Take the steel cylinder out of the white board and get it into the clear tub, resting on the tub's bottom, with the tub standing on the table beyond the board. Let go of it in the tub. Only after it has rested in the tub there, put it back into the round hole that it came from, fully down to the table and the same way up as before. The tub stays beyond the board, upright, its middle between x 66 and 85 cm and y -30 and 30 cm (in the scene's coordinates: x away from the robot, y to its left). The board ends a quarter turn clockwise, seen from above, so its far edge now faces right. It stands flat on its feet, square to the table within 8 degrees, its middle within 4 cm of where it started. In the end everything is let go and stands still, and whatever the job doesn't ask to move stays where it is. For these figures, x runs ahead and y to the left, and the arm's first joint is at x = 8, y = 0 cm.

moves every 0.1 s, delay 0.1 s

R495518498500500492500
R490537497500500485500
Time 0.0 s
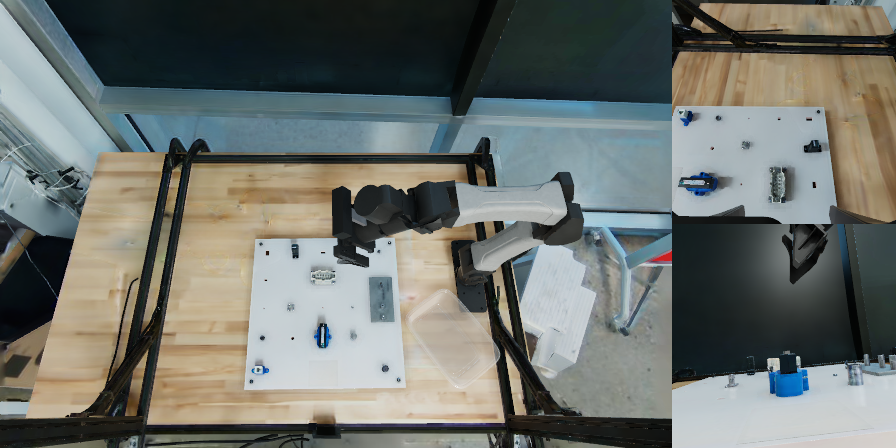C565 R503709330425566502501498600074

R486555495500500478492
R487570493500500471492
R491573492499500469493
R494568492499501470500
R496565492499501471493
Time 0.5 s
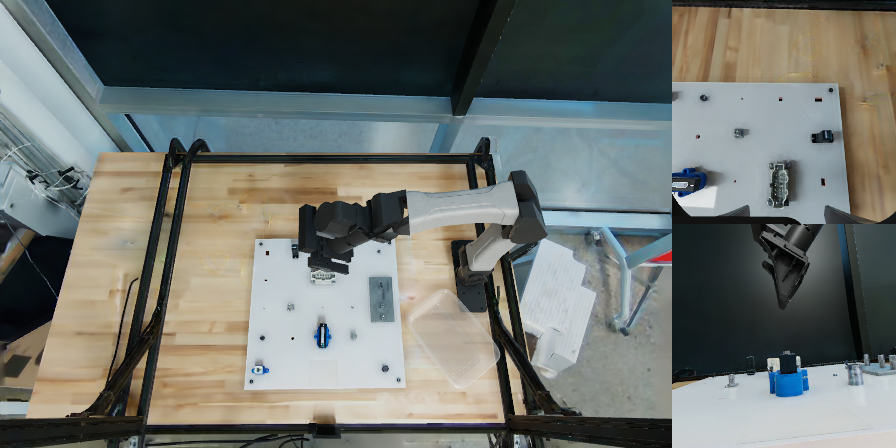C565 R495727329442582501500498600061

R498565492499501470500
R504549493499500477500
R511532495500500484500
R516516496500500489500
R513510495499500492500
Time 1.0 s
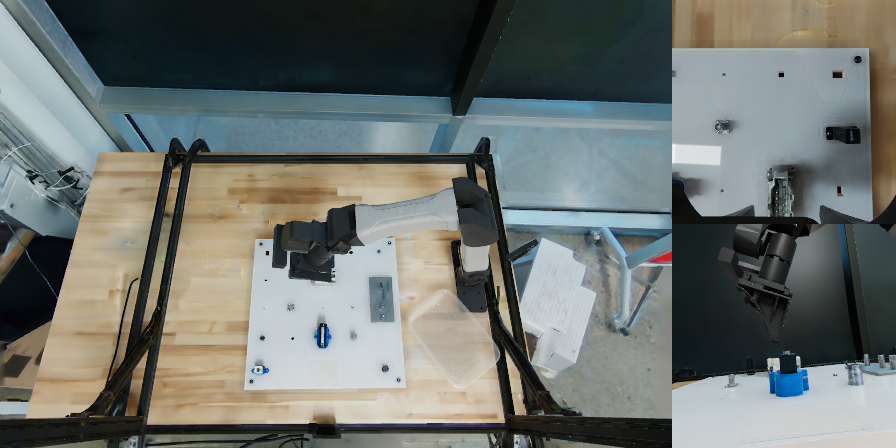C565 R491743328462592501500499600057

R512509496499500493500
R511509496499500493500
R509509496499500494500
R506508497500500495500
R503507498500500496500
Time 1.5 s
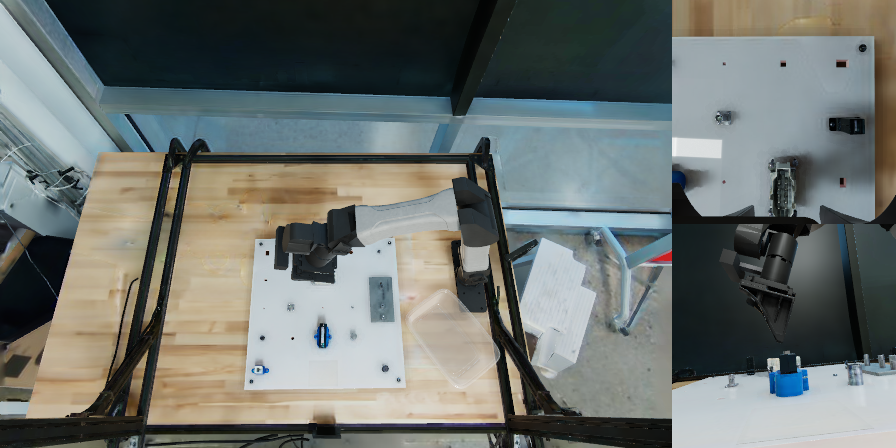C565 R493743328466594501500499600057

R501505499
R500503500
hold
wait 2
R500510500500500498494
R500519500500500495494
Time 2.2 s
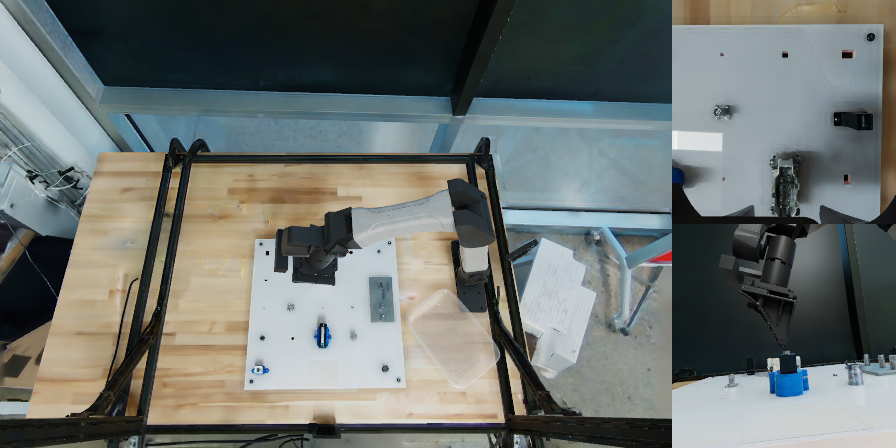C565 R494745327469595501500499600056

R501526499500500494500
R500521499500500495500
R500516499500500497493
R499512499500500498493
R499513499500500498500
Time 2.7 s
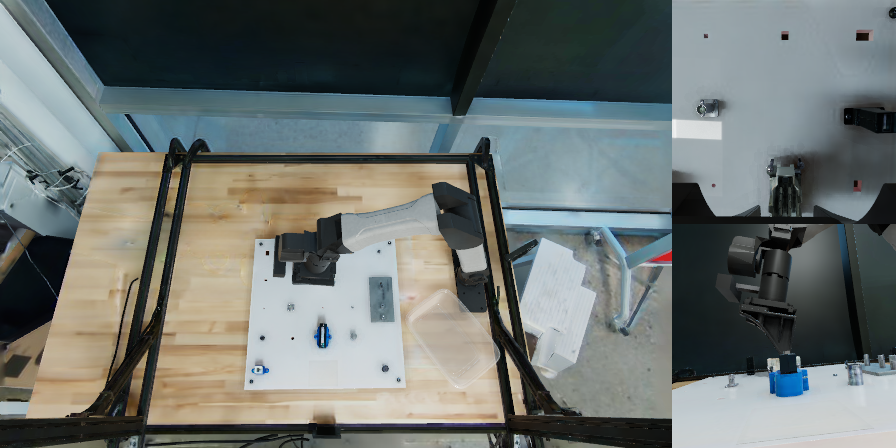C565 R495752327476597501500499600044

R499514499500500498500
R498513499500500498500
R498511498
R497511498499500499500
R497510498
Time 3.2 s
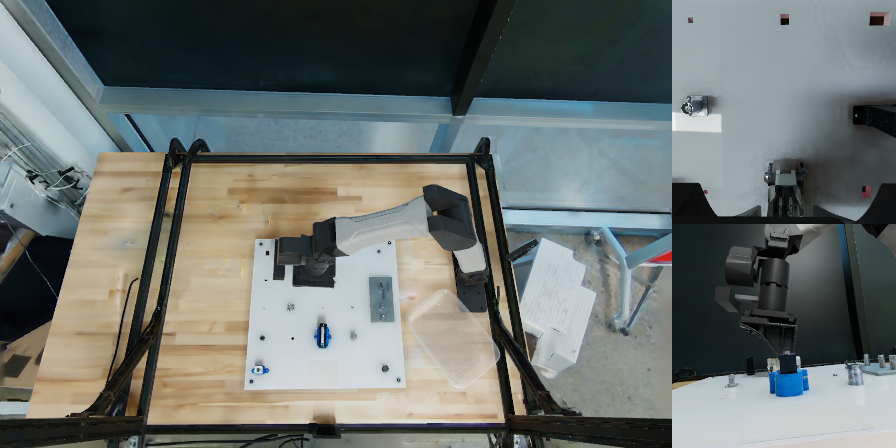C565 R496757327481598502501498600045

R496508499
R496505499
R495503499
R495502499
R495502500
R495502500
R496502500
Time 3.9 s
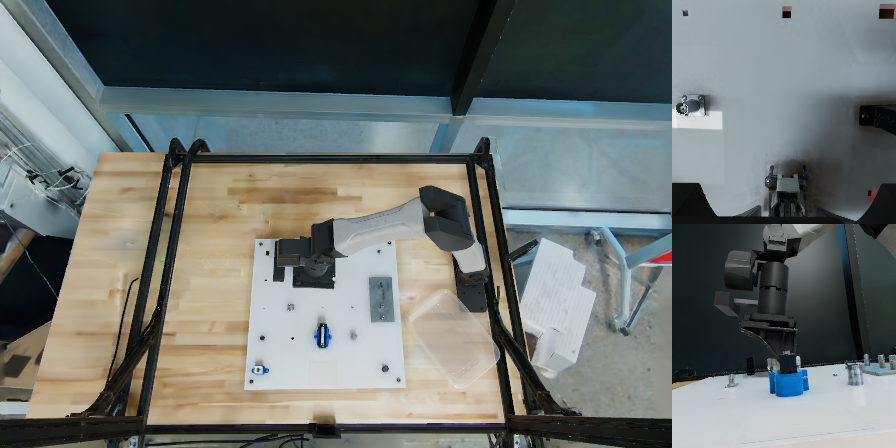C565 R496758327482598501500499600045

R497503500
R499503500
R501503500
R503503501
R504503501
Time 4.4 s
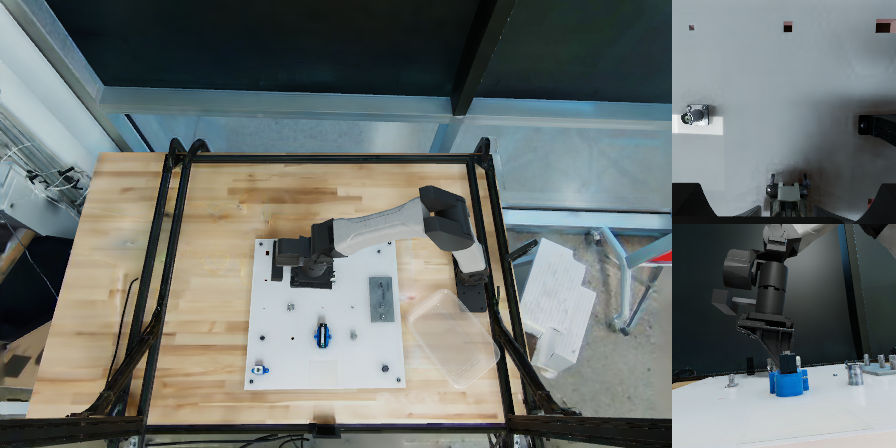C565 R494758327479598501500499600045

R504502501
R504502501501500498460
R503502501501500498460
R503502501501500498470
R503501501500500498473
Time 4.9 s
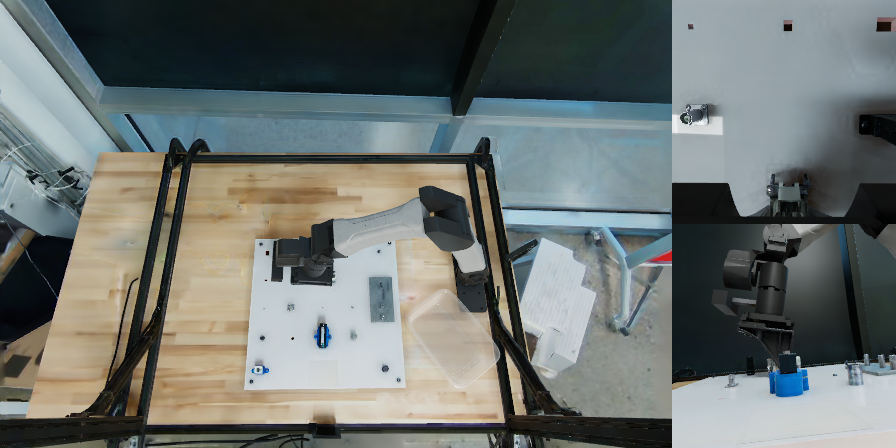C565 R494758327480598501501499600028

R503501501500499498473
R503502501500499498473
R500495501503500498490
R496488501505500498490
R496488501505500498490
R496489500504499500490
R496489500503499501490
R496489500503499502490
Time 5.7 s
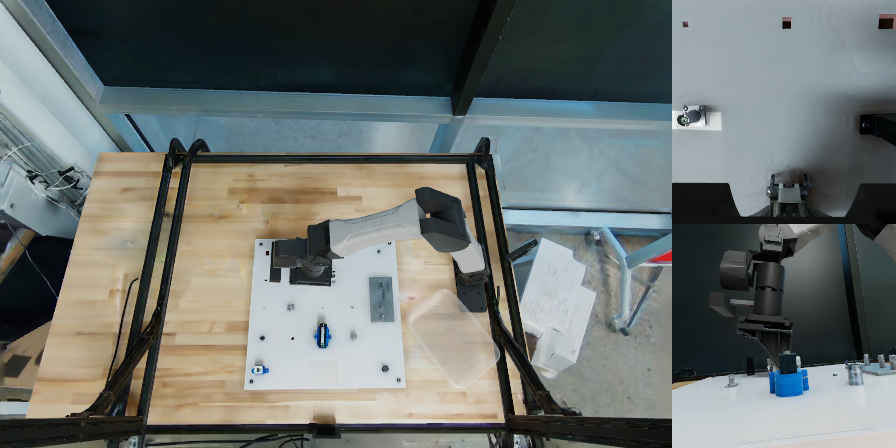C565 R494758327483598502501498600027

R496489500503499502490
R496489500503499502490
R496489501503499502490
R496489501503499502490
R496489501502499502490
R496490501
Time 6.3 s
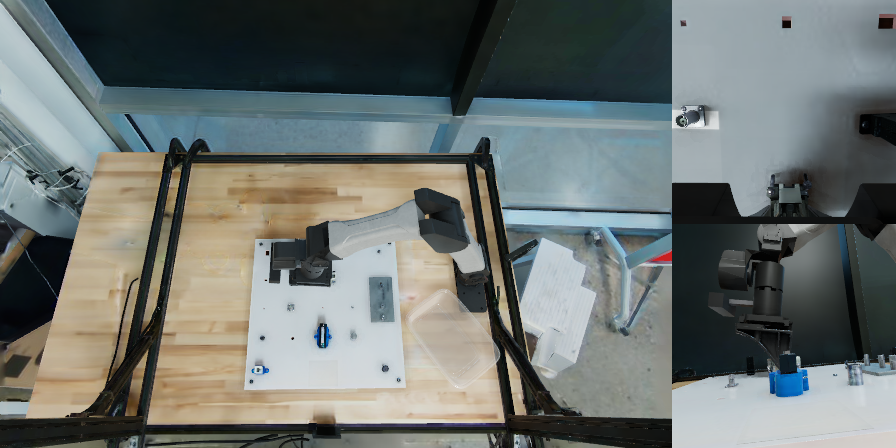C565 R494758327484599504501497600027

R496490501
R496490501500499503490
R496490501500499503490
R496491501
R497491501
R497492501
R497492501
R497492500
R497493501
R497493501
R497493500
R497493500
R497493500
R497494500
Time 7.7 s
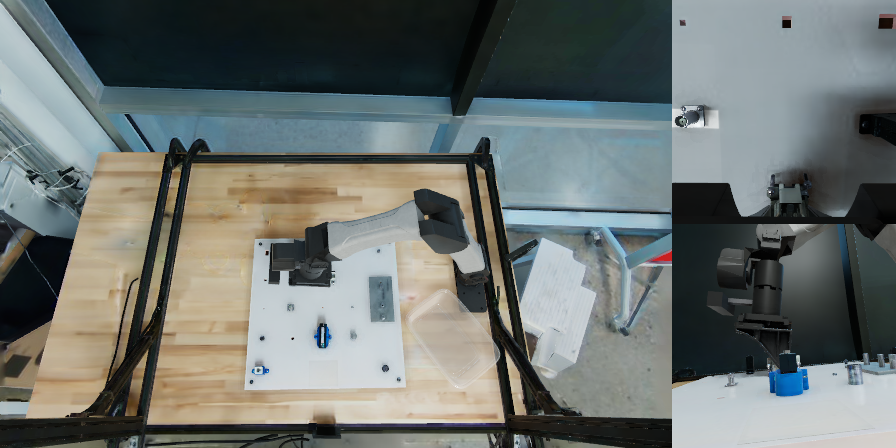C565 R494758327484599505501495600027

R498494500
R498495500
R498495500
R499497500
hold
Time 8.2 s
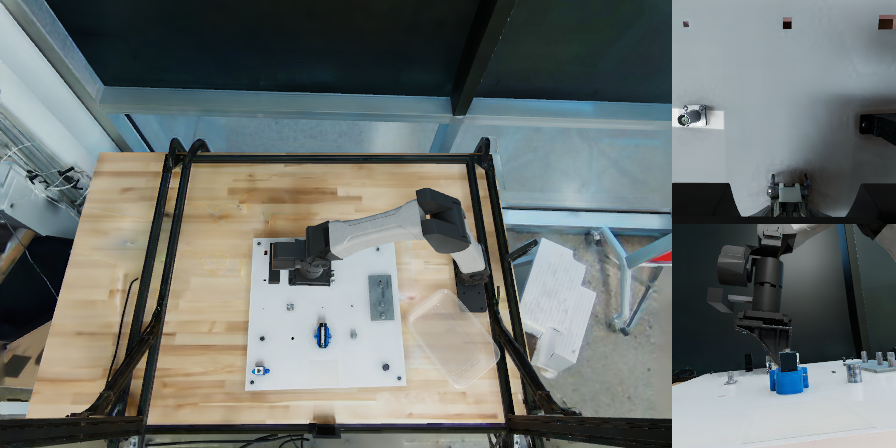C565 R494757327483598505499495600027

hold
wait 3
R495501502500503500490
R491501505500505500490
R491501506500509500490
R492503507500512500490
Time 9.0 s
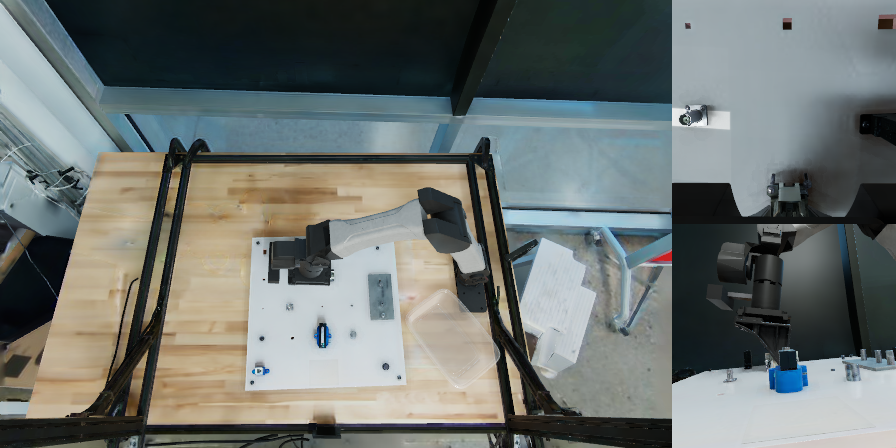C565 R493755327482598505499495600027

R493508508499518500490
R493510511499523500490
R493510512499528500490
R491510513500532500490
R491511512501533500490
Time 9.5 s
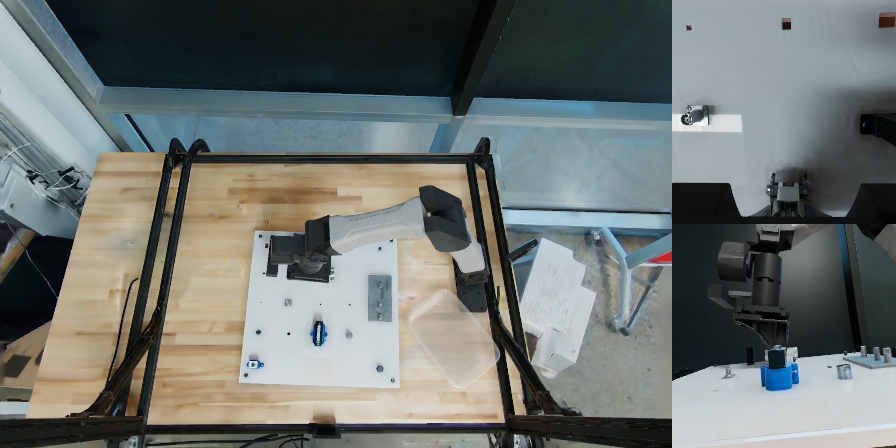C565 R494753328483598506509496600027

R490512511501533501490
R491515509500533500490
R491516507500533500490
R490516505500533500490
R489517504499533500490
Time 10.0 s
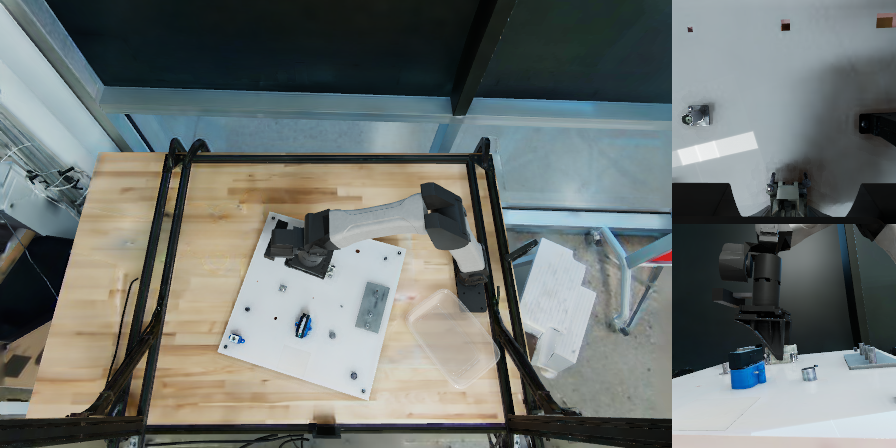C565 R493752331485598512535494594027

R488518502499532500490
R486519501499532500490
R484520497499532500490
R482522494498532500490
R482523490498532500490
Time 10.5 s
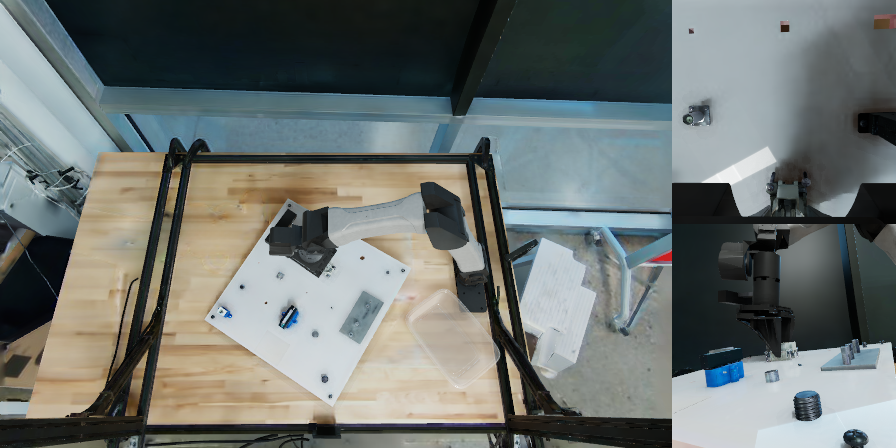C565 R493750332489598518558492581027

R483523487498532500490
R485523484498531500490
R488523482498531500490
R492523478498530500490
R494523476498530500490
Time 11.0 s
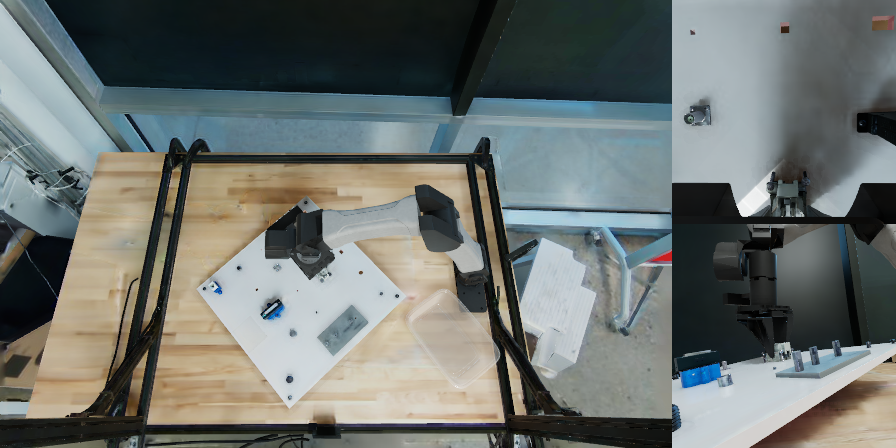C565 R491750329493598521578492562027

R499523474498530500490
R503523475498531500490
R511523475499531500490
R519522475499531500490
R529519477499531499490
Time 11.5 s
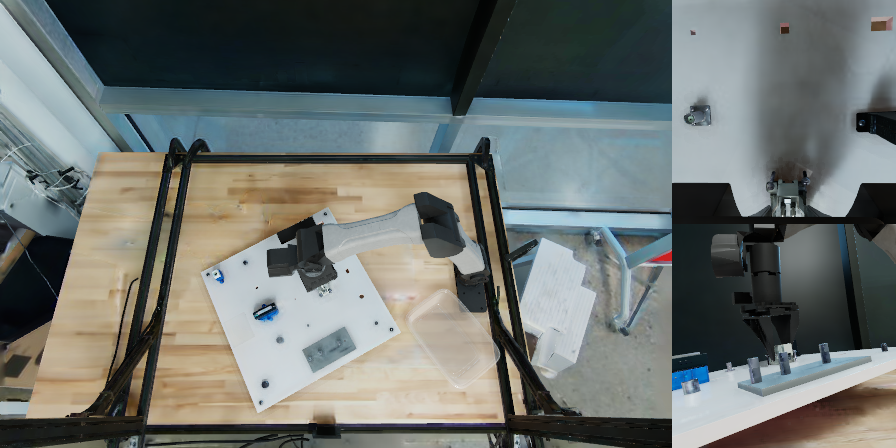C565 R492751321497598522590493543027

R537515479499532498490
R543512481499531497490
R545511481500531497490
R536512486500528497490
R526513490500525497490
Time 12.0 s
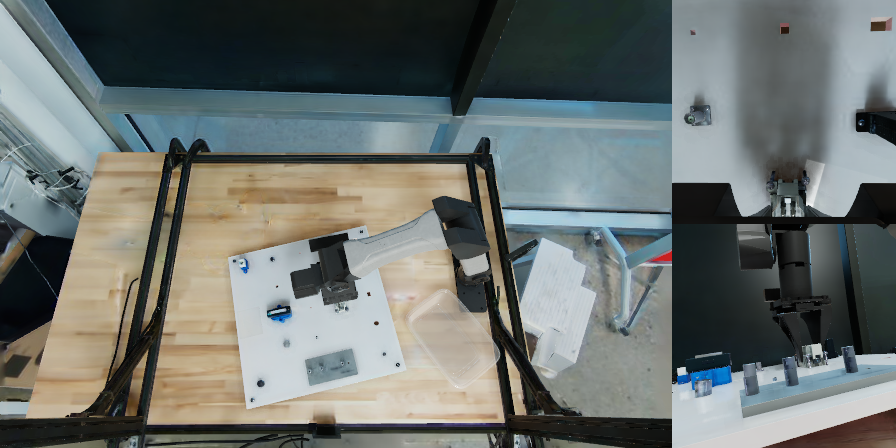C565 R505753310501598521599496516027

R516513496501519497490
R510514500501515497490
R508515502501513497490
R507515503501511497490
R507518503501511498490
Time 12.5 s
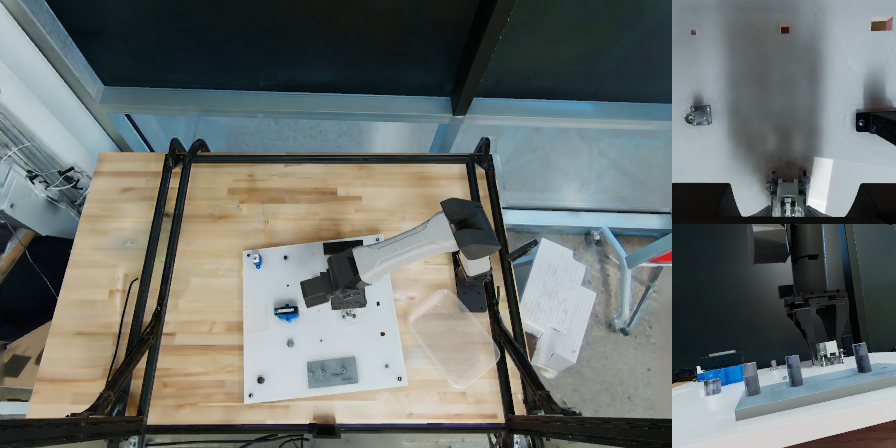C565 R509752307503598520600496506027

R507521503501510499490
R506522503501510500490
R504521503501509500490
R504518503501509499490
R504516503502508498490
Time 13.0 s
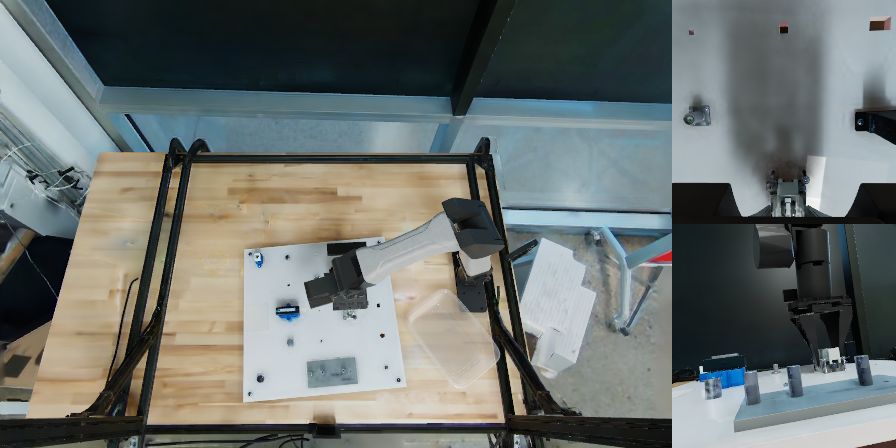C565 R510755307501598520600498504027

R505515504502508498490
R505514504502508498490
R505514504502508498490
R505514504502508497490
R504512504502507497490
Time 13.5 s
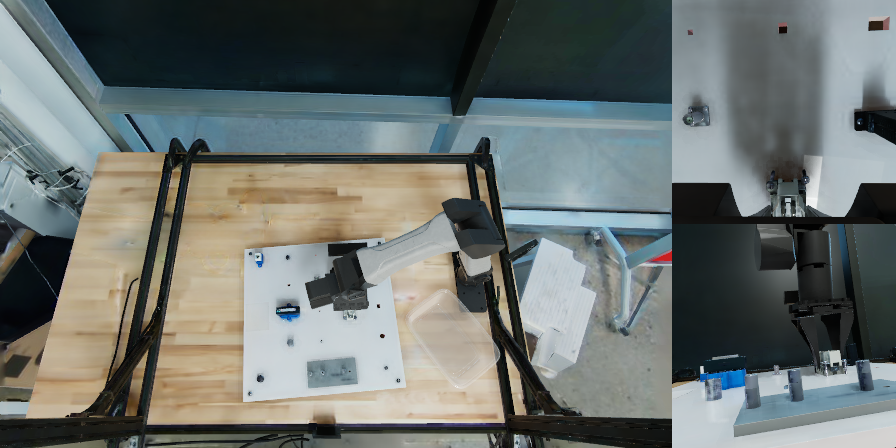C565 R510756307501598520600499503027

R503510504502506497490
R503509504502505497490
R503508503502503497490
R502507503501501498490
R501507503
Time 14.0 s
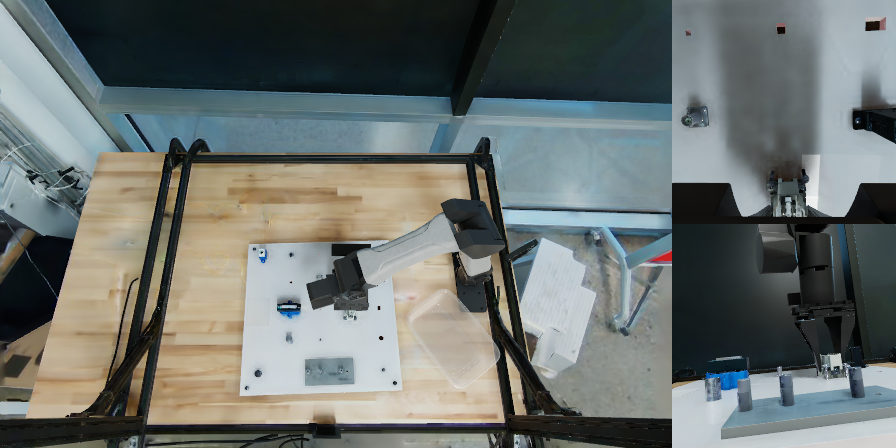C565 R510757307502598520600499498027

R501507503
R502507503
R502506503
R502506503
R502506503
R502506503
R502506502
R502506502
R502506502
R502506502501501498524
R502506502501500498524
R502505502501500498523
R503502497500496498500
R504498492499494499500
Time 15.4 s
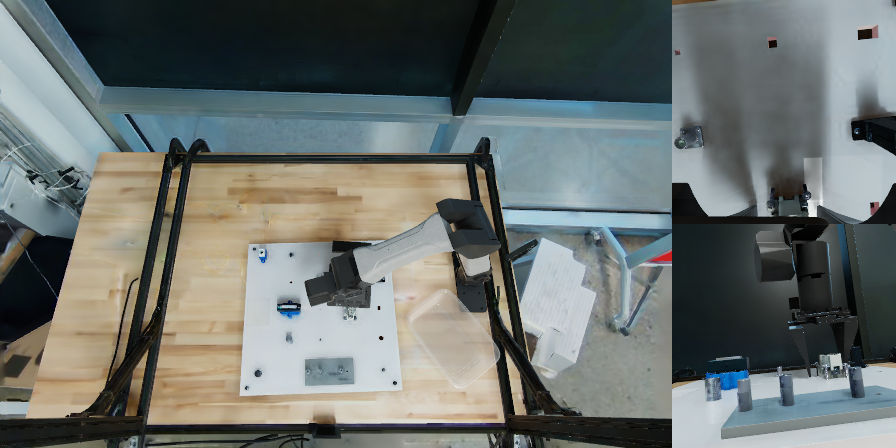C565 R510759310504597522600497492051

R503497492499494500500
R503497493499495500500
R503478494499495500500
R502459495499496500500
R503441495498478501500
R504430494498459502500
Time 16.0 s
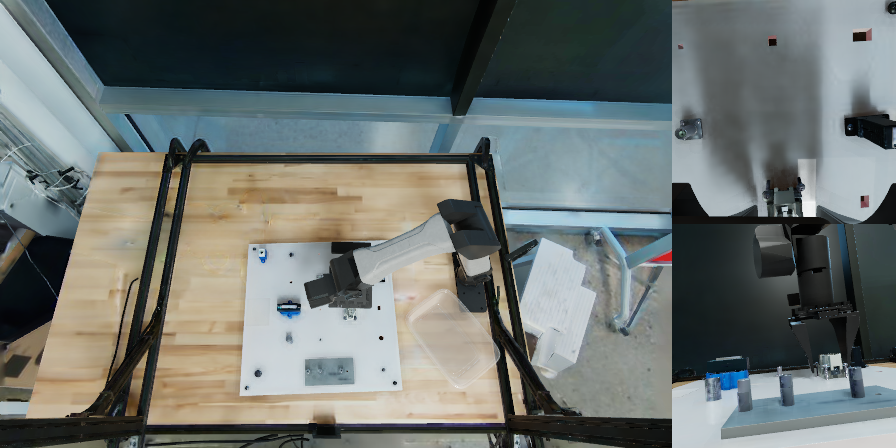C565 R510755309505597522600495497051

R512442493500443505500
R518458492503434507500
R522474492505430508500
R521485492506428510500
R516489491505428512500
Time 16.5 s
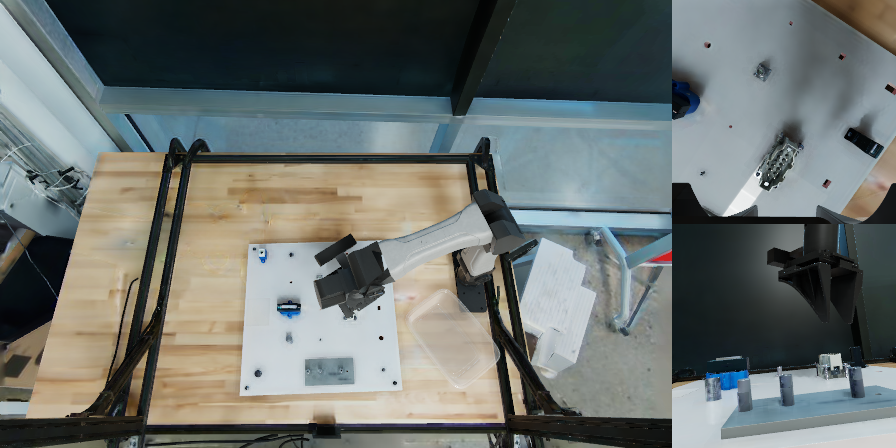C565 R516739305487597519579499561051

R512488489504428515500
R510487485502428516500
R510488482500427516500
R511491479496427514500
R512493478492427511500
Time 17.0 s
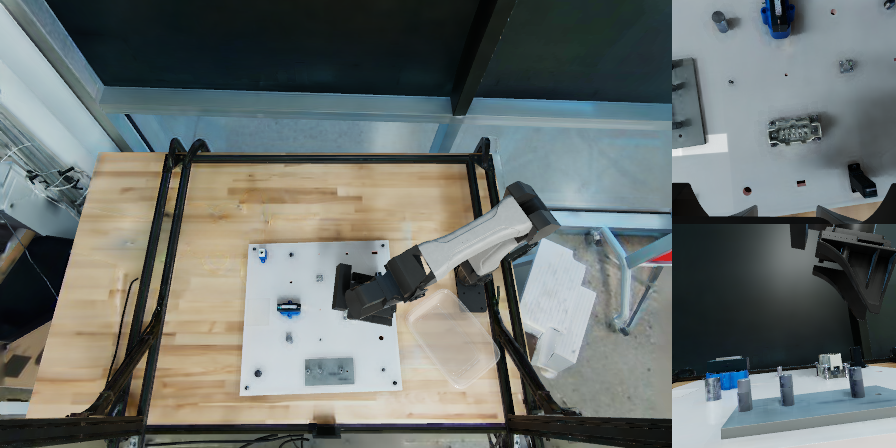C565 R526739303467594503503498600051

R514495477486427507495
R517497475481427504495
R520499475477427501500
R523501476476428499500
R528503477476427497495
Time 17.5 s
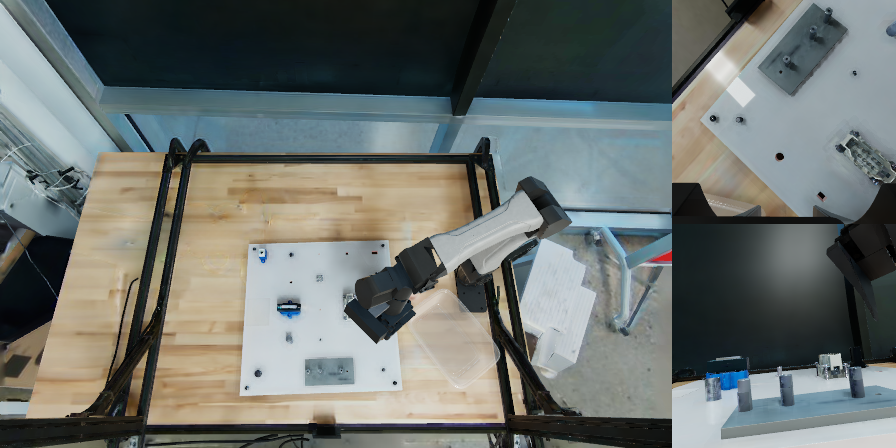C565 R533739297481591462427512567045

R533506478477427494495
R532502479476428494494
R529497480474429495500
R522494485478441497500
R515493490484453498500
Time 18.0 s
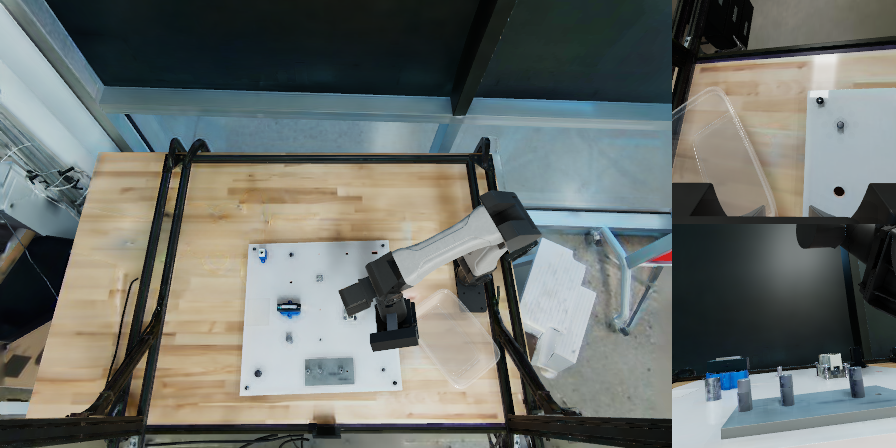C565 R542745292533579448406529484037

R511490493489470500500
R506490495492483501500
R504491497494492501500
R501493497496496500500
R500493496497498500500
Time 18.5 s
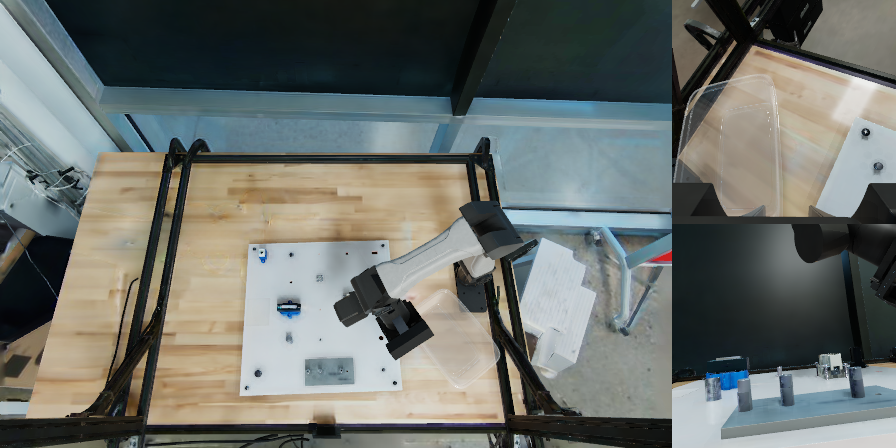C565 R545745290550573454417527452037

R499494496
R498495496
R499497497
R500498497
hold
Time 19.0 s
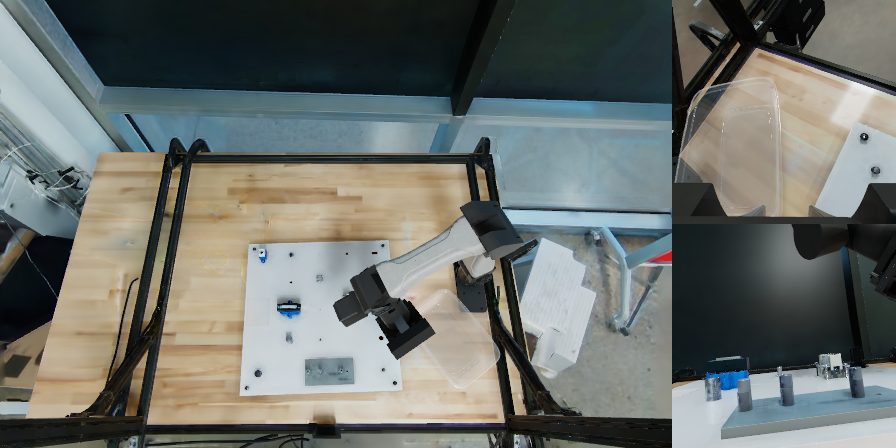C565 R545743290551573453417525450037

hold
hold
hold
hold
R505511500503500496500
R509520499505499493500
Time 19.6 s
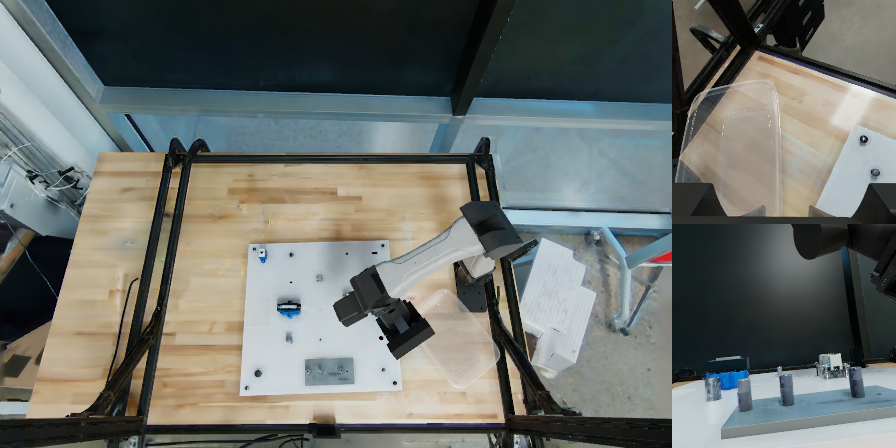C565 R545743289551572453417525450037

R511525499506498491500
R509521501505499493500
R508519502505500495492
R507518503505501496492
R507519502505500496500
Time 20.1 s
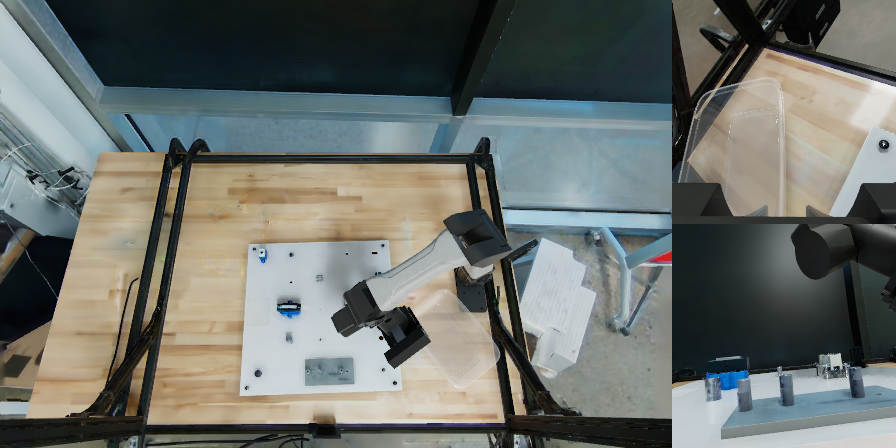C565 R548749288559569458422536449029

R506519503505500496500
R505518503504500497500
R505517503504500498500
R505516503504500498500
R506516503504500498500
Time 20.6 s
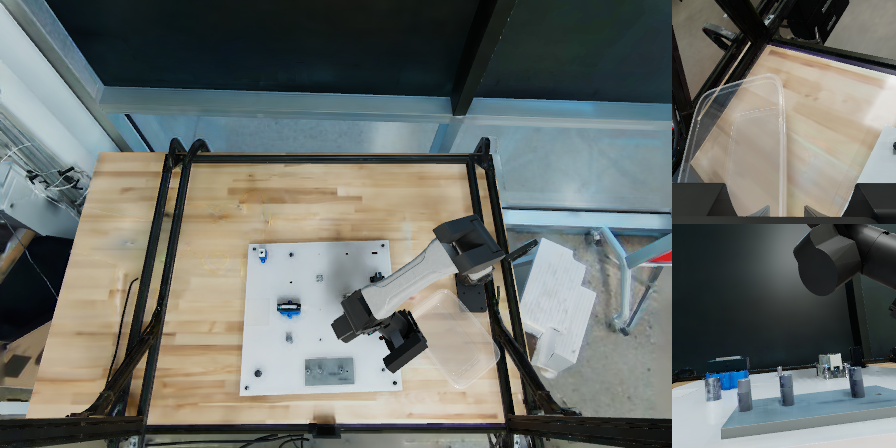C565 R550753288564567461425542449029

R504514504503500499500
R503512504
R502509504
R501509504
R502509504
R502509504
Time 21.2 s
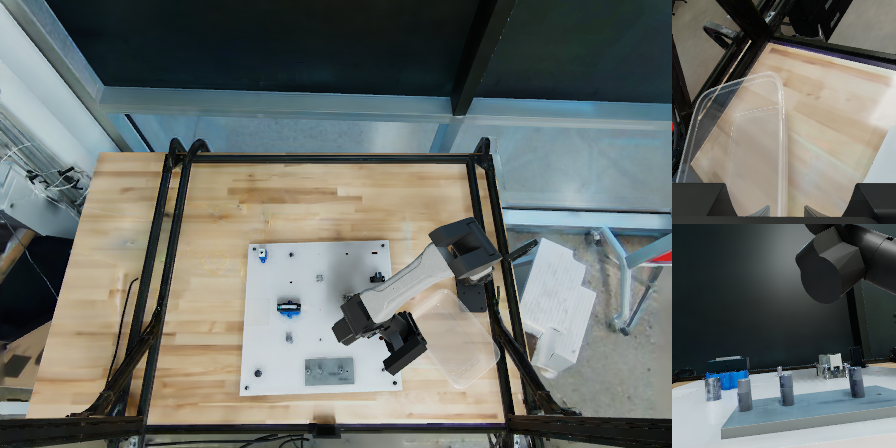C565 R550754288565566462426544449029

R501507503
R499504502
R498503502
R500502502
R500501503
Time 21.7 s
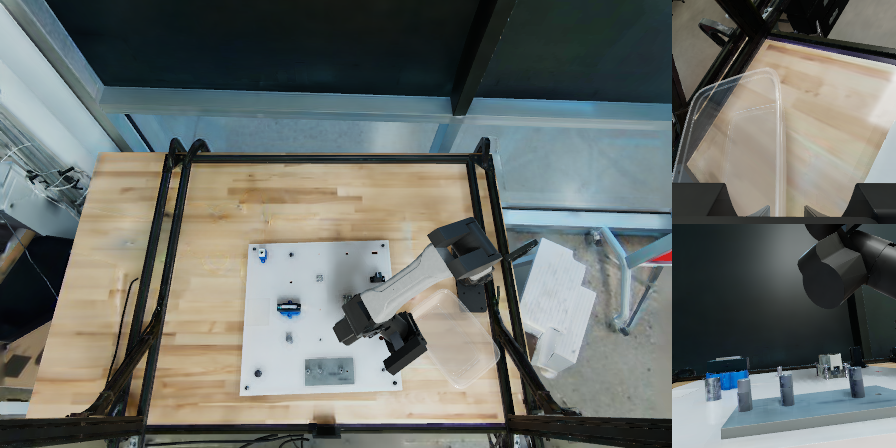C565 R551756288564566462425544450029

R501500502
hold
hold
hold
R501499500500500499470
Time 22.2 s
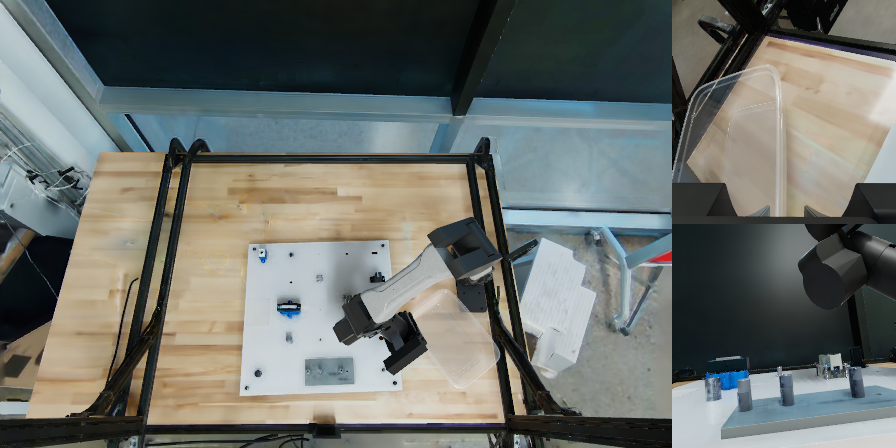C565 R551757288564567463425544450029

R501499500500500499470
R501499500500500499484
R500499500500500500495
R500499500500500500495
R500499500500500500495
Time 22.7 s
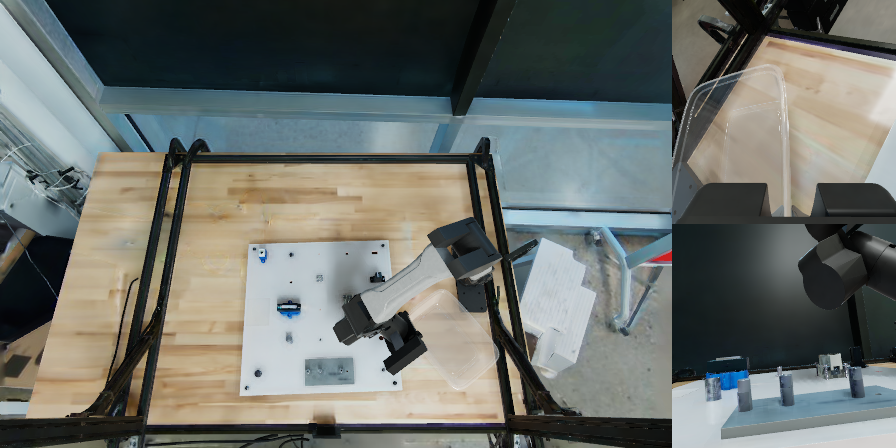C565 R551757288564567463425544450005

R494484500500505500495
R488468499500510500495
R485465498500518500495
R484465496499524501495
R488468496498528500495
R488469493497530501495
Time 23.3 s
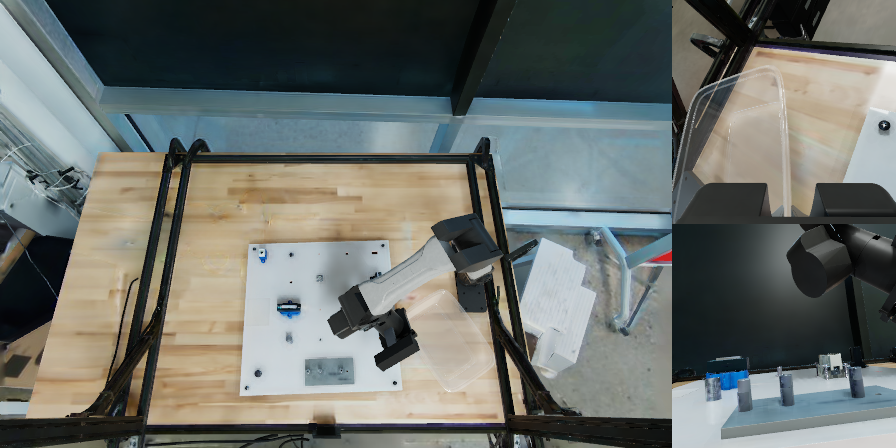C565 R547751289559568457420547463005

R487473491496531502495
R486476491496531502495
R482476491496531502495
R478475491495531502495
R473474491495531503495
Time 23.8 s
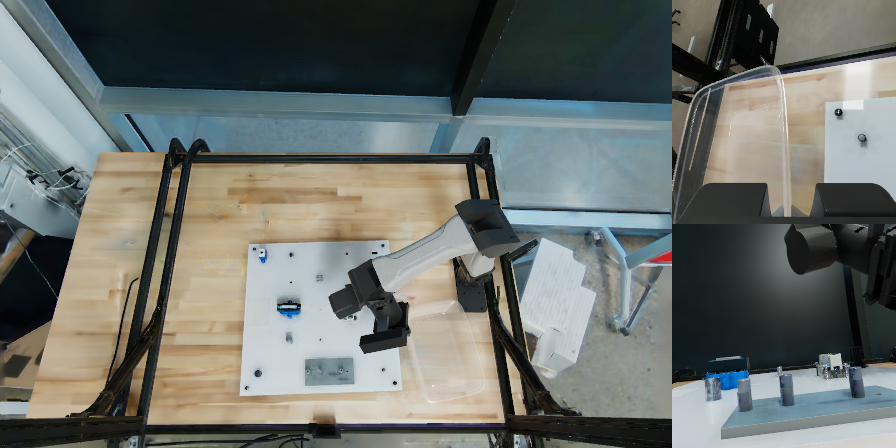C565 R544745289541569441412547493005

R470473493495531503495
R464472495495531503495
R460471498495531503495
R454473504495530503495
R449473507495529505495
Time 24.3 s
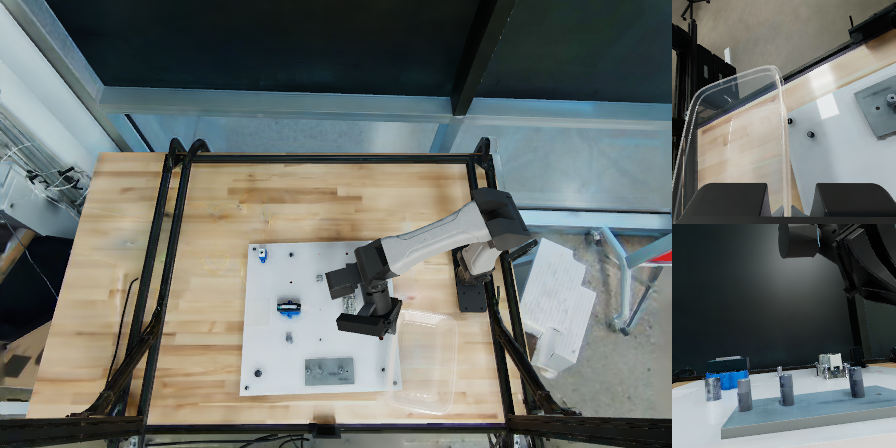C565 R535740289520570432415547523005

R457474505495521507495
R457477508495518507495
R456480511496517506495
R450482517496518506495
R458487513497514505495
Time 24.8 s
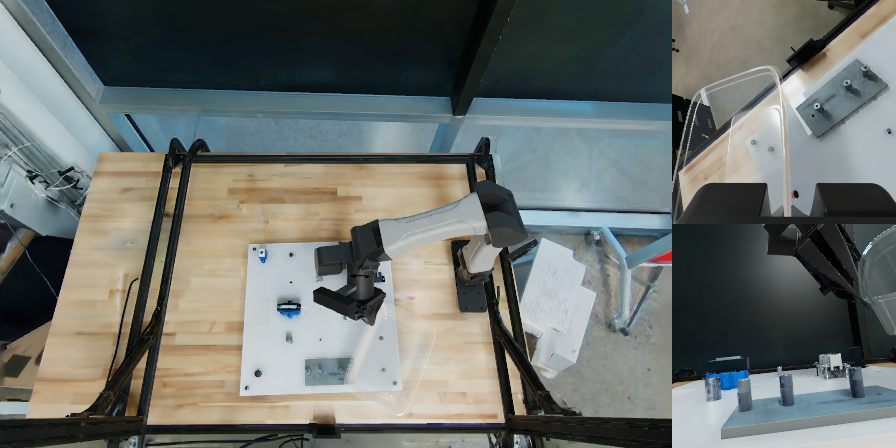C565 R520736294498570428425547547005

R459490514497513504495
R458490515498514504495
R450488519498516505495
R457488518499514505495
R456488518499514505495
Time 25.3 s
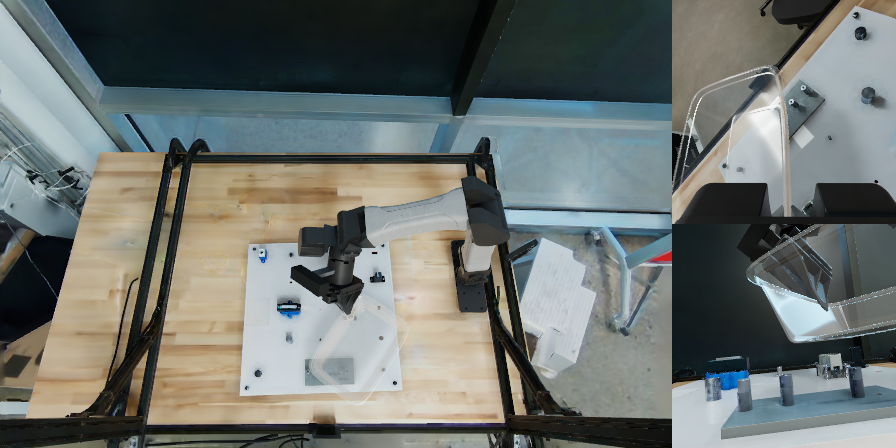C565 R507736301486569429435547559005

R456489519499515504495
R450489522500517504495
R458490520500514505495
R458489521500515505495
R457488521500516505495
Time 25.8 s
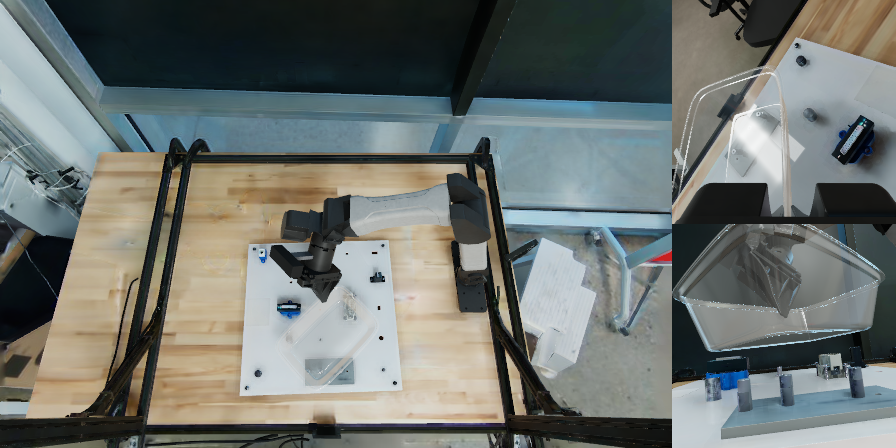C565 R495735307475569432444547569005

R449488524500518505495
R457489521500514505495
R457489522500515505495
R456488523500516504495
R450488526500518504495
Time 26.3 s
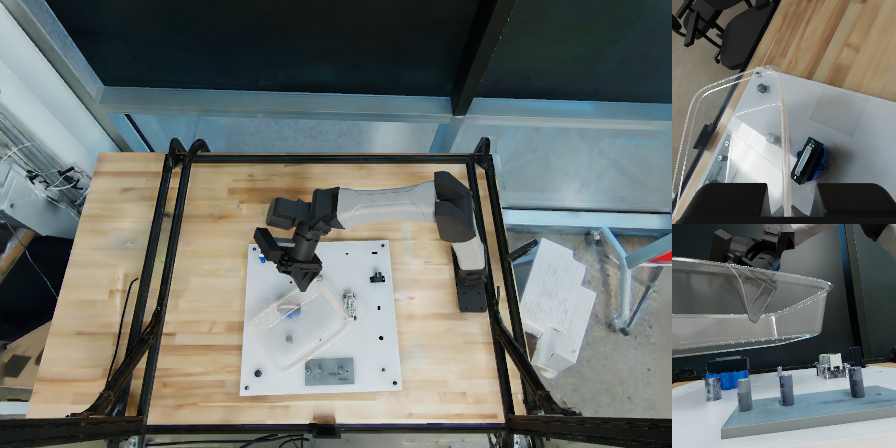C565 R482735313464570438457546577005

R458488523500515505495
R459489524500515504495
R458488524500516504495
R451487527500517504495
R462489523500515504495
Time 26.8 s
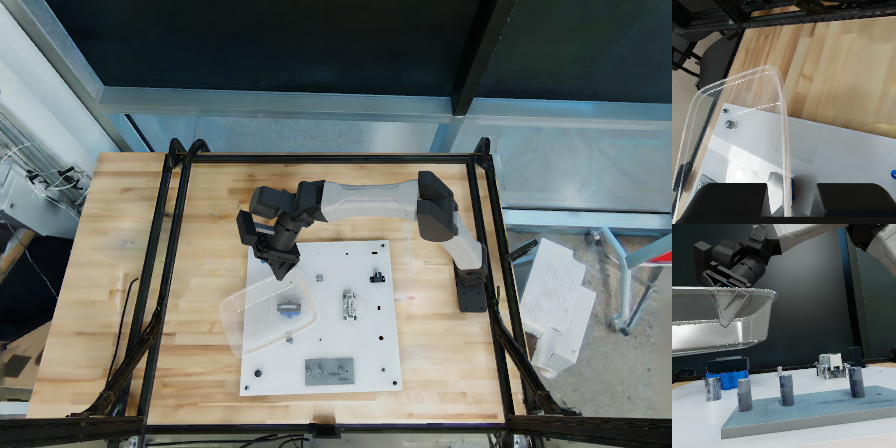C565 R467735321452570447472545585005

R461491524500518503495
R460492525500522503495
R463491521500519504495
R461497520500517504495
R457501518500515504495
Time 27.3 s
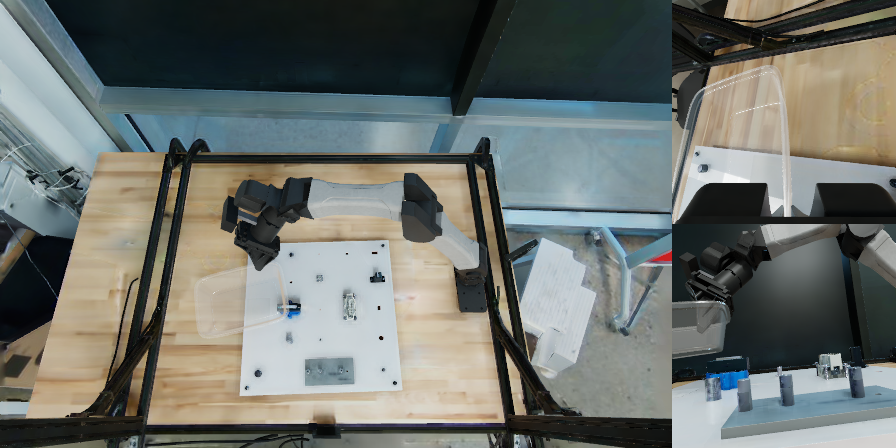C565 R455736327443571458490544589005

R450505519500516505495
R462503516500512504495
R466507511500514503495
R464509508500516504495
R461511507500517505495
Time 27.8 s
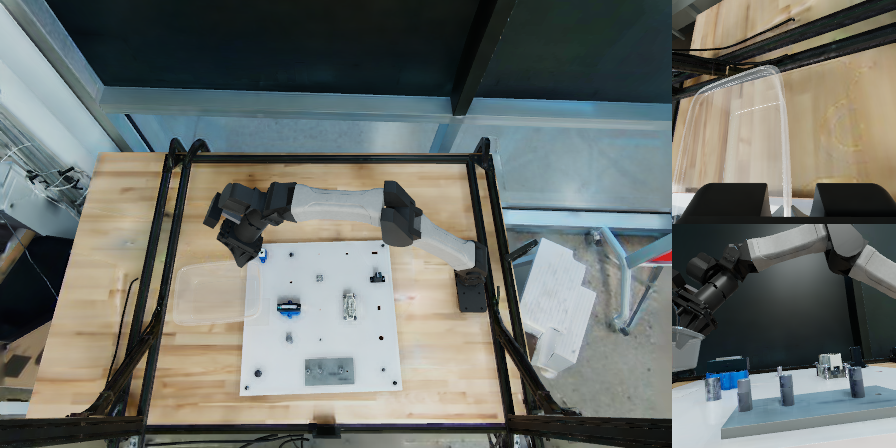C565 R442743331438572468504543590005

R466507505500514505495
R475509501500509505495
R481506500500505505495
R483504500500503506495
R485509501500502505495
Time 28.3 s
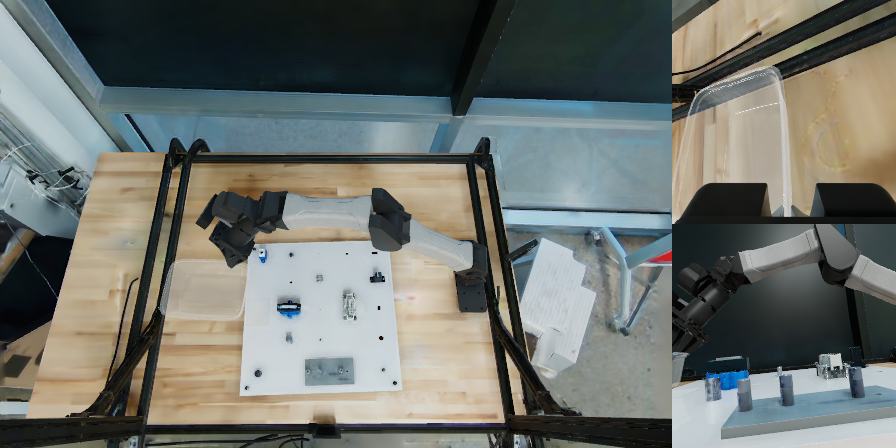C565 R434750333434572477516543589005

R488513500500501504495
R490513499500501503495
R491512499
R491511499
R492510498
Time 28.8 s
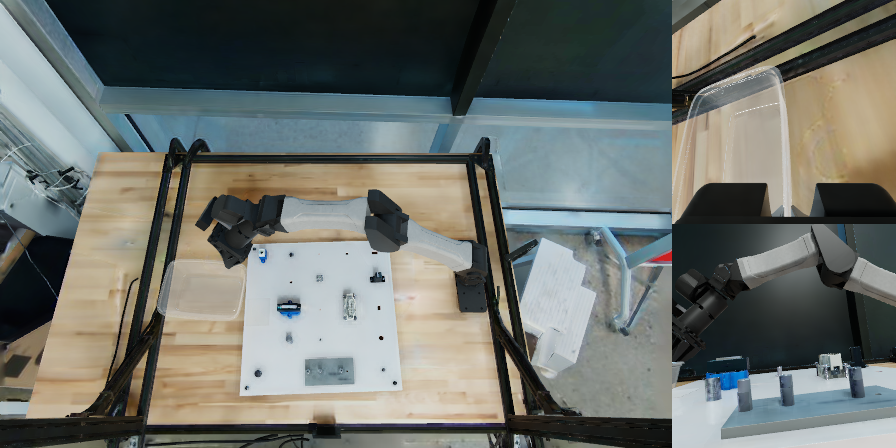C565 R432754334433571478516542589005

R493511498
R495510498
R496509498
R497508498
R498508498
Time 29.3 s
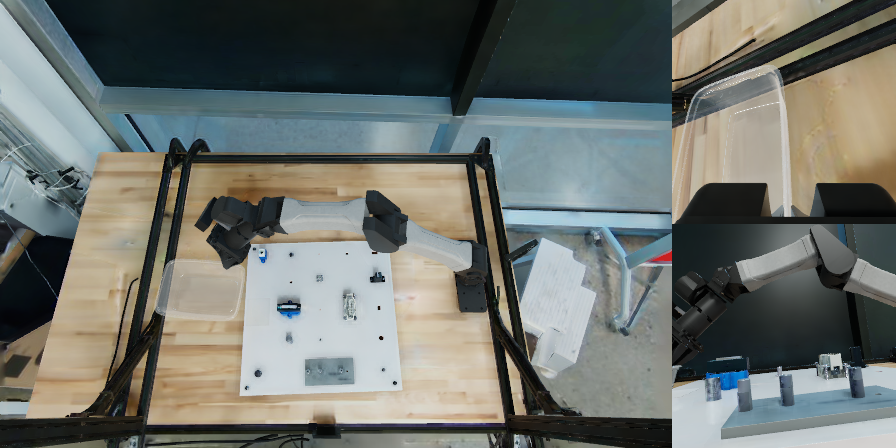C565 R431755334431569479515543589005

R498508498
R498508498
R499508498
R500507498
R501505499
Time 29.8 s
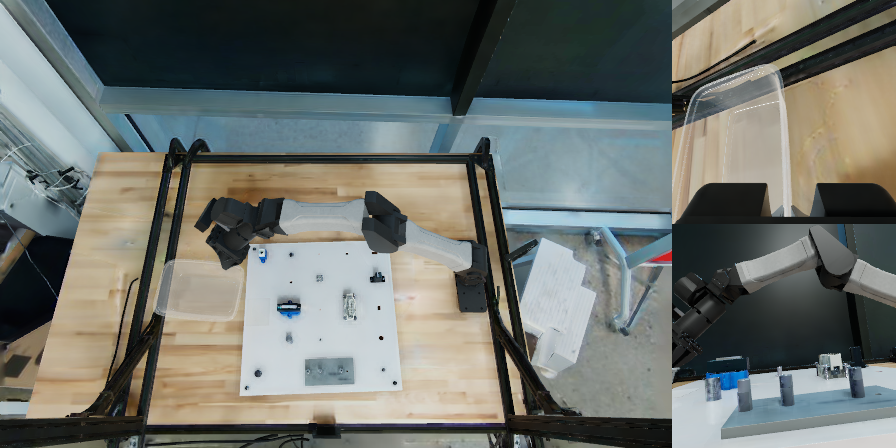C565 R430755334430568479515543589005

R501504500
R502504500
R502504500
R502504500
R502503500
R502503500
R502503500
R502503500
R502503500
R502503500
R502503500500500499531
R502503500500500499531
R501502500500500499527
R499495500500500501505
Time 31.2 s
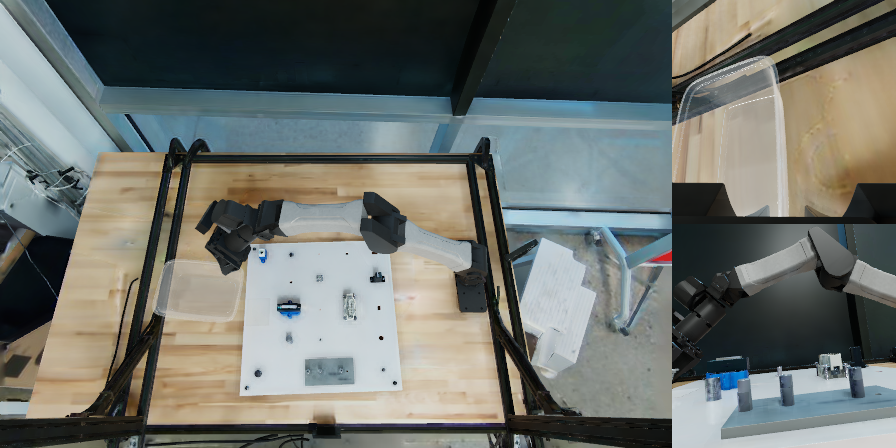C565 R430759333432570478516543589034

R497486501
R495482501500500504500
R495483501500500504500
R495483501500500504500
R495483501500500504500
R501463507500500504500
R507443514500500504500
R515425516500500504500
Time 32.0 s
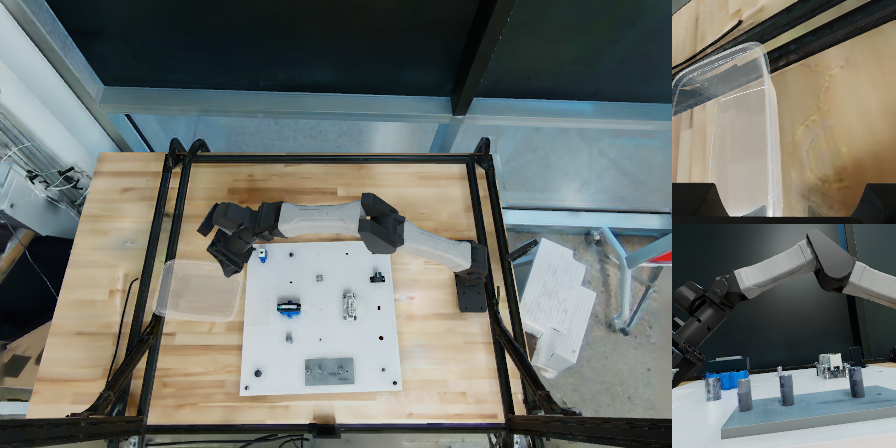C565 R432761333434572478518543589036

R520409516500499506500
R529421500506493510500
R538442481511486512500
R545471462515482511500
R539490451518480513500
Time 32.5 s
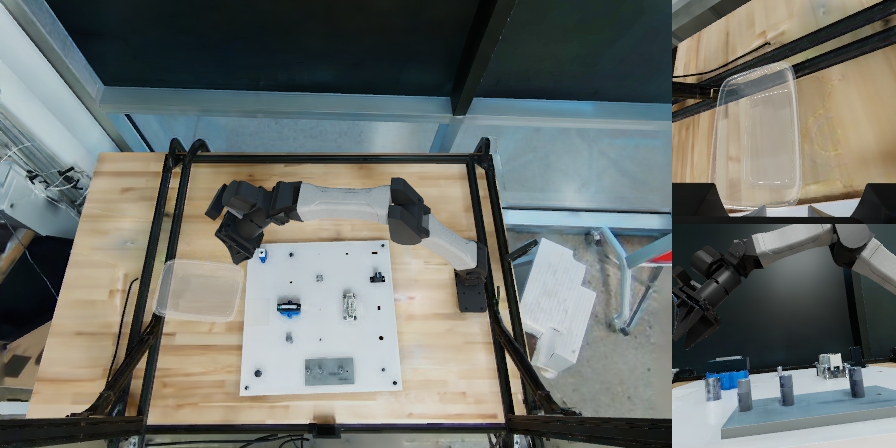C565 R444738333432571479512539591036

R533498446519479514505
R531497449519480516505
R528489456519482518506
R527482461519483520500
R525483462517486520500
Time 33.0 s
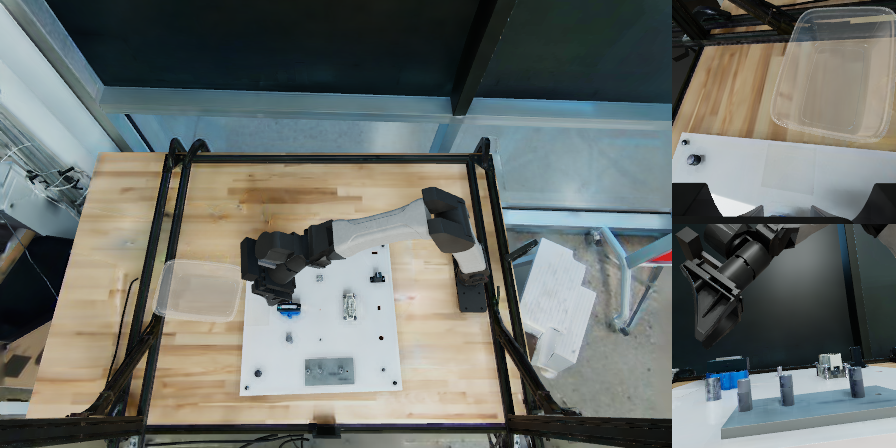C565 R464742309435571473482520596041

R526488461515487518500
R527502461511493514500
R528512463507497510500
R516509479504501508500
R503500494501503507500
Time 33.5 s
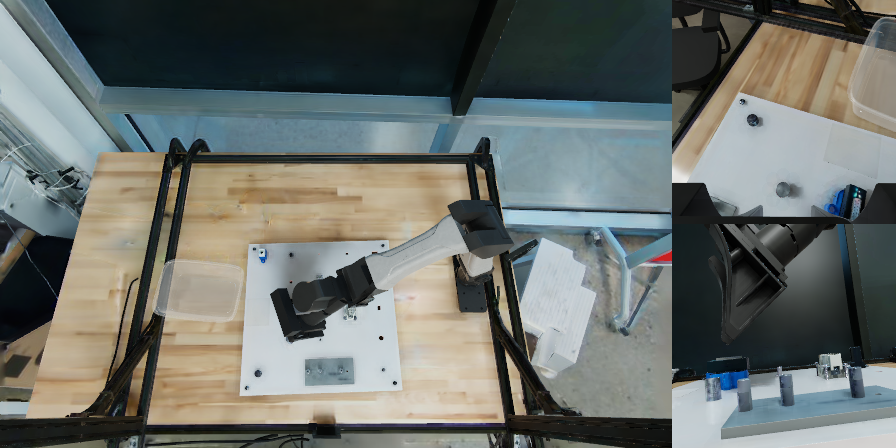C565 R478744291432568472465503593042

R491489503499504507500
R488486508498505507500
R492488507498504506500
R493489507498503505500
R495491506498503504500
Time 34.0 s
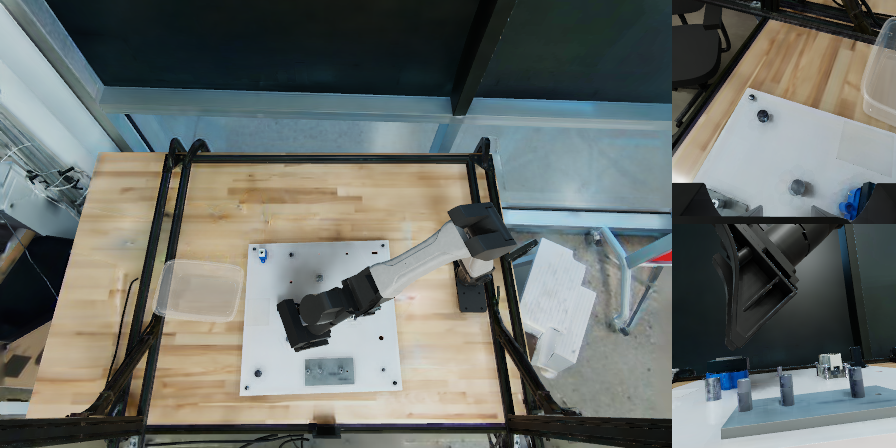C565 R480746287430567473464500593042

R498495504
hold
R503504500
R503504500
R502503499
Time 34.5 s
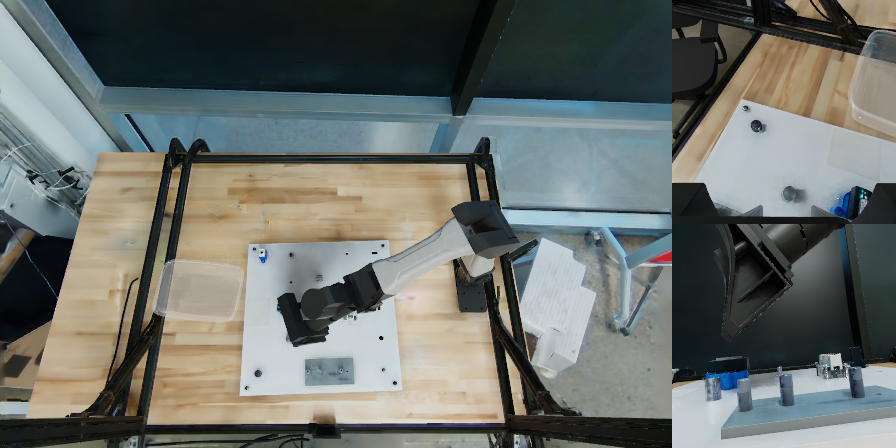C565 R478743289427563474467500594042

hold
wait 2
R496512498501499499496
R492521498
R489527497
R491529498
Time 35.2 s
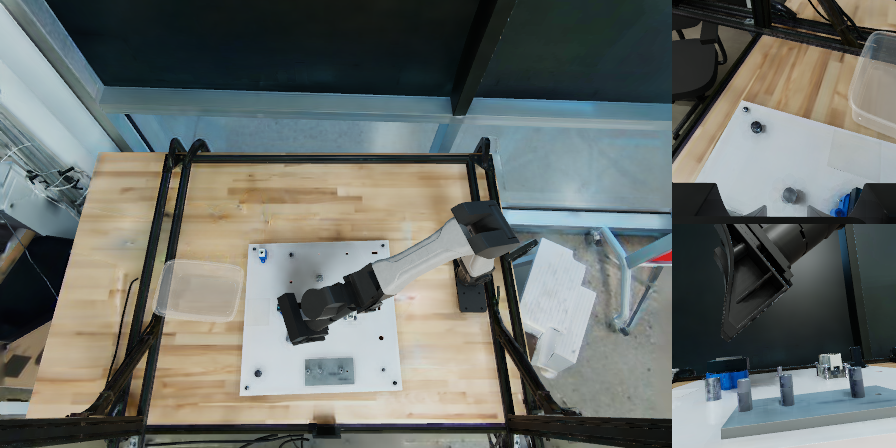C565 R477743289426562474467500594036

R492532499501499497494
R493529499501499498494
R492528499
R494528500
R495528500501499497500
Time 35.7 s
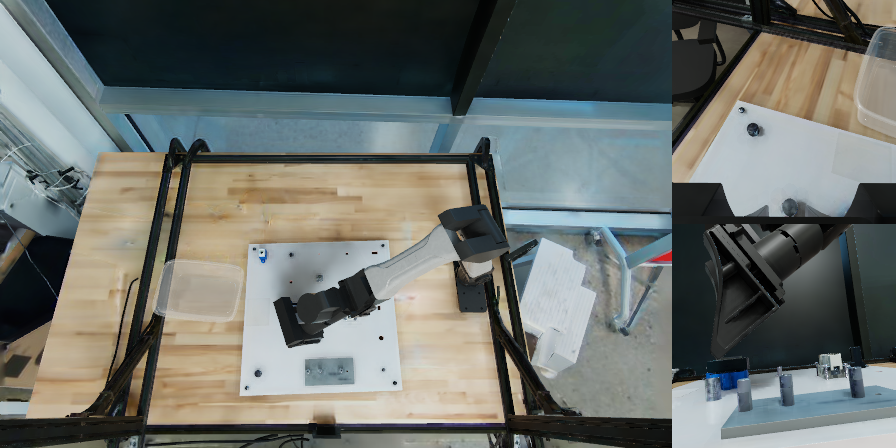C565 R475749288426561474467500594032

R495527501502499497500
R495527501502499497500
R495526500501499497500
R496523501
R497520501
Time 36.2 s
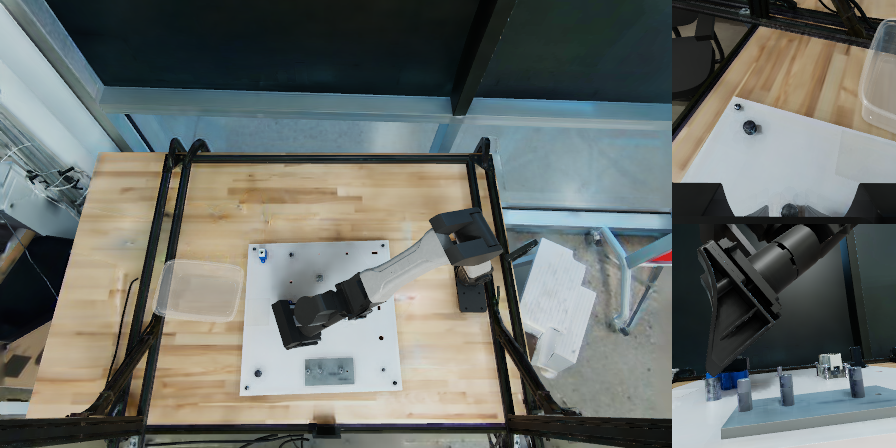C565 R473753288426562474467500594032

R498517501
R498517501501499498500
R499518501502499497500
R500519501502499497500
R501517501502499497500
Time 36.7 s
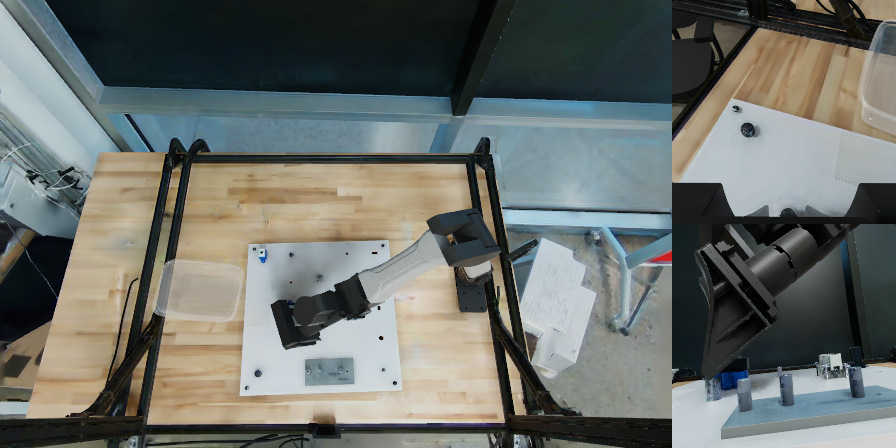C565 R473754288426562474467500595032

R500510501
R499502500
hold
R499498499
hold
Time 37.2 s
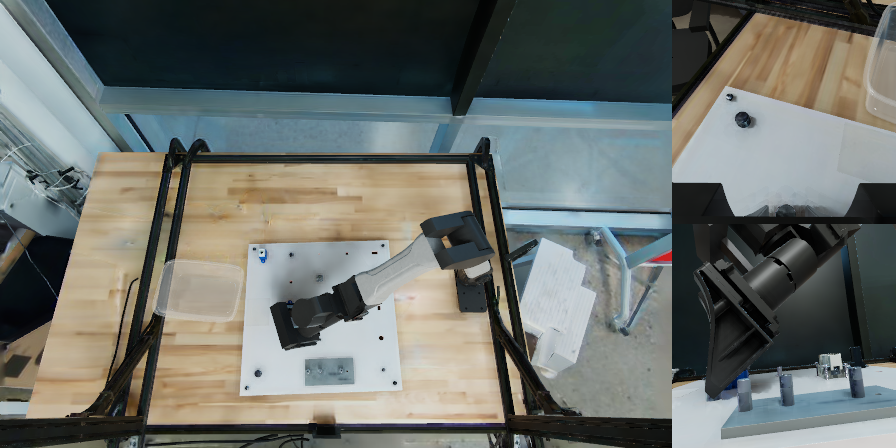C565 R473758288427564475467500595032

hold
hold
R500499499499500500468
R500499499499500500468
R499499500500500500483
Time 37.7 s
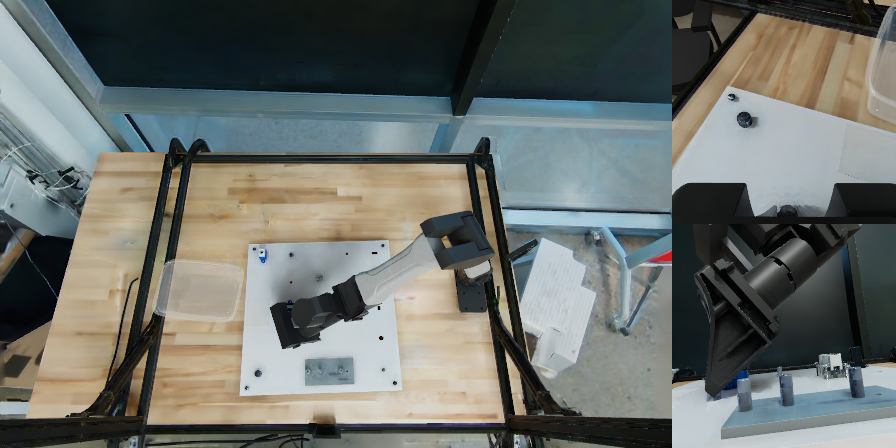C565 R473758288428564474466500594015

R499499502500501500487
R499499502500501500487
R499499502500501500487
R498495501
R496490500
R496484501
R496478500
R496473500
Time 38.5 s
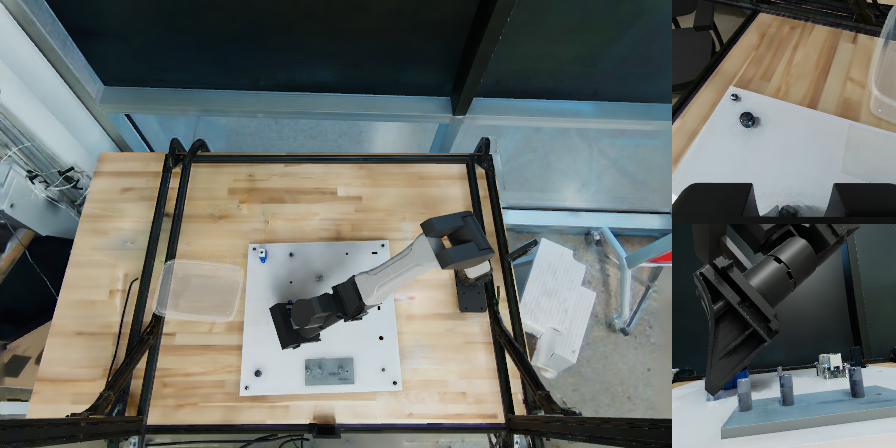C565 R473757287428564473466501594013

R497468501
R497461501
R497454501499501503490
R487439506499501504490
R478426511499501505490
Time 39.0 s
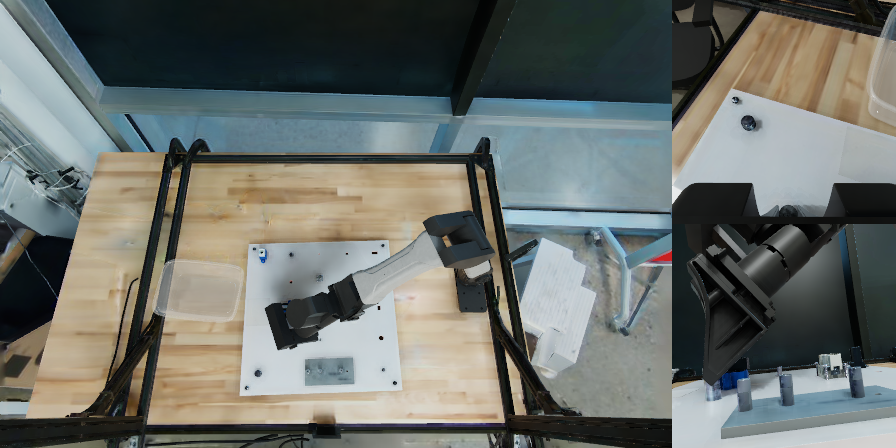C565 R473754287431567474466501594013

R467432519499501506490
R458444526499501507490
R466469526499499503490
R474496521500496497490
R478514516501494492490
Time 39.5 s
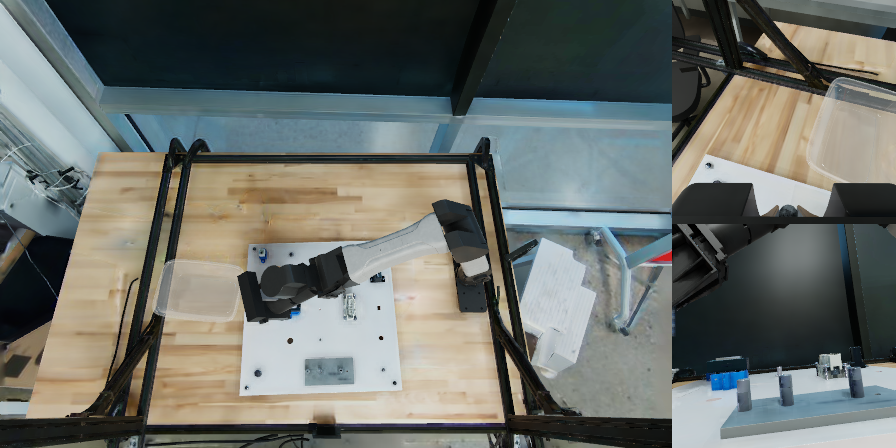C565 R456731298422558478472498596013

R478516513500494492490
R475507514499494494490
R473498515499495497490
R471493514499495499490
R471495514499495499490
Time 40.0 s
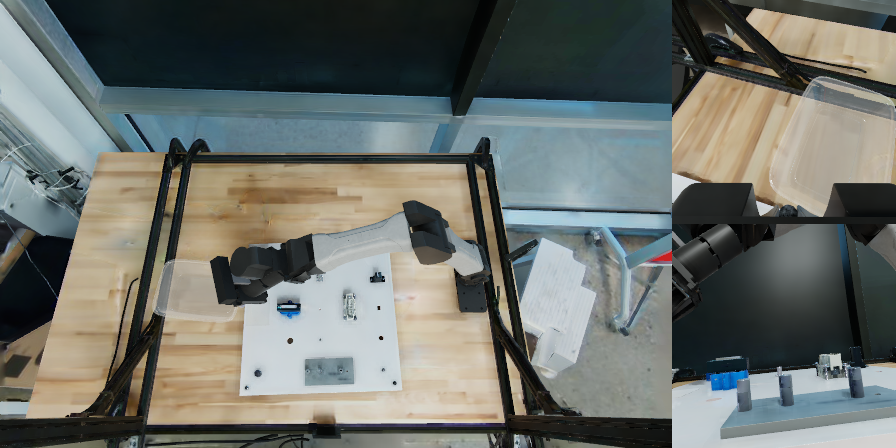C565 R443736308425563479471499596013

R472500514498494497490
R475504513498494496490
R482520510498495495490
R491532505499495494490
R496538499499495493490
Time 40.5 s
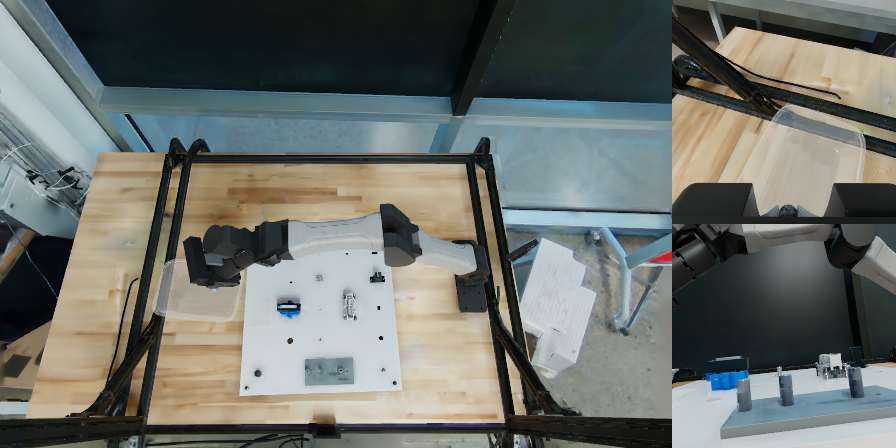C565 R428737317423560478471498596013

R499528494498495495490
R500520492498495497490
R501512492498496500490
R500511493498496501490
R501515493498496500490
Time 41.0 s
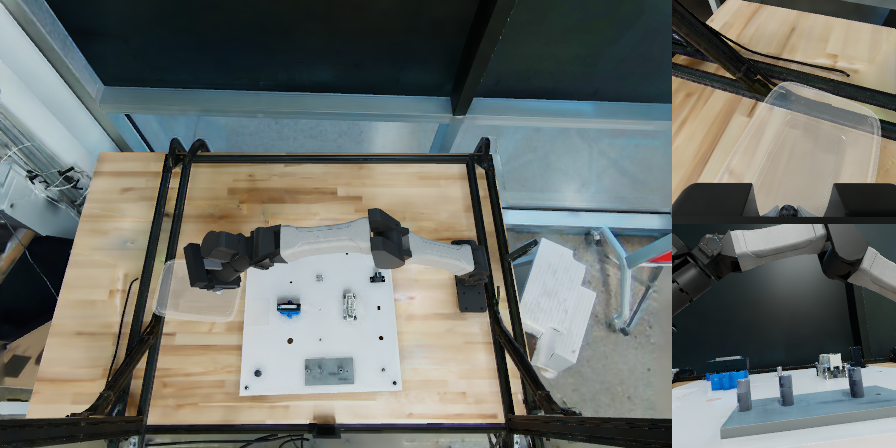C565 R427748318427565478470499595013

R500509493498496501490
R497504493498496503490
R497506493498497503490
R498507493498497502490
R498507493498497502490
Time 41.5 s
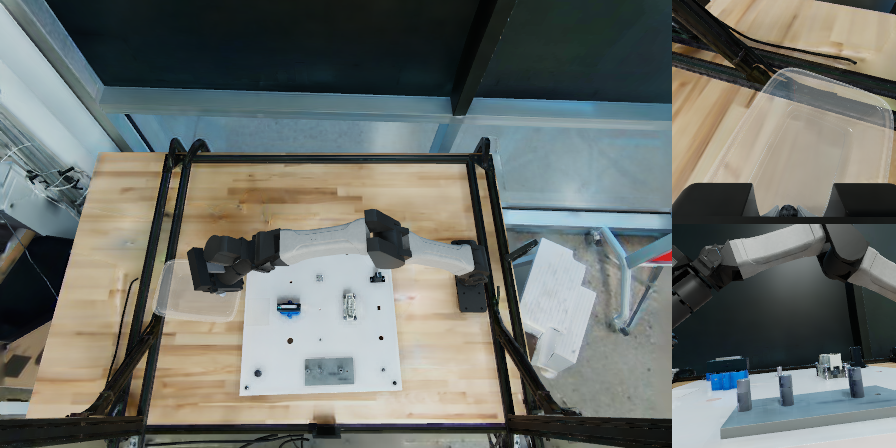C565 R427754318428566477470499595013

R498504493498497502490
R498504493498497502490
R499503493498497501490
R500502493498497501490
R500502493498497500490
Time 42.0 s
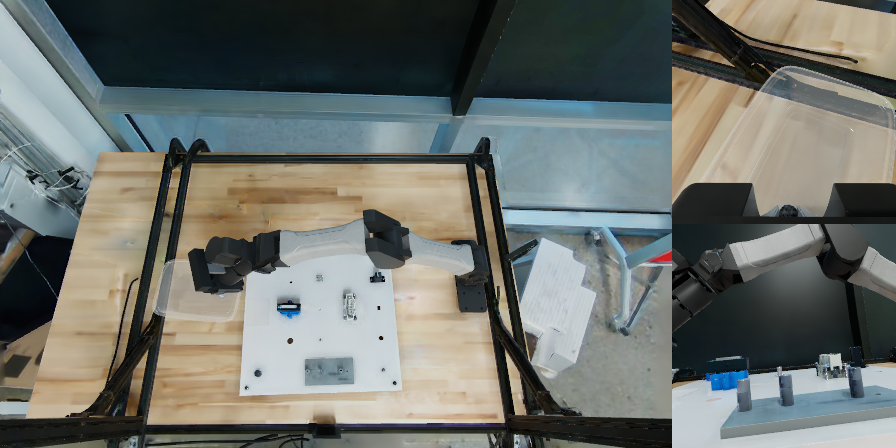C565 R427755318427565477470499595013

R500502493498497500490
R501502493498497500490
R501502494498497500490
R500502495
R501503497
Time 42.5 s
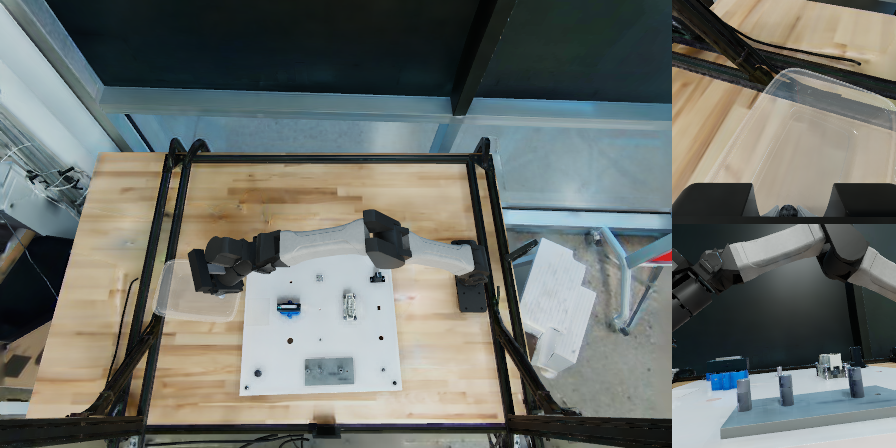C565 R427755317427564475468500595013

R501503498
R501503499
R501502500
R500502500
hold
hold
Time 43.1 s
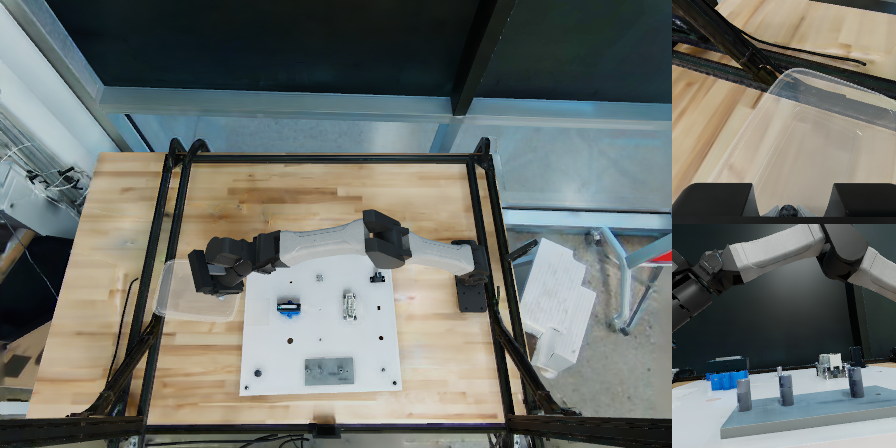C565 R427755316428564474467501594013

hold
hold
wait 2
R500499500500500501506
R500501500
R500501500500500500514
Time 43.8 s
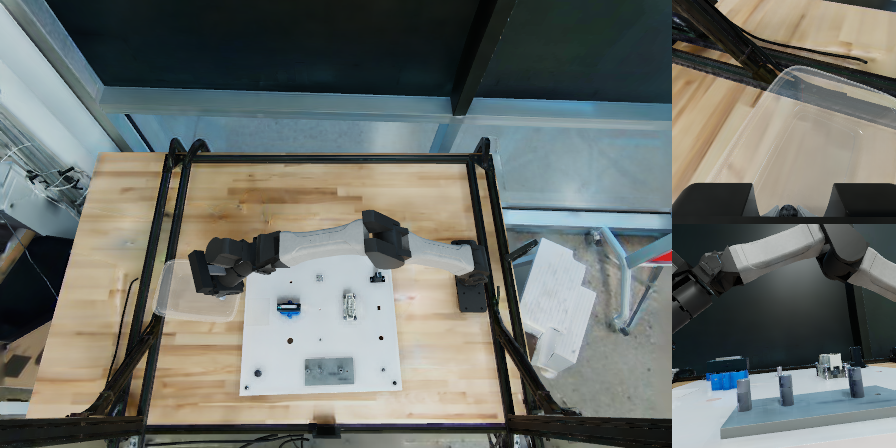C565 R427756316428564474467501594013

hold
R501499500500500500519
R501499500500500500506
R501499500500500500505
hold
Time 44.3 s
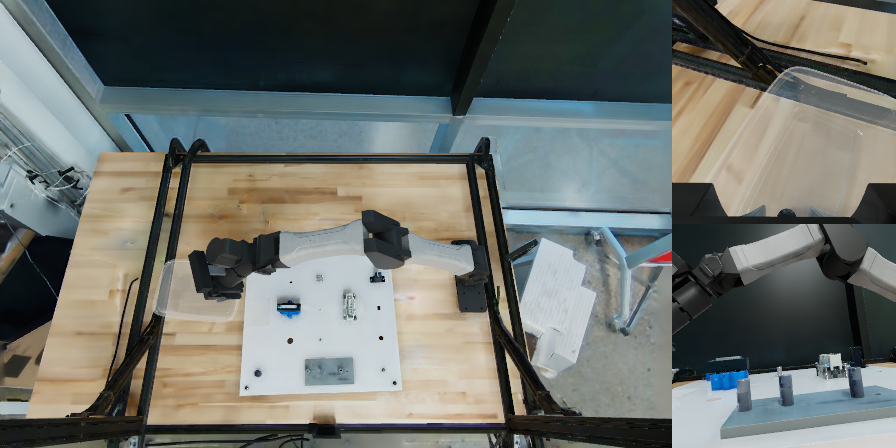C565 R426757316427563474467501594037

hold
hold
hold
R501498500
R500487500
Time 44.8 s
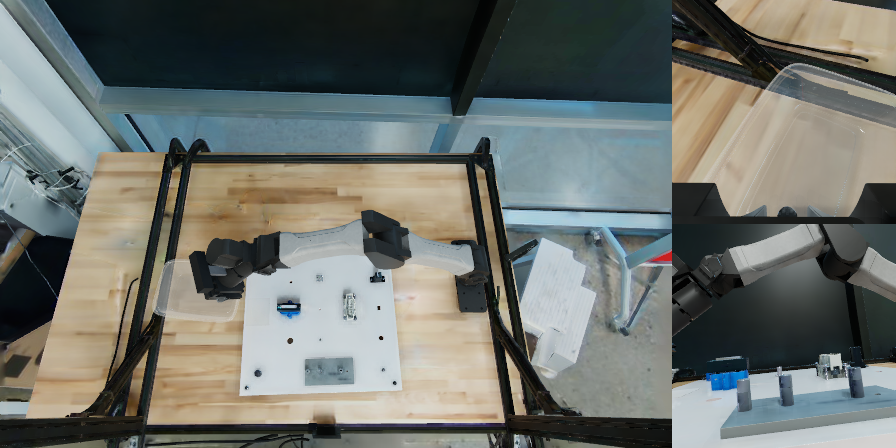C565 R427757316428564474467501594035

R500476500
R503465501
R506455503
R512455505
R518452507
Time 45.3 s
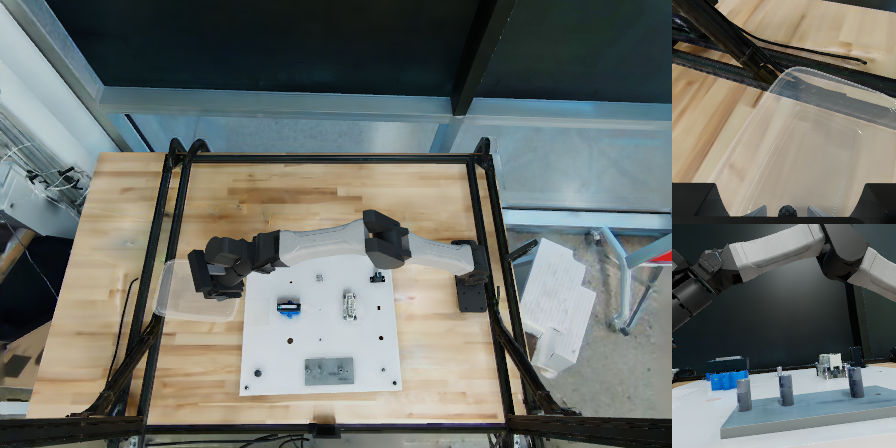C565 R428755316429565474467501594035

R515452507
R510458506500500503500
R504468506
R505480505
R505483504
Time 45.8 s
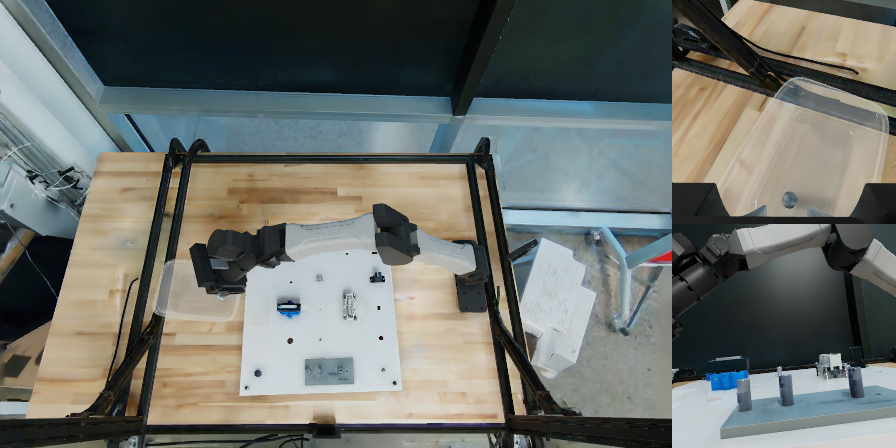C565 R430747317428564474466501594035

R504482504
R503482504
R501481503
R499481501500501503500
R497485500500500503500
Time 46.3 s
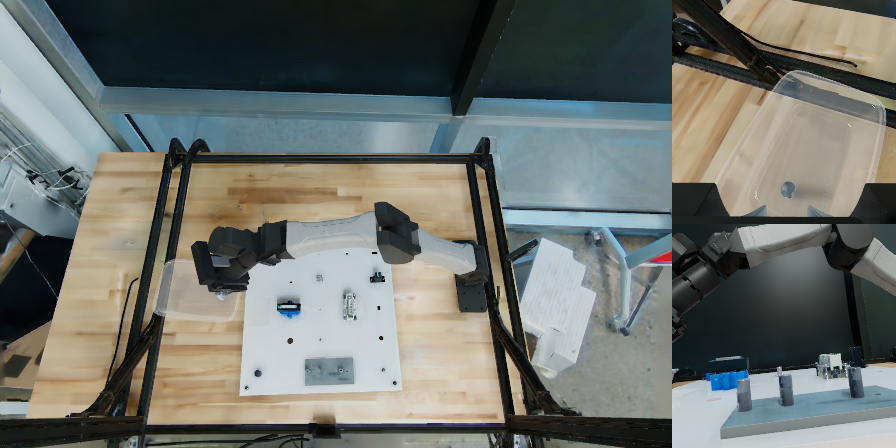C565 R432746318429566474467502594035

R497491499
R498498499
R500503499
R500504499
R500504499
R500504499
R500504499
R500504499
R500504499
R500504499
R500504499
R496514498
R493523497
R491530497
R491530498
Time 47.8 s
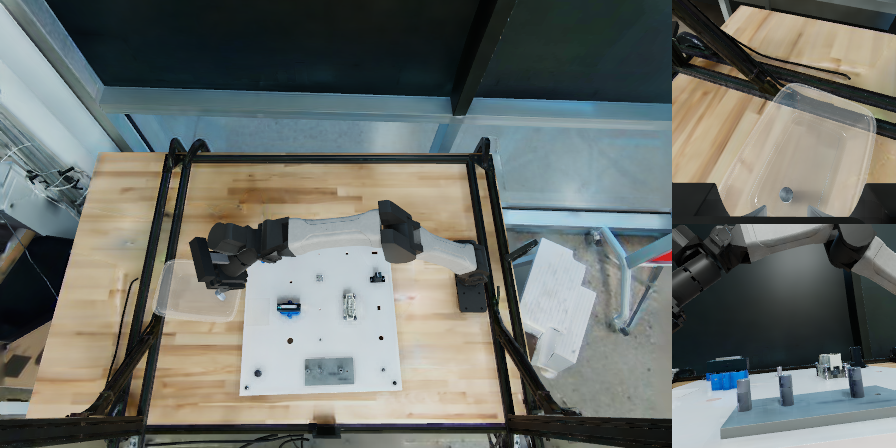C565 R431742318427564474467501594035

R489535499
R490539499
R490540498
R490536498
R491532497
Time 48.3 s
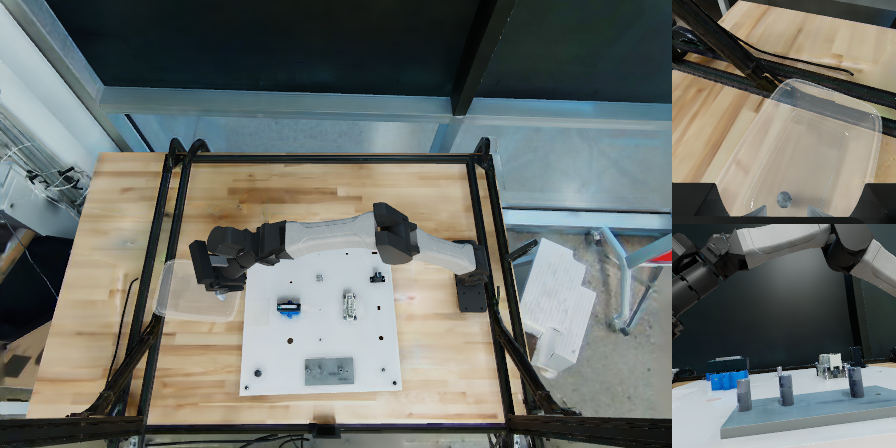C565 R430747318428564474467501594035

R490529497
R490528497
R490529497
R491528497
R492525497
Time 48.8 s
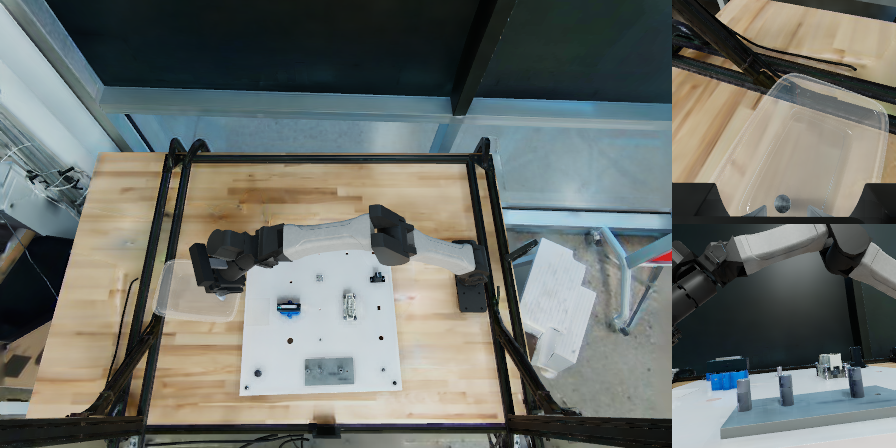C565 R429751318428564474467501594035

R493522497
R493519497
R493519497
R496519497
R498514498
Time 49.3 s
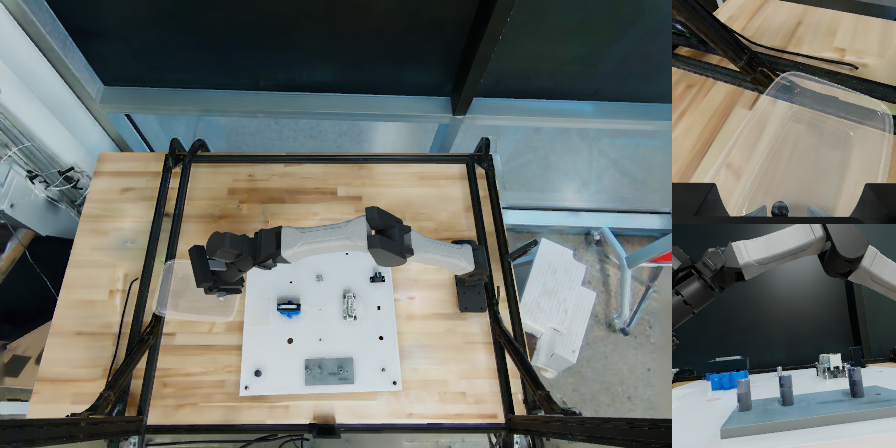C565 R427754318427564474467501594035

R500506498
hold
R499497501
R500498501
R501499502
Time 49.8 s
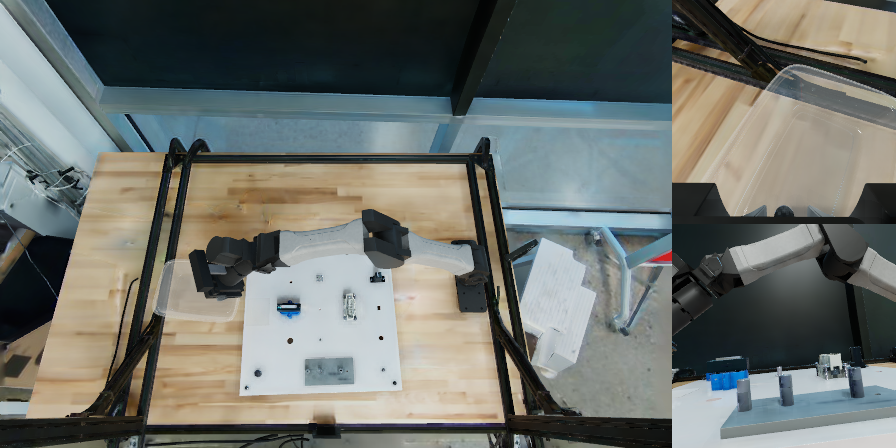C565 R427757317428564473466501594035

R501499502
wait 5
R501499501500501500464
R501499501500501500464
R501499500500500500479
R501499500500500500487
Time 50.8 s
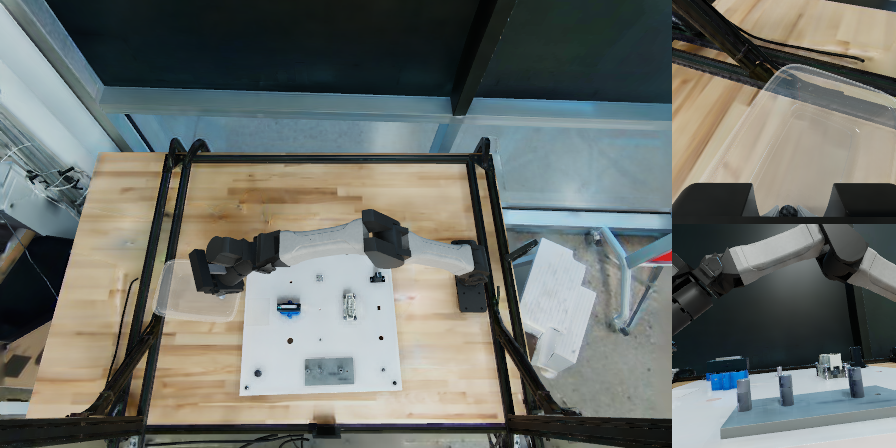C565 R427757317427564474467501594013

R501499500500500500487
R501500500500500500487
R503483500
R504467500
R505452500
R506436500
R506429500499500503490
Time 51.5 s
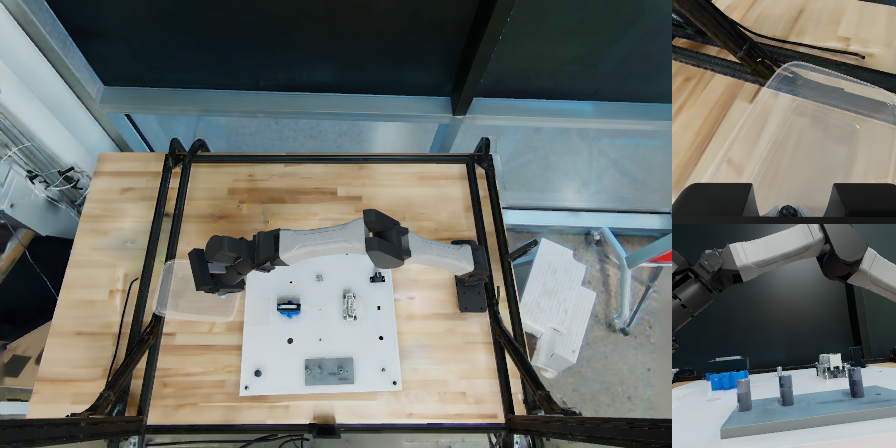C565 R428753317429566474467501594013

R510432500
R520445500
R525449500
R535452501
R543456501
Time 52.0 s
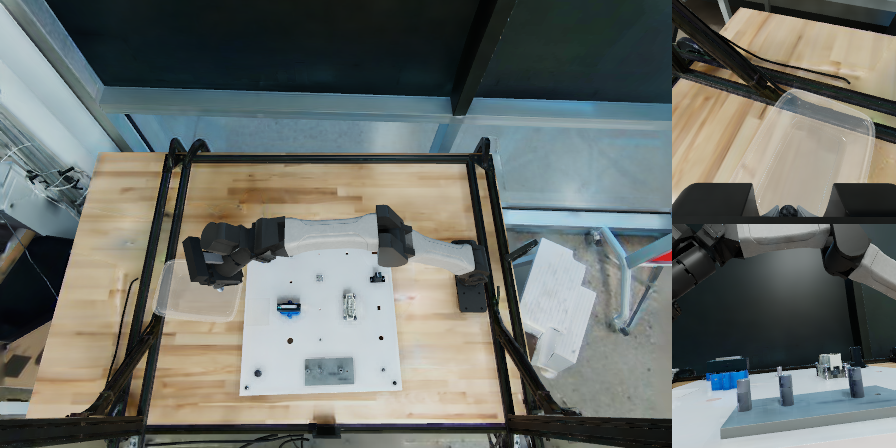C565 R431738317429566474467502595013

R534463500500500504490
R524465492500500507490
R520470485501499508490
R521477482501499505490
R520479472501499503490
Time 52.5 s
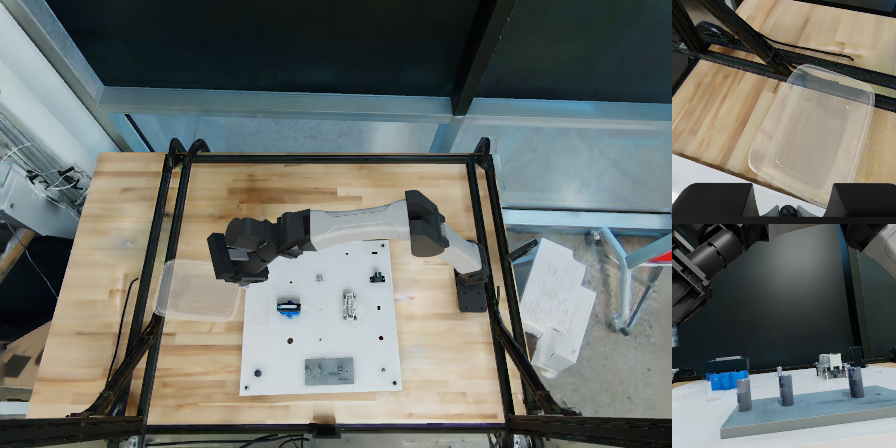C565 R448733316433570475468503595013

R516479466501500503490
R518483463501500502490
R513483473
R515484475501501501490
R516485475502502500490
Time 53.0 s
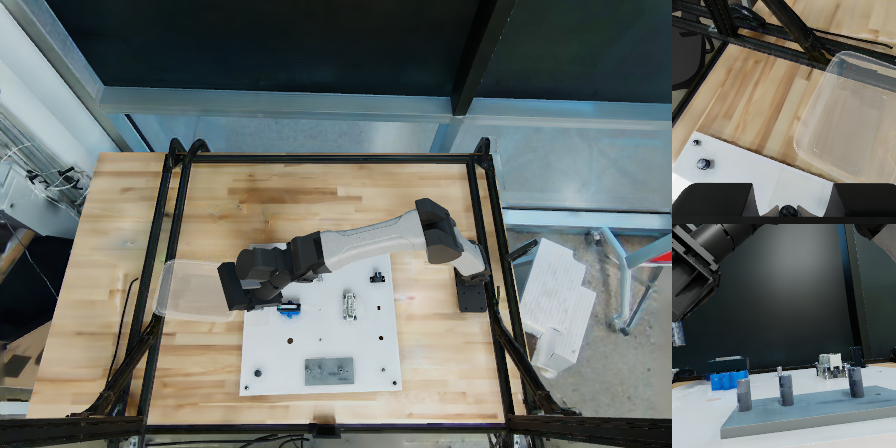C565 R456734302437573474465502594013

R522488470502503498490
R520488477502502498490
R524497478502501497490
R526505483502502496490
R527510485502502495490
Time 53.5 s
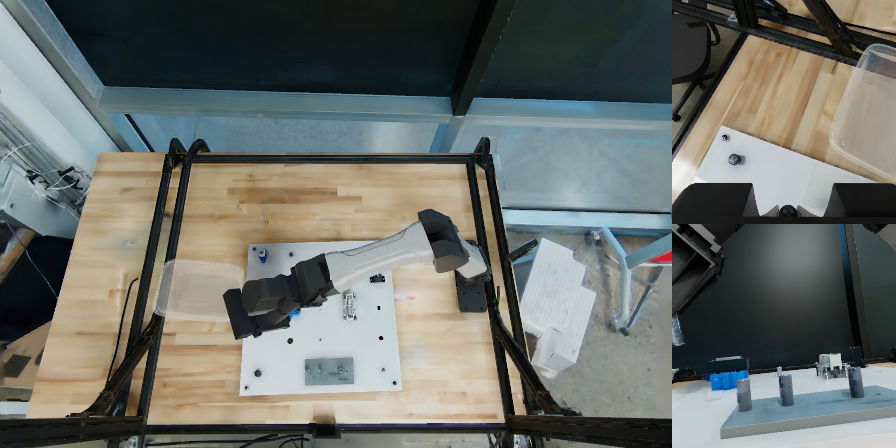C565 R462736291440576477465501594013

R519503489502502497490
R513501491
R509501496500501501490
R508503500
R504500499499501503490
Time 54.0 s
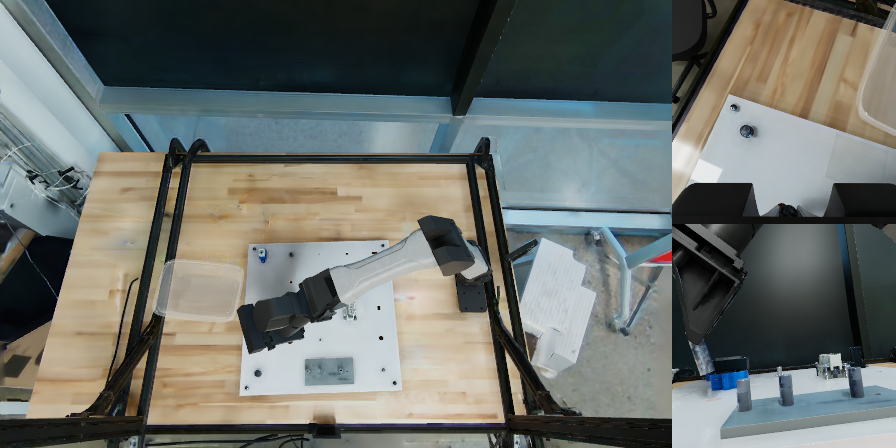C565 R470745288447582480466500594013

R500493497499501505490
R497488495498500506490
R495485494498500507490
R496486494498500506490
R498487494498500506490
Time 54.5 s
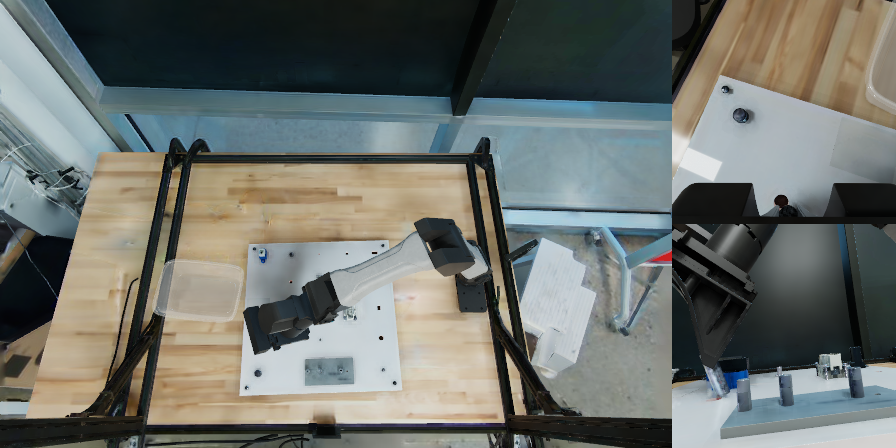C565 R472751289448584482467500594013

R499490495498500505490
R499490495498499504490
R499490495499499504490
R499490495499499503490
R499490495499499503490
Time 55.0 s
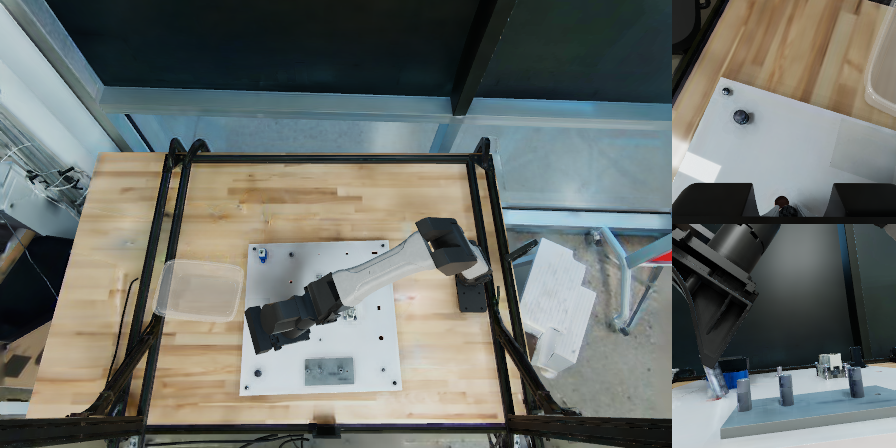C565 R472751289447583482468500595013

R499490495499499503490
R499490496499499503490
R499490496499500503490
R498490498499500503490
R497491499499500503490
R497493500
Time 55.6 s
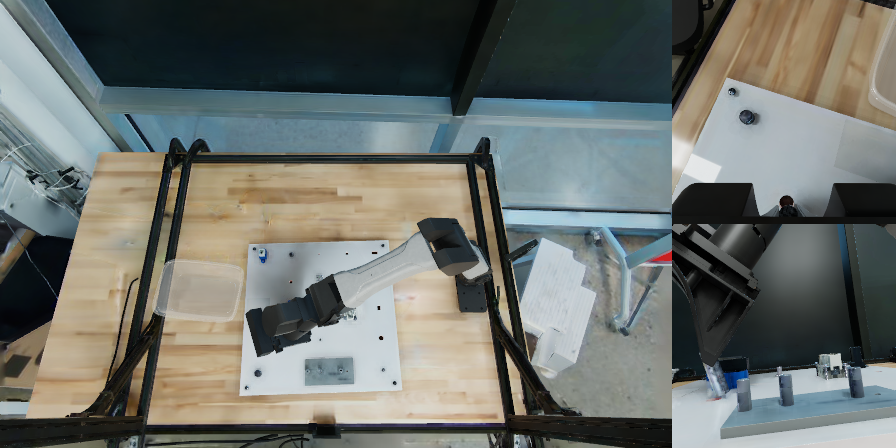C565 R473750287446582481467500594013

R498497500
hold
R500502501
R500502501
R500502501
R500502501
R500502501
R500502501
R500502501
R500502501
R500502501
R501506500
R502510500
R502513500
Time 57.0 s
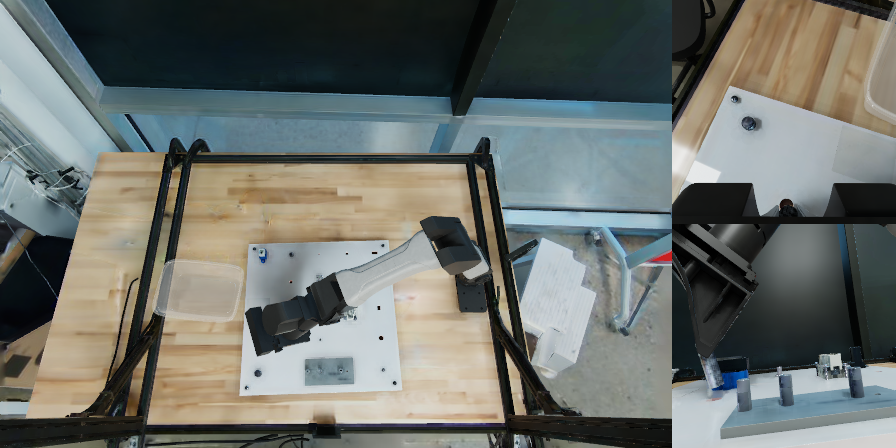C565 R472748287444581481467500594013

R502514500
R500511499
R498509498
R497508498
R498509498
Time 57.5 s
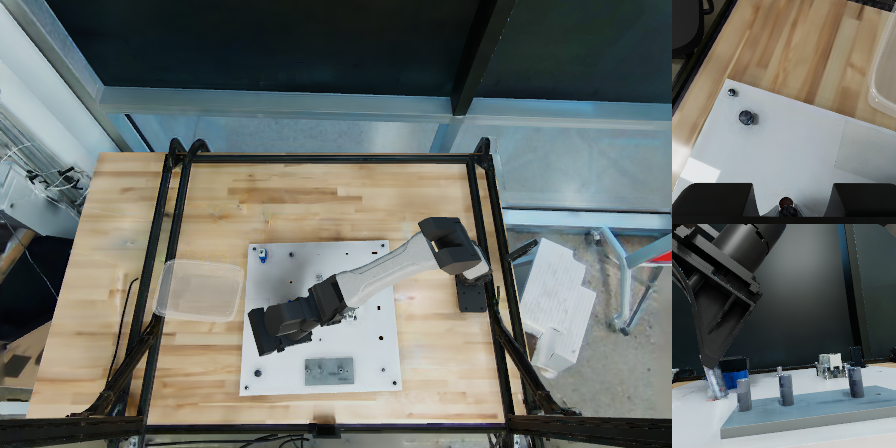C565 R473751288444581481467500594013

R498510498
R498511499
R499511499
R499512499
R499512499
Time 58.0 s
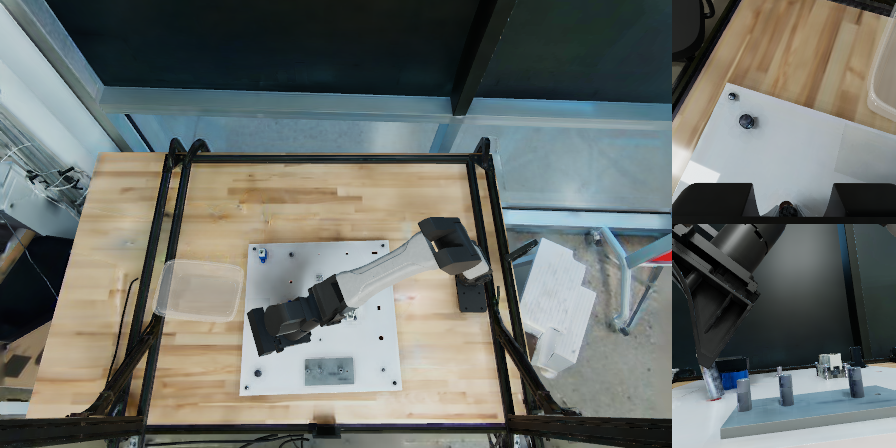C565 R472751287443580480467500594013

R500512499
R501512499500500499490
R502512500500500500490
R504511501499500502490
R504508502499500503490
R506504503499500504490
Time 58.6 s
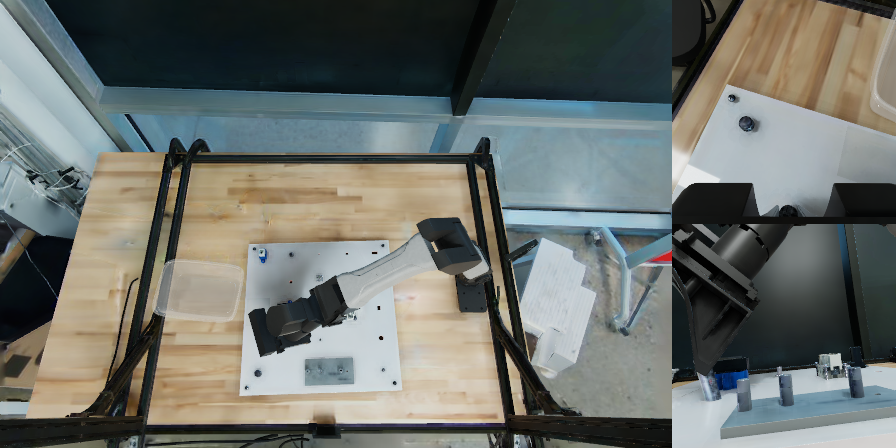C565 R471752287441578479467500594013

R506504503499500504490
R507503503498500505490
R507503503498500505490
R507503503498500505490
R507502503499500504490
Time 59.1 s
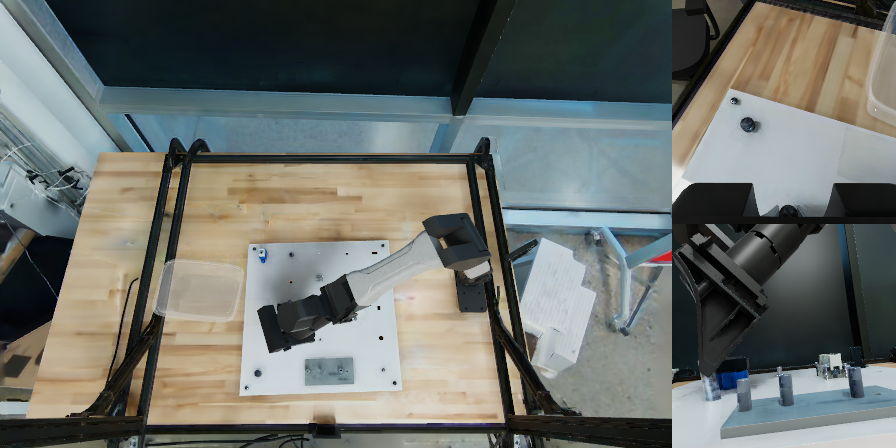C565 R472753287434572477467500594013

R506502503499500504490
R506501503499500503490
R505500502499500503490
R504496502
R504493502
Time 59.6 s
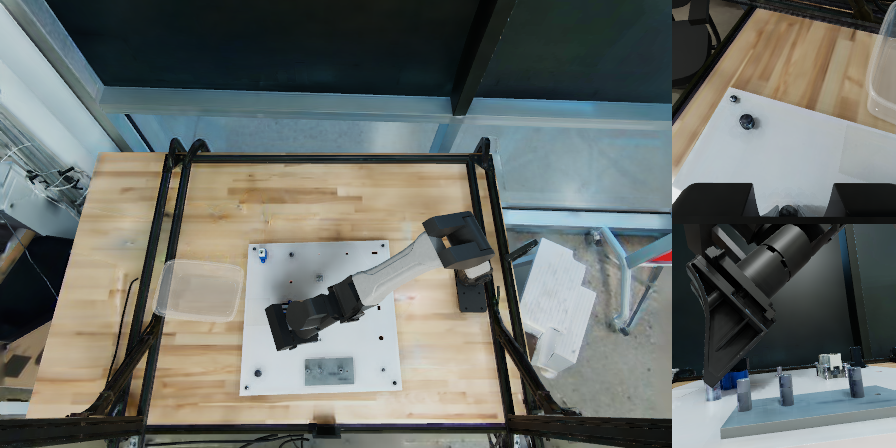C565 R473755287430568476467500594013

R503491502
R504491502
R504491502
R503491502
R503493502
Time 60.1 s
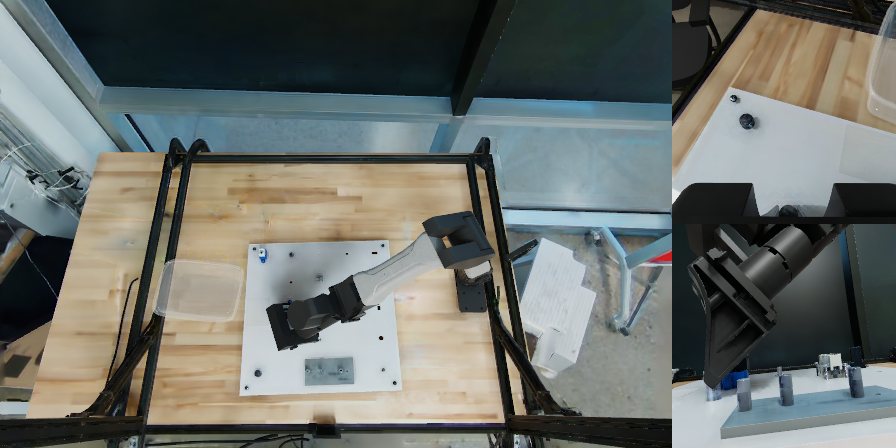C565 R473755287430567475467500594013

R503495502
R503500501
R502503501
R502504501
R502504501
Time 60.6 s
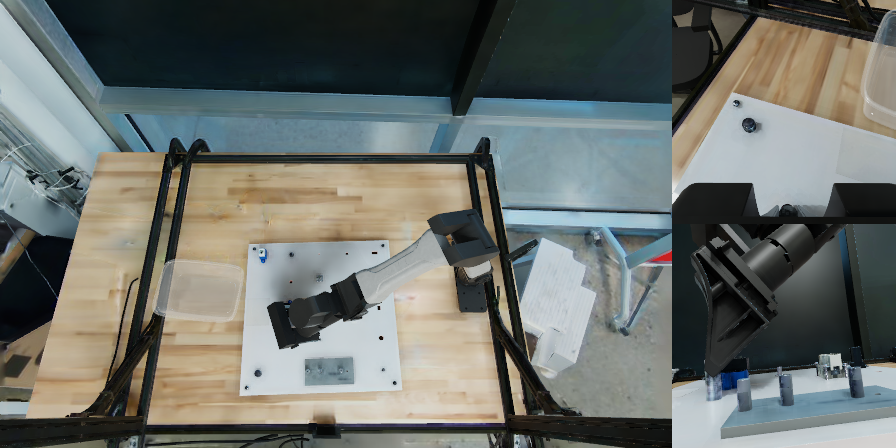C565 R473753287429566475467500594013

R502504501
R502504501
R502504501
R502503501
R502503501
R502503501
R501507501
R501511500500500500490
R500514500
R500517500
R499516500
R499517500
R499516500
R499516500
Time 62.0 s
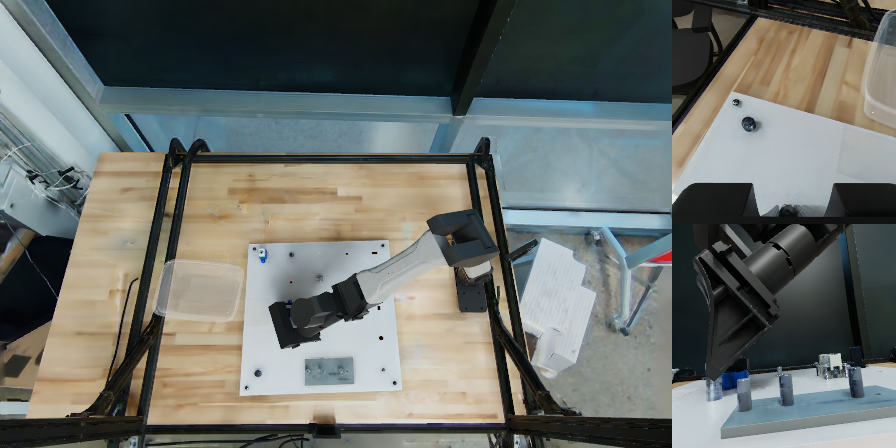C565 R473754287428565475467500594013

R499516500
R499516500
R499515500
R499512499
R499505500
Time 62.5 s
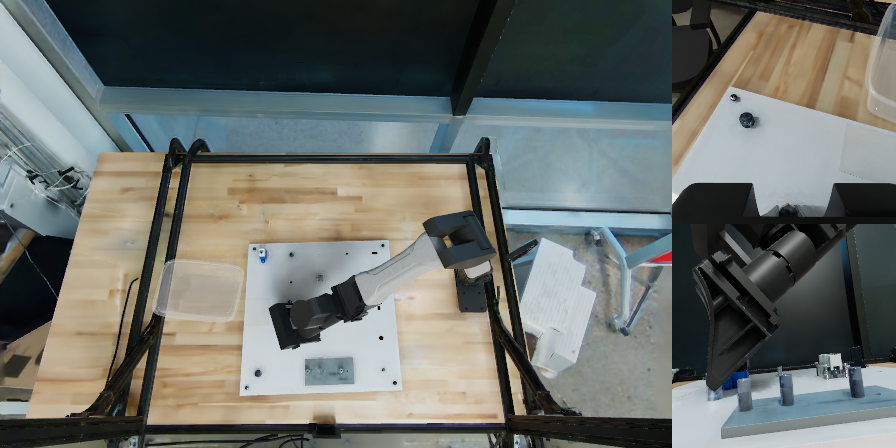C565 R473757287429566475467500594013

hold
hold
hold
R499497499500500500514
R499495499500500500513
R499490500500500500527
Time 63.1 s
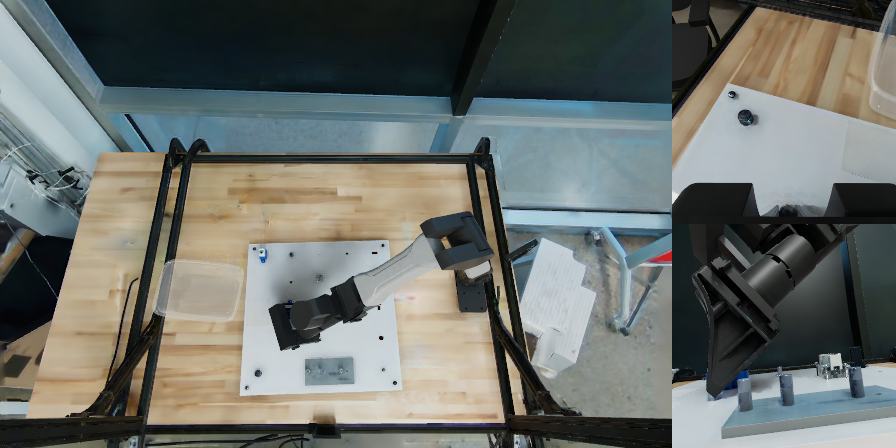C565 R474758288429566475467500594021

R498484499500500501511
R497474499499500502519
R498465497499499502510
R502453498498499503520
R506442498497498504511
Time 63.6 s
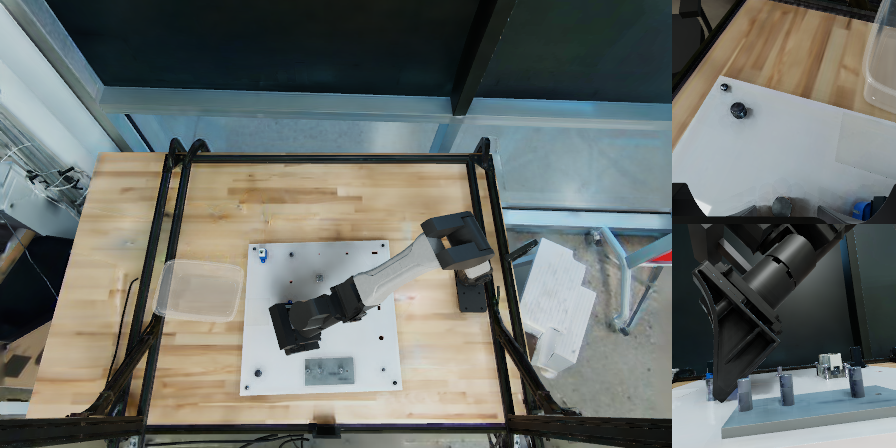C565 R475758289431569479469499595055

R509432499496498507516
R510427500495498510508
R505439498495498510506
R502457496495498508500
R501475496497498504500
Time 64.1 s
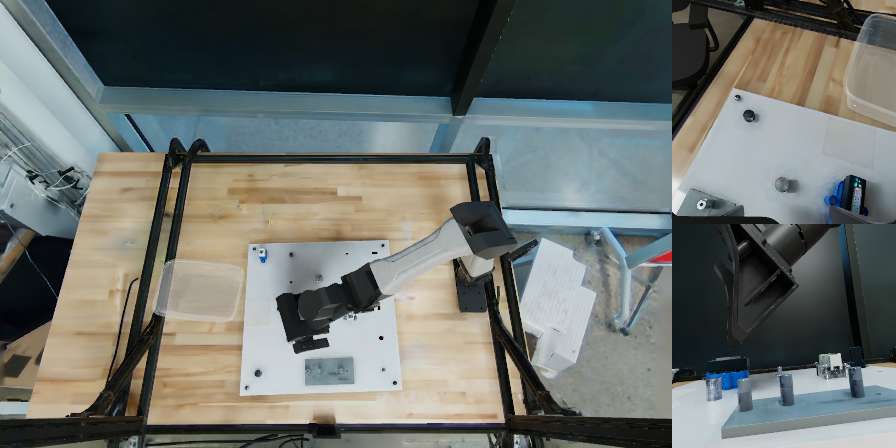C565 R479744291429567478469499595074

R501483496498498503500
R500482496497498503500
R499481495497498504500
R498481495497498504500
R498482496497498504500
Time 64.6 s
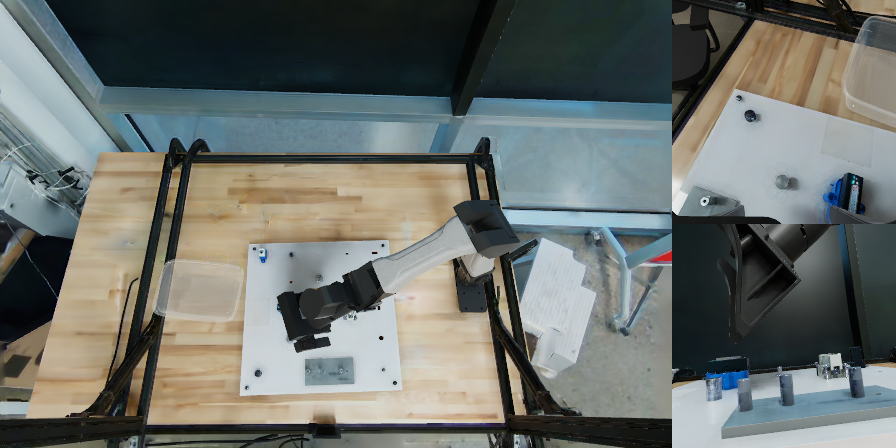C565 R480743291430567478469499595074

R498484496497498504500
R498489497498499503500
R497495498
R497498499
R497499499
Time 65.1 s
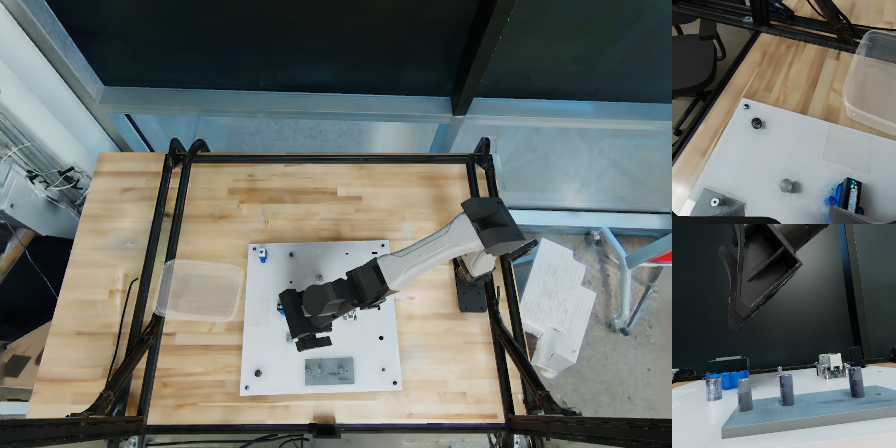C565 R480739290428565475468500595074

R497499499
R497499499
R497499499
R497499499
R497499499
R497499499
R497499499
R497499499
R498499500
R498500500
hold
R500502500
R500502500
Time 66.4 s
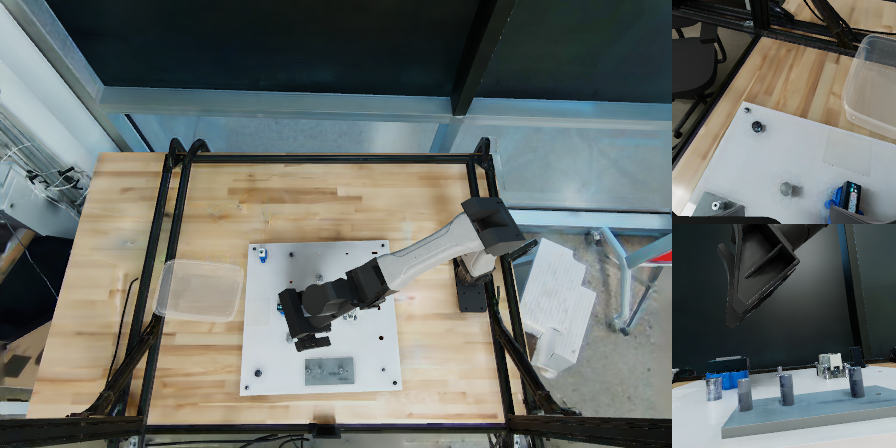C565 R480738290427564475467500595074

R500502500
R500502500
R500502500
R500502500
R500503501
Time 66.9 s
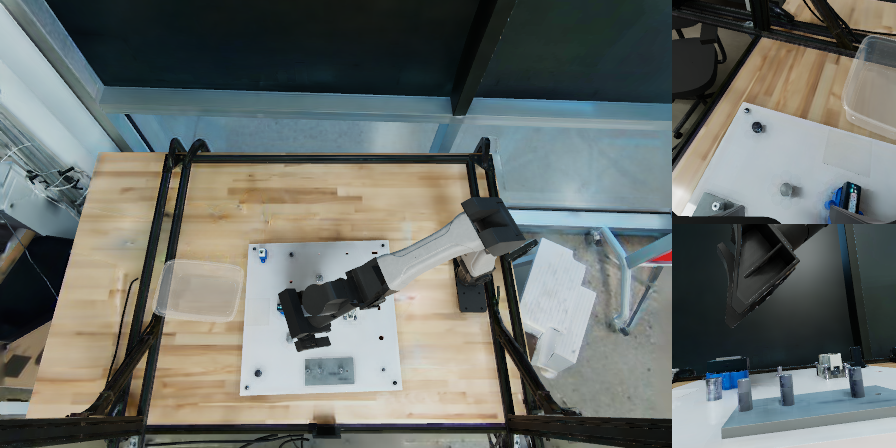C565 R479738290427564475467500595074

done
